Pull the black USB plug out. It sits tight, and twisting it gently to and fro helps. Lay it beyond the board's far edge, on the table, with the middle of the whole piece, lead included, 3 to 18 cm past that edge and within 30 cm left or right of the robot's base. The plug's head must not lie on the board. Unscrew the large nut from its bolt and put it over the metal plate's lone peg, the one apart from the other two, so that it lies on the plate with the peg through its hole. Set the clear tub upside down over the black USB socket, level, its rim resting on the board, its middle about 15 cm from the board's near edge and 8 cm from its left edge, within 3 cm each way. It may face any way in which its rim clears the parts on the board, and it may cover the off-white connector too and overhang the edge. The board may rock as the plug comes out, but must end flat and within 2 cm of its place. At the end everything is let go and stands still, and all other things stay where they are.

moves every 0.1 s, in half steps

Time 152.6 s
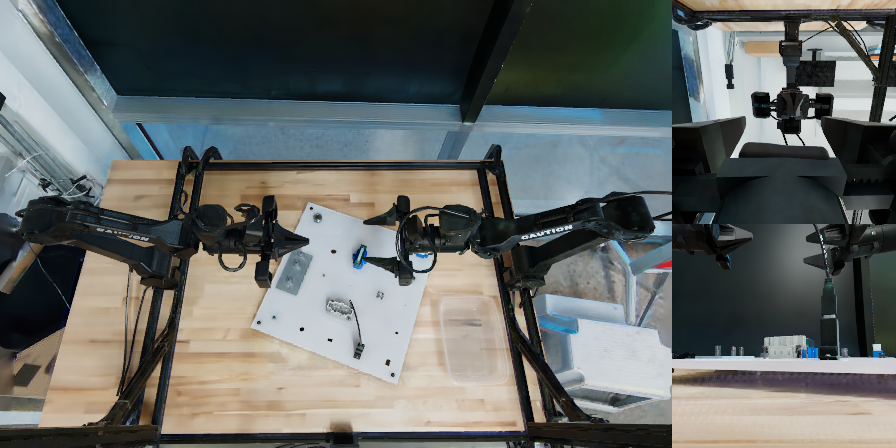C564 R512695336401512503497500400080

R509516476499504497491
R519532454499508496491
R523542442498512493494
R514526467499508496500
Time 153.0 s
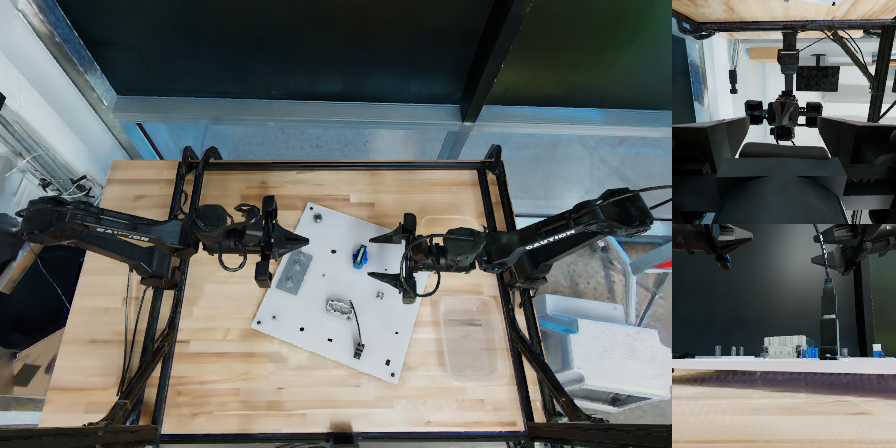C564 R516700328401515508492501400072

R514526467499508496490
R519536454499508496490
R523542442498512495494
R514528467499508496500
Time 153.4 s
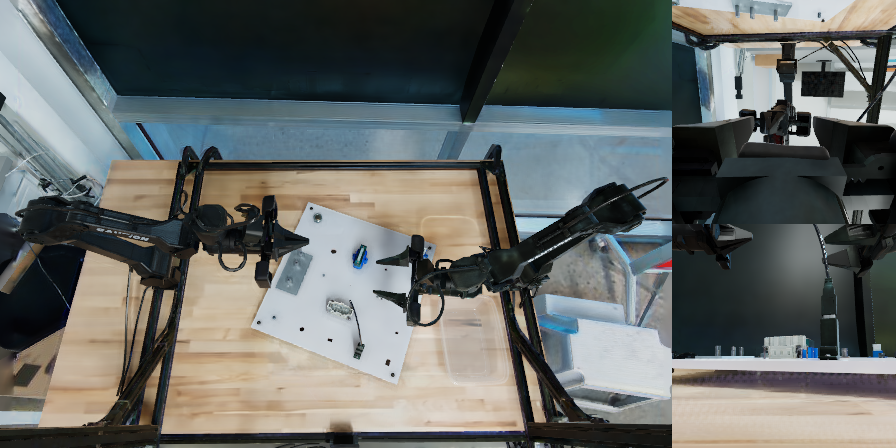C564 R519706319402517514486501401062

R512528466499508496490
R515538454499508496490
R519542443500510494494
R513548447498512493493
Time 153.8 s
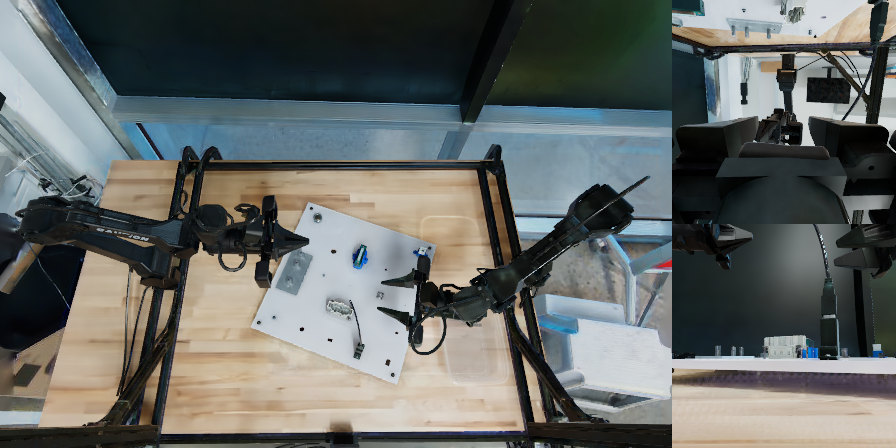C564 R522713310404520520480502402052

R507550445498512495493
R505550446499510496500
R500550449500510494495
R494552451500510494500
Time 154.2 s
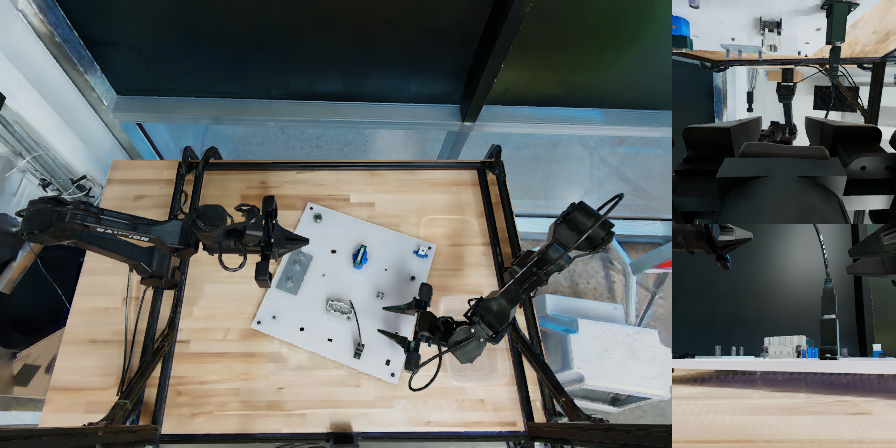C564 R523723299406523527473503404044

R491550454498510495500
R495532468499506497500
R496526477499506497500
R496526477
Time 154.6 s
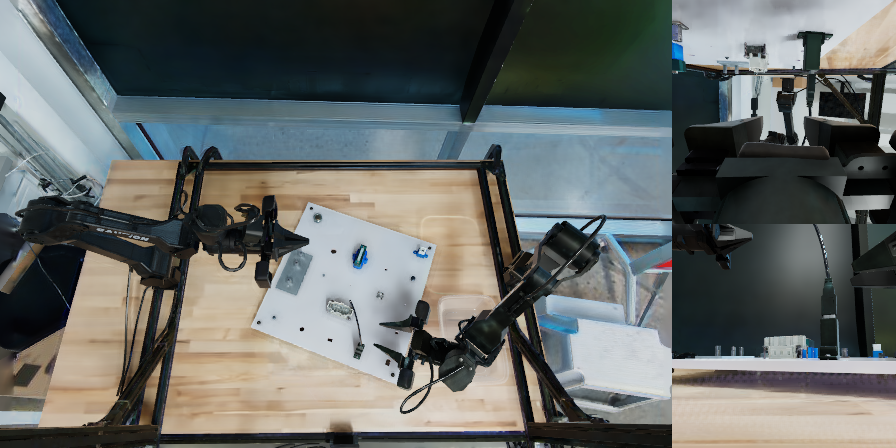C564 R521730293408525531469503405043

R496526477501504498500
R494520481501504498500
R497518486
R498514489499502497500
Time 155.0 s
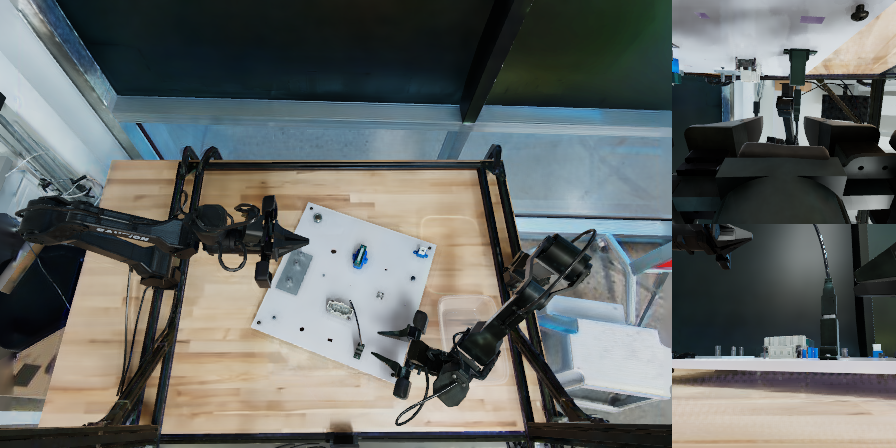C564 R520734290409526533467503406043

R497512490
R498510493
R498510493500502500500
R498510493
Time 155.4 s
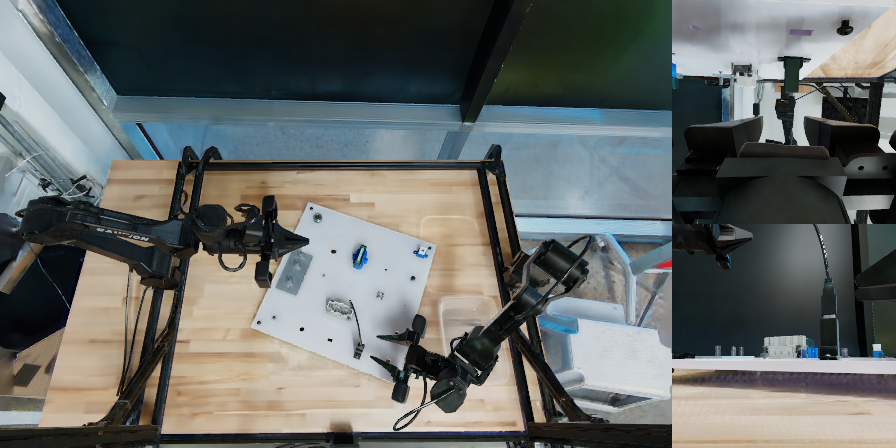C564 R520735288410527534466503406043

R498510493501502498500
R499506496
hold
hold
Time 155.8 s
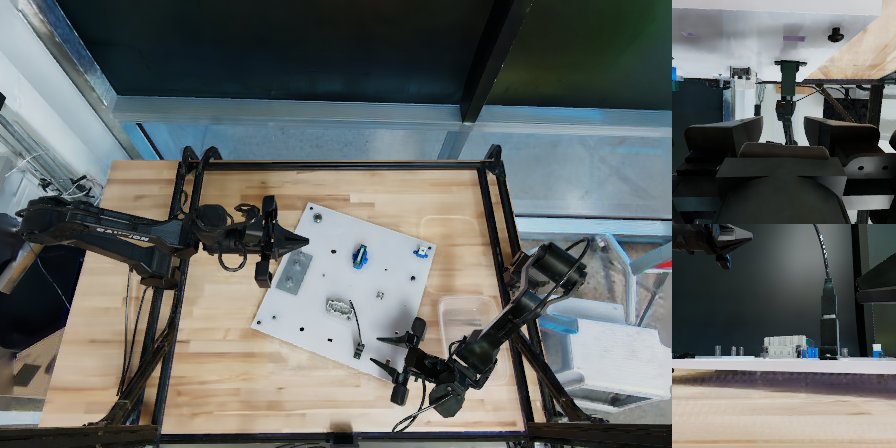C564 R520736287410527535465503406043

hold
hold
R485506505500500500491
R471508509500500500491
R468510512500502500494
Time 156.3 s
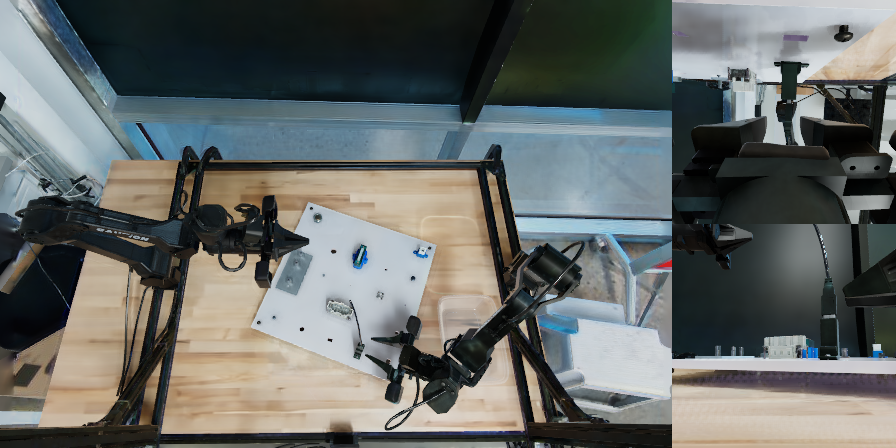C564 R517737288410527535464503407035

R483504505
R488504504500500500494
R486506503500498500494
R485506505
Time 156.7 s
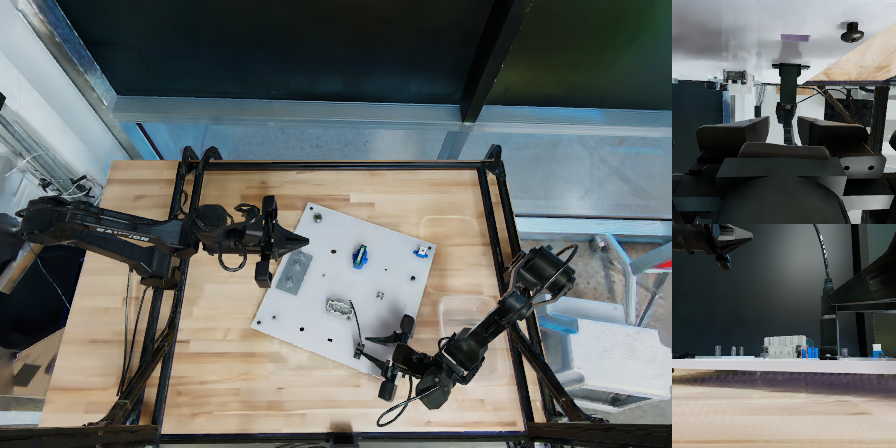C564 R514739289410527535464503407029

R488506504
R489504502
R489504502
R489502502
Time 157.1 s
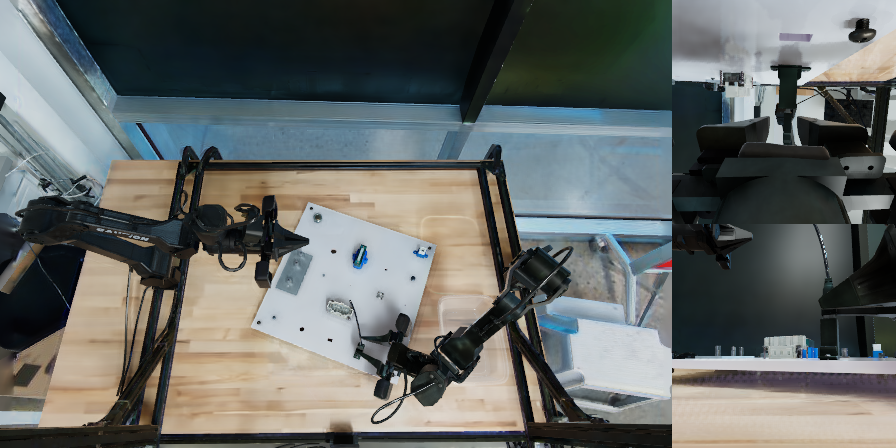C564 R511739290410527535465503407029

R492502504
hold
hold
hold
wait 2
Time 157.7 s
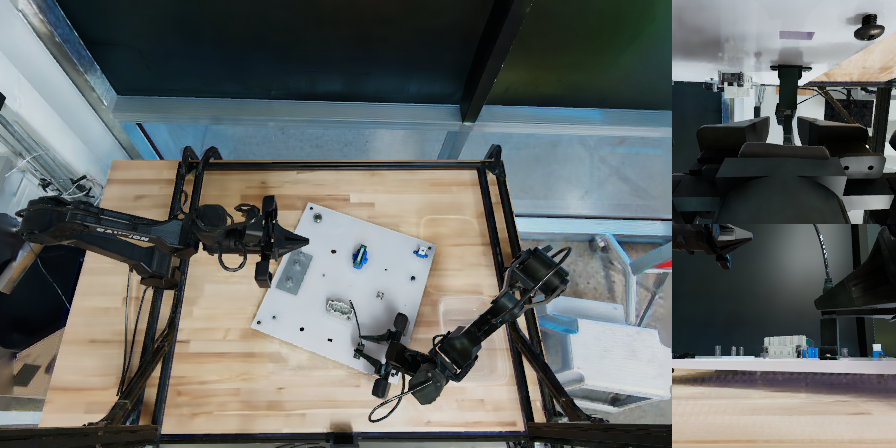C564 R511739290410527535465503407029

R500502500500500500472
R500500500500500500472
R501500498500500500484
R499500502500502500494
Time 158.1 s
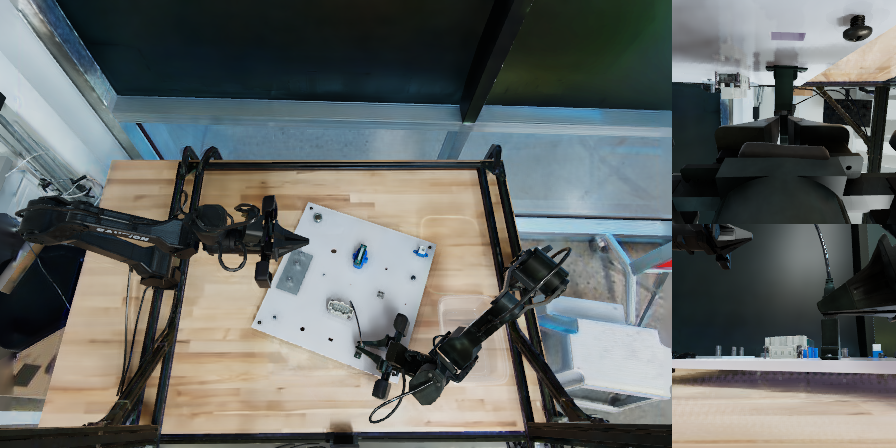C564 R511740290410527534465502406007

R499500502500502500494
R500500500500500500494
hold
hold
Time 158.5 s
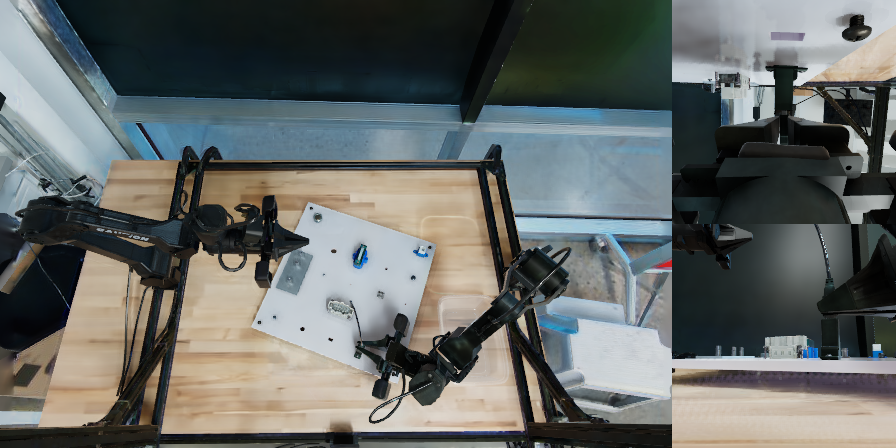C564 R511740290410527534465502406007

hold
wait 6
R500498500500494500494
R500496500500488500494
R500494500500504500494
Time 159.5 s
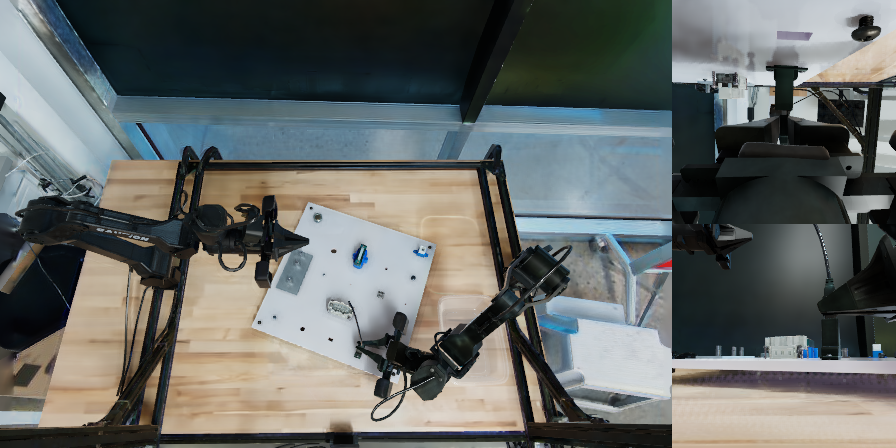C564 R511740290409528531469502405007

R499492502500522500494
R498488499499506502494
R501490498499482502494
R500488500499494502494
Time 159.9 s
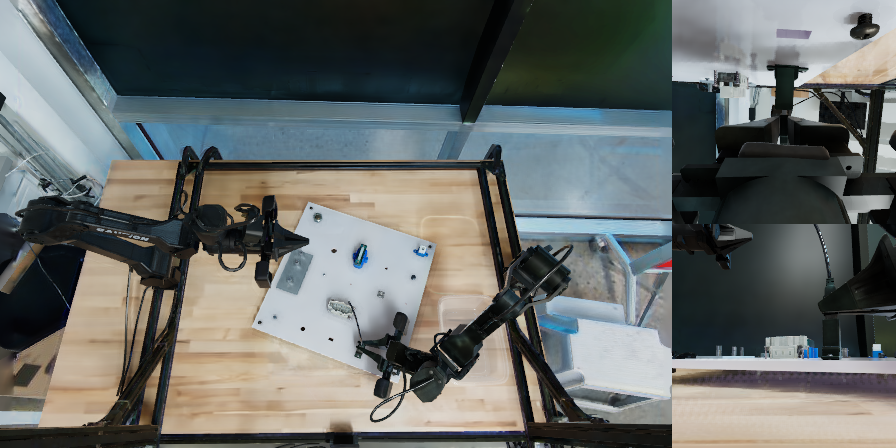C564 R511740290410529532468504405007

R500488500499518502494
R499486497499506502494
R497486497499484502494
R498484499499492502494
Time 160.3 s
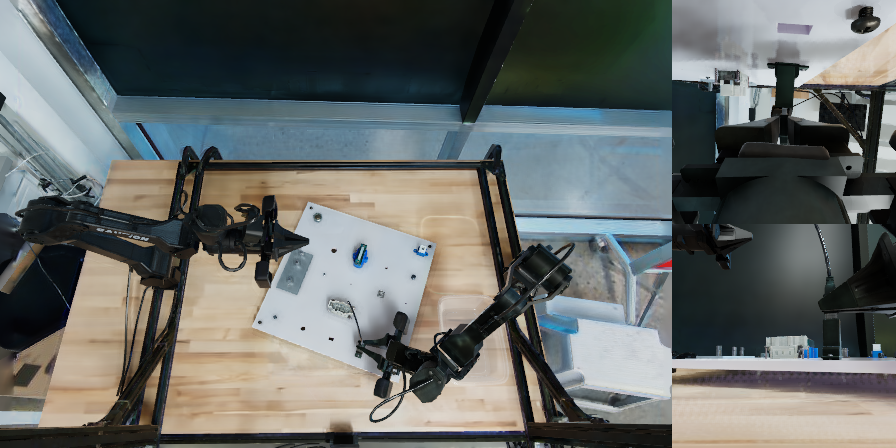C564 R511739290410530532468506405007

R498482499497514503494
R498476499496512505494
R499476497499498504494
R499474496500492500494
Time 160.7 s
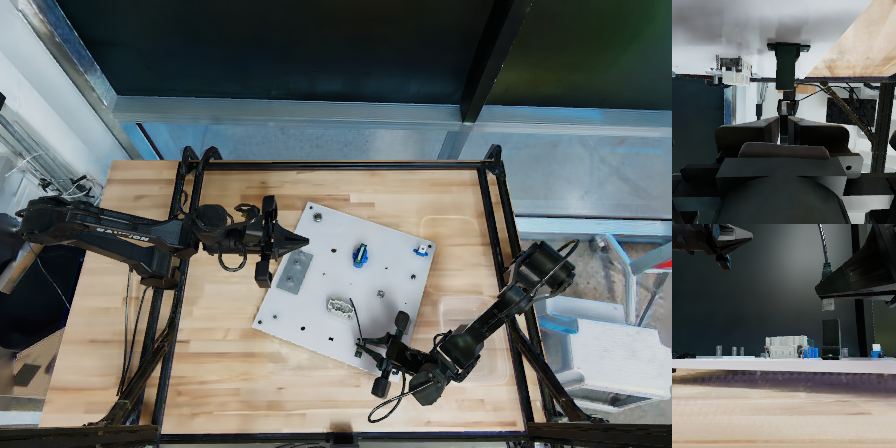C564 R511735291411527536463504407007

R501464496
R501476498
R499490497
R499498497
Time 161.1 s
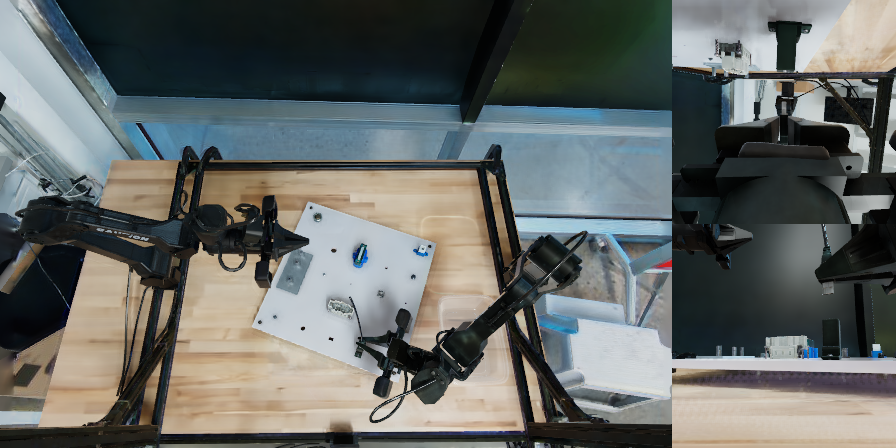C564 R510730290410527535465504407007

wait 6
R499496519510494491494
R499494538520488480494
R497490548527484474494
R499490544526482475494
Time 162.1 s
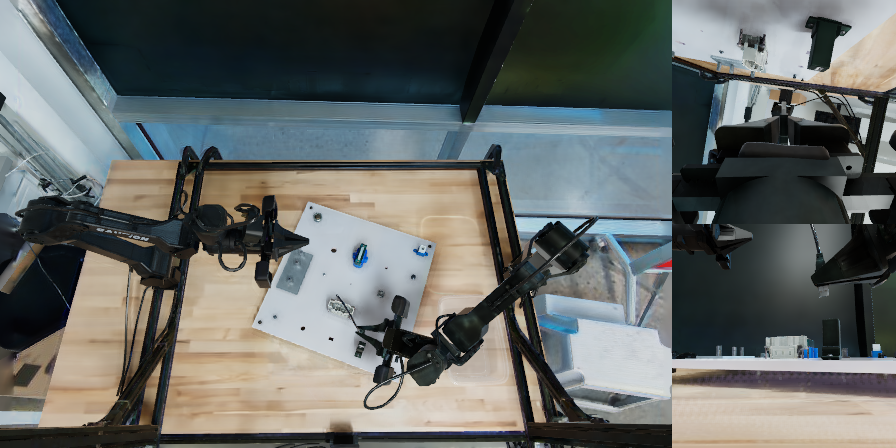C564 R510729298412535532474520405007

R498490546524484475494
R498492546524484475494
R498492546526482475494
R498490546526482475494
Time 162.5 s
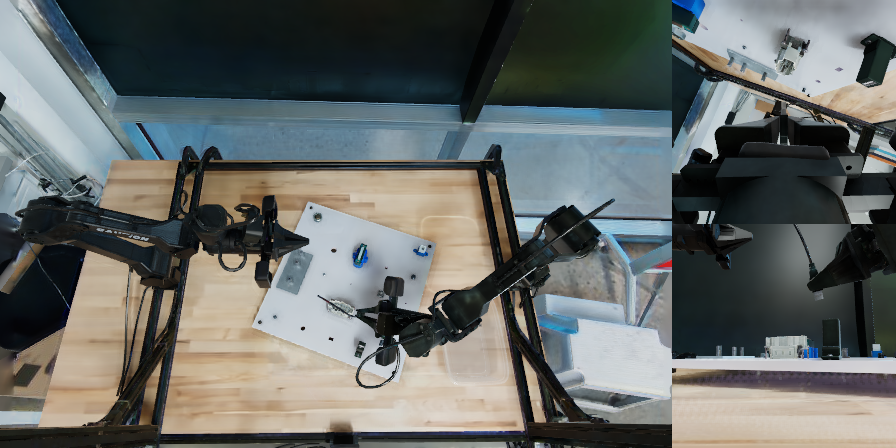C564 R510728307416546528490539408007

R498490546526482475494
R498492546524484475494
R497492548524484475494
R497492550526482475494
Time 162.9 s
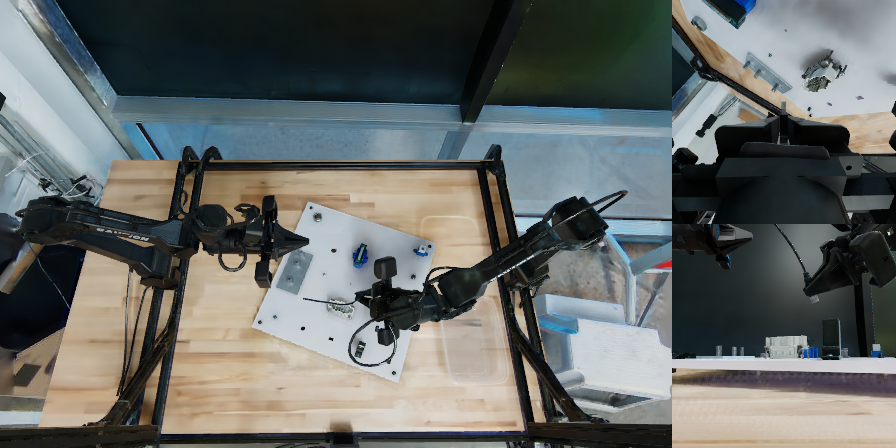C564 R510726315421555527507552415007

R493494555525482477494
R490496558523484477494
R488498562523486478494
R486500563523486478494
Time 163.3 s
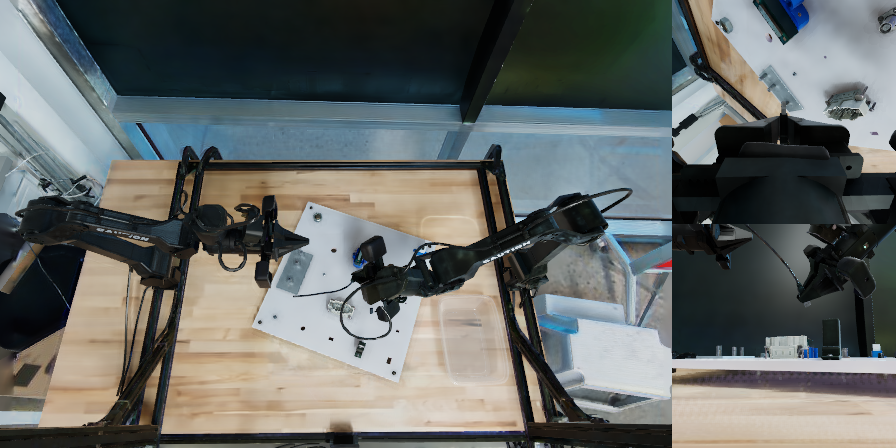C564 R508726329429564529527563427007

R484506569521484478494
R481504570520486480494
R487504542513492488494
R485506541512492490494
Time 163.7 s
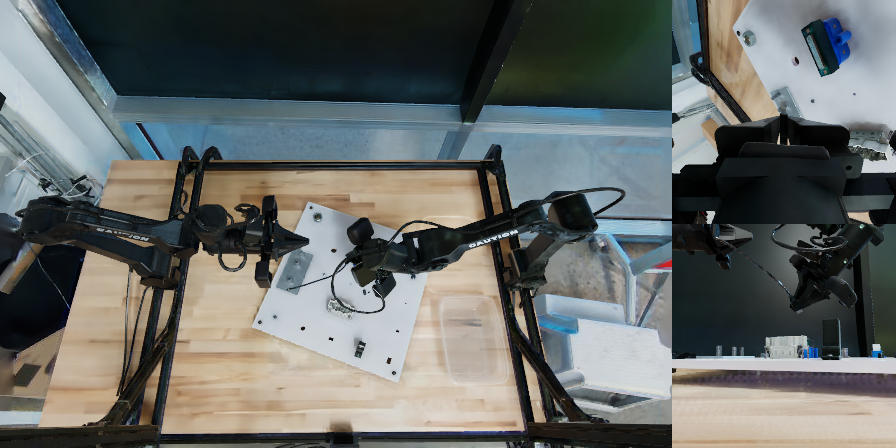C564 R505727340435569531541566437007

R479508556513490488494
R483508553511492487494
R482508549510492489494
R479512556513492488494
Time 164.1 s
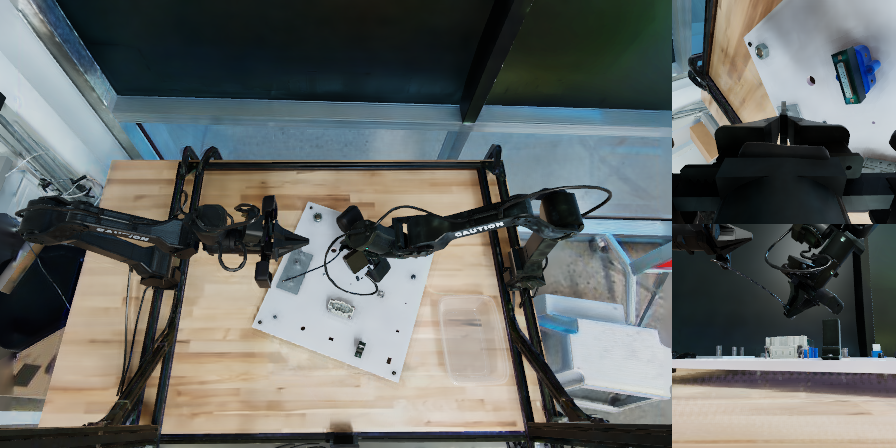C564 R502729349439572532548566443007

R479510558512492490494
R478510556510492489494
R476514561510492489494
R477512564512492490494
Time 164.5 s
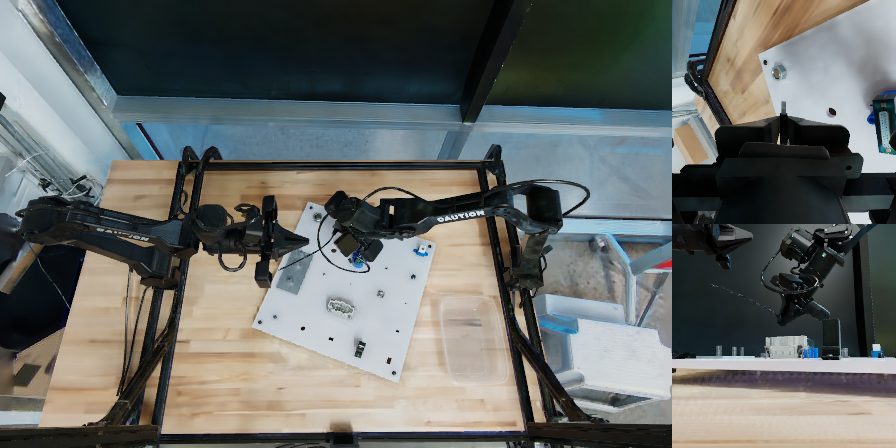C564 R497732364443575534558566452007

R475514563512492490494
R470514564510492491494
R472516566510492491494
R483510541506496494494
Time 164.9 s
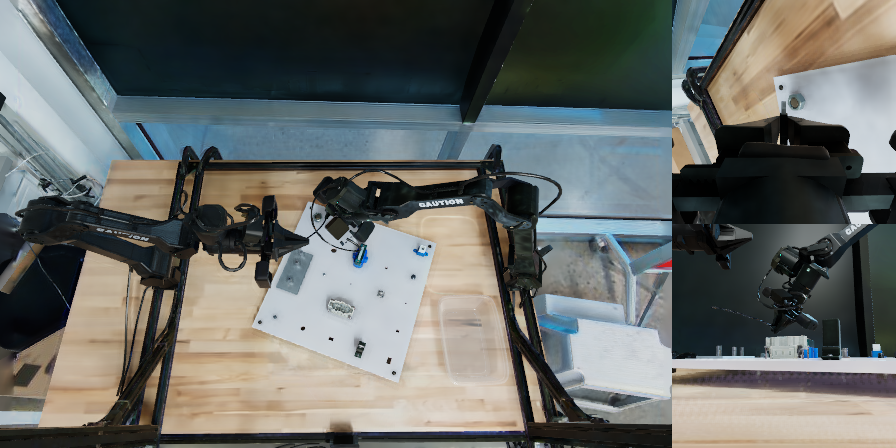C564 R493735375446576536564565459007

R483510541506496494494
R476514553508494490494
R475516570510494489494
R482508543506494494494
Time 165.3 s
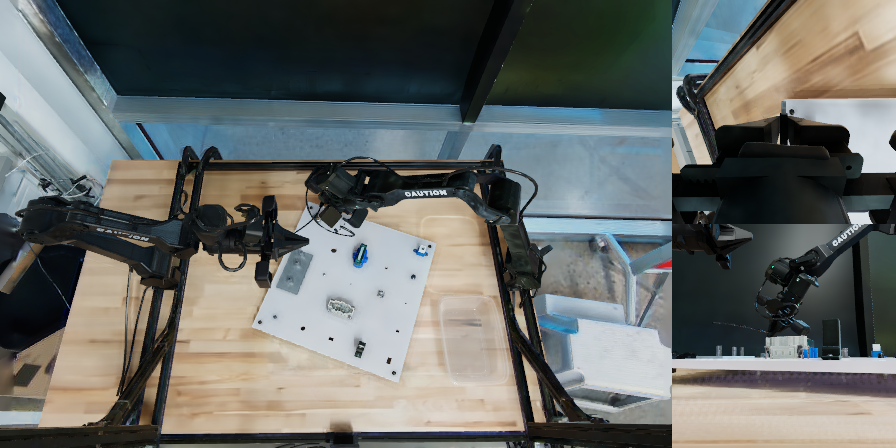C564 R489738387450578539570562465007

R483510541506496494494
R476512553509494493494
R472514566510492491494
R482510543506496494494
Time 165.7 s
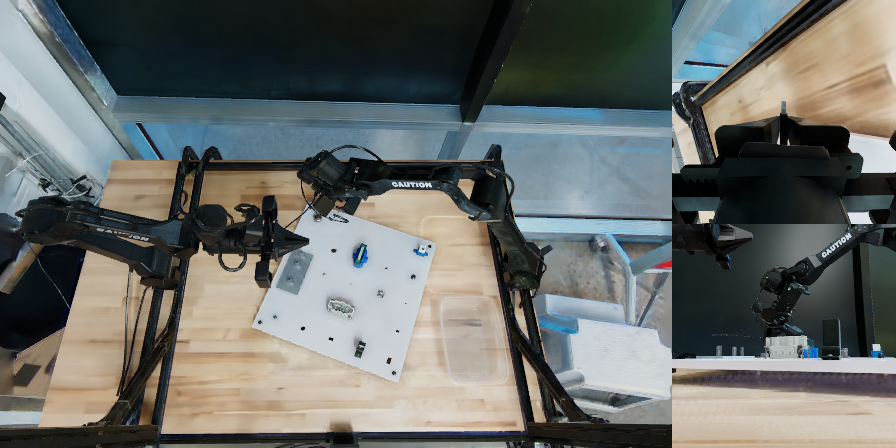C564 R485740396452578540574560471007

R481512540506496494494
R473520550507494492494
R474520559509494493494
R479530546506496494494
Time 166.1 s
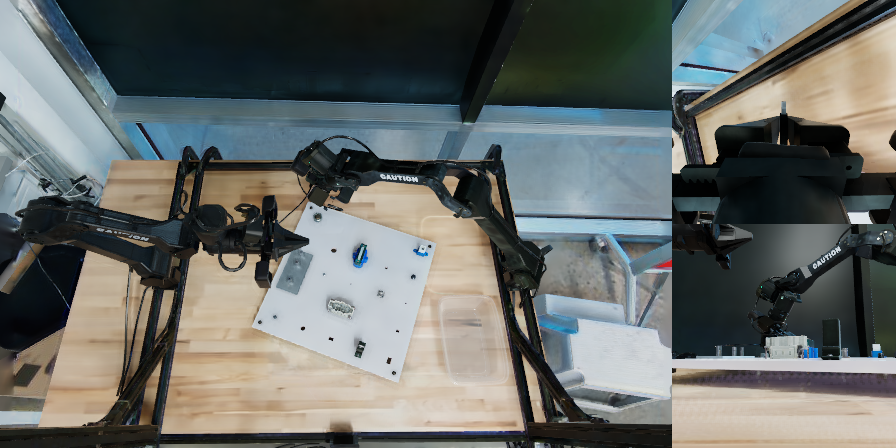C564 R480745407455579542578558476007

R478532530506496496494
R482530521503496497494
R490518511
R493518508
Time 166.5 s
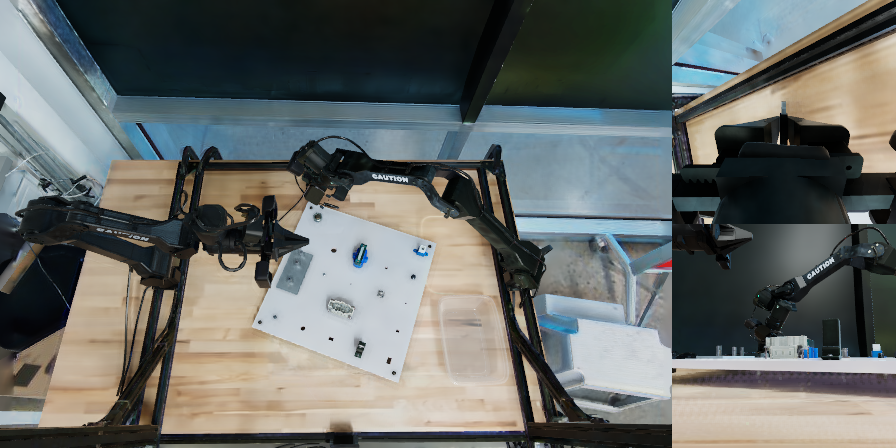C564 R478750410456579543580556479007

R492518504
R491520501
R493516502
R495512502
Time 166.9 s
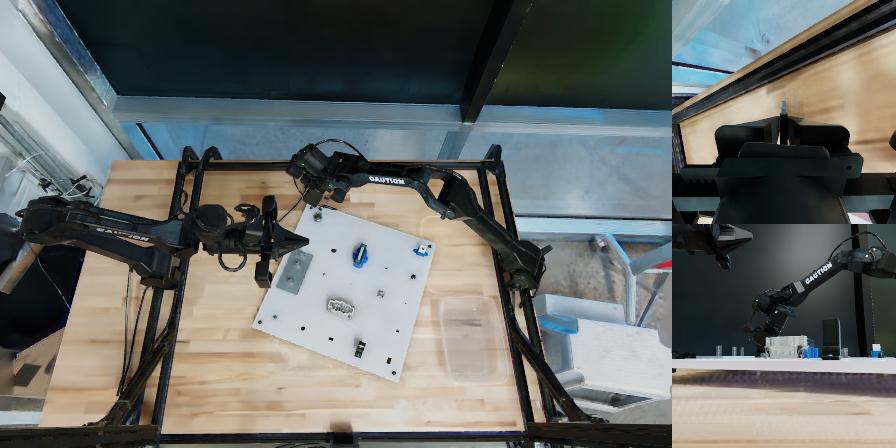C564 R477754411456579543580556479007

R495510502
R495510502
R495512502
R496510501
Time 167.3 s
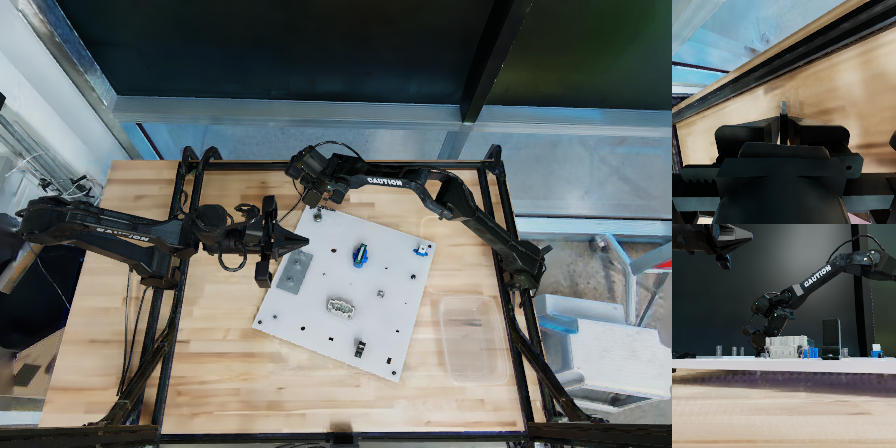C564 R476756411456579542580556479007

R497504501
hold
hold
hold
R500500500501502498517
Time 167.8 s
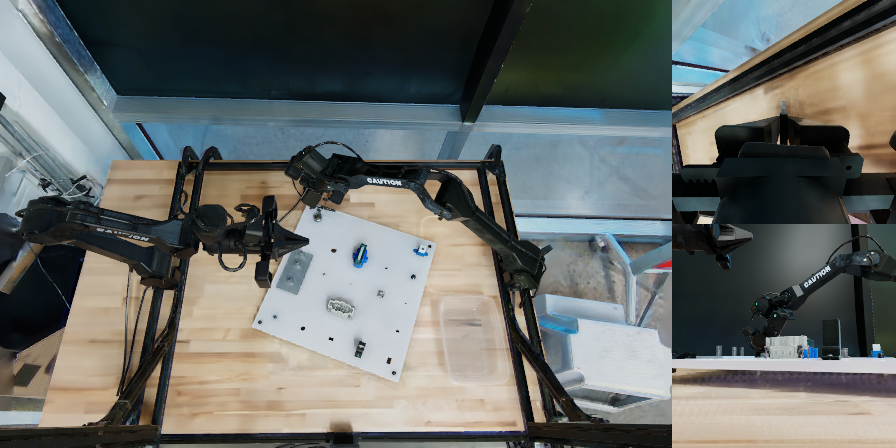C564 R475757411455579542580557479007

R499502497501500498517
R500500500500500500513
hold
hold
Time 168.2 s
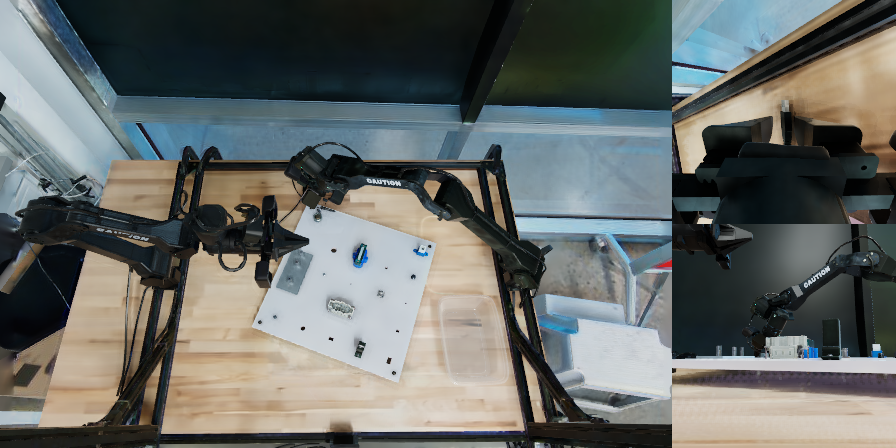C564 R476757411456579543580556479022

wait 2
R516464485
R532428469499502502500
R528436470497510509500
R517464476494518517500
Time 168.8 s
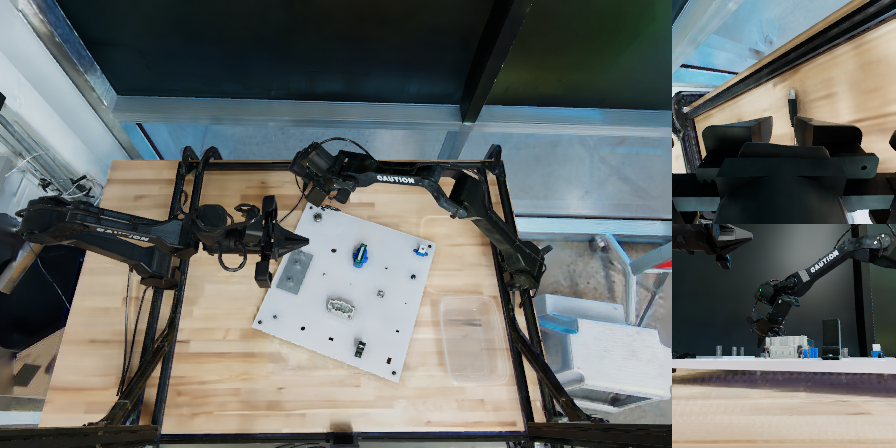C564 R480746406454578543576559475022

R512490483490526522500
R509496486487528523500
R507496488487528525505
R505498485489526526505
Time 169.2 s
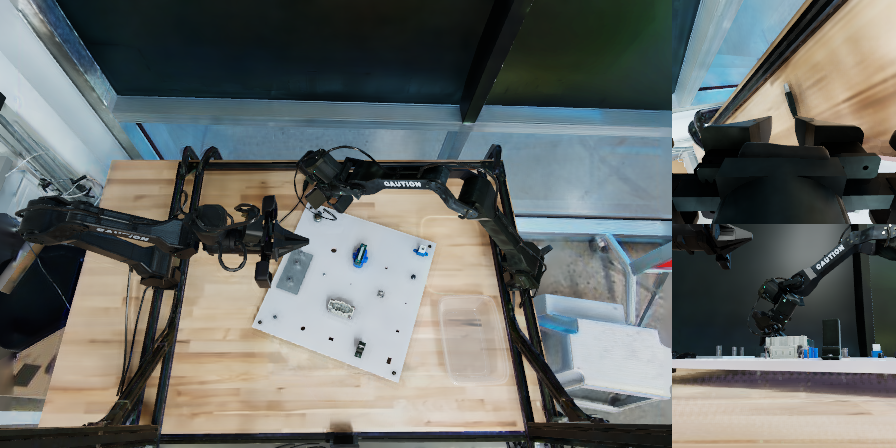C564 R481745404451573547559568457025

R507498486489528524505
R507494486489528526500
R507496486489528526500
R507498486489528526500
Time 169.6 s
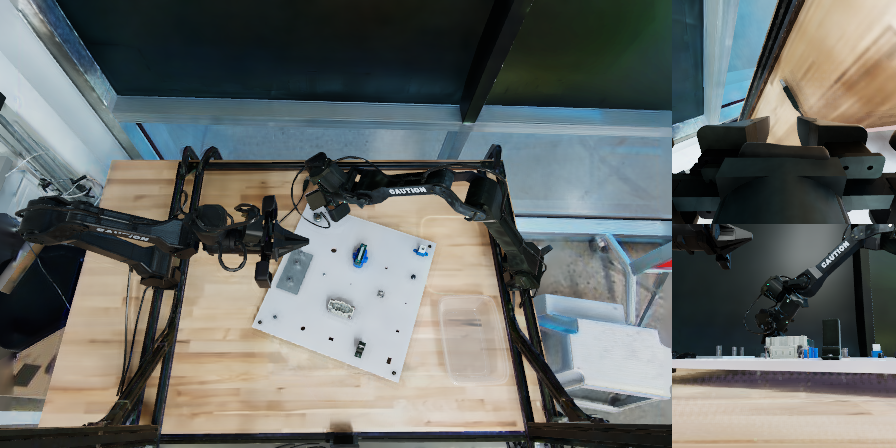C564 R483744401448568552537573442028

R507498486487528523500
R507498486487526523500
R507496486489528526505
R508498484489528526505
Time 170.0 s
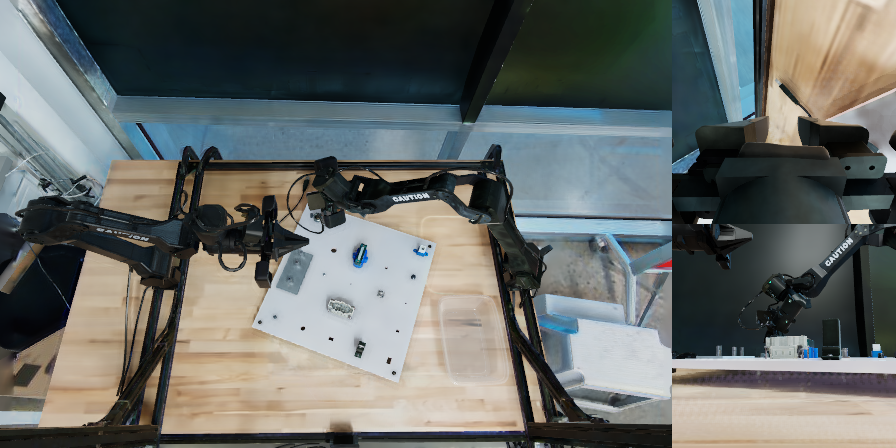C564 R484743398448564557515573433030

R507496486489528526505
R507496486489526524500
R505498487489528524500
R505502485487528523500
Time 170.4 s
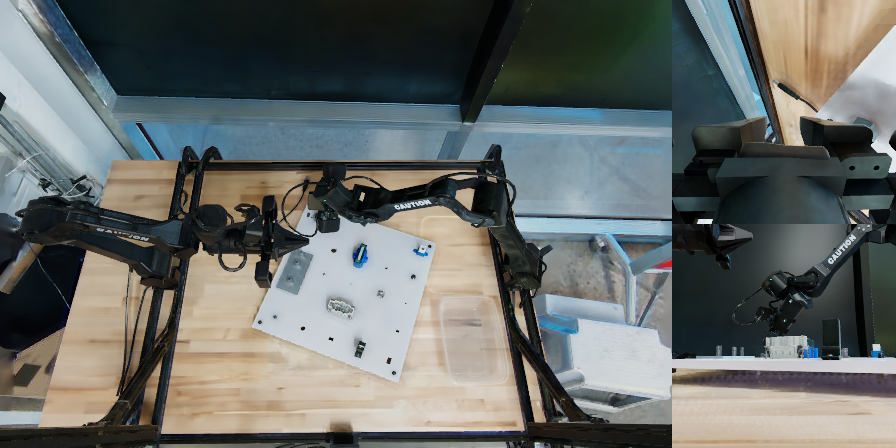C564 R485742395450559564486567427034

R505498485489528526500
R505502485489528526500
R504502482489528526500
R504502484487528525500
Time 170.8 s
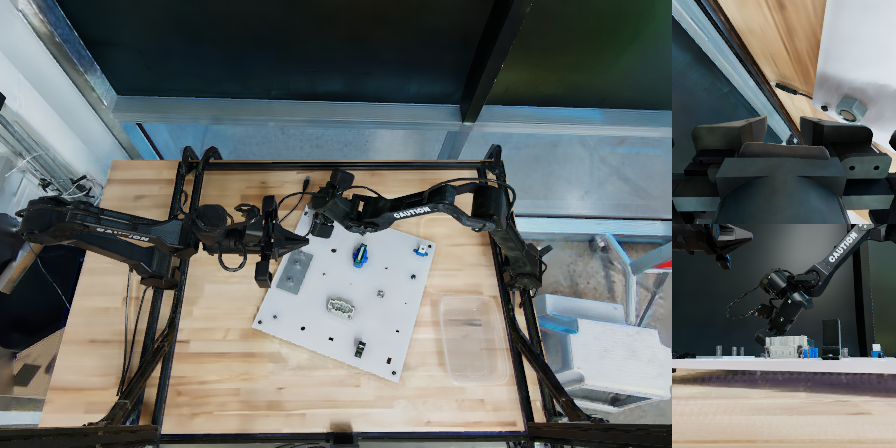C564 R486742392453555569460557428034

R505506485487528523500
R504506484489528524500
R502506482489528526500
R502506482489528526500
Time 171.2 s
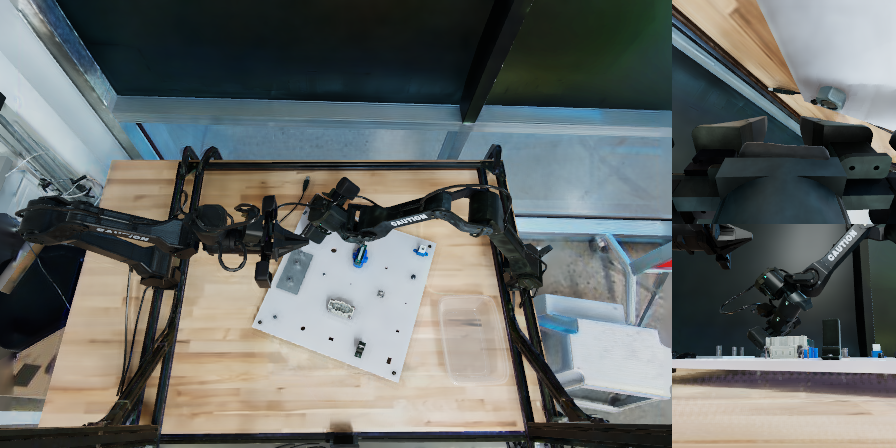C564 R486743388458552574438543435034

R502508484489528526500
R502510484489528524500
R501510481487526523500
R501506481487526525500
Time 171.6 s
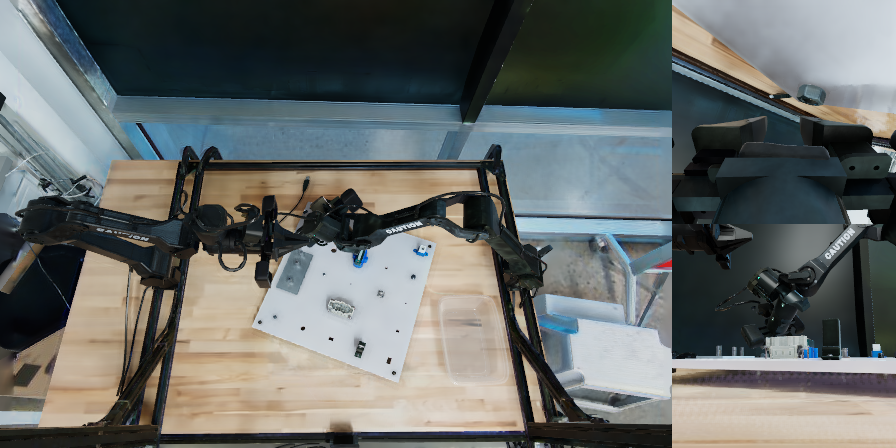C564 R487745385464551578420527446034

R500506483489526524500
R500506487493522519500
R502506490492518516500
R502506490493516514500
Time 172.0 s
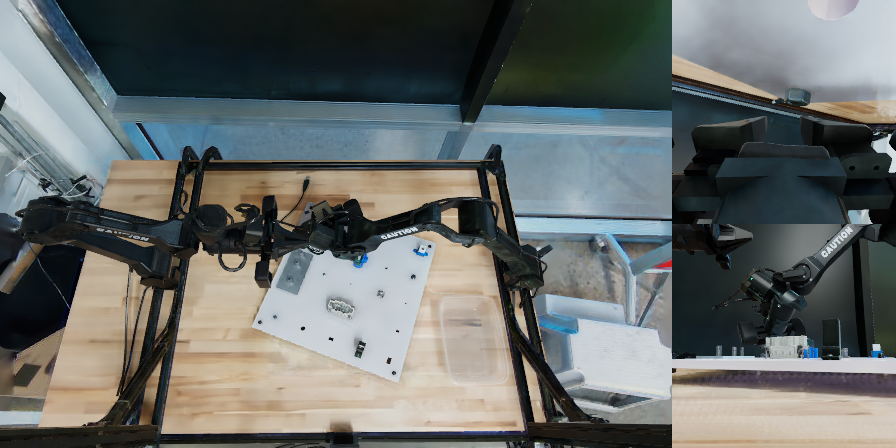C564 R487746382468551580412515456034

R500504489493518514500
R500506487495518515500
R501504492496512511500
R499504496498506506500
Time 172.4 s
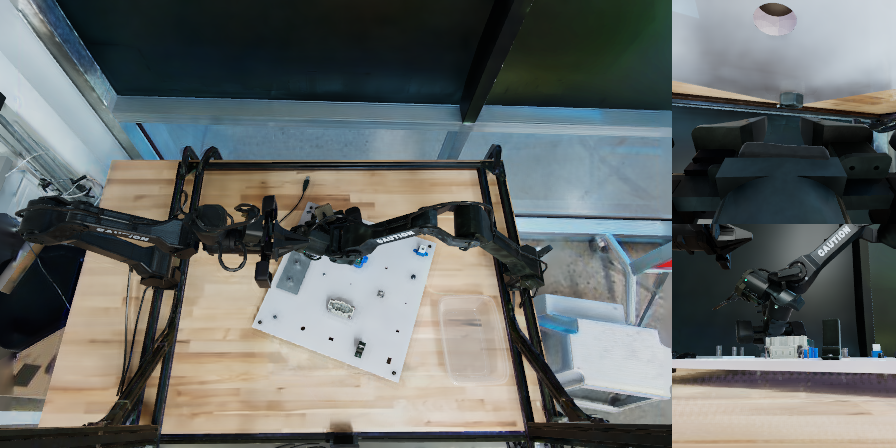C564 R487746380473551581406503466034

hold
hold
hold
hold
R502510501494500498500
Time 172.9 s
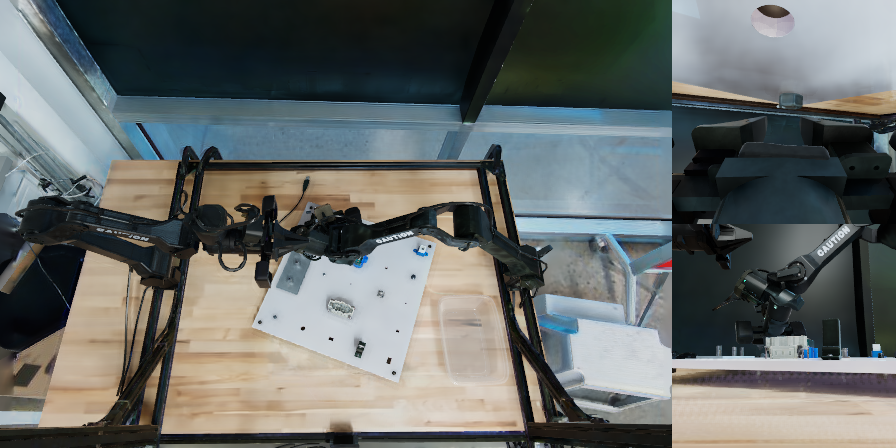C564 R487747380473552581406504466034

R500516500489500496500
R500520500487500495500
R499510497492500497500
R501508498494500498500
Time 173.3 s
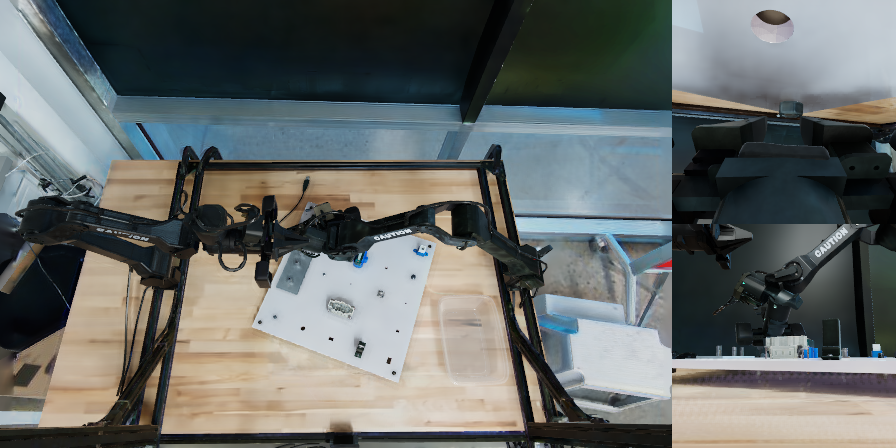C564 R487749380475557578406503467034

R500514500494500498500
R500518500492498497500
R501520498491498495500
R503520499491500495500
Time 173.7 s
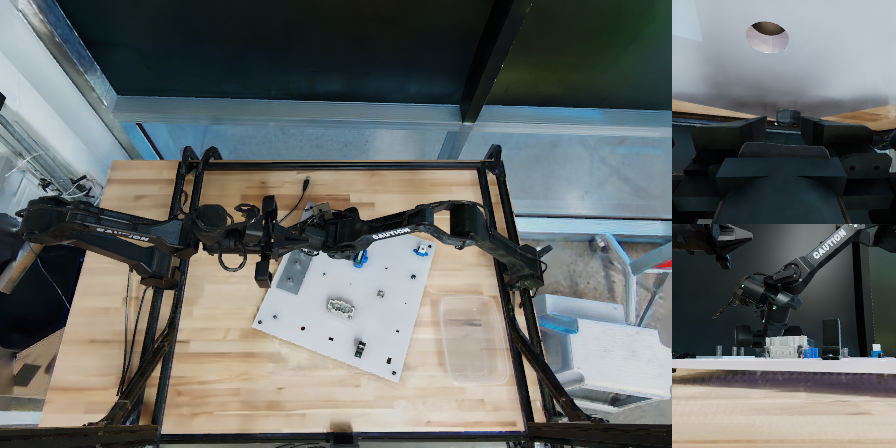C564 R486751380474561575406502466035

R503512499
R501504503
R502504501
R503504499
hold
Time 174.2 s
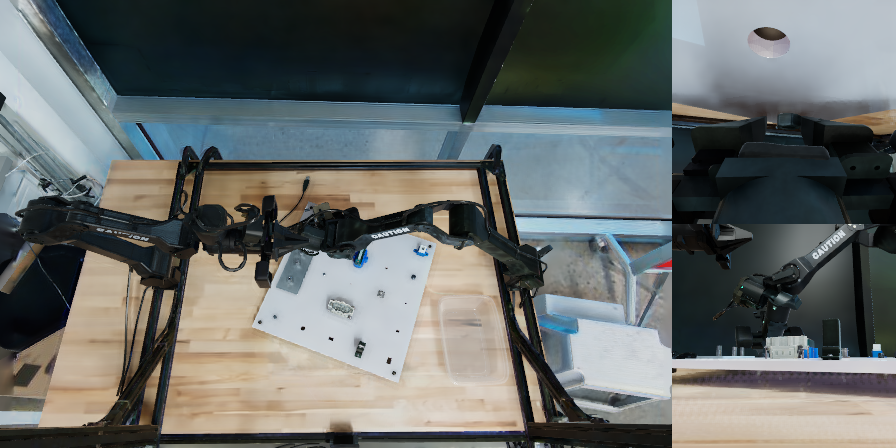C564 R487752380475563574406503466035

R502502501501500498465
R500502500500500500465
R502500501500500500477
R500502500500500500477
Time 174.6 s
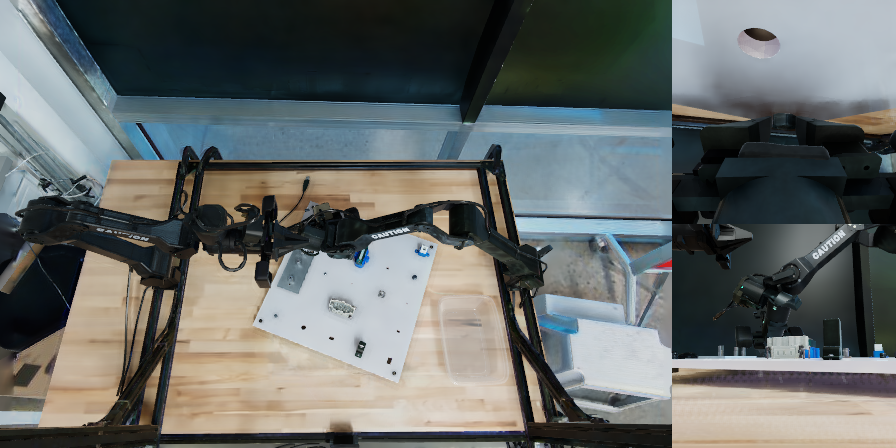C564 R487752380475563574406503466025

R500504500500500500477
hold
hold
hold
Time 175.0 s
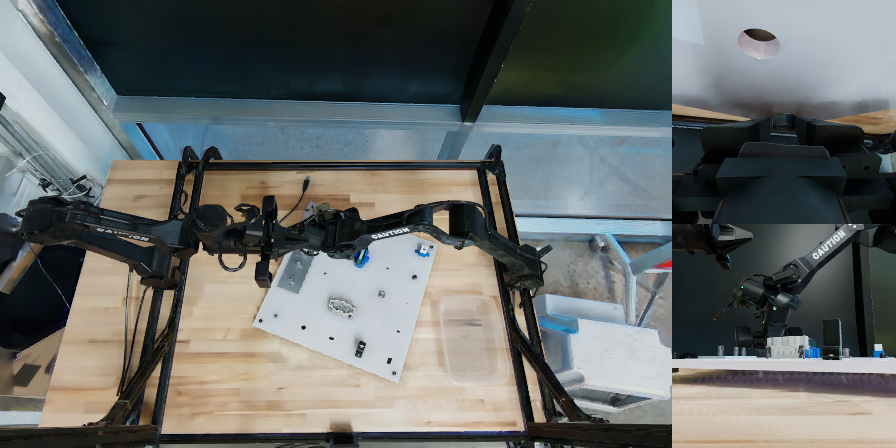C564 R487752380475563574406503466025

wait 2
R500498500500484500490
R499496502500466500490
R498496499501456498490
R498498499501458498490
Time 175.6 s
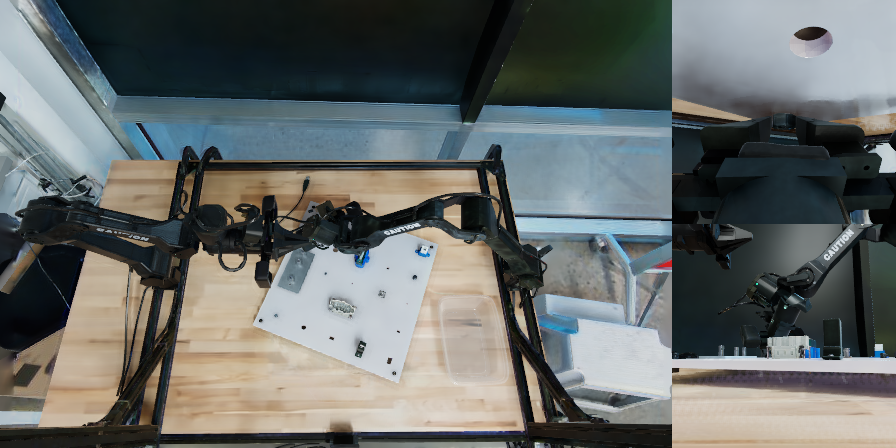C564 R487752380463563568414503450025

R496496499500458500490
R496496499499458502490
R498496499499458502490
R496494499499458502490
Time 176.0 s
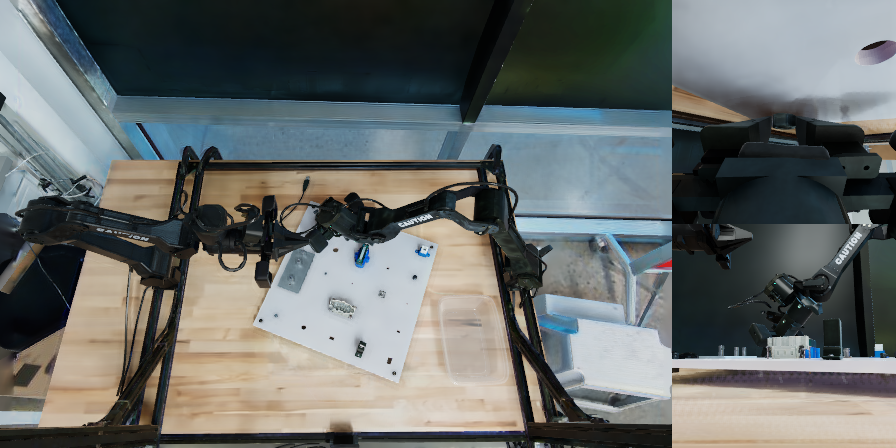C564 R487752379443564551434501425025

R496494499499458502490
R498496499500458500490
R498496499500458500490
R499496497502458501490
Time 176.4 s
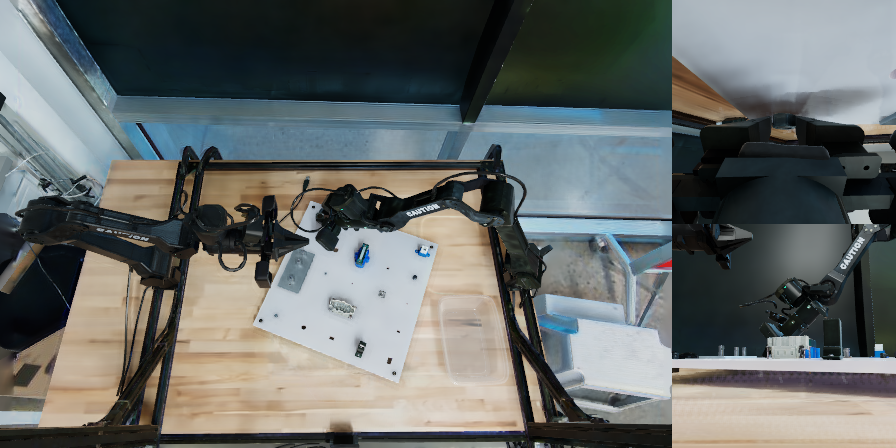C564 R487752379431565531459500409025

R496494499501458503490
R498496499499458502490
R498496499500458500490
R498494499500458500490
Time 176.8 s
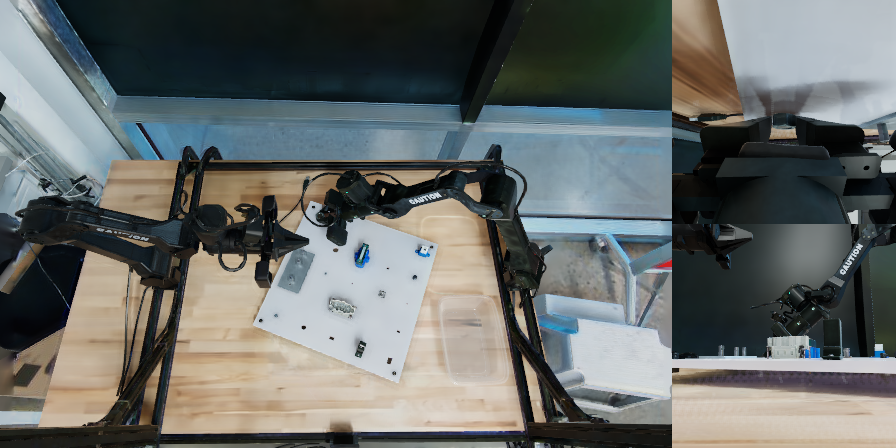C564 R487752379425565509487499401025

R497492497501458503490
R497492497501458503490
R498492499499458502490
R498490499500458500490
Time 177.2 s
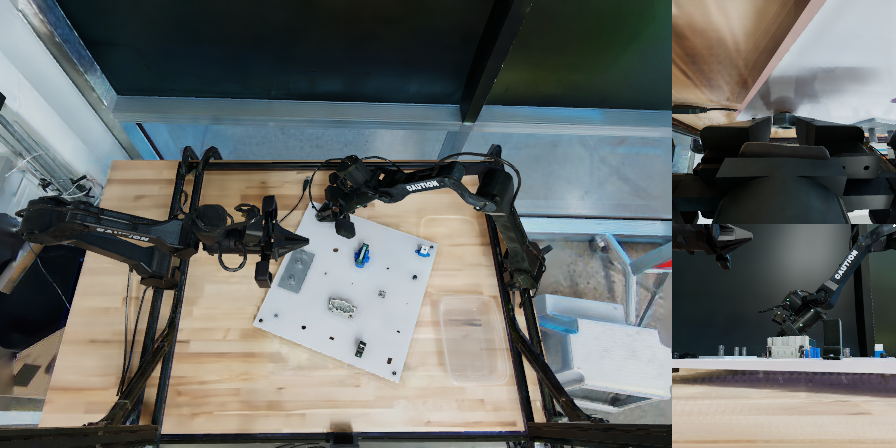C564 R487752379425565486516497401025

R499484497502474501490
R498476499501492503490
R496464499
R498454499
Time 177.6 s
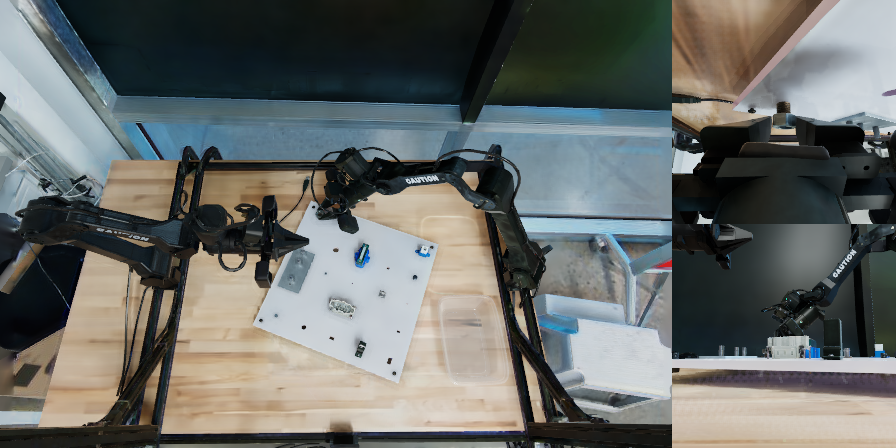C564 R487748379426565481522497403025

R498464499
R496482501
R496494501
R496492499
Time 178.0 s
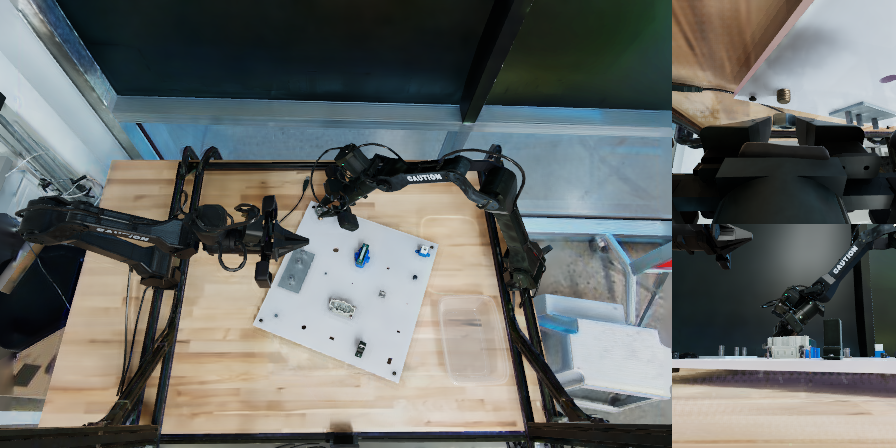C564 R487745379426565481522497403025

R498494499
R498494499
R498496499
R498496499
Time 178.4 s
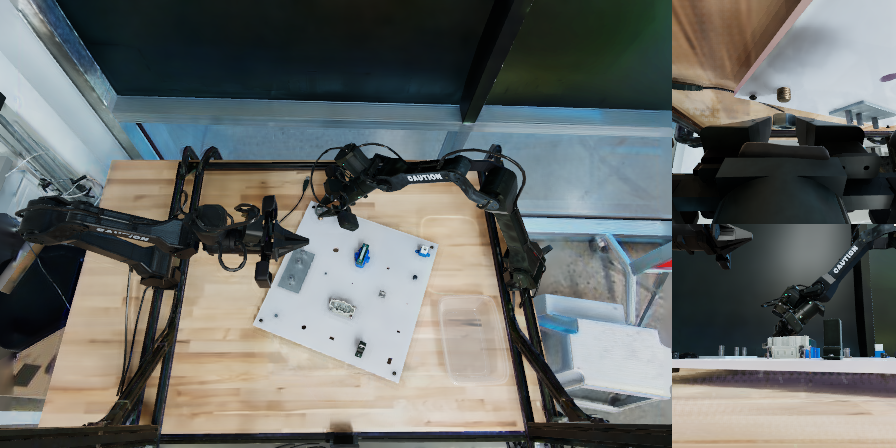C564 R486745379426565481523497403025

R498496499
hold
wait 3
R493494472500494500490
R489490443500488500490
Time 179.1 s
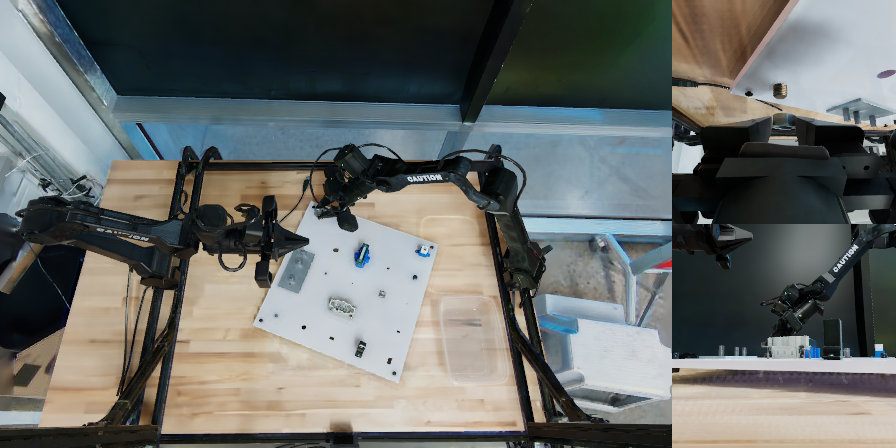C564 R486744378426564480523497403025

R488490423501486498490
R492494452500492500490
R489496455500492500490
R484496443500492500490
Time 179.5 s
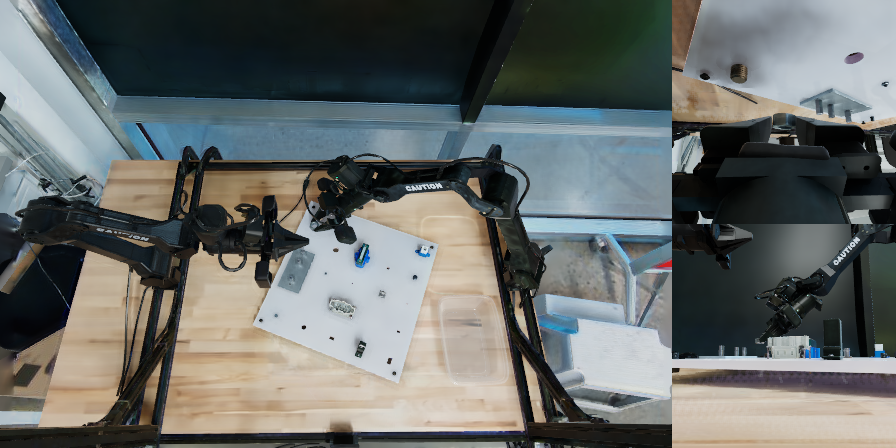C564 R483742365428564474532498405025

R480496427500490500490
R489498454499494497490
R485500458500494500490
R477502447500494500490
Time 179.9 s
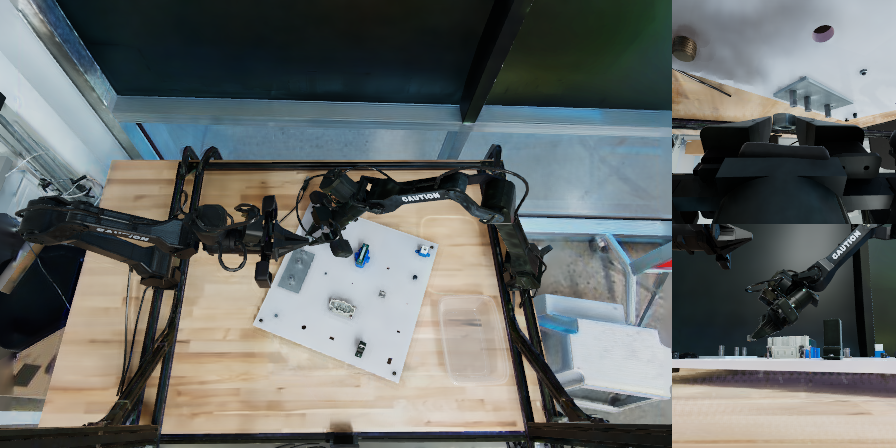C564 R480741356429564471536498407025

R472504430500492500490
R482500455
R484502462
R479504458501498498490
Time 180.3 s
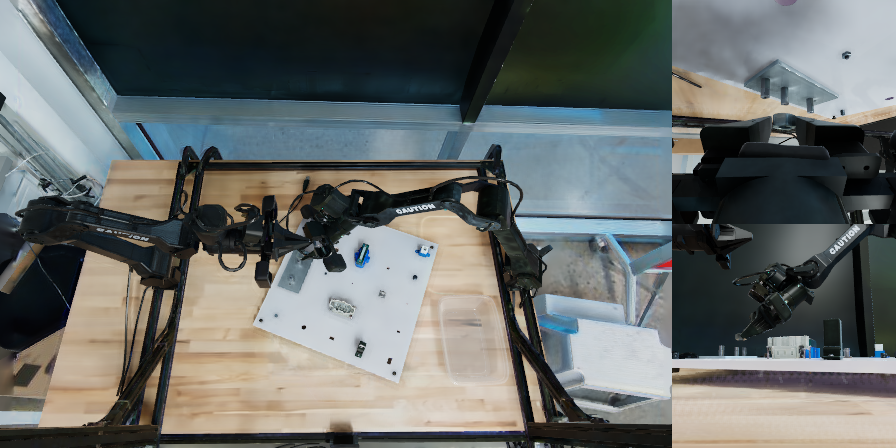C564 R476741346430564468540498408025

R477506451
R483504466
R485504477
R486506480
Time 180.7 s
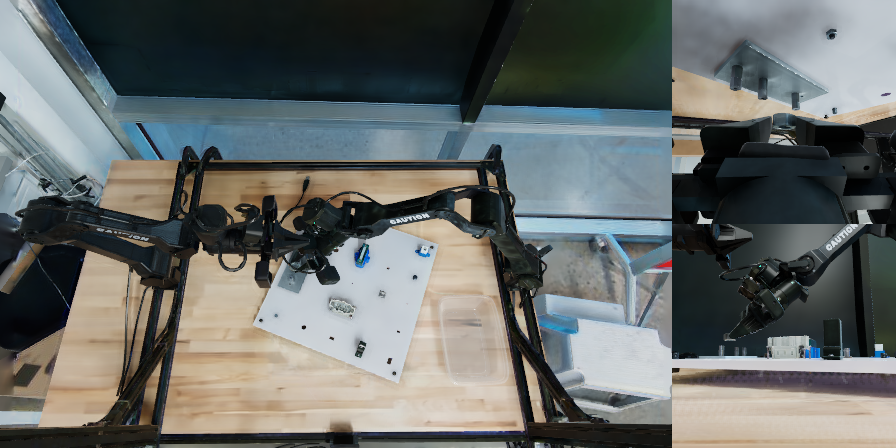C564 R471742337431565468541498409025

R490508481
R491504484
R492504486
R493504489
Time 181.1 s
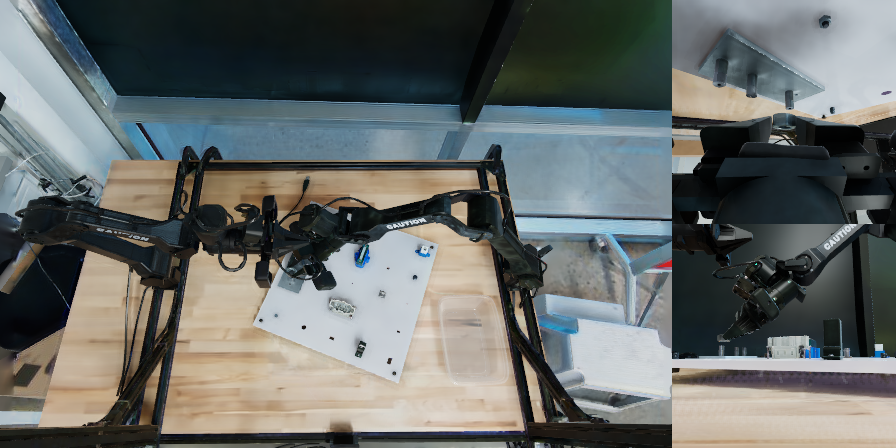C564 R470743334431565468541498409025

R493504489
R493506489
R493502491
R498504495
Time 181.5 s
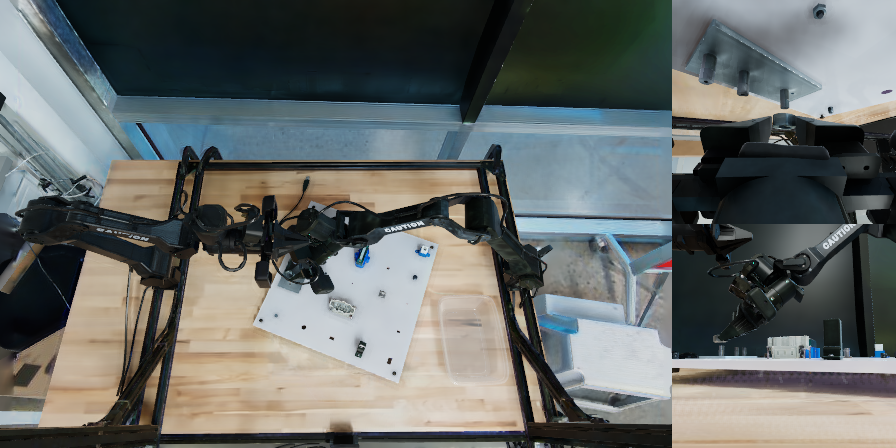C564 R468744332431565468541498409025

hold
R500504500
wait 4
R506504502
R509504503
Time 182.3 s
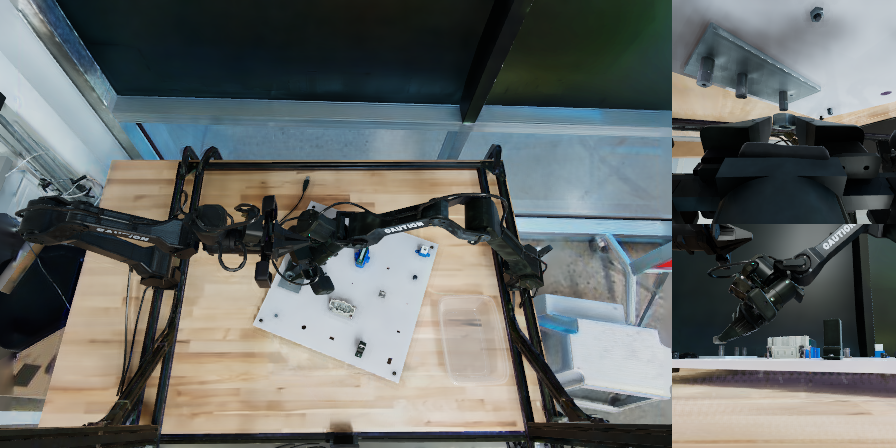C564 R469745332432565468541498409025

R510504502
R504504499
R500508500
R499508497
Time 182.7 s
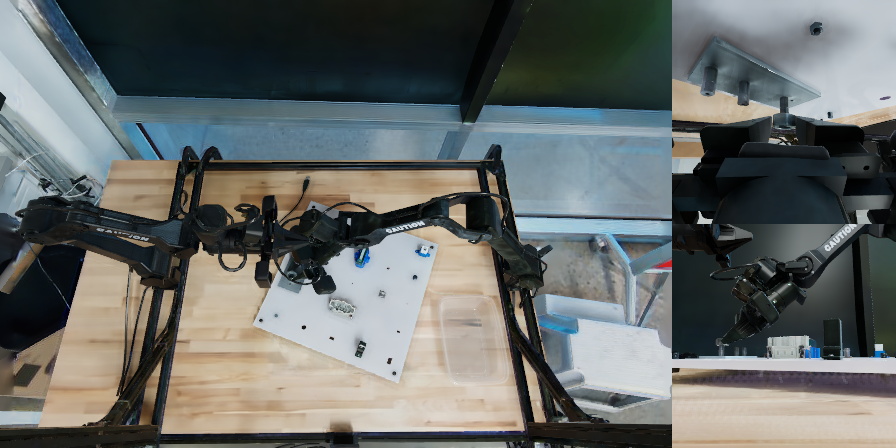C564 R470746333431565468541498409025

R501512498
R501512498
R501514498
R501514498
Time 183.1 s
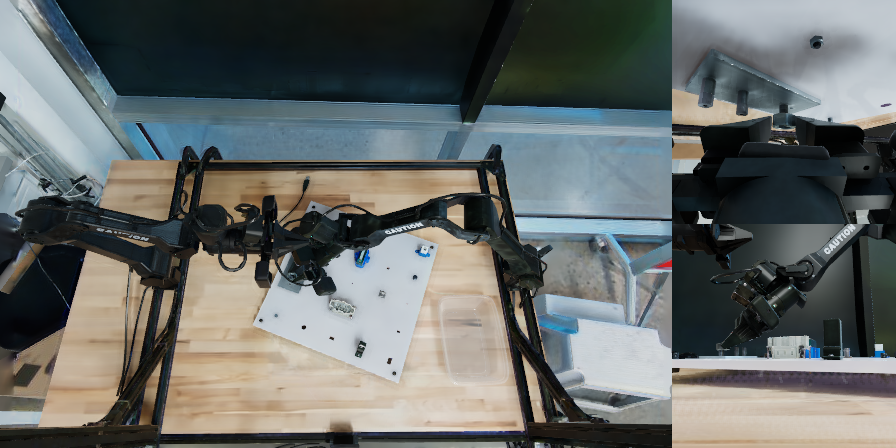C564 R470748333431565468541498409025

R501512498
R500512500
R501512498
R501514498
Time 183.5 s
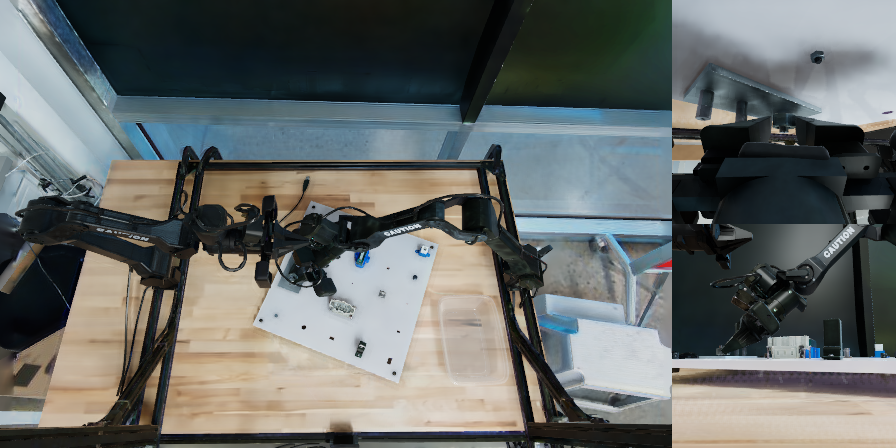C564 R470750333431565468541498409025

R500512500
R501508498
R501506498
R500500500
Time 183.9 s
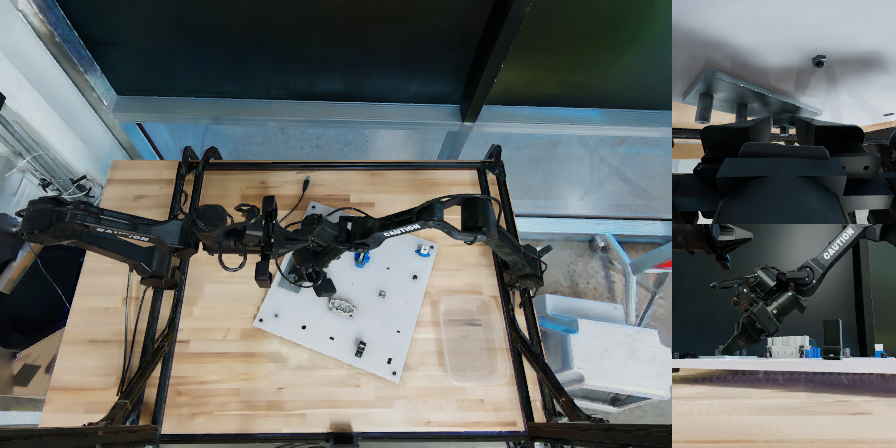C564 R470751333431565468541498409025

R500500500
hold
hold
hold
R501502498500500500514
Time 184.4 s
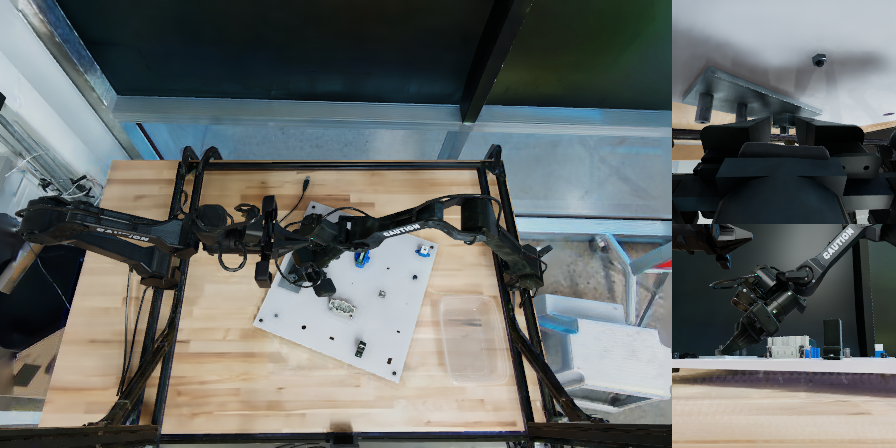C564 R470751333431565468541498409025

R501502498500500500512
R500502500500500500510
hold
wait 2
R503498503
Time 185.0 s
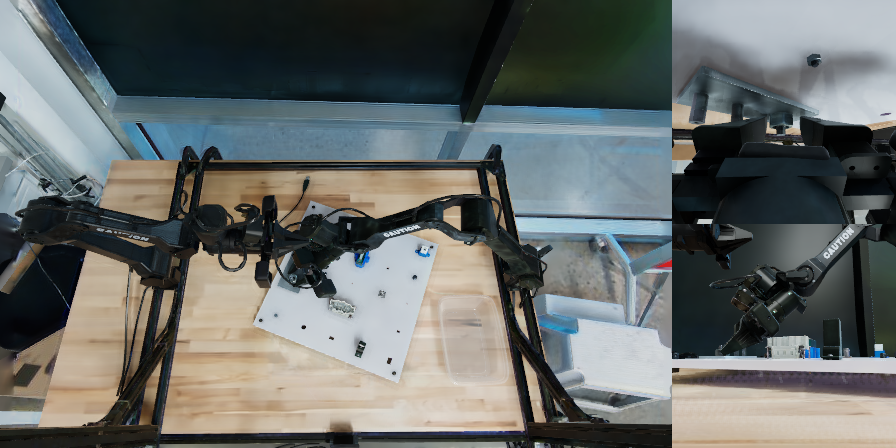C564 R470751332431565467541498409034

R506496502
R537466516
R566438524498500499500
R575440517494500494500
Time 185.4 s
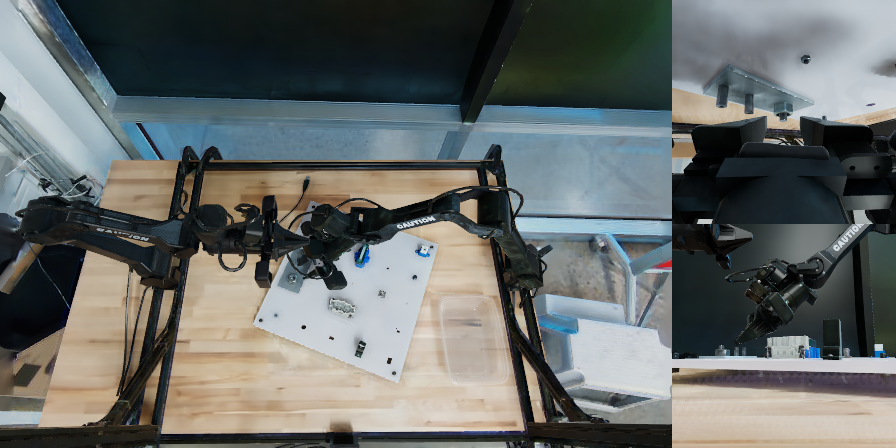C564 R478743336431565468540497408035

R571458498491500488500
R569468491488500485500
R543480494493500491500
R541482492493500491500
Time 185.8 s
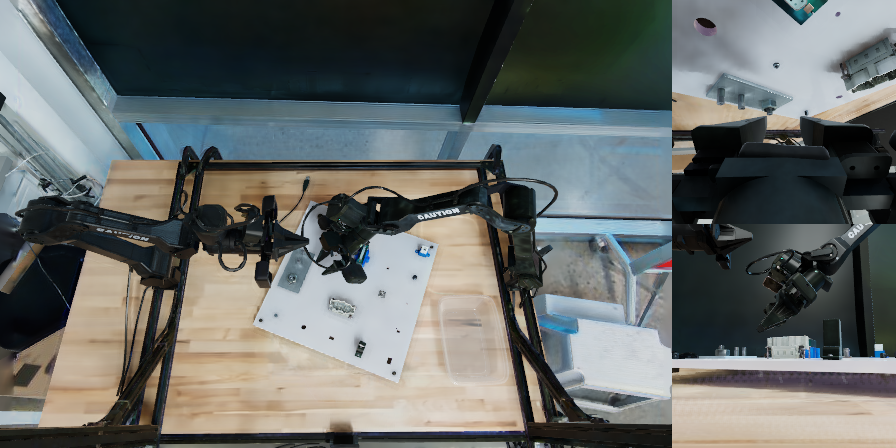C564 R489738336436568464539489409035

R558480487490502488500
R572474484487502484500
R546484489490500488500
R546484489490500488500
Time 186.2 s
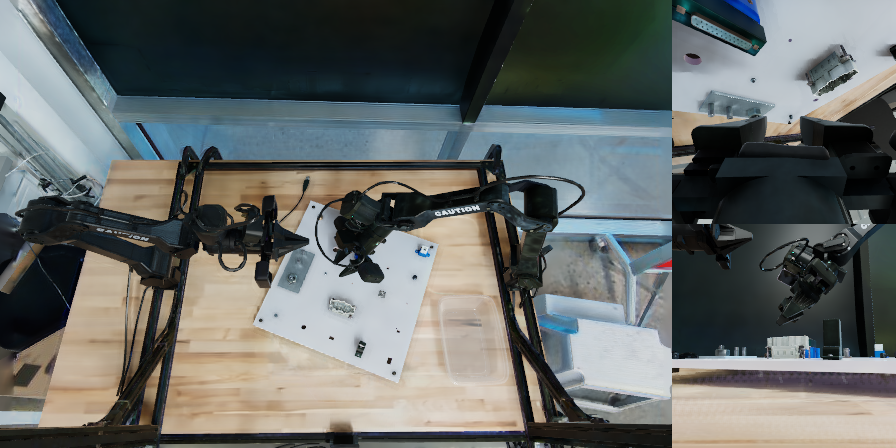C564 R500734333442571460536478409035

R558480487488500485500
R571476485487500484500
R546484489491500490500
R548486490491502488500
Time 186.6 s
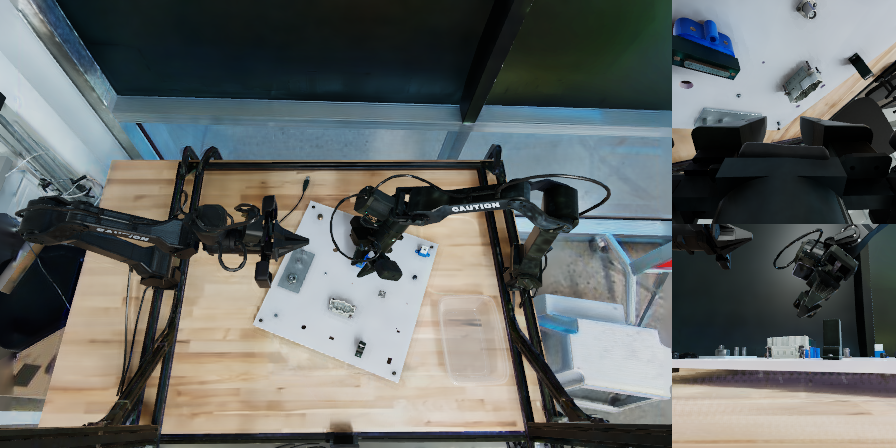C564 R511730331448573455533469411035

R562484488488502485500
R574482484485500482500
R546488489491500490500
R546490489493500491500
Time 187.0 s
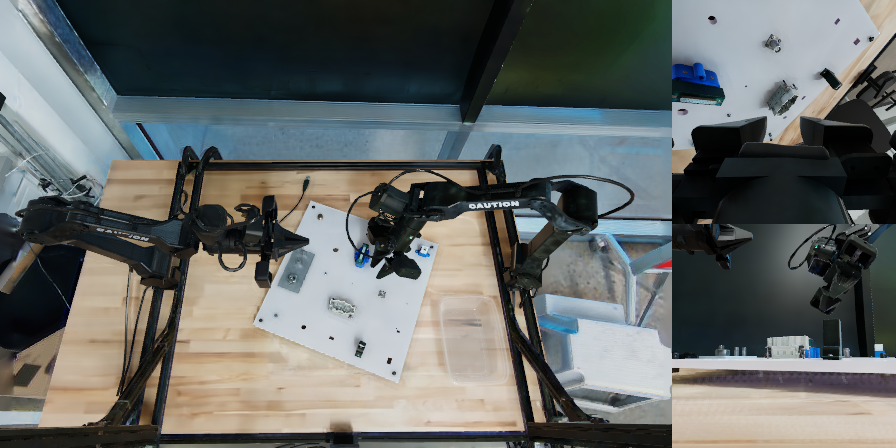C564 R523727329455574450529459413035

R562490488490500488500
R575488487485502482500
R548494490490500488500
R545494493493500491500
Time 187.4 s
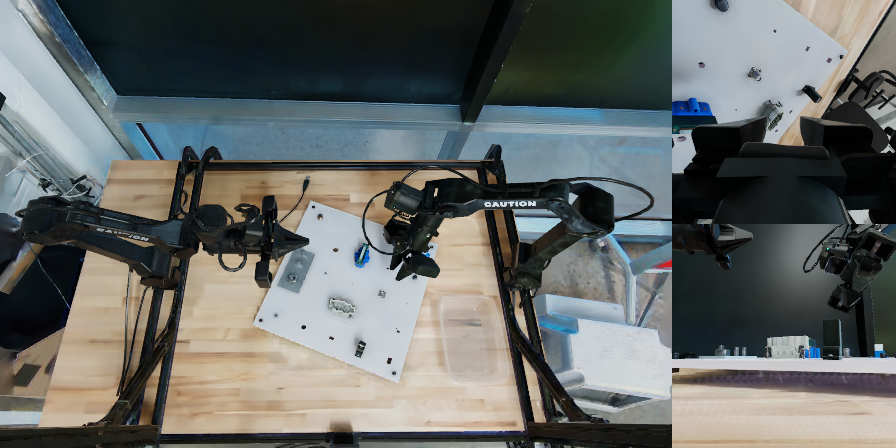C564 R534725327461574445523450416035

R560498492490502488500
R574498489487502484500
R548500492491500488500
R545500493493500491500
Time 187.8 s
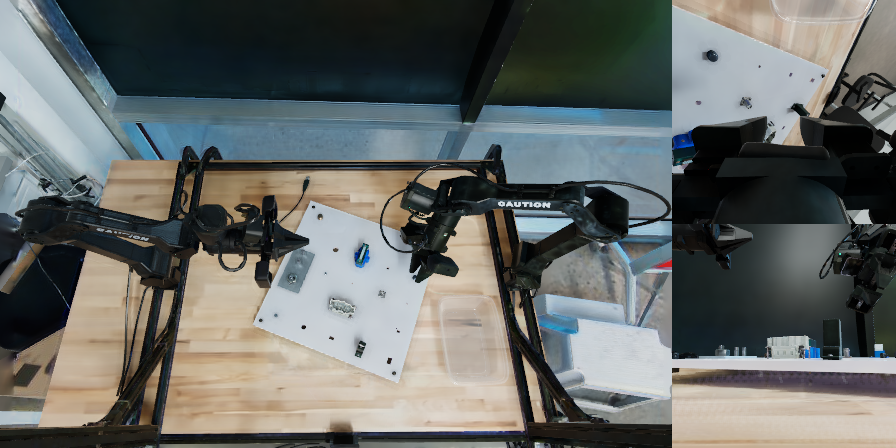C564 R545725326467573441518443420035

R560504492490500488500
R576506489487502484500
R548502492491500490500
R545504493493500491500
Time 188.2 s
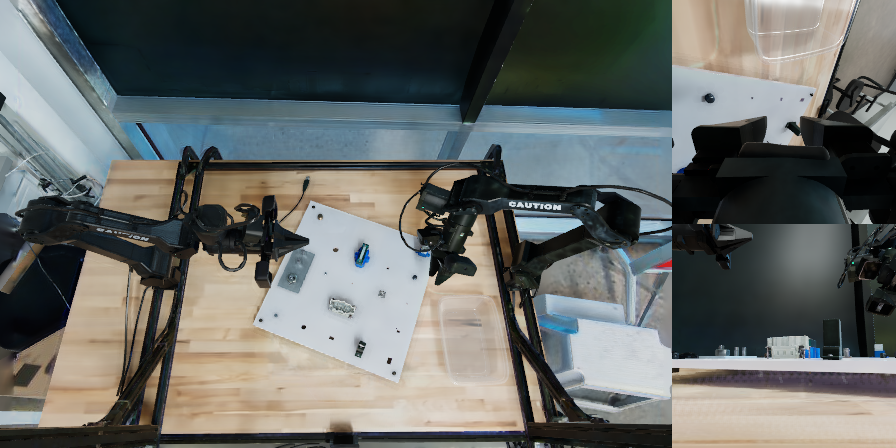C564 R557725324472571436512436424035

R561506490491500488500
R576510491487502484500
R549504494491500490500
R547508494493500491500
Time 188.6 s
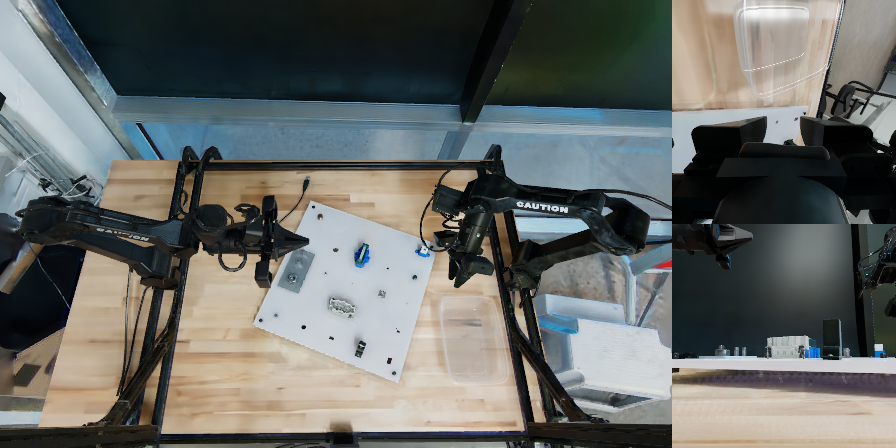C564 R568726323478569431506431428035

R558514491491500488500
R565518492488502487500
R542510496494500494500
R523518500
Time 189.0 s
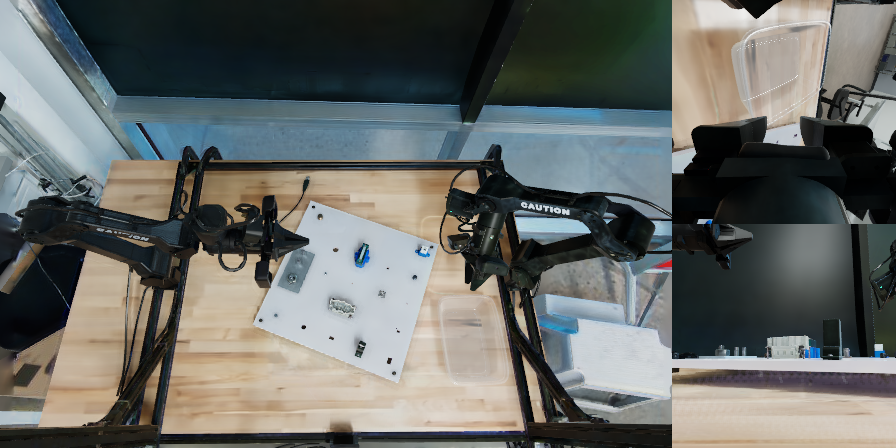C564 R579729322482566427501426433035

R515528501
R514530503498500499500
R510524502
R508520501
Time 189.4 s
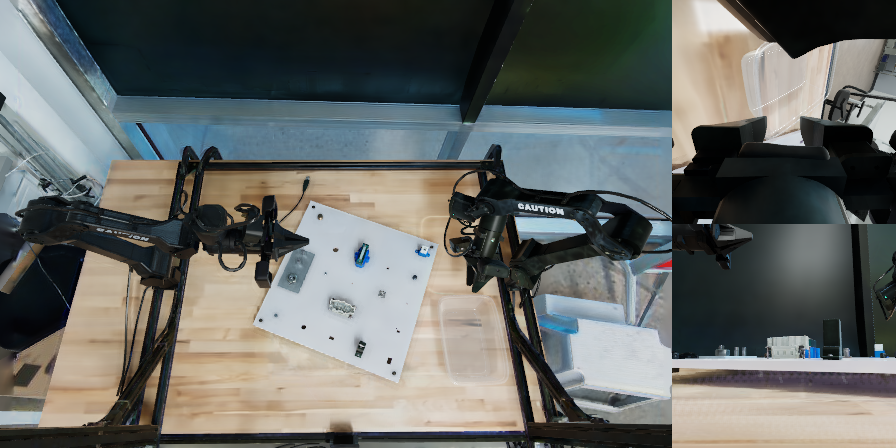C564 R581735322482566427501426433035

R506516500
R506512500
R506510500
R504510499499500497500
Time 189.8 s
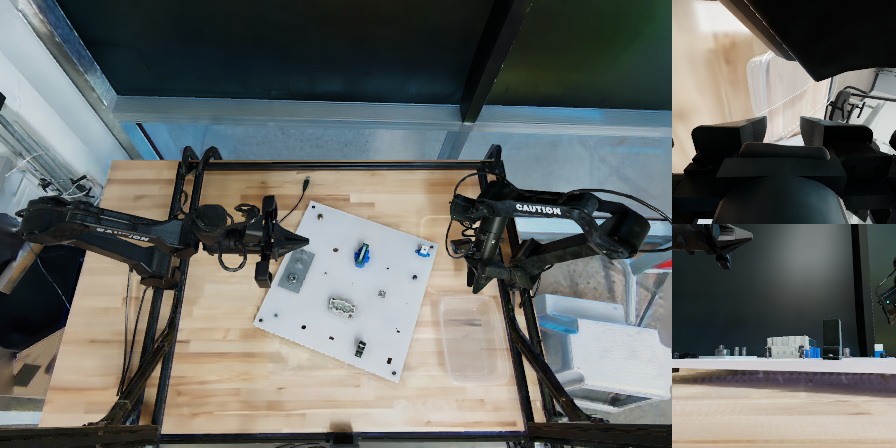C564 R582737322482566427501426433035

R504512499
R504510499
R503504499
R500502500
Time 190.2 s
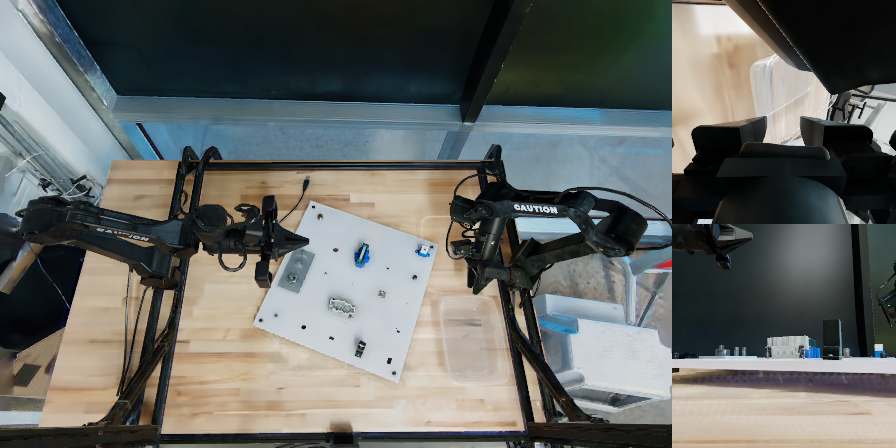C564 R583739322482566427500425433035

hold
hold
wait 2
R497510497
R495522492
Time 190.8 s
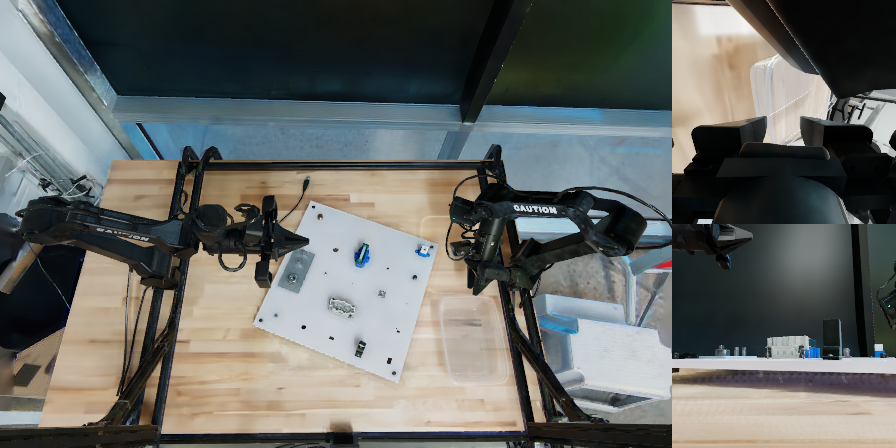C564 R583740322483566426500425433035

R493526489
R495522492
R496516492
R497508497
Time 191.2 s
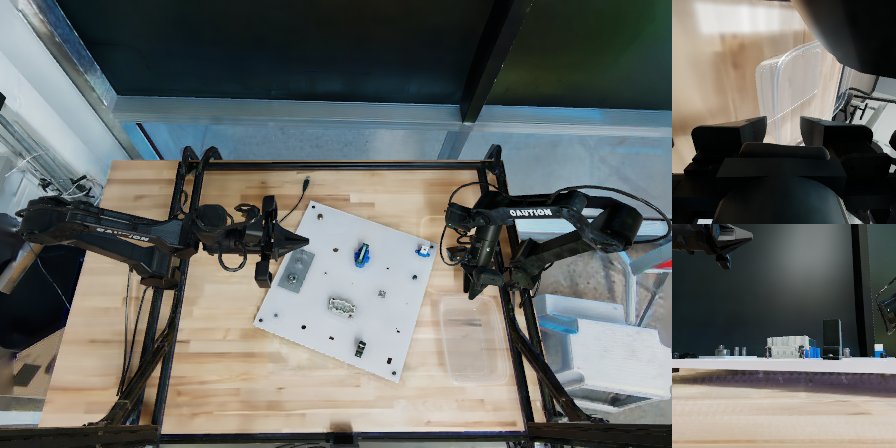C564 R582744320482566427501426433035

R497508497499500502495
R498510495500500500495
R498512495
R498510495
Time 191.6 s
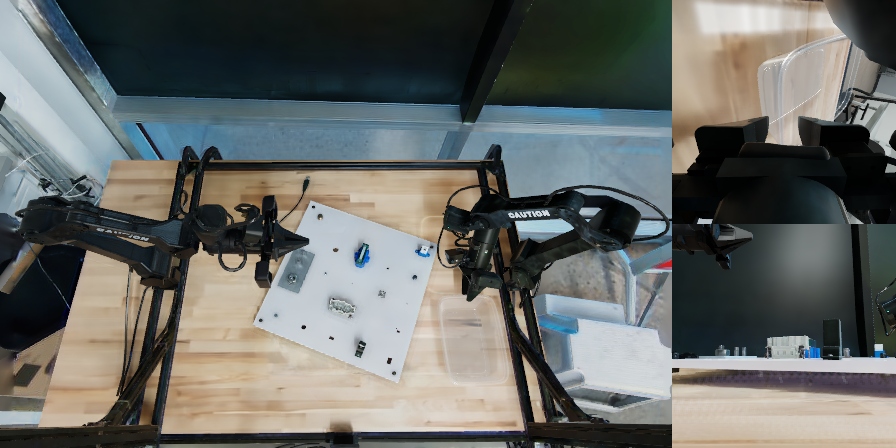C564 R581746320482566427500426433031

R497510497
R499506497
hold
hold
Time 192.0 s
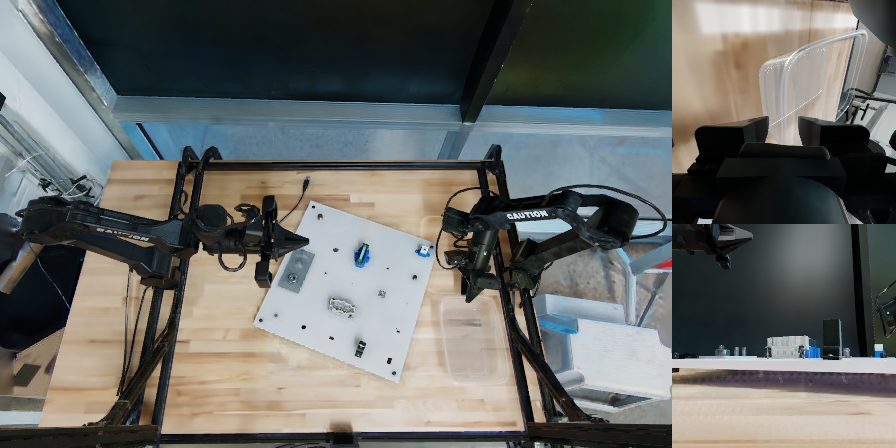C564 R581747319482566427500426433031

hold
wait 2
R498500499500500500470
R498500499500500500470
R500500500500500500483
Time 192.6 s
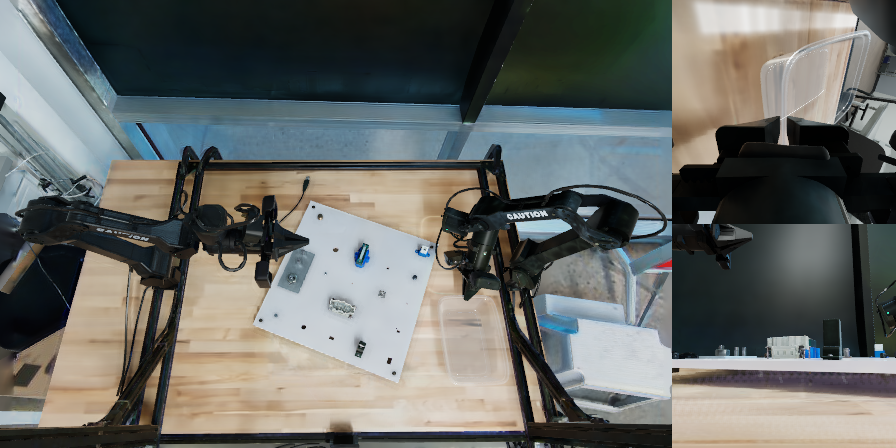C564 R581747319482566427500426433006

R500500500499500502495
R500500500499500502495
R500500500500500500495
hold
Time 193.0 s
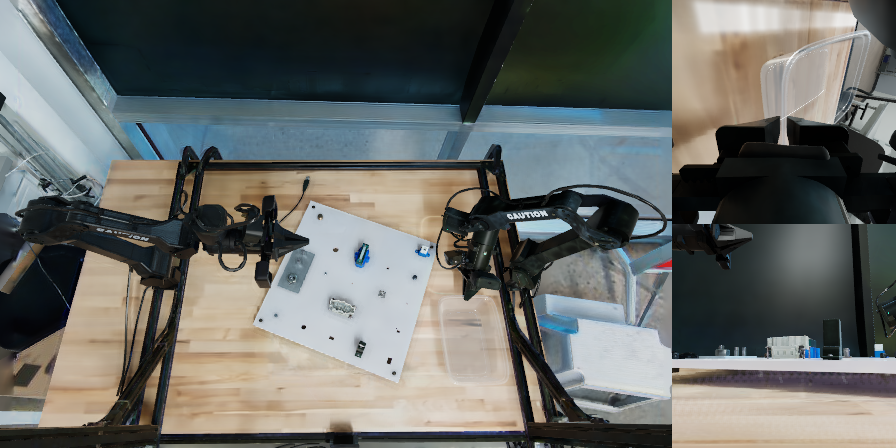C564 R581747319482566427501426433006

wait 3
R475462497507498505495
R450422497516496510495
R437404496521496512495
R440406495521496512495
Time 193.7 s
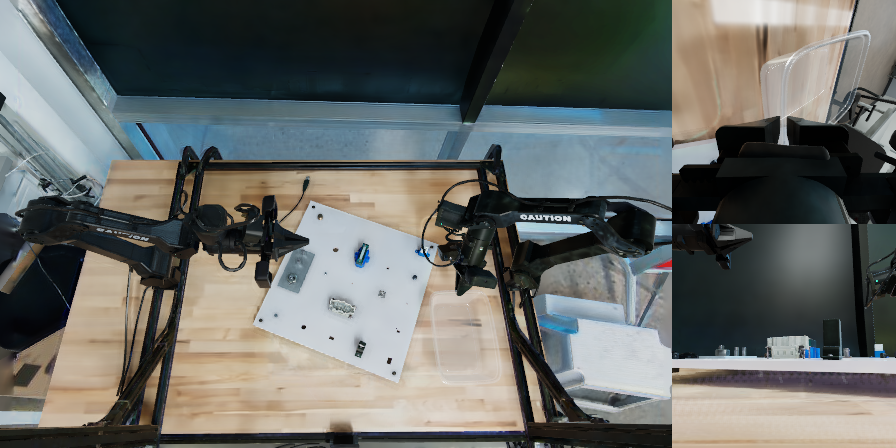C564 R571733319480572434506433426006

R445416493524496515495
R448424490526496516495
R452436485530494517495
R453444483532494518495
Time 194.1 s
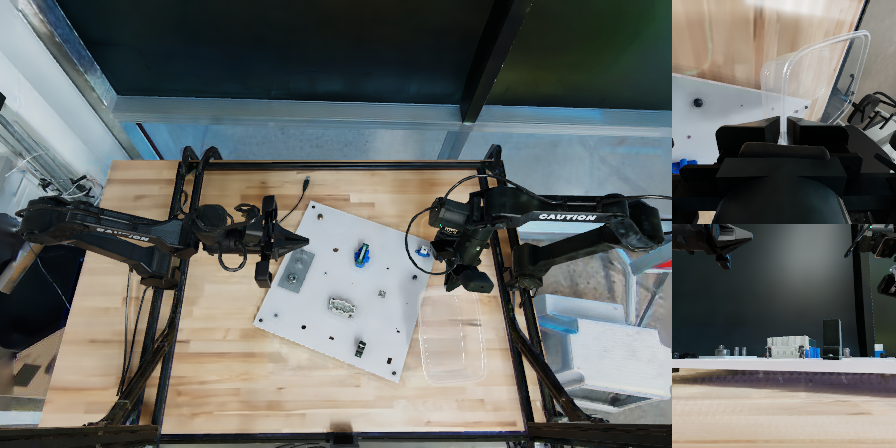C564 R562720317475580446514448416006

R456448482533492521495
R455448484535492521495
R456448482535492521495
R456448482533494521495
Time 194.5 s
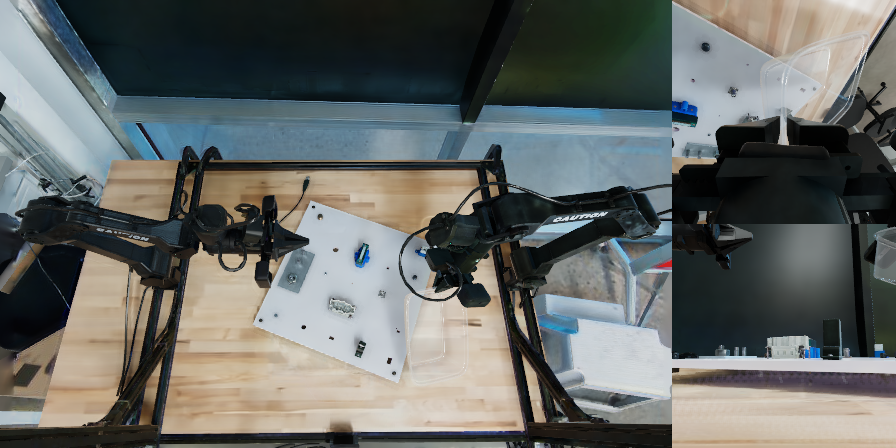C564 R553710314466587465526473407006

R456448482533494521495
R457450482533494521495
R457450482535494521495
R457450482535494521495
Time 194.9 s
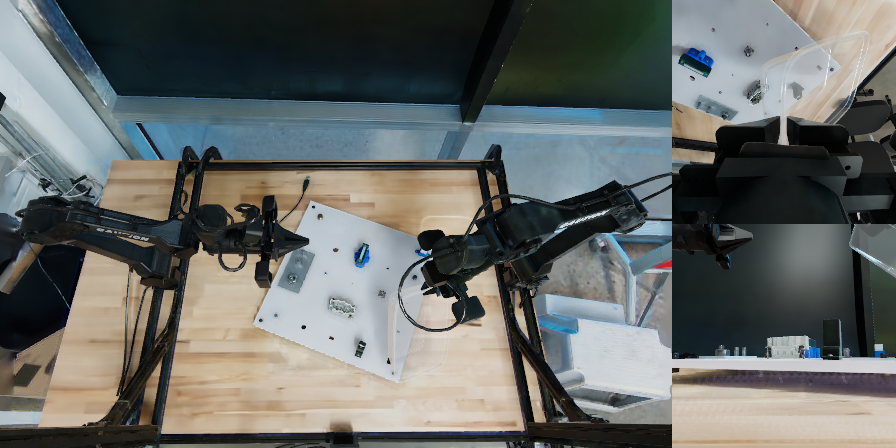C564 R543699310454587485534502406006

R457456482534492519495
R459460483533492521495
R461464486535492521495
R461466486535494521495
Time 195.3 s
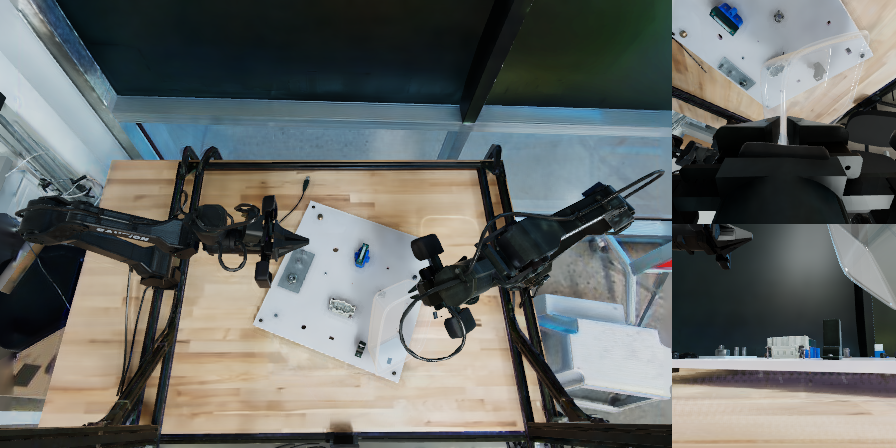C564 R534692306442582503537529412006

R461470486533494521495
R462472488533494521495
R464480489535492521495
R465482490535492521495
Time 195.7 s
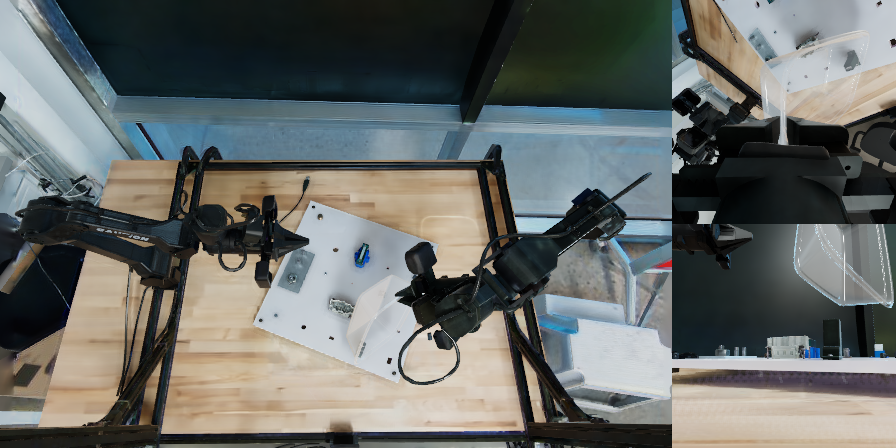C564 R527687304431570517536554424006

R465488490536492519495
R467490490533492521495
R469496491533494521495
R471496492533494521495
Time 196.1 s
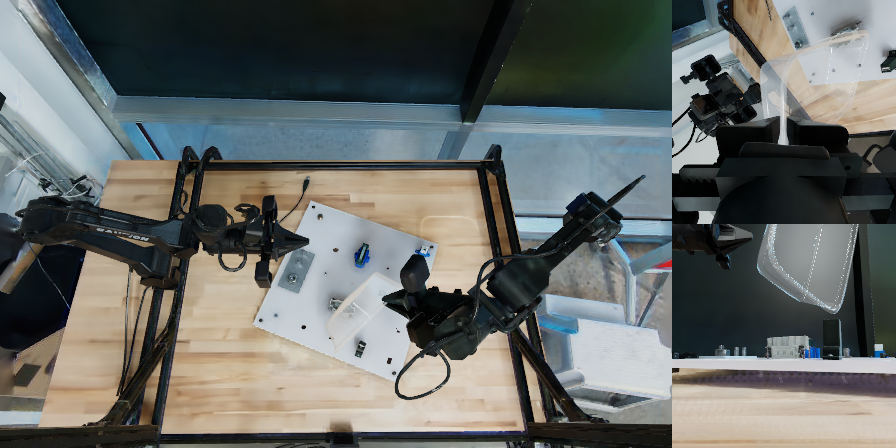C564 R520686302421555527531575441006

R474502490534494519495
R475504493534492519495
R481512495532492518495
R483516494531494520495
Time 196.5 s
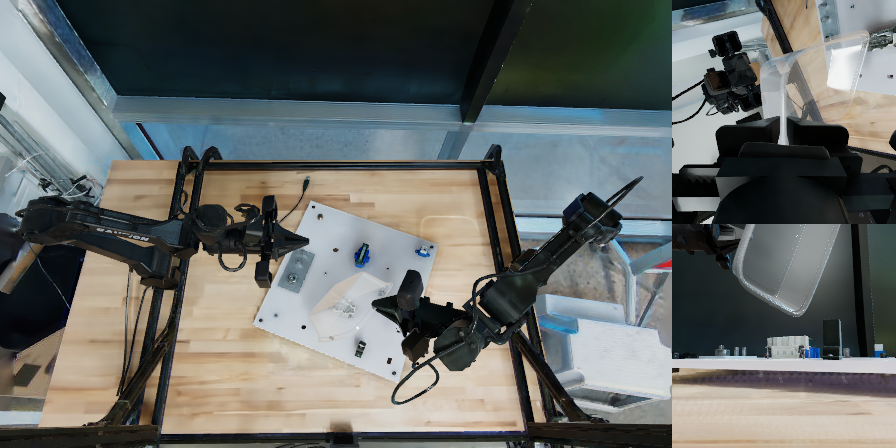C564 R515688300413537533524590462006

R485520495529494519495
R488524498530494517495
R490526498528494517495
R494522498522496515495
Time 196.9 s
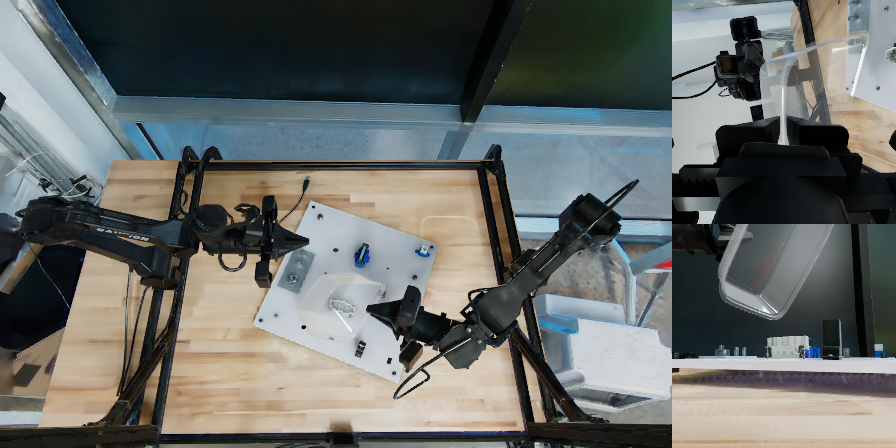C564 R513693300408520534514597482006

R496518499517496511495
R498508499511498506495
R498508499509500505495
R496508499509498505495
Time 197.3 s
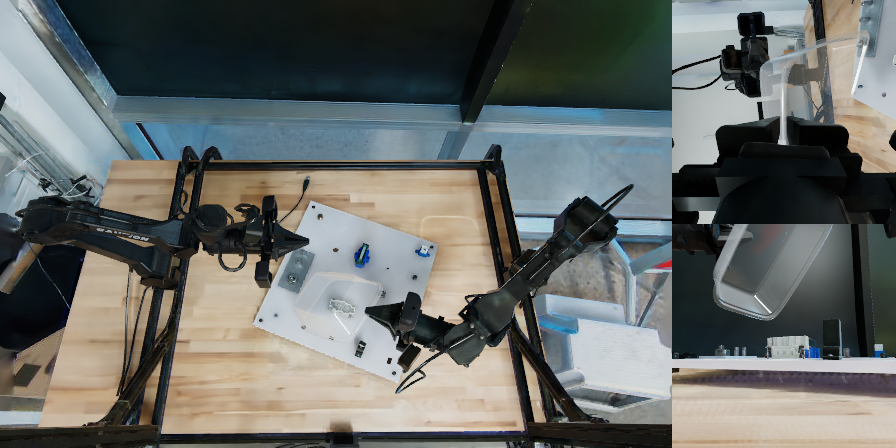C564 R513695299407513534510599489006

R496512499511498506495
R496512499511498506495
R498512499509498505495
R498508499509498505495
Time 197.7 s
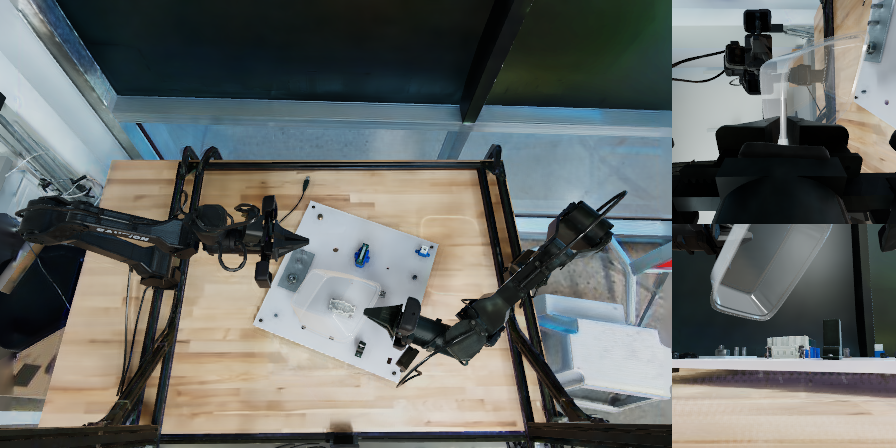C564 R512698300406507534506600497006

hold
hold
hold
hold
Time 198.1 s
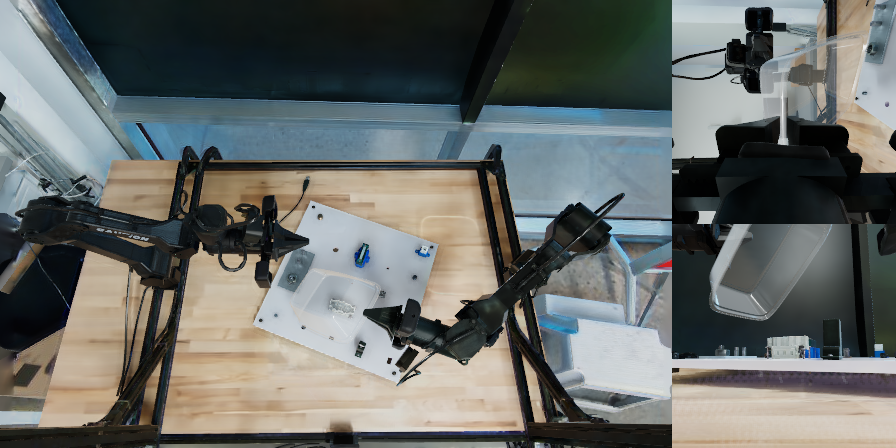C564 R512698299406506533506600499006

hold
hold
hold
hold
R504530499497500501495
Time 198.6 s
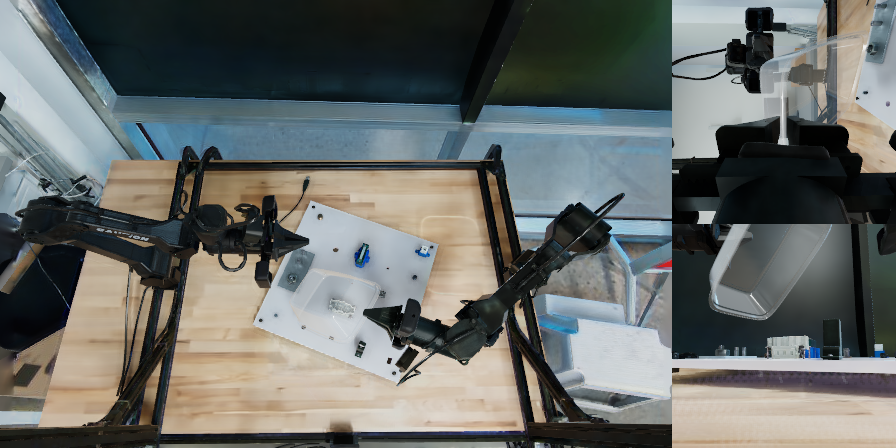C564 R512699299406505533505600498006

R509552499496500505495
R510552497
R507540498
R507536498497500501495
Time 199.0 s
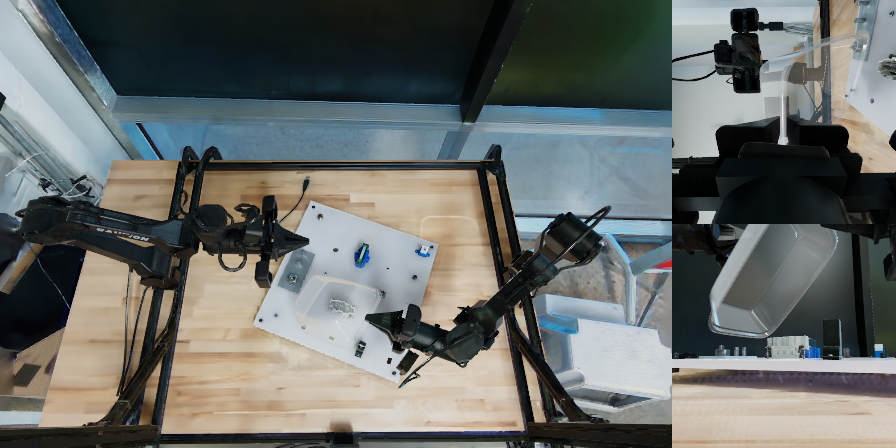C564 R514708299406504533503600496006

R504534499
R504526499
R503514499
R502512501
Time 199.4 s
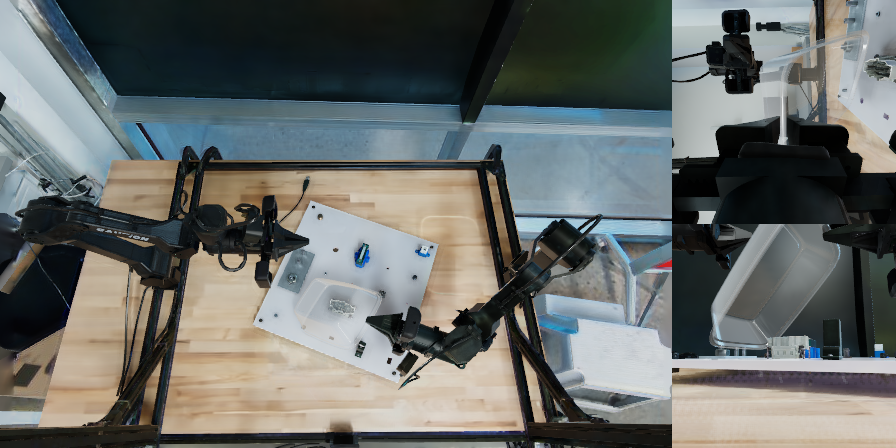C564 R514712299406504533502600496006

R500514500
R500516500
R500514500
R500512500
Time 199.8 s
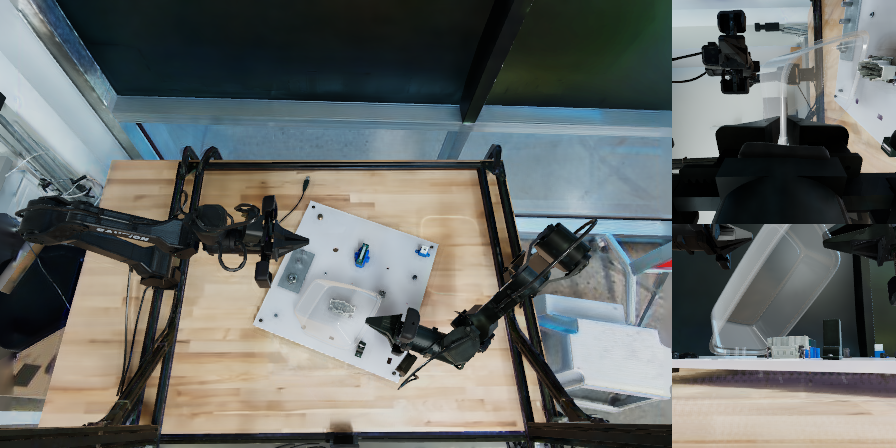C564 R514714299406504533502600496006

R501514503
R501510503
R501506503
R500504500
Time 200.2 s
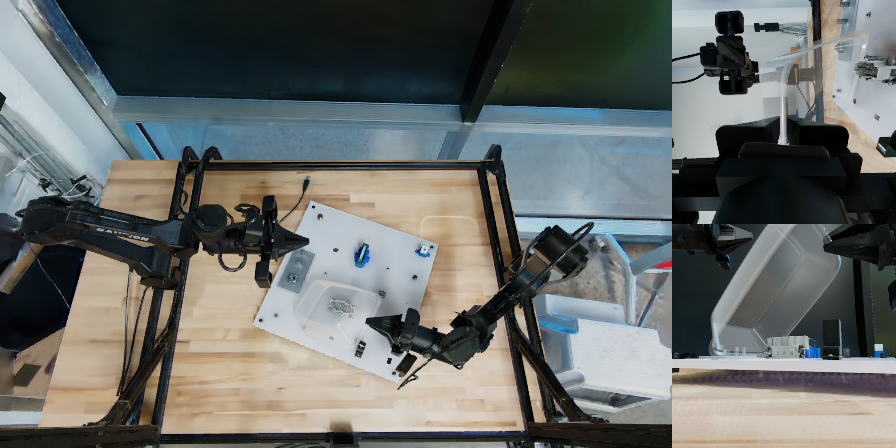C564 R514716299406503533502600495006

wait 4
R504502495504500495517
R508504490508500490517
R513508488505500491529
R515508488500500494518
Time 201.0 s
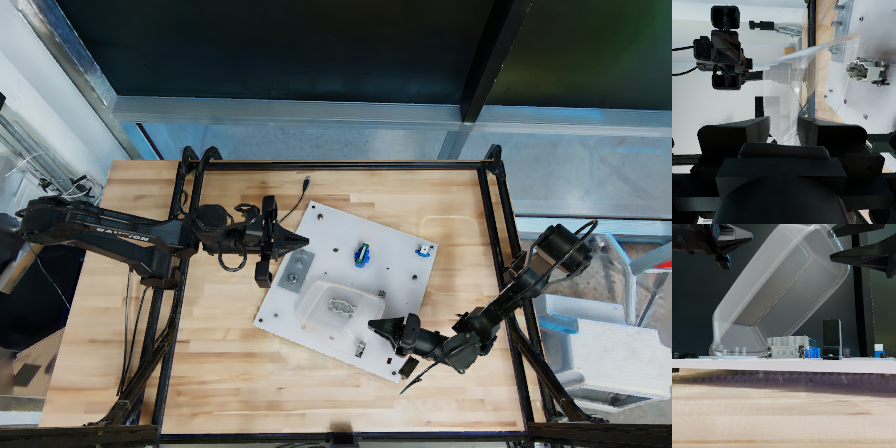C564 R516717297406508533508600499032

R513514488495500490526
R513516488494500487518
R510516491494500487526
R510516491496500488517
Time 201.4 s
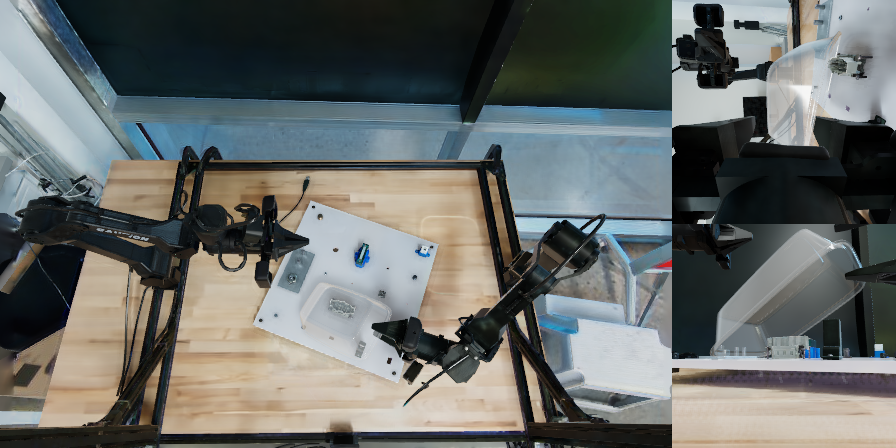C564 R519721295407517533516599496064

R508520490496500488520
R508524490494498487511
R509532493494498487506
R508538490494500487500
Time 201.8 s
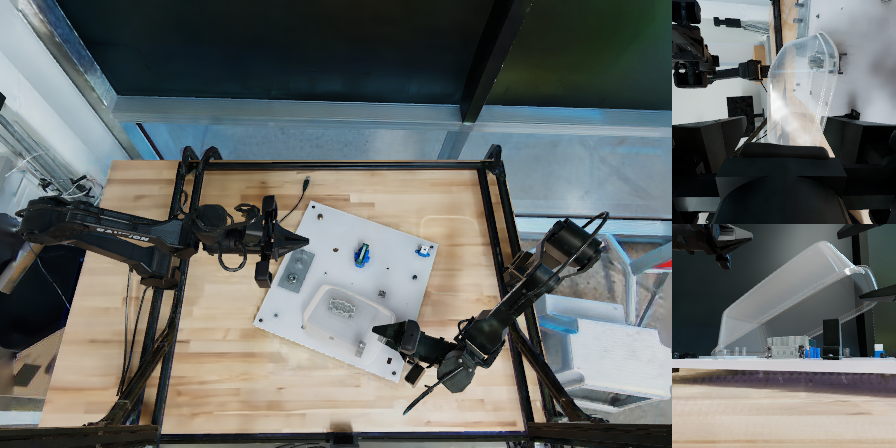C564 R520726294408525532524597493079

R507540492496500488500
R505542493496500488500
R502544494495500485500
R502546494494498483500
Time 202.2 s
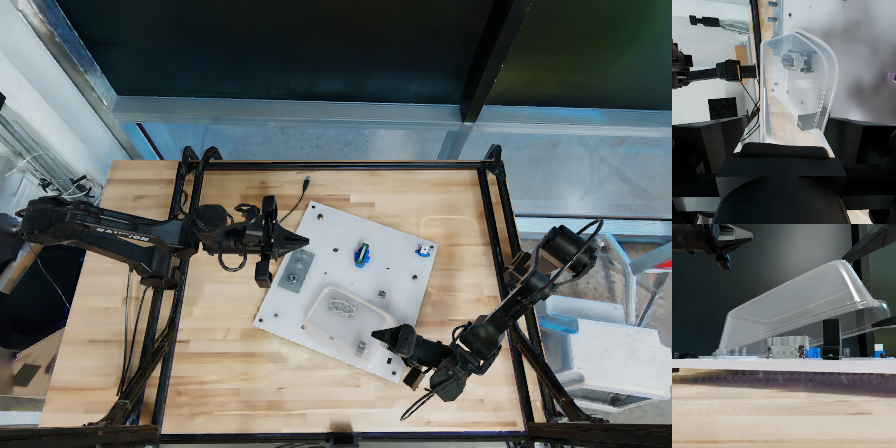C564 R522734293411534531533594491079

R501538496493498485500
R499530497495500485500
R499522497496500488500
R499516497495500490500
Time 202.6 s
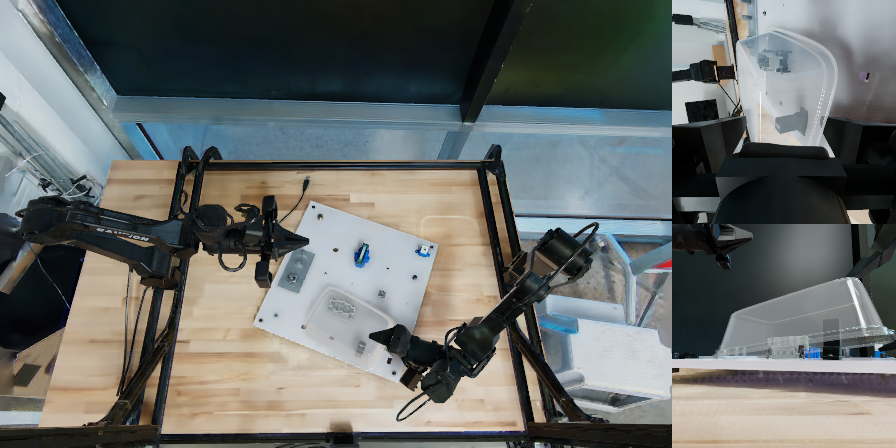C564 R522741293416545530543589487079

R504508495496500494500
R509500493
R514500490
R514500490
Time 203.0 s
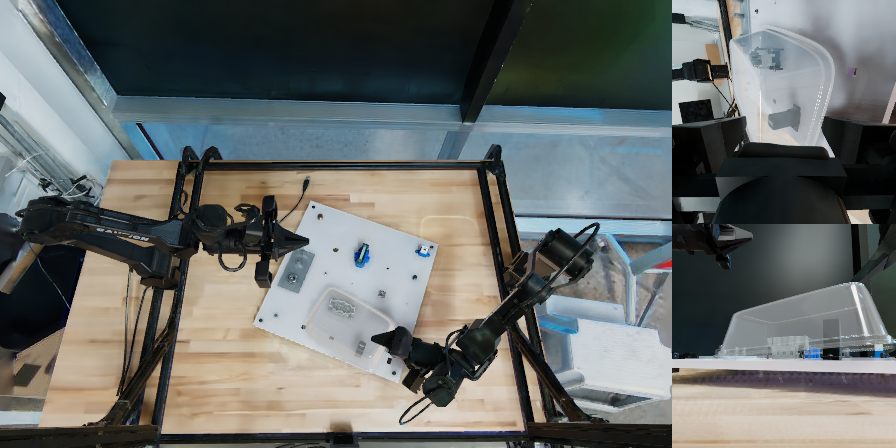C564 R524743291417548529545588486079

R519500490
R519498488
R519498488
R517498487
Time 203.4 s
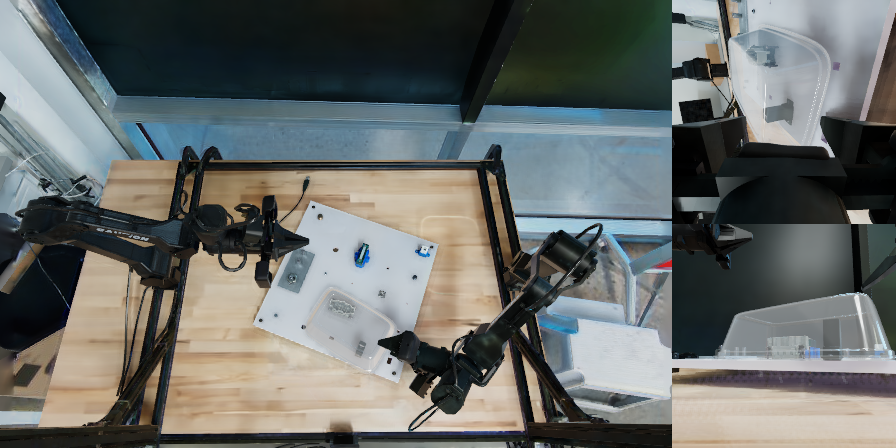C564 R528743289417547529545588486079

R523466485
R526434480
R519416488
R508414495
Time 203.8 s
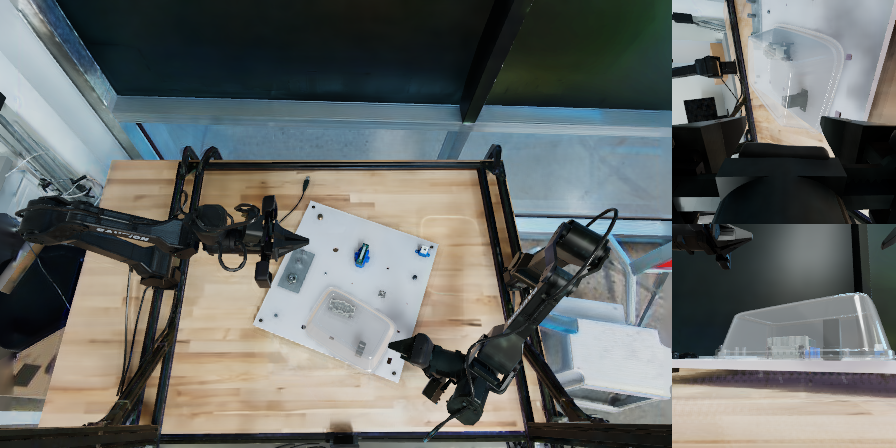C564 R532731286417547529545588486079

R503412497
R503412497
R503448497
R500482500
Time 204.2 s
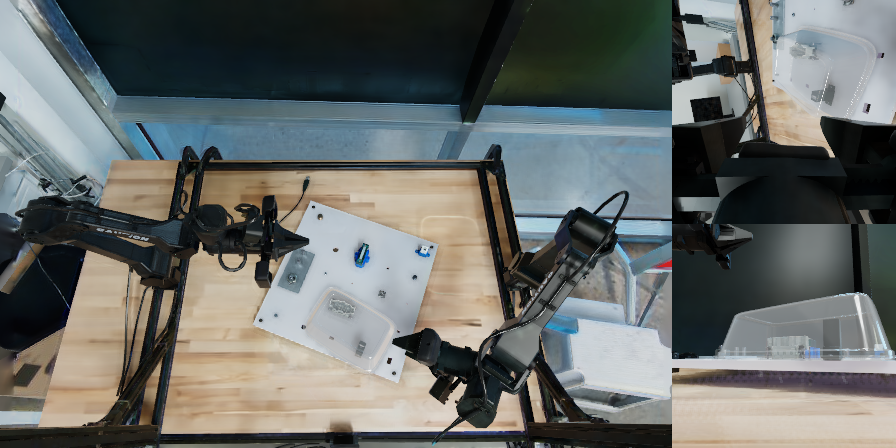C564 R532717286417547529545588486079

hold
hold
hold
hold
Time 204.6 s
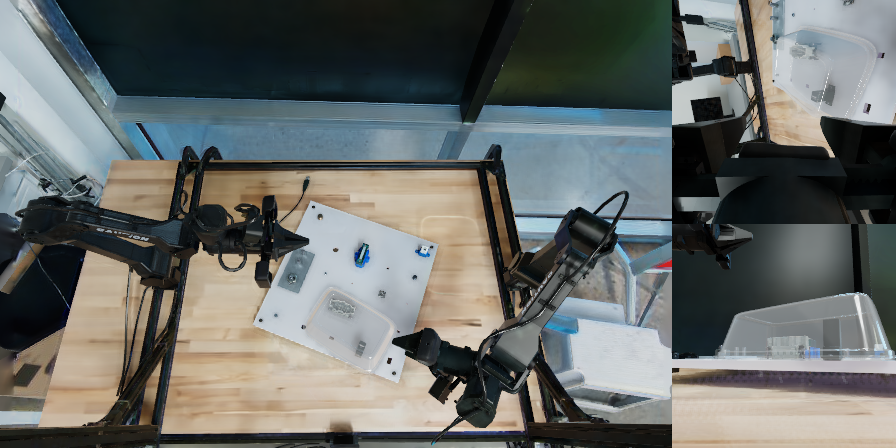C564 R532718286417547529545588485079

hold
hold
hold
hold
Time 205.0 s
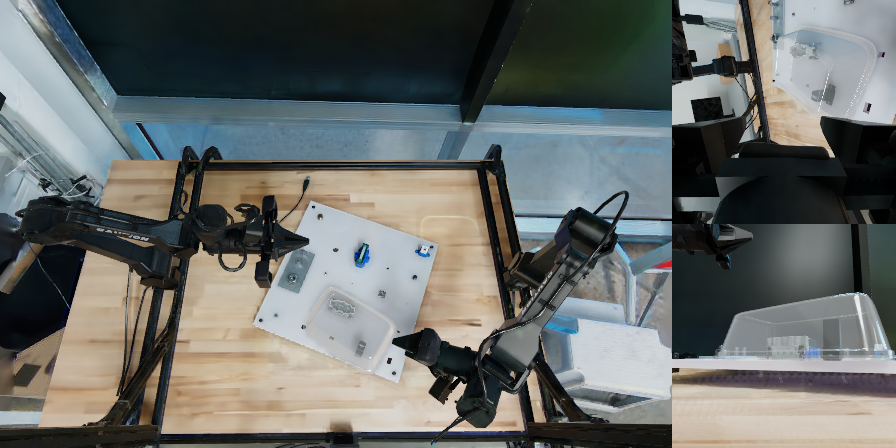C564 R532717286417547529545588485079

hold
hold
hold
hold
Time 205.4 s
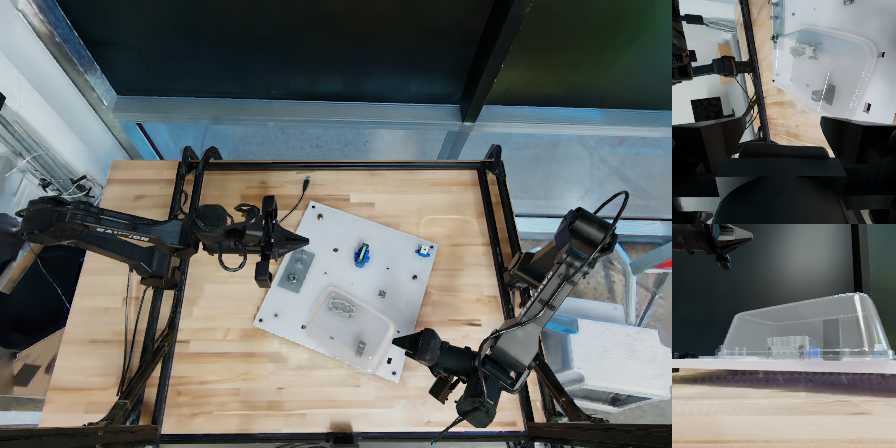C564 R532717286417547529545588485079

done
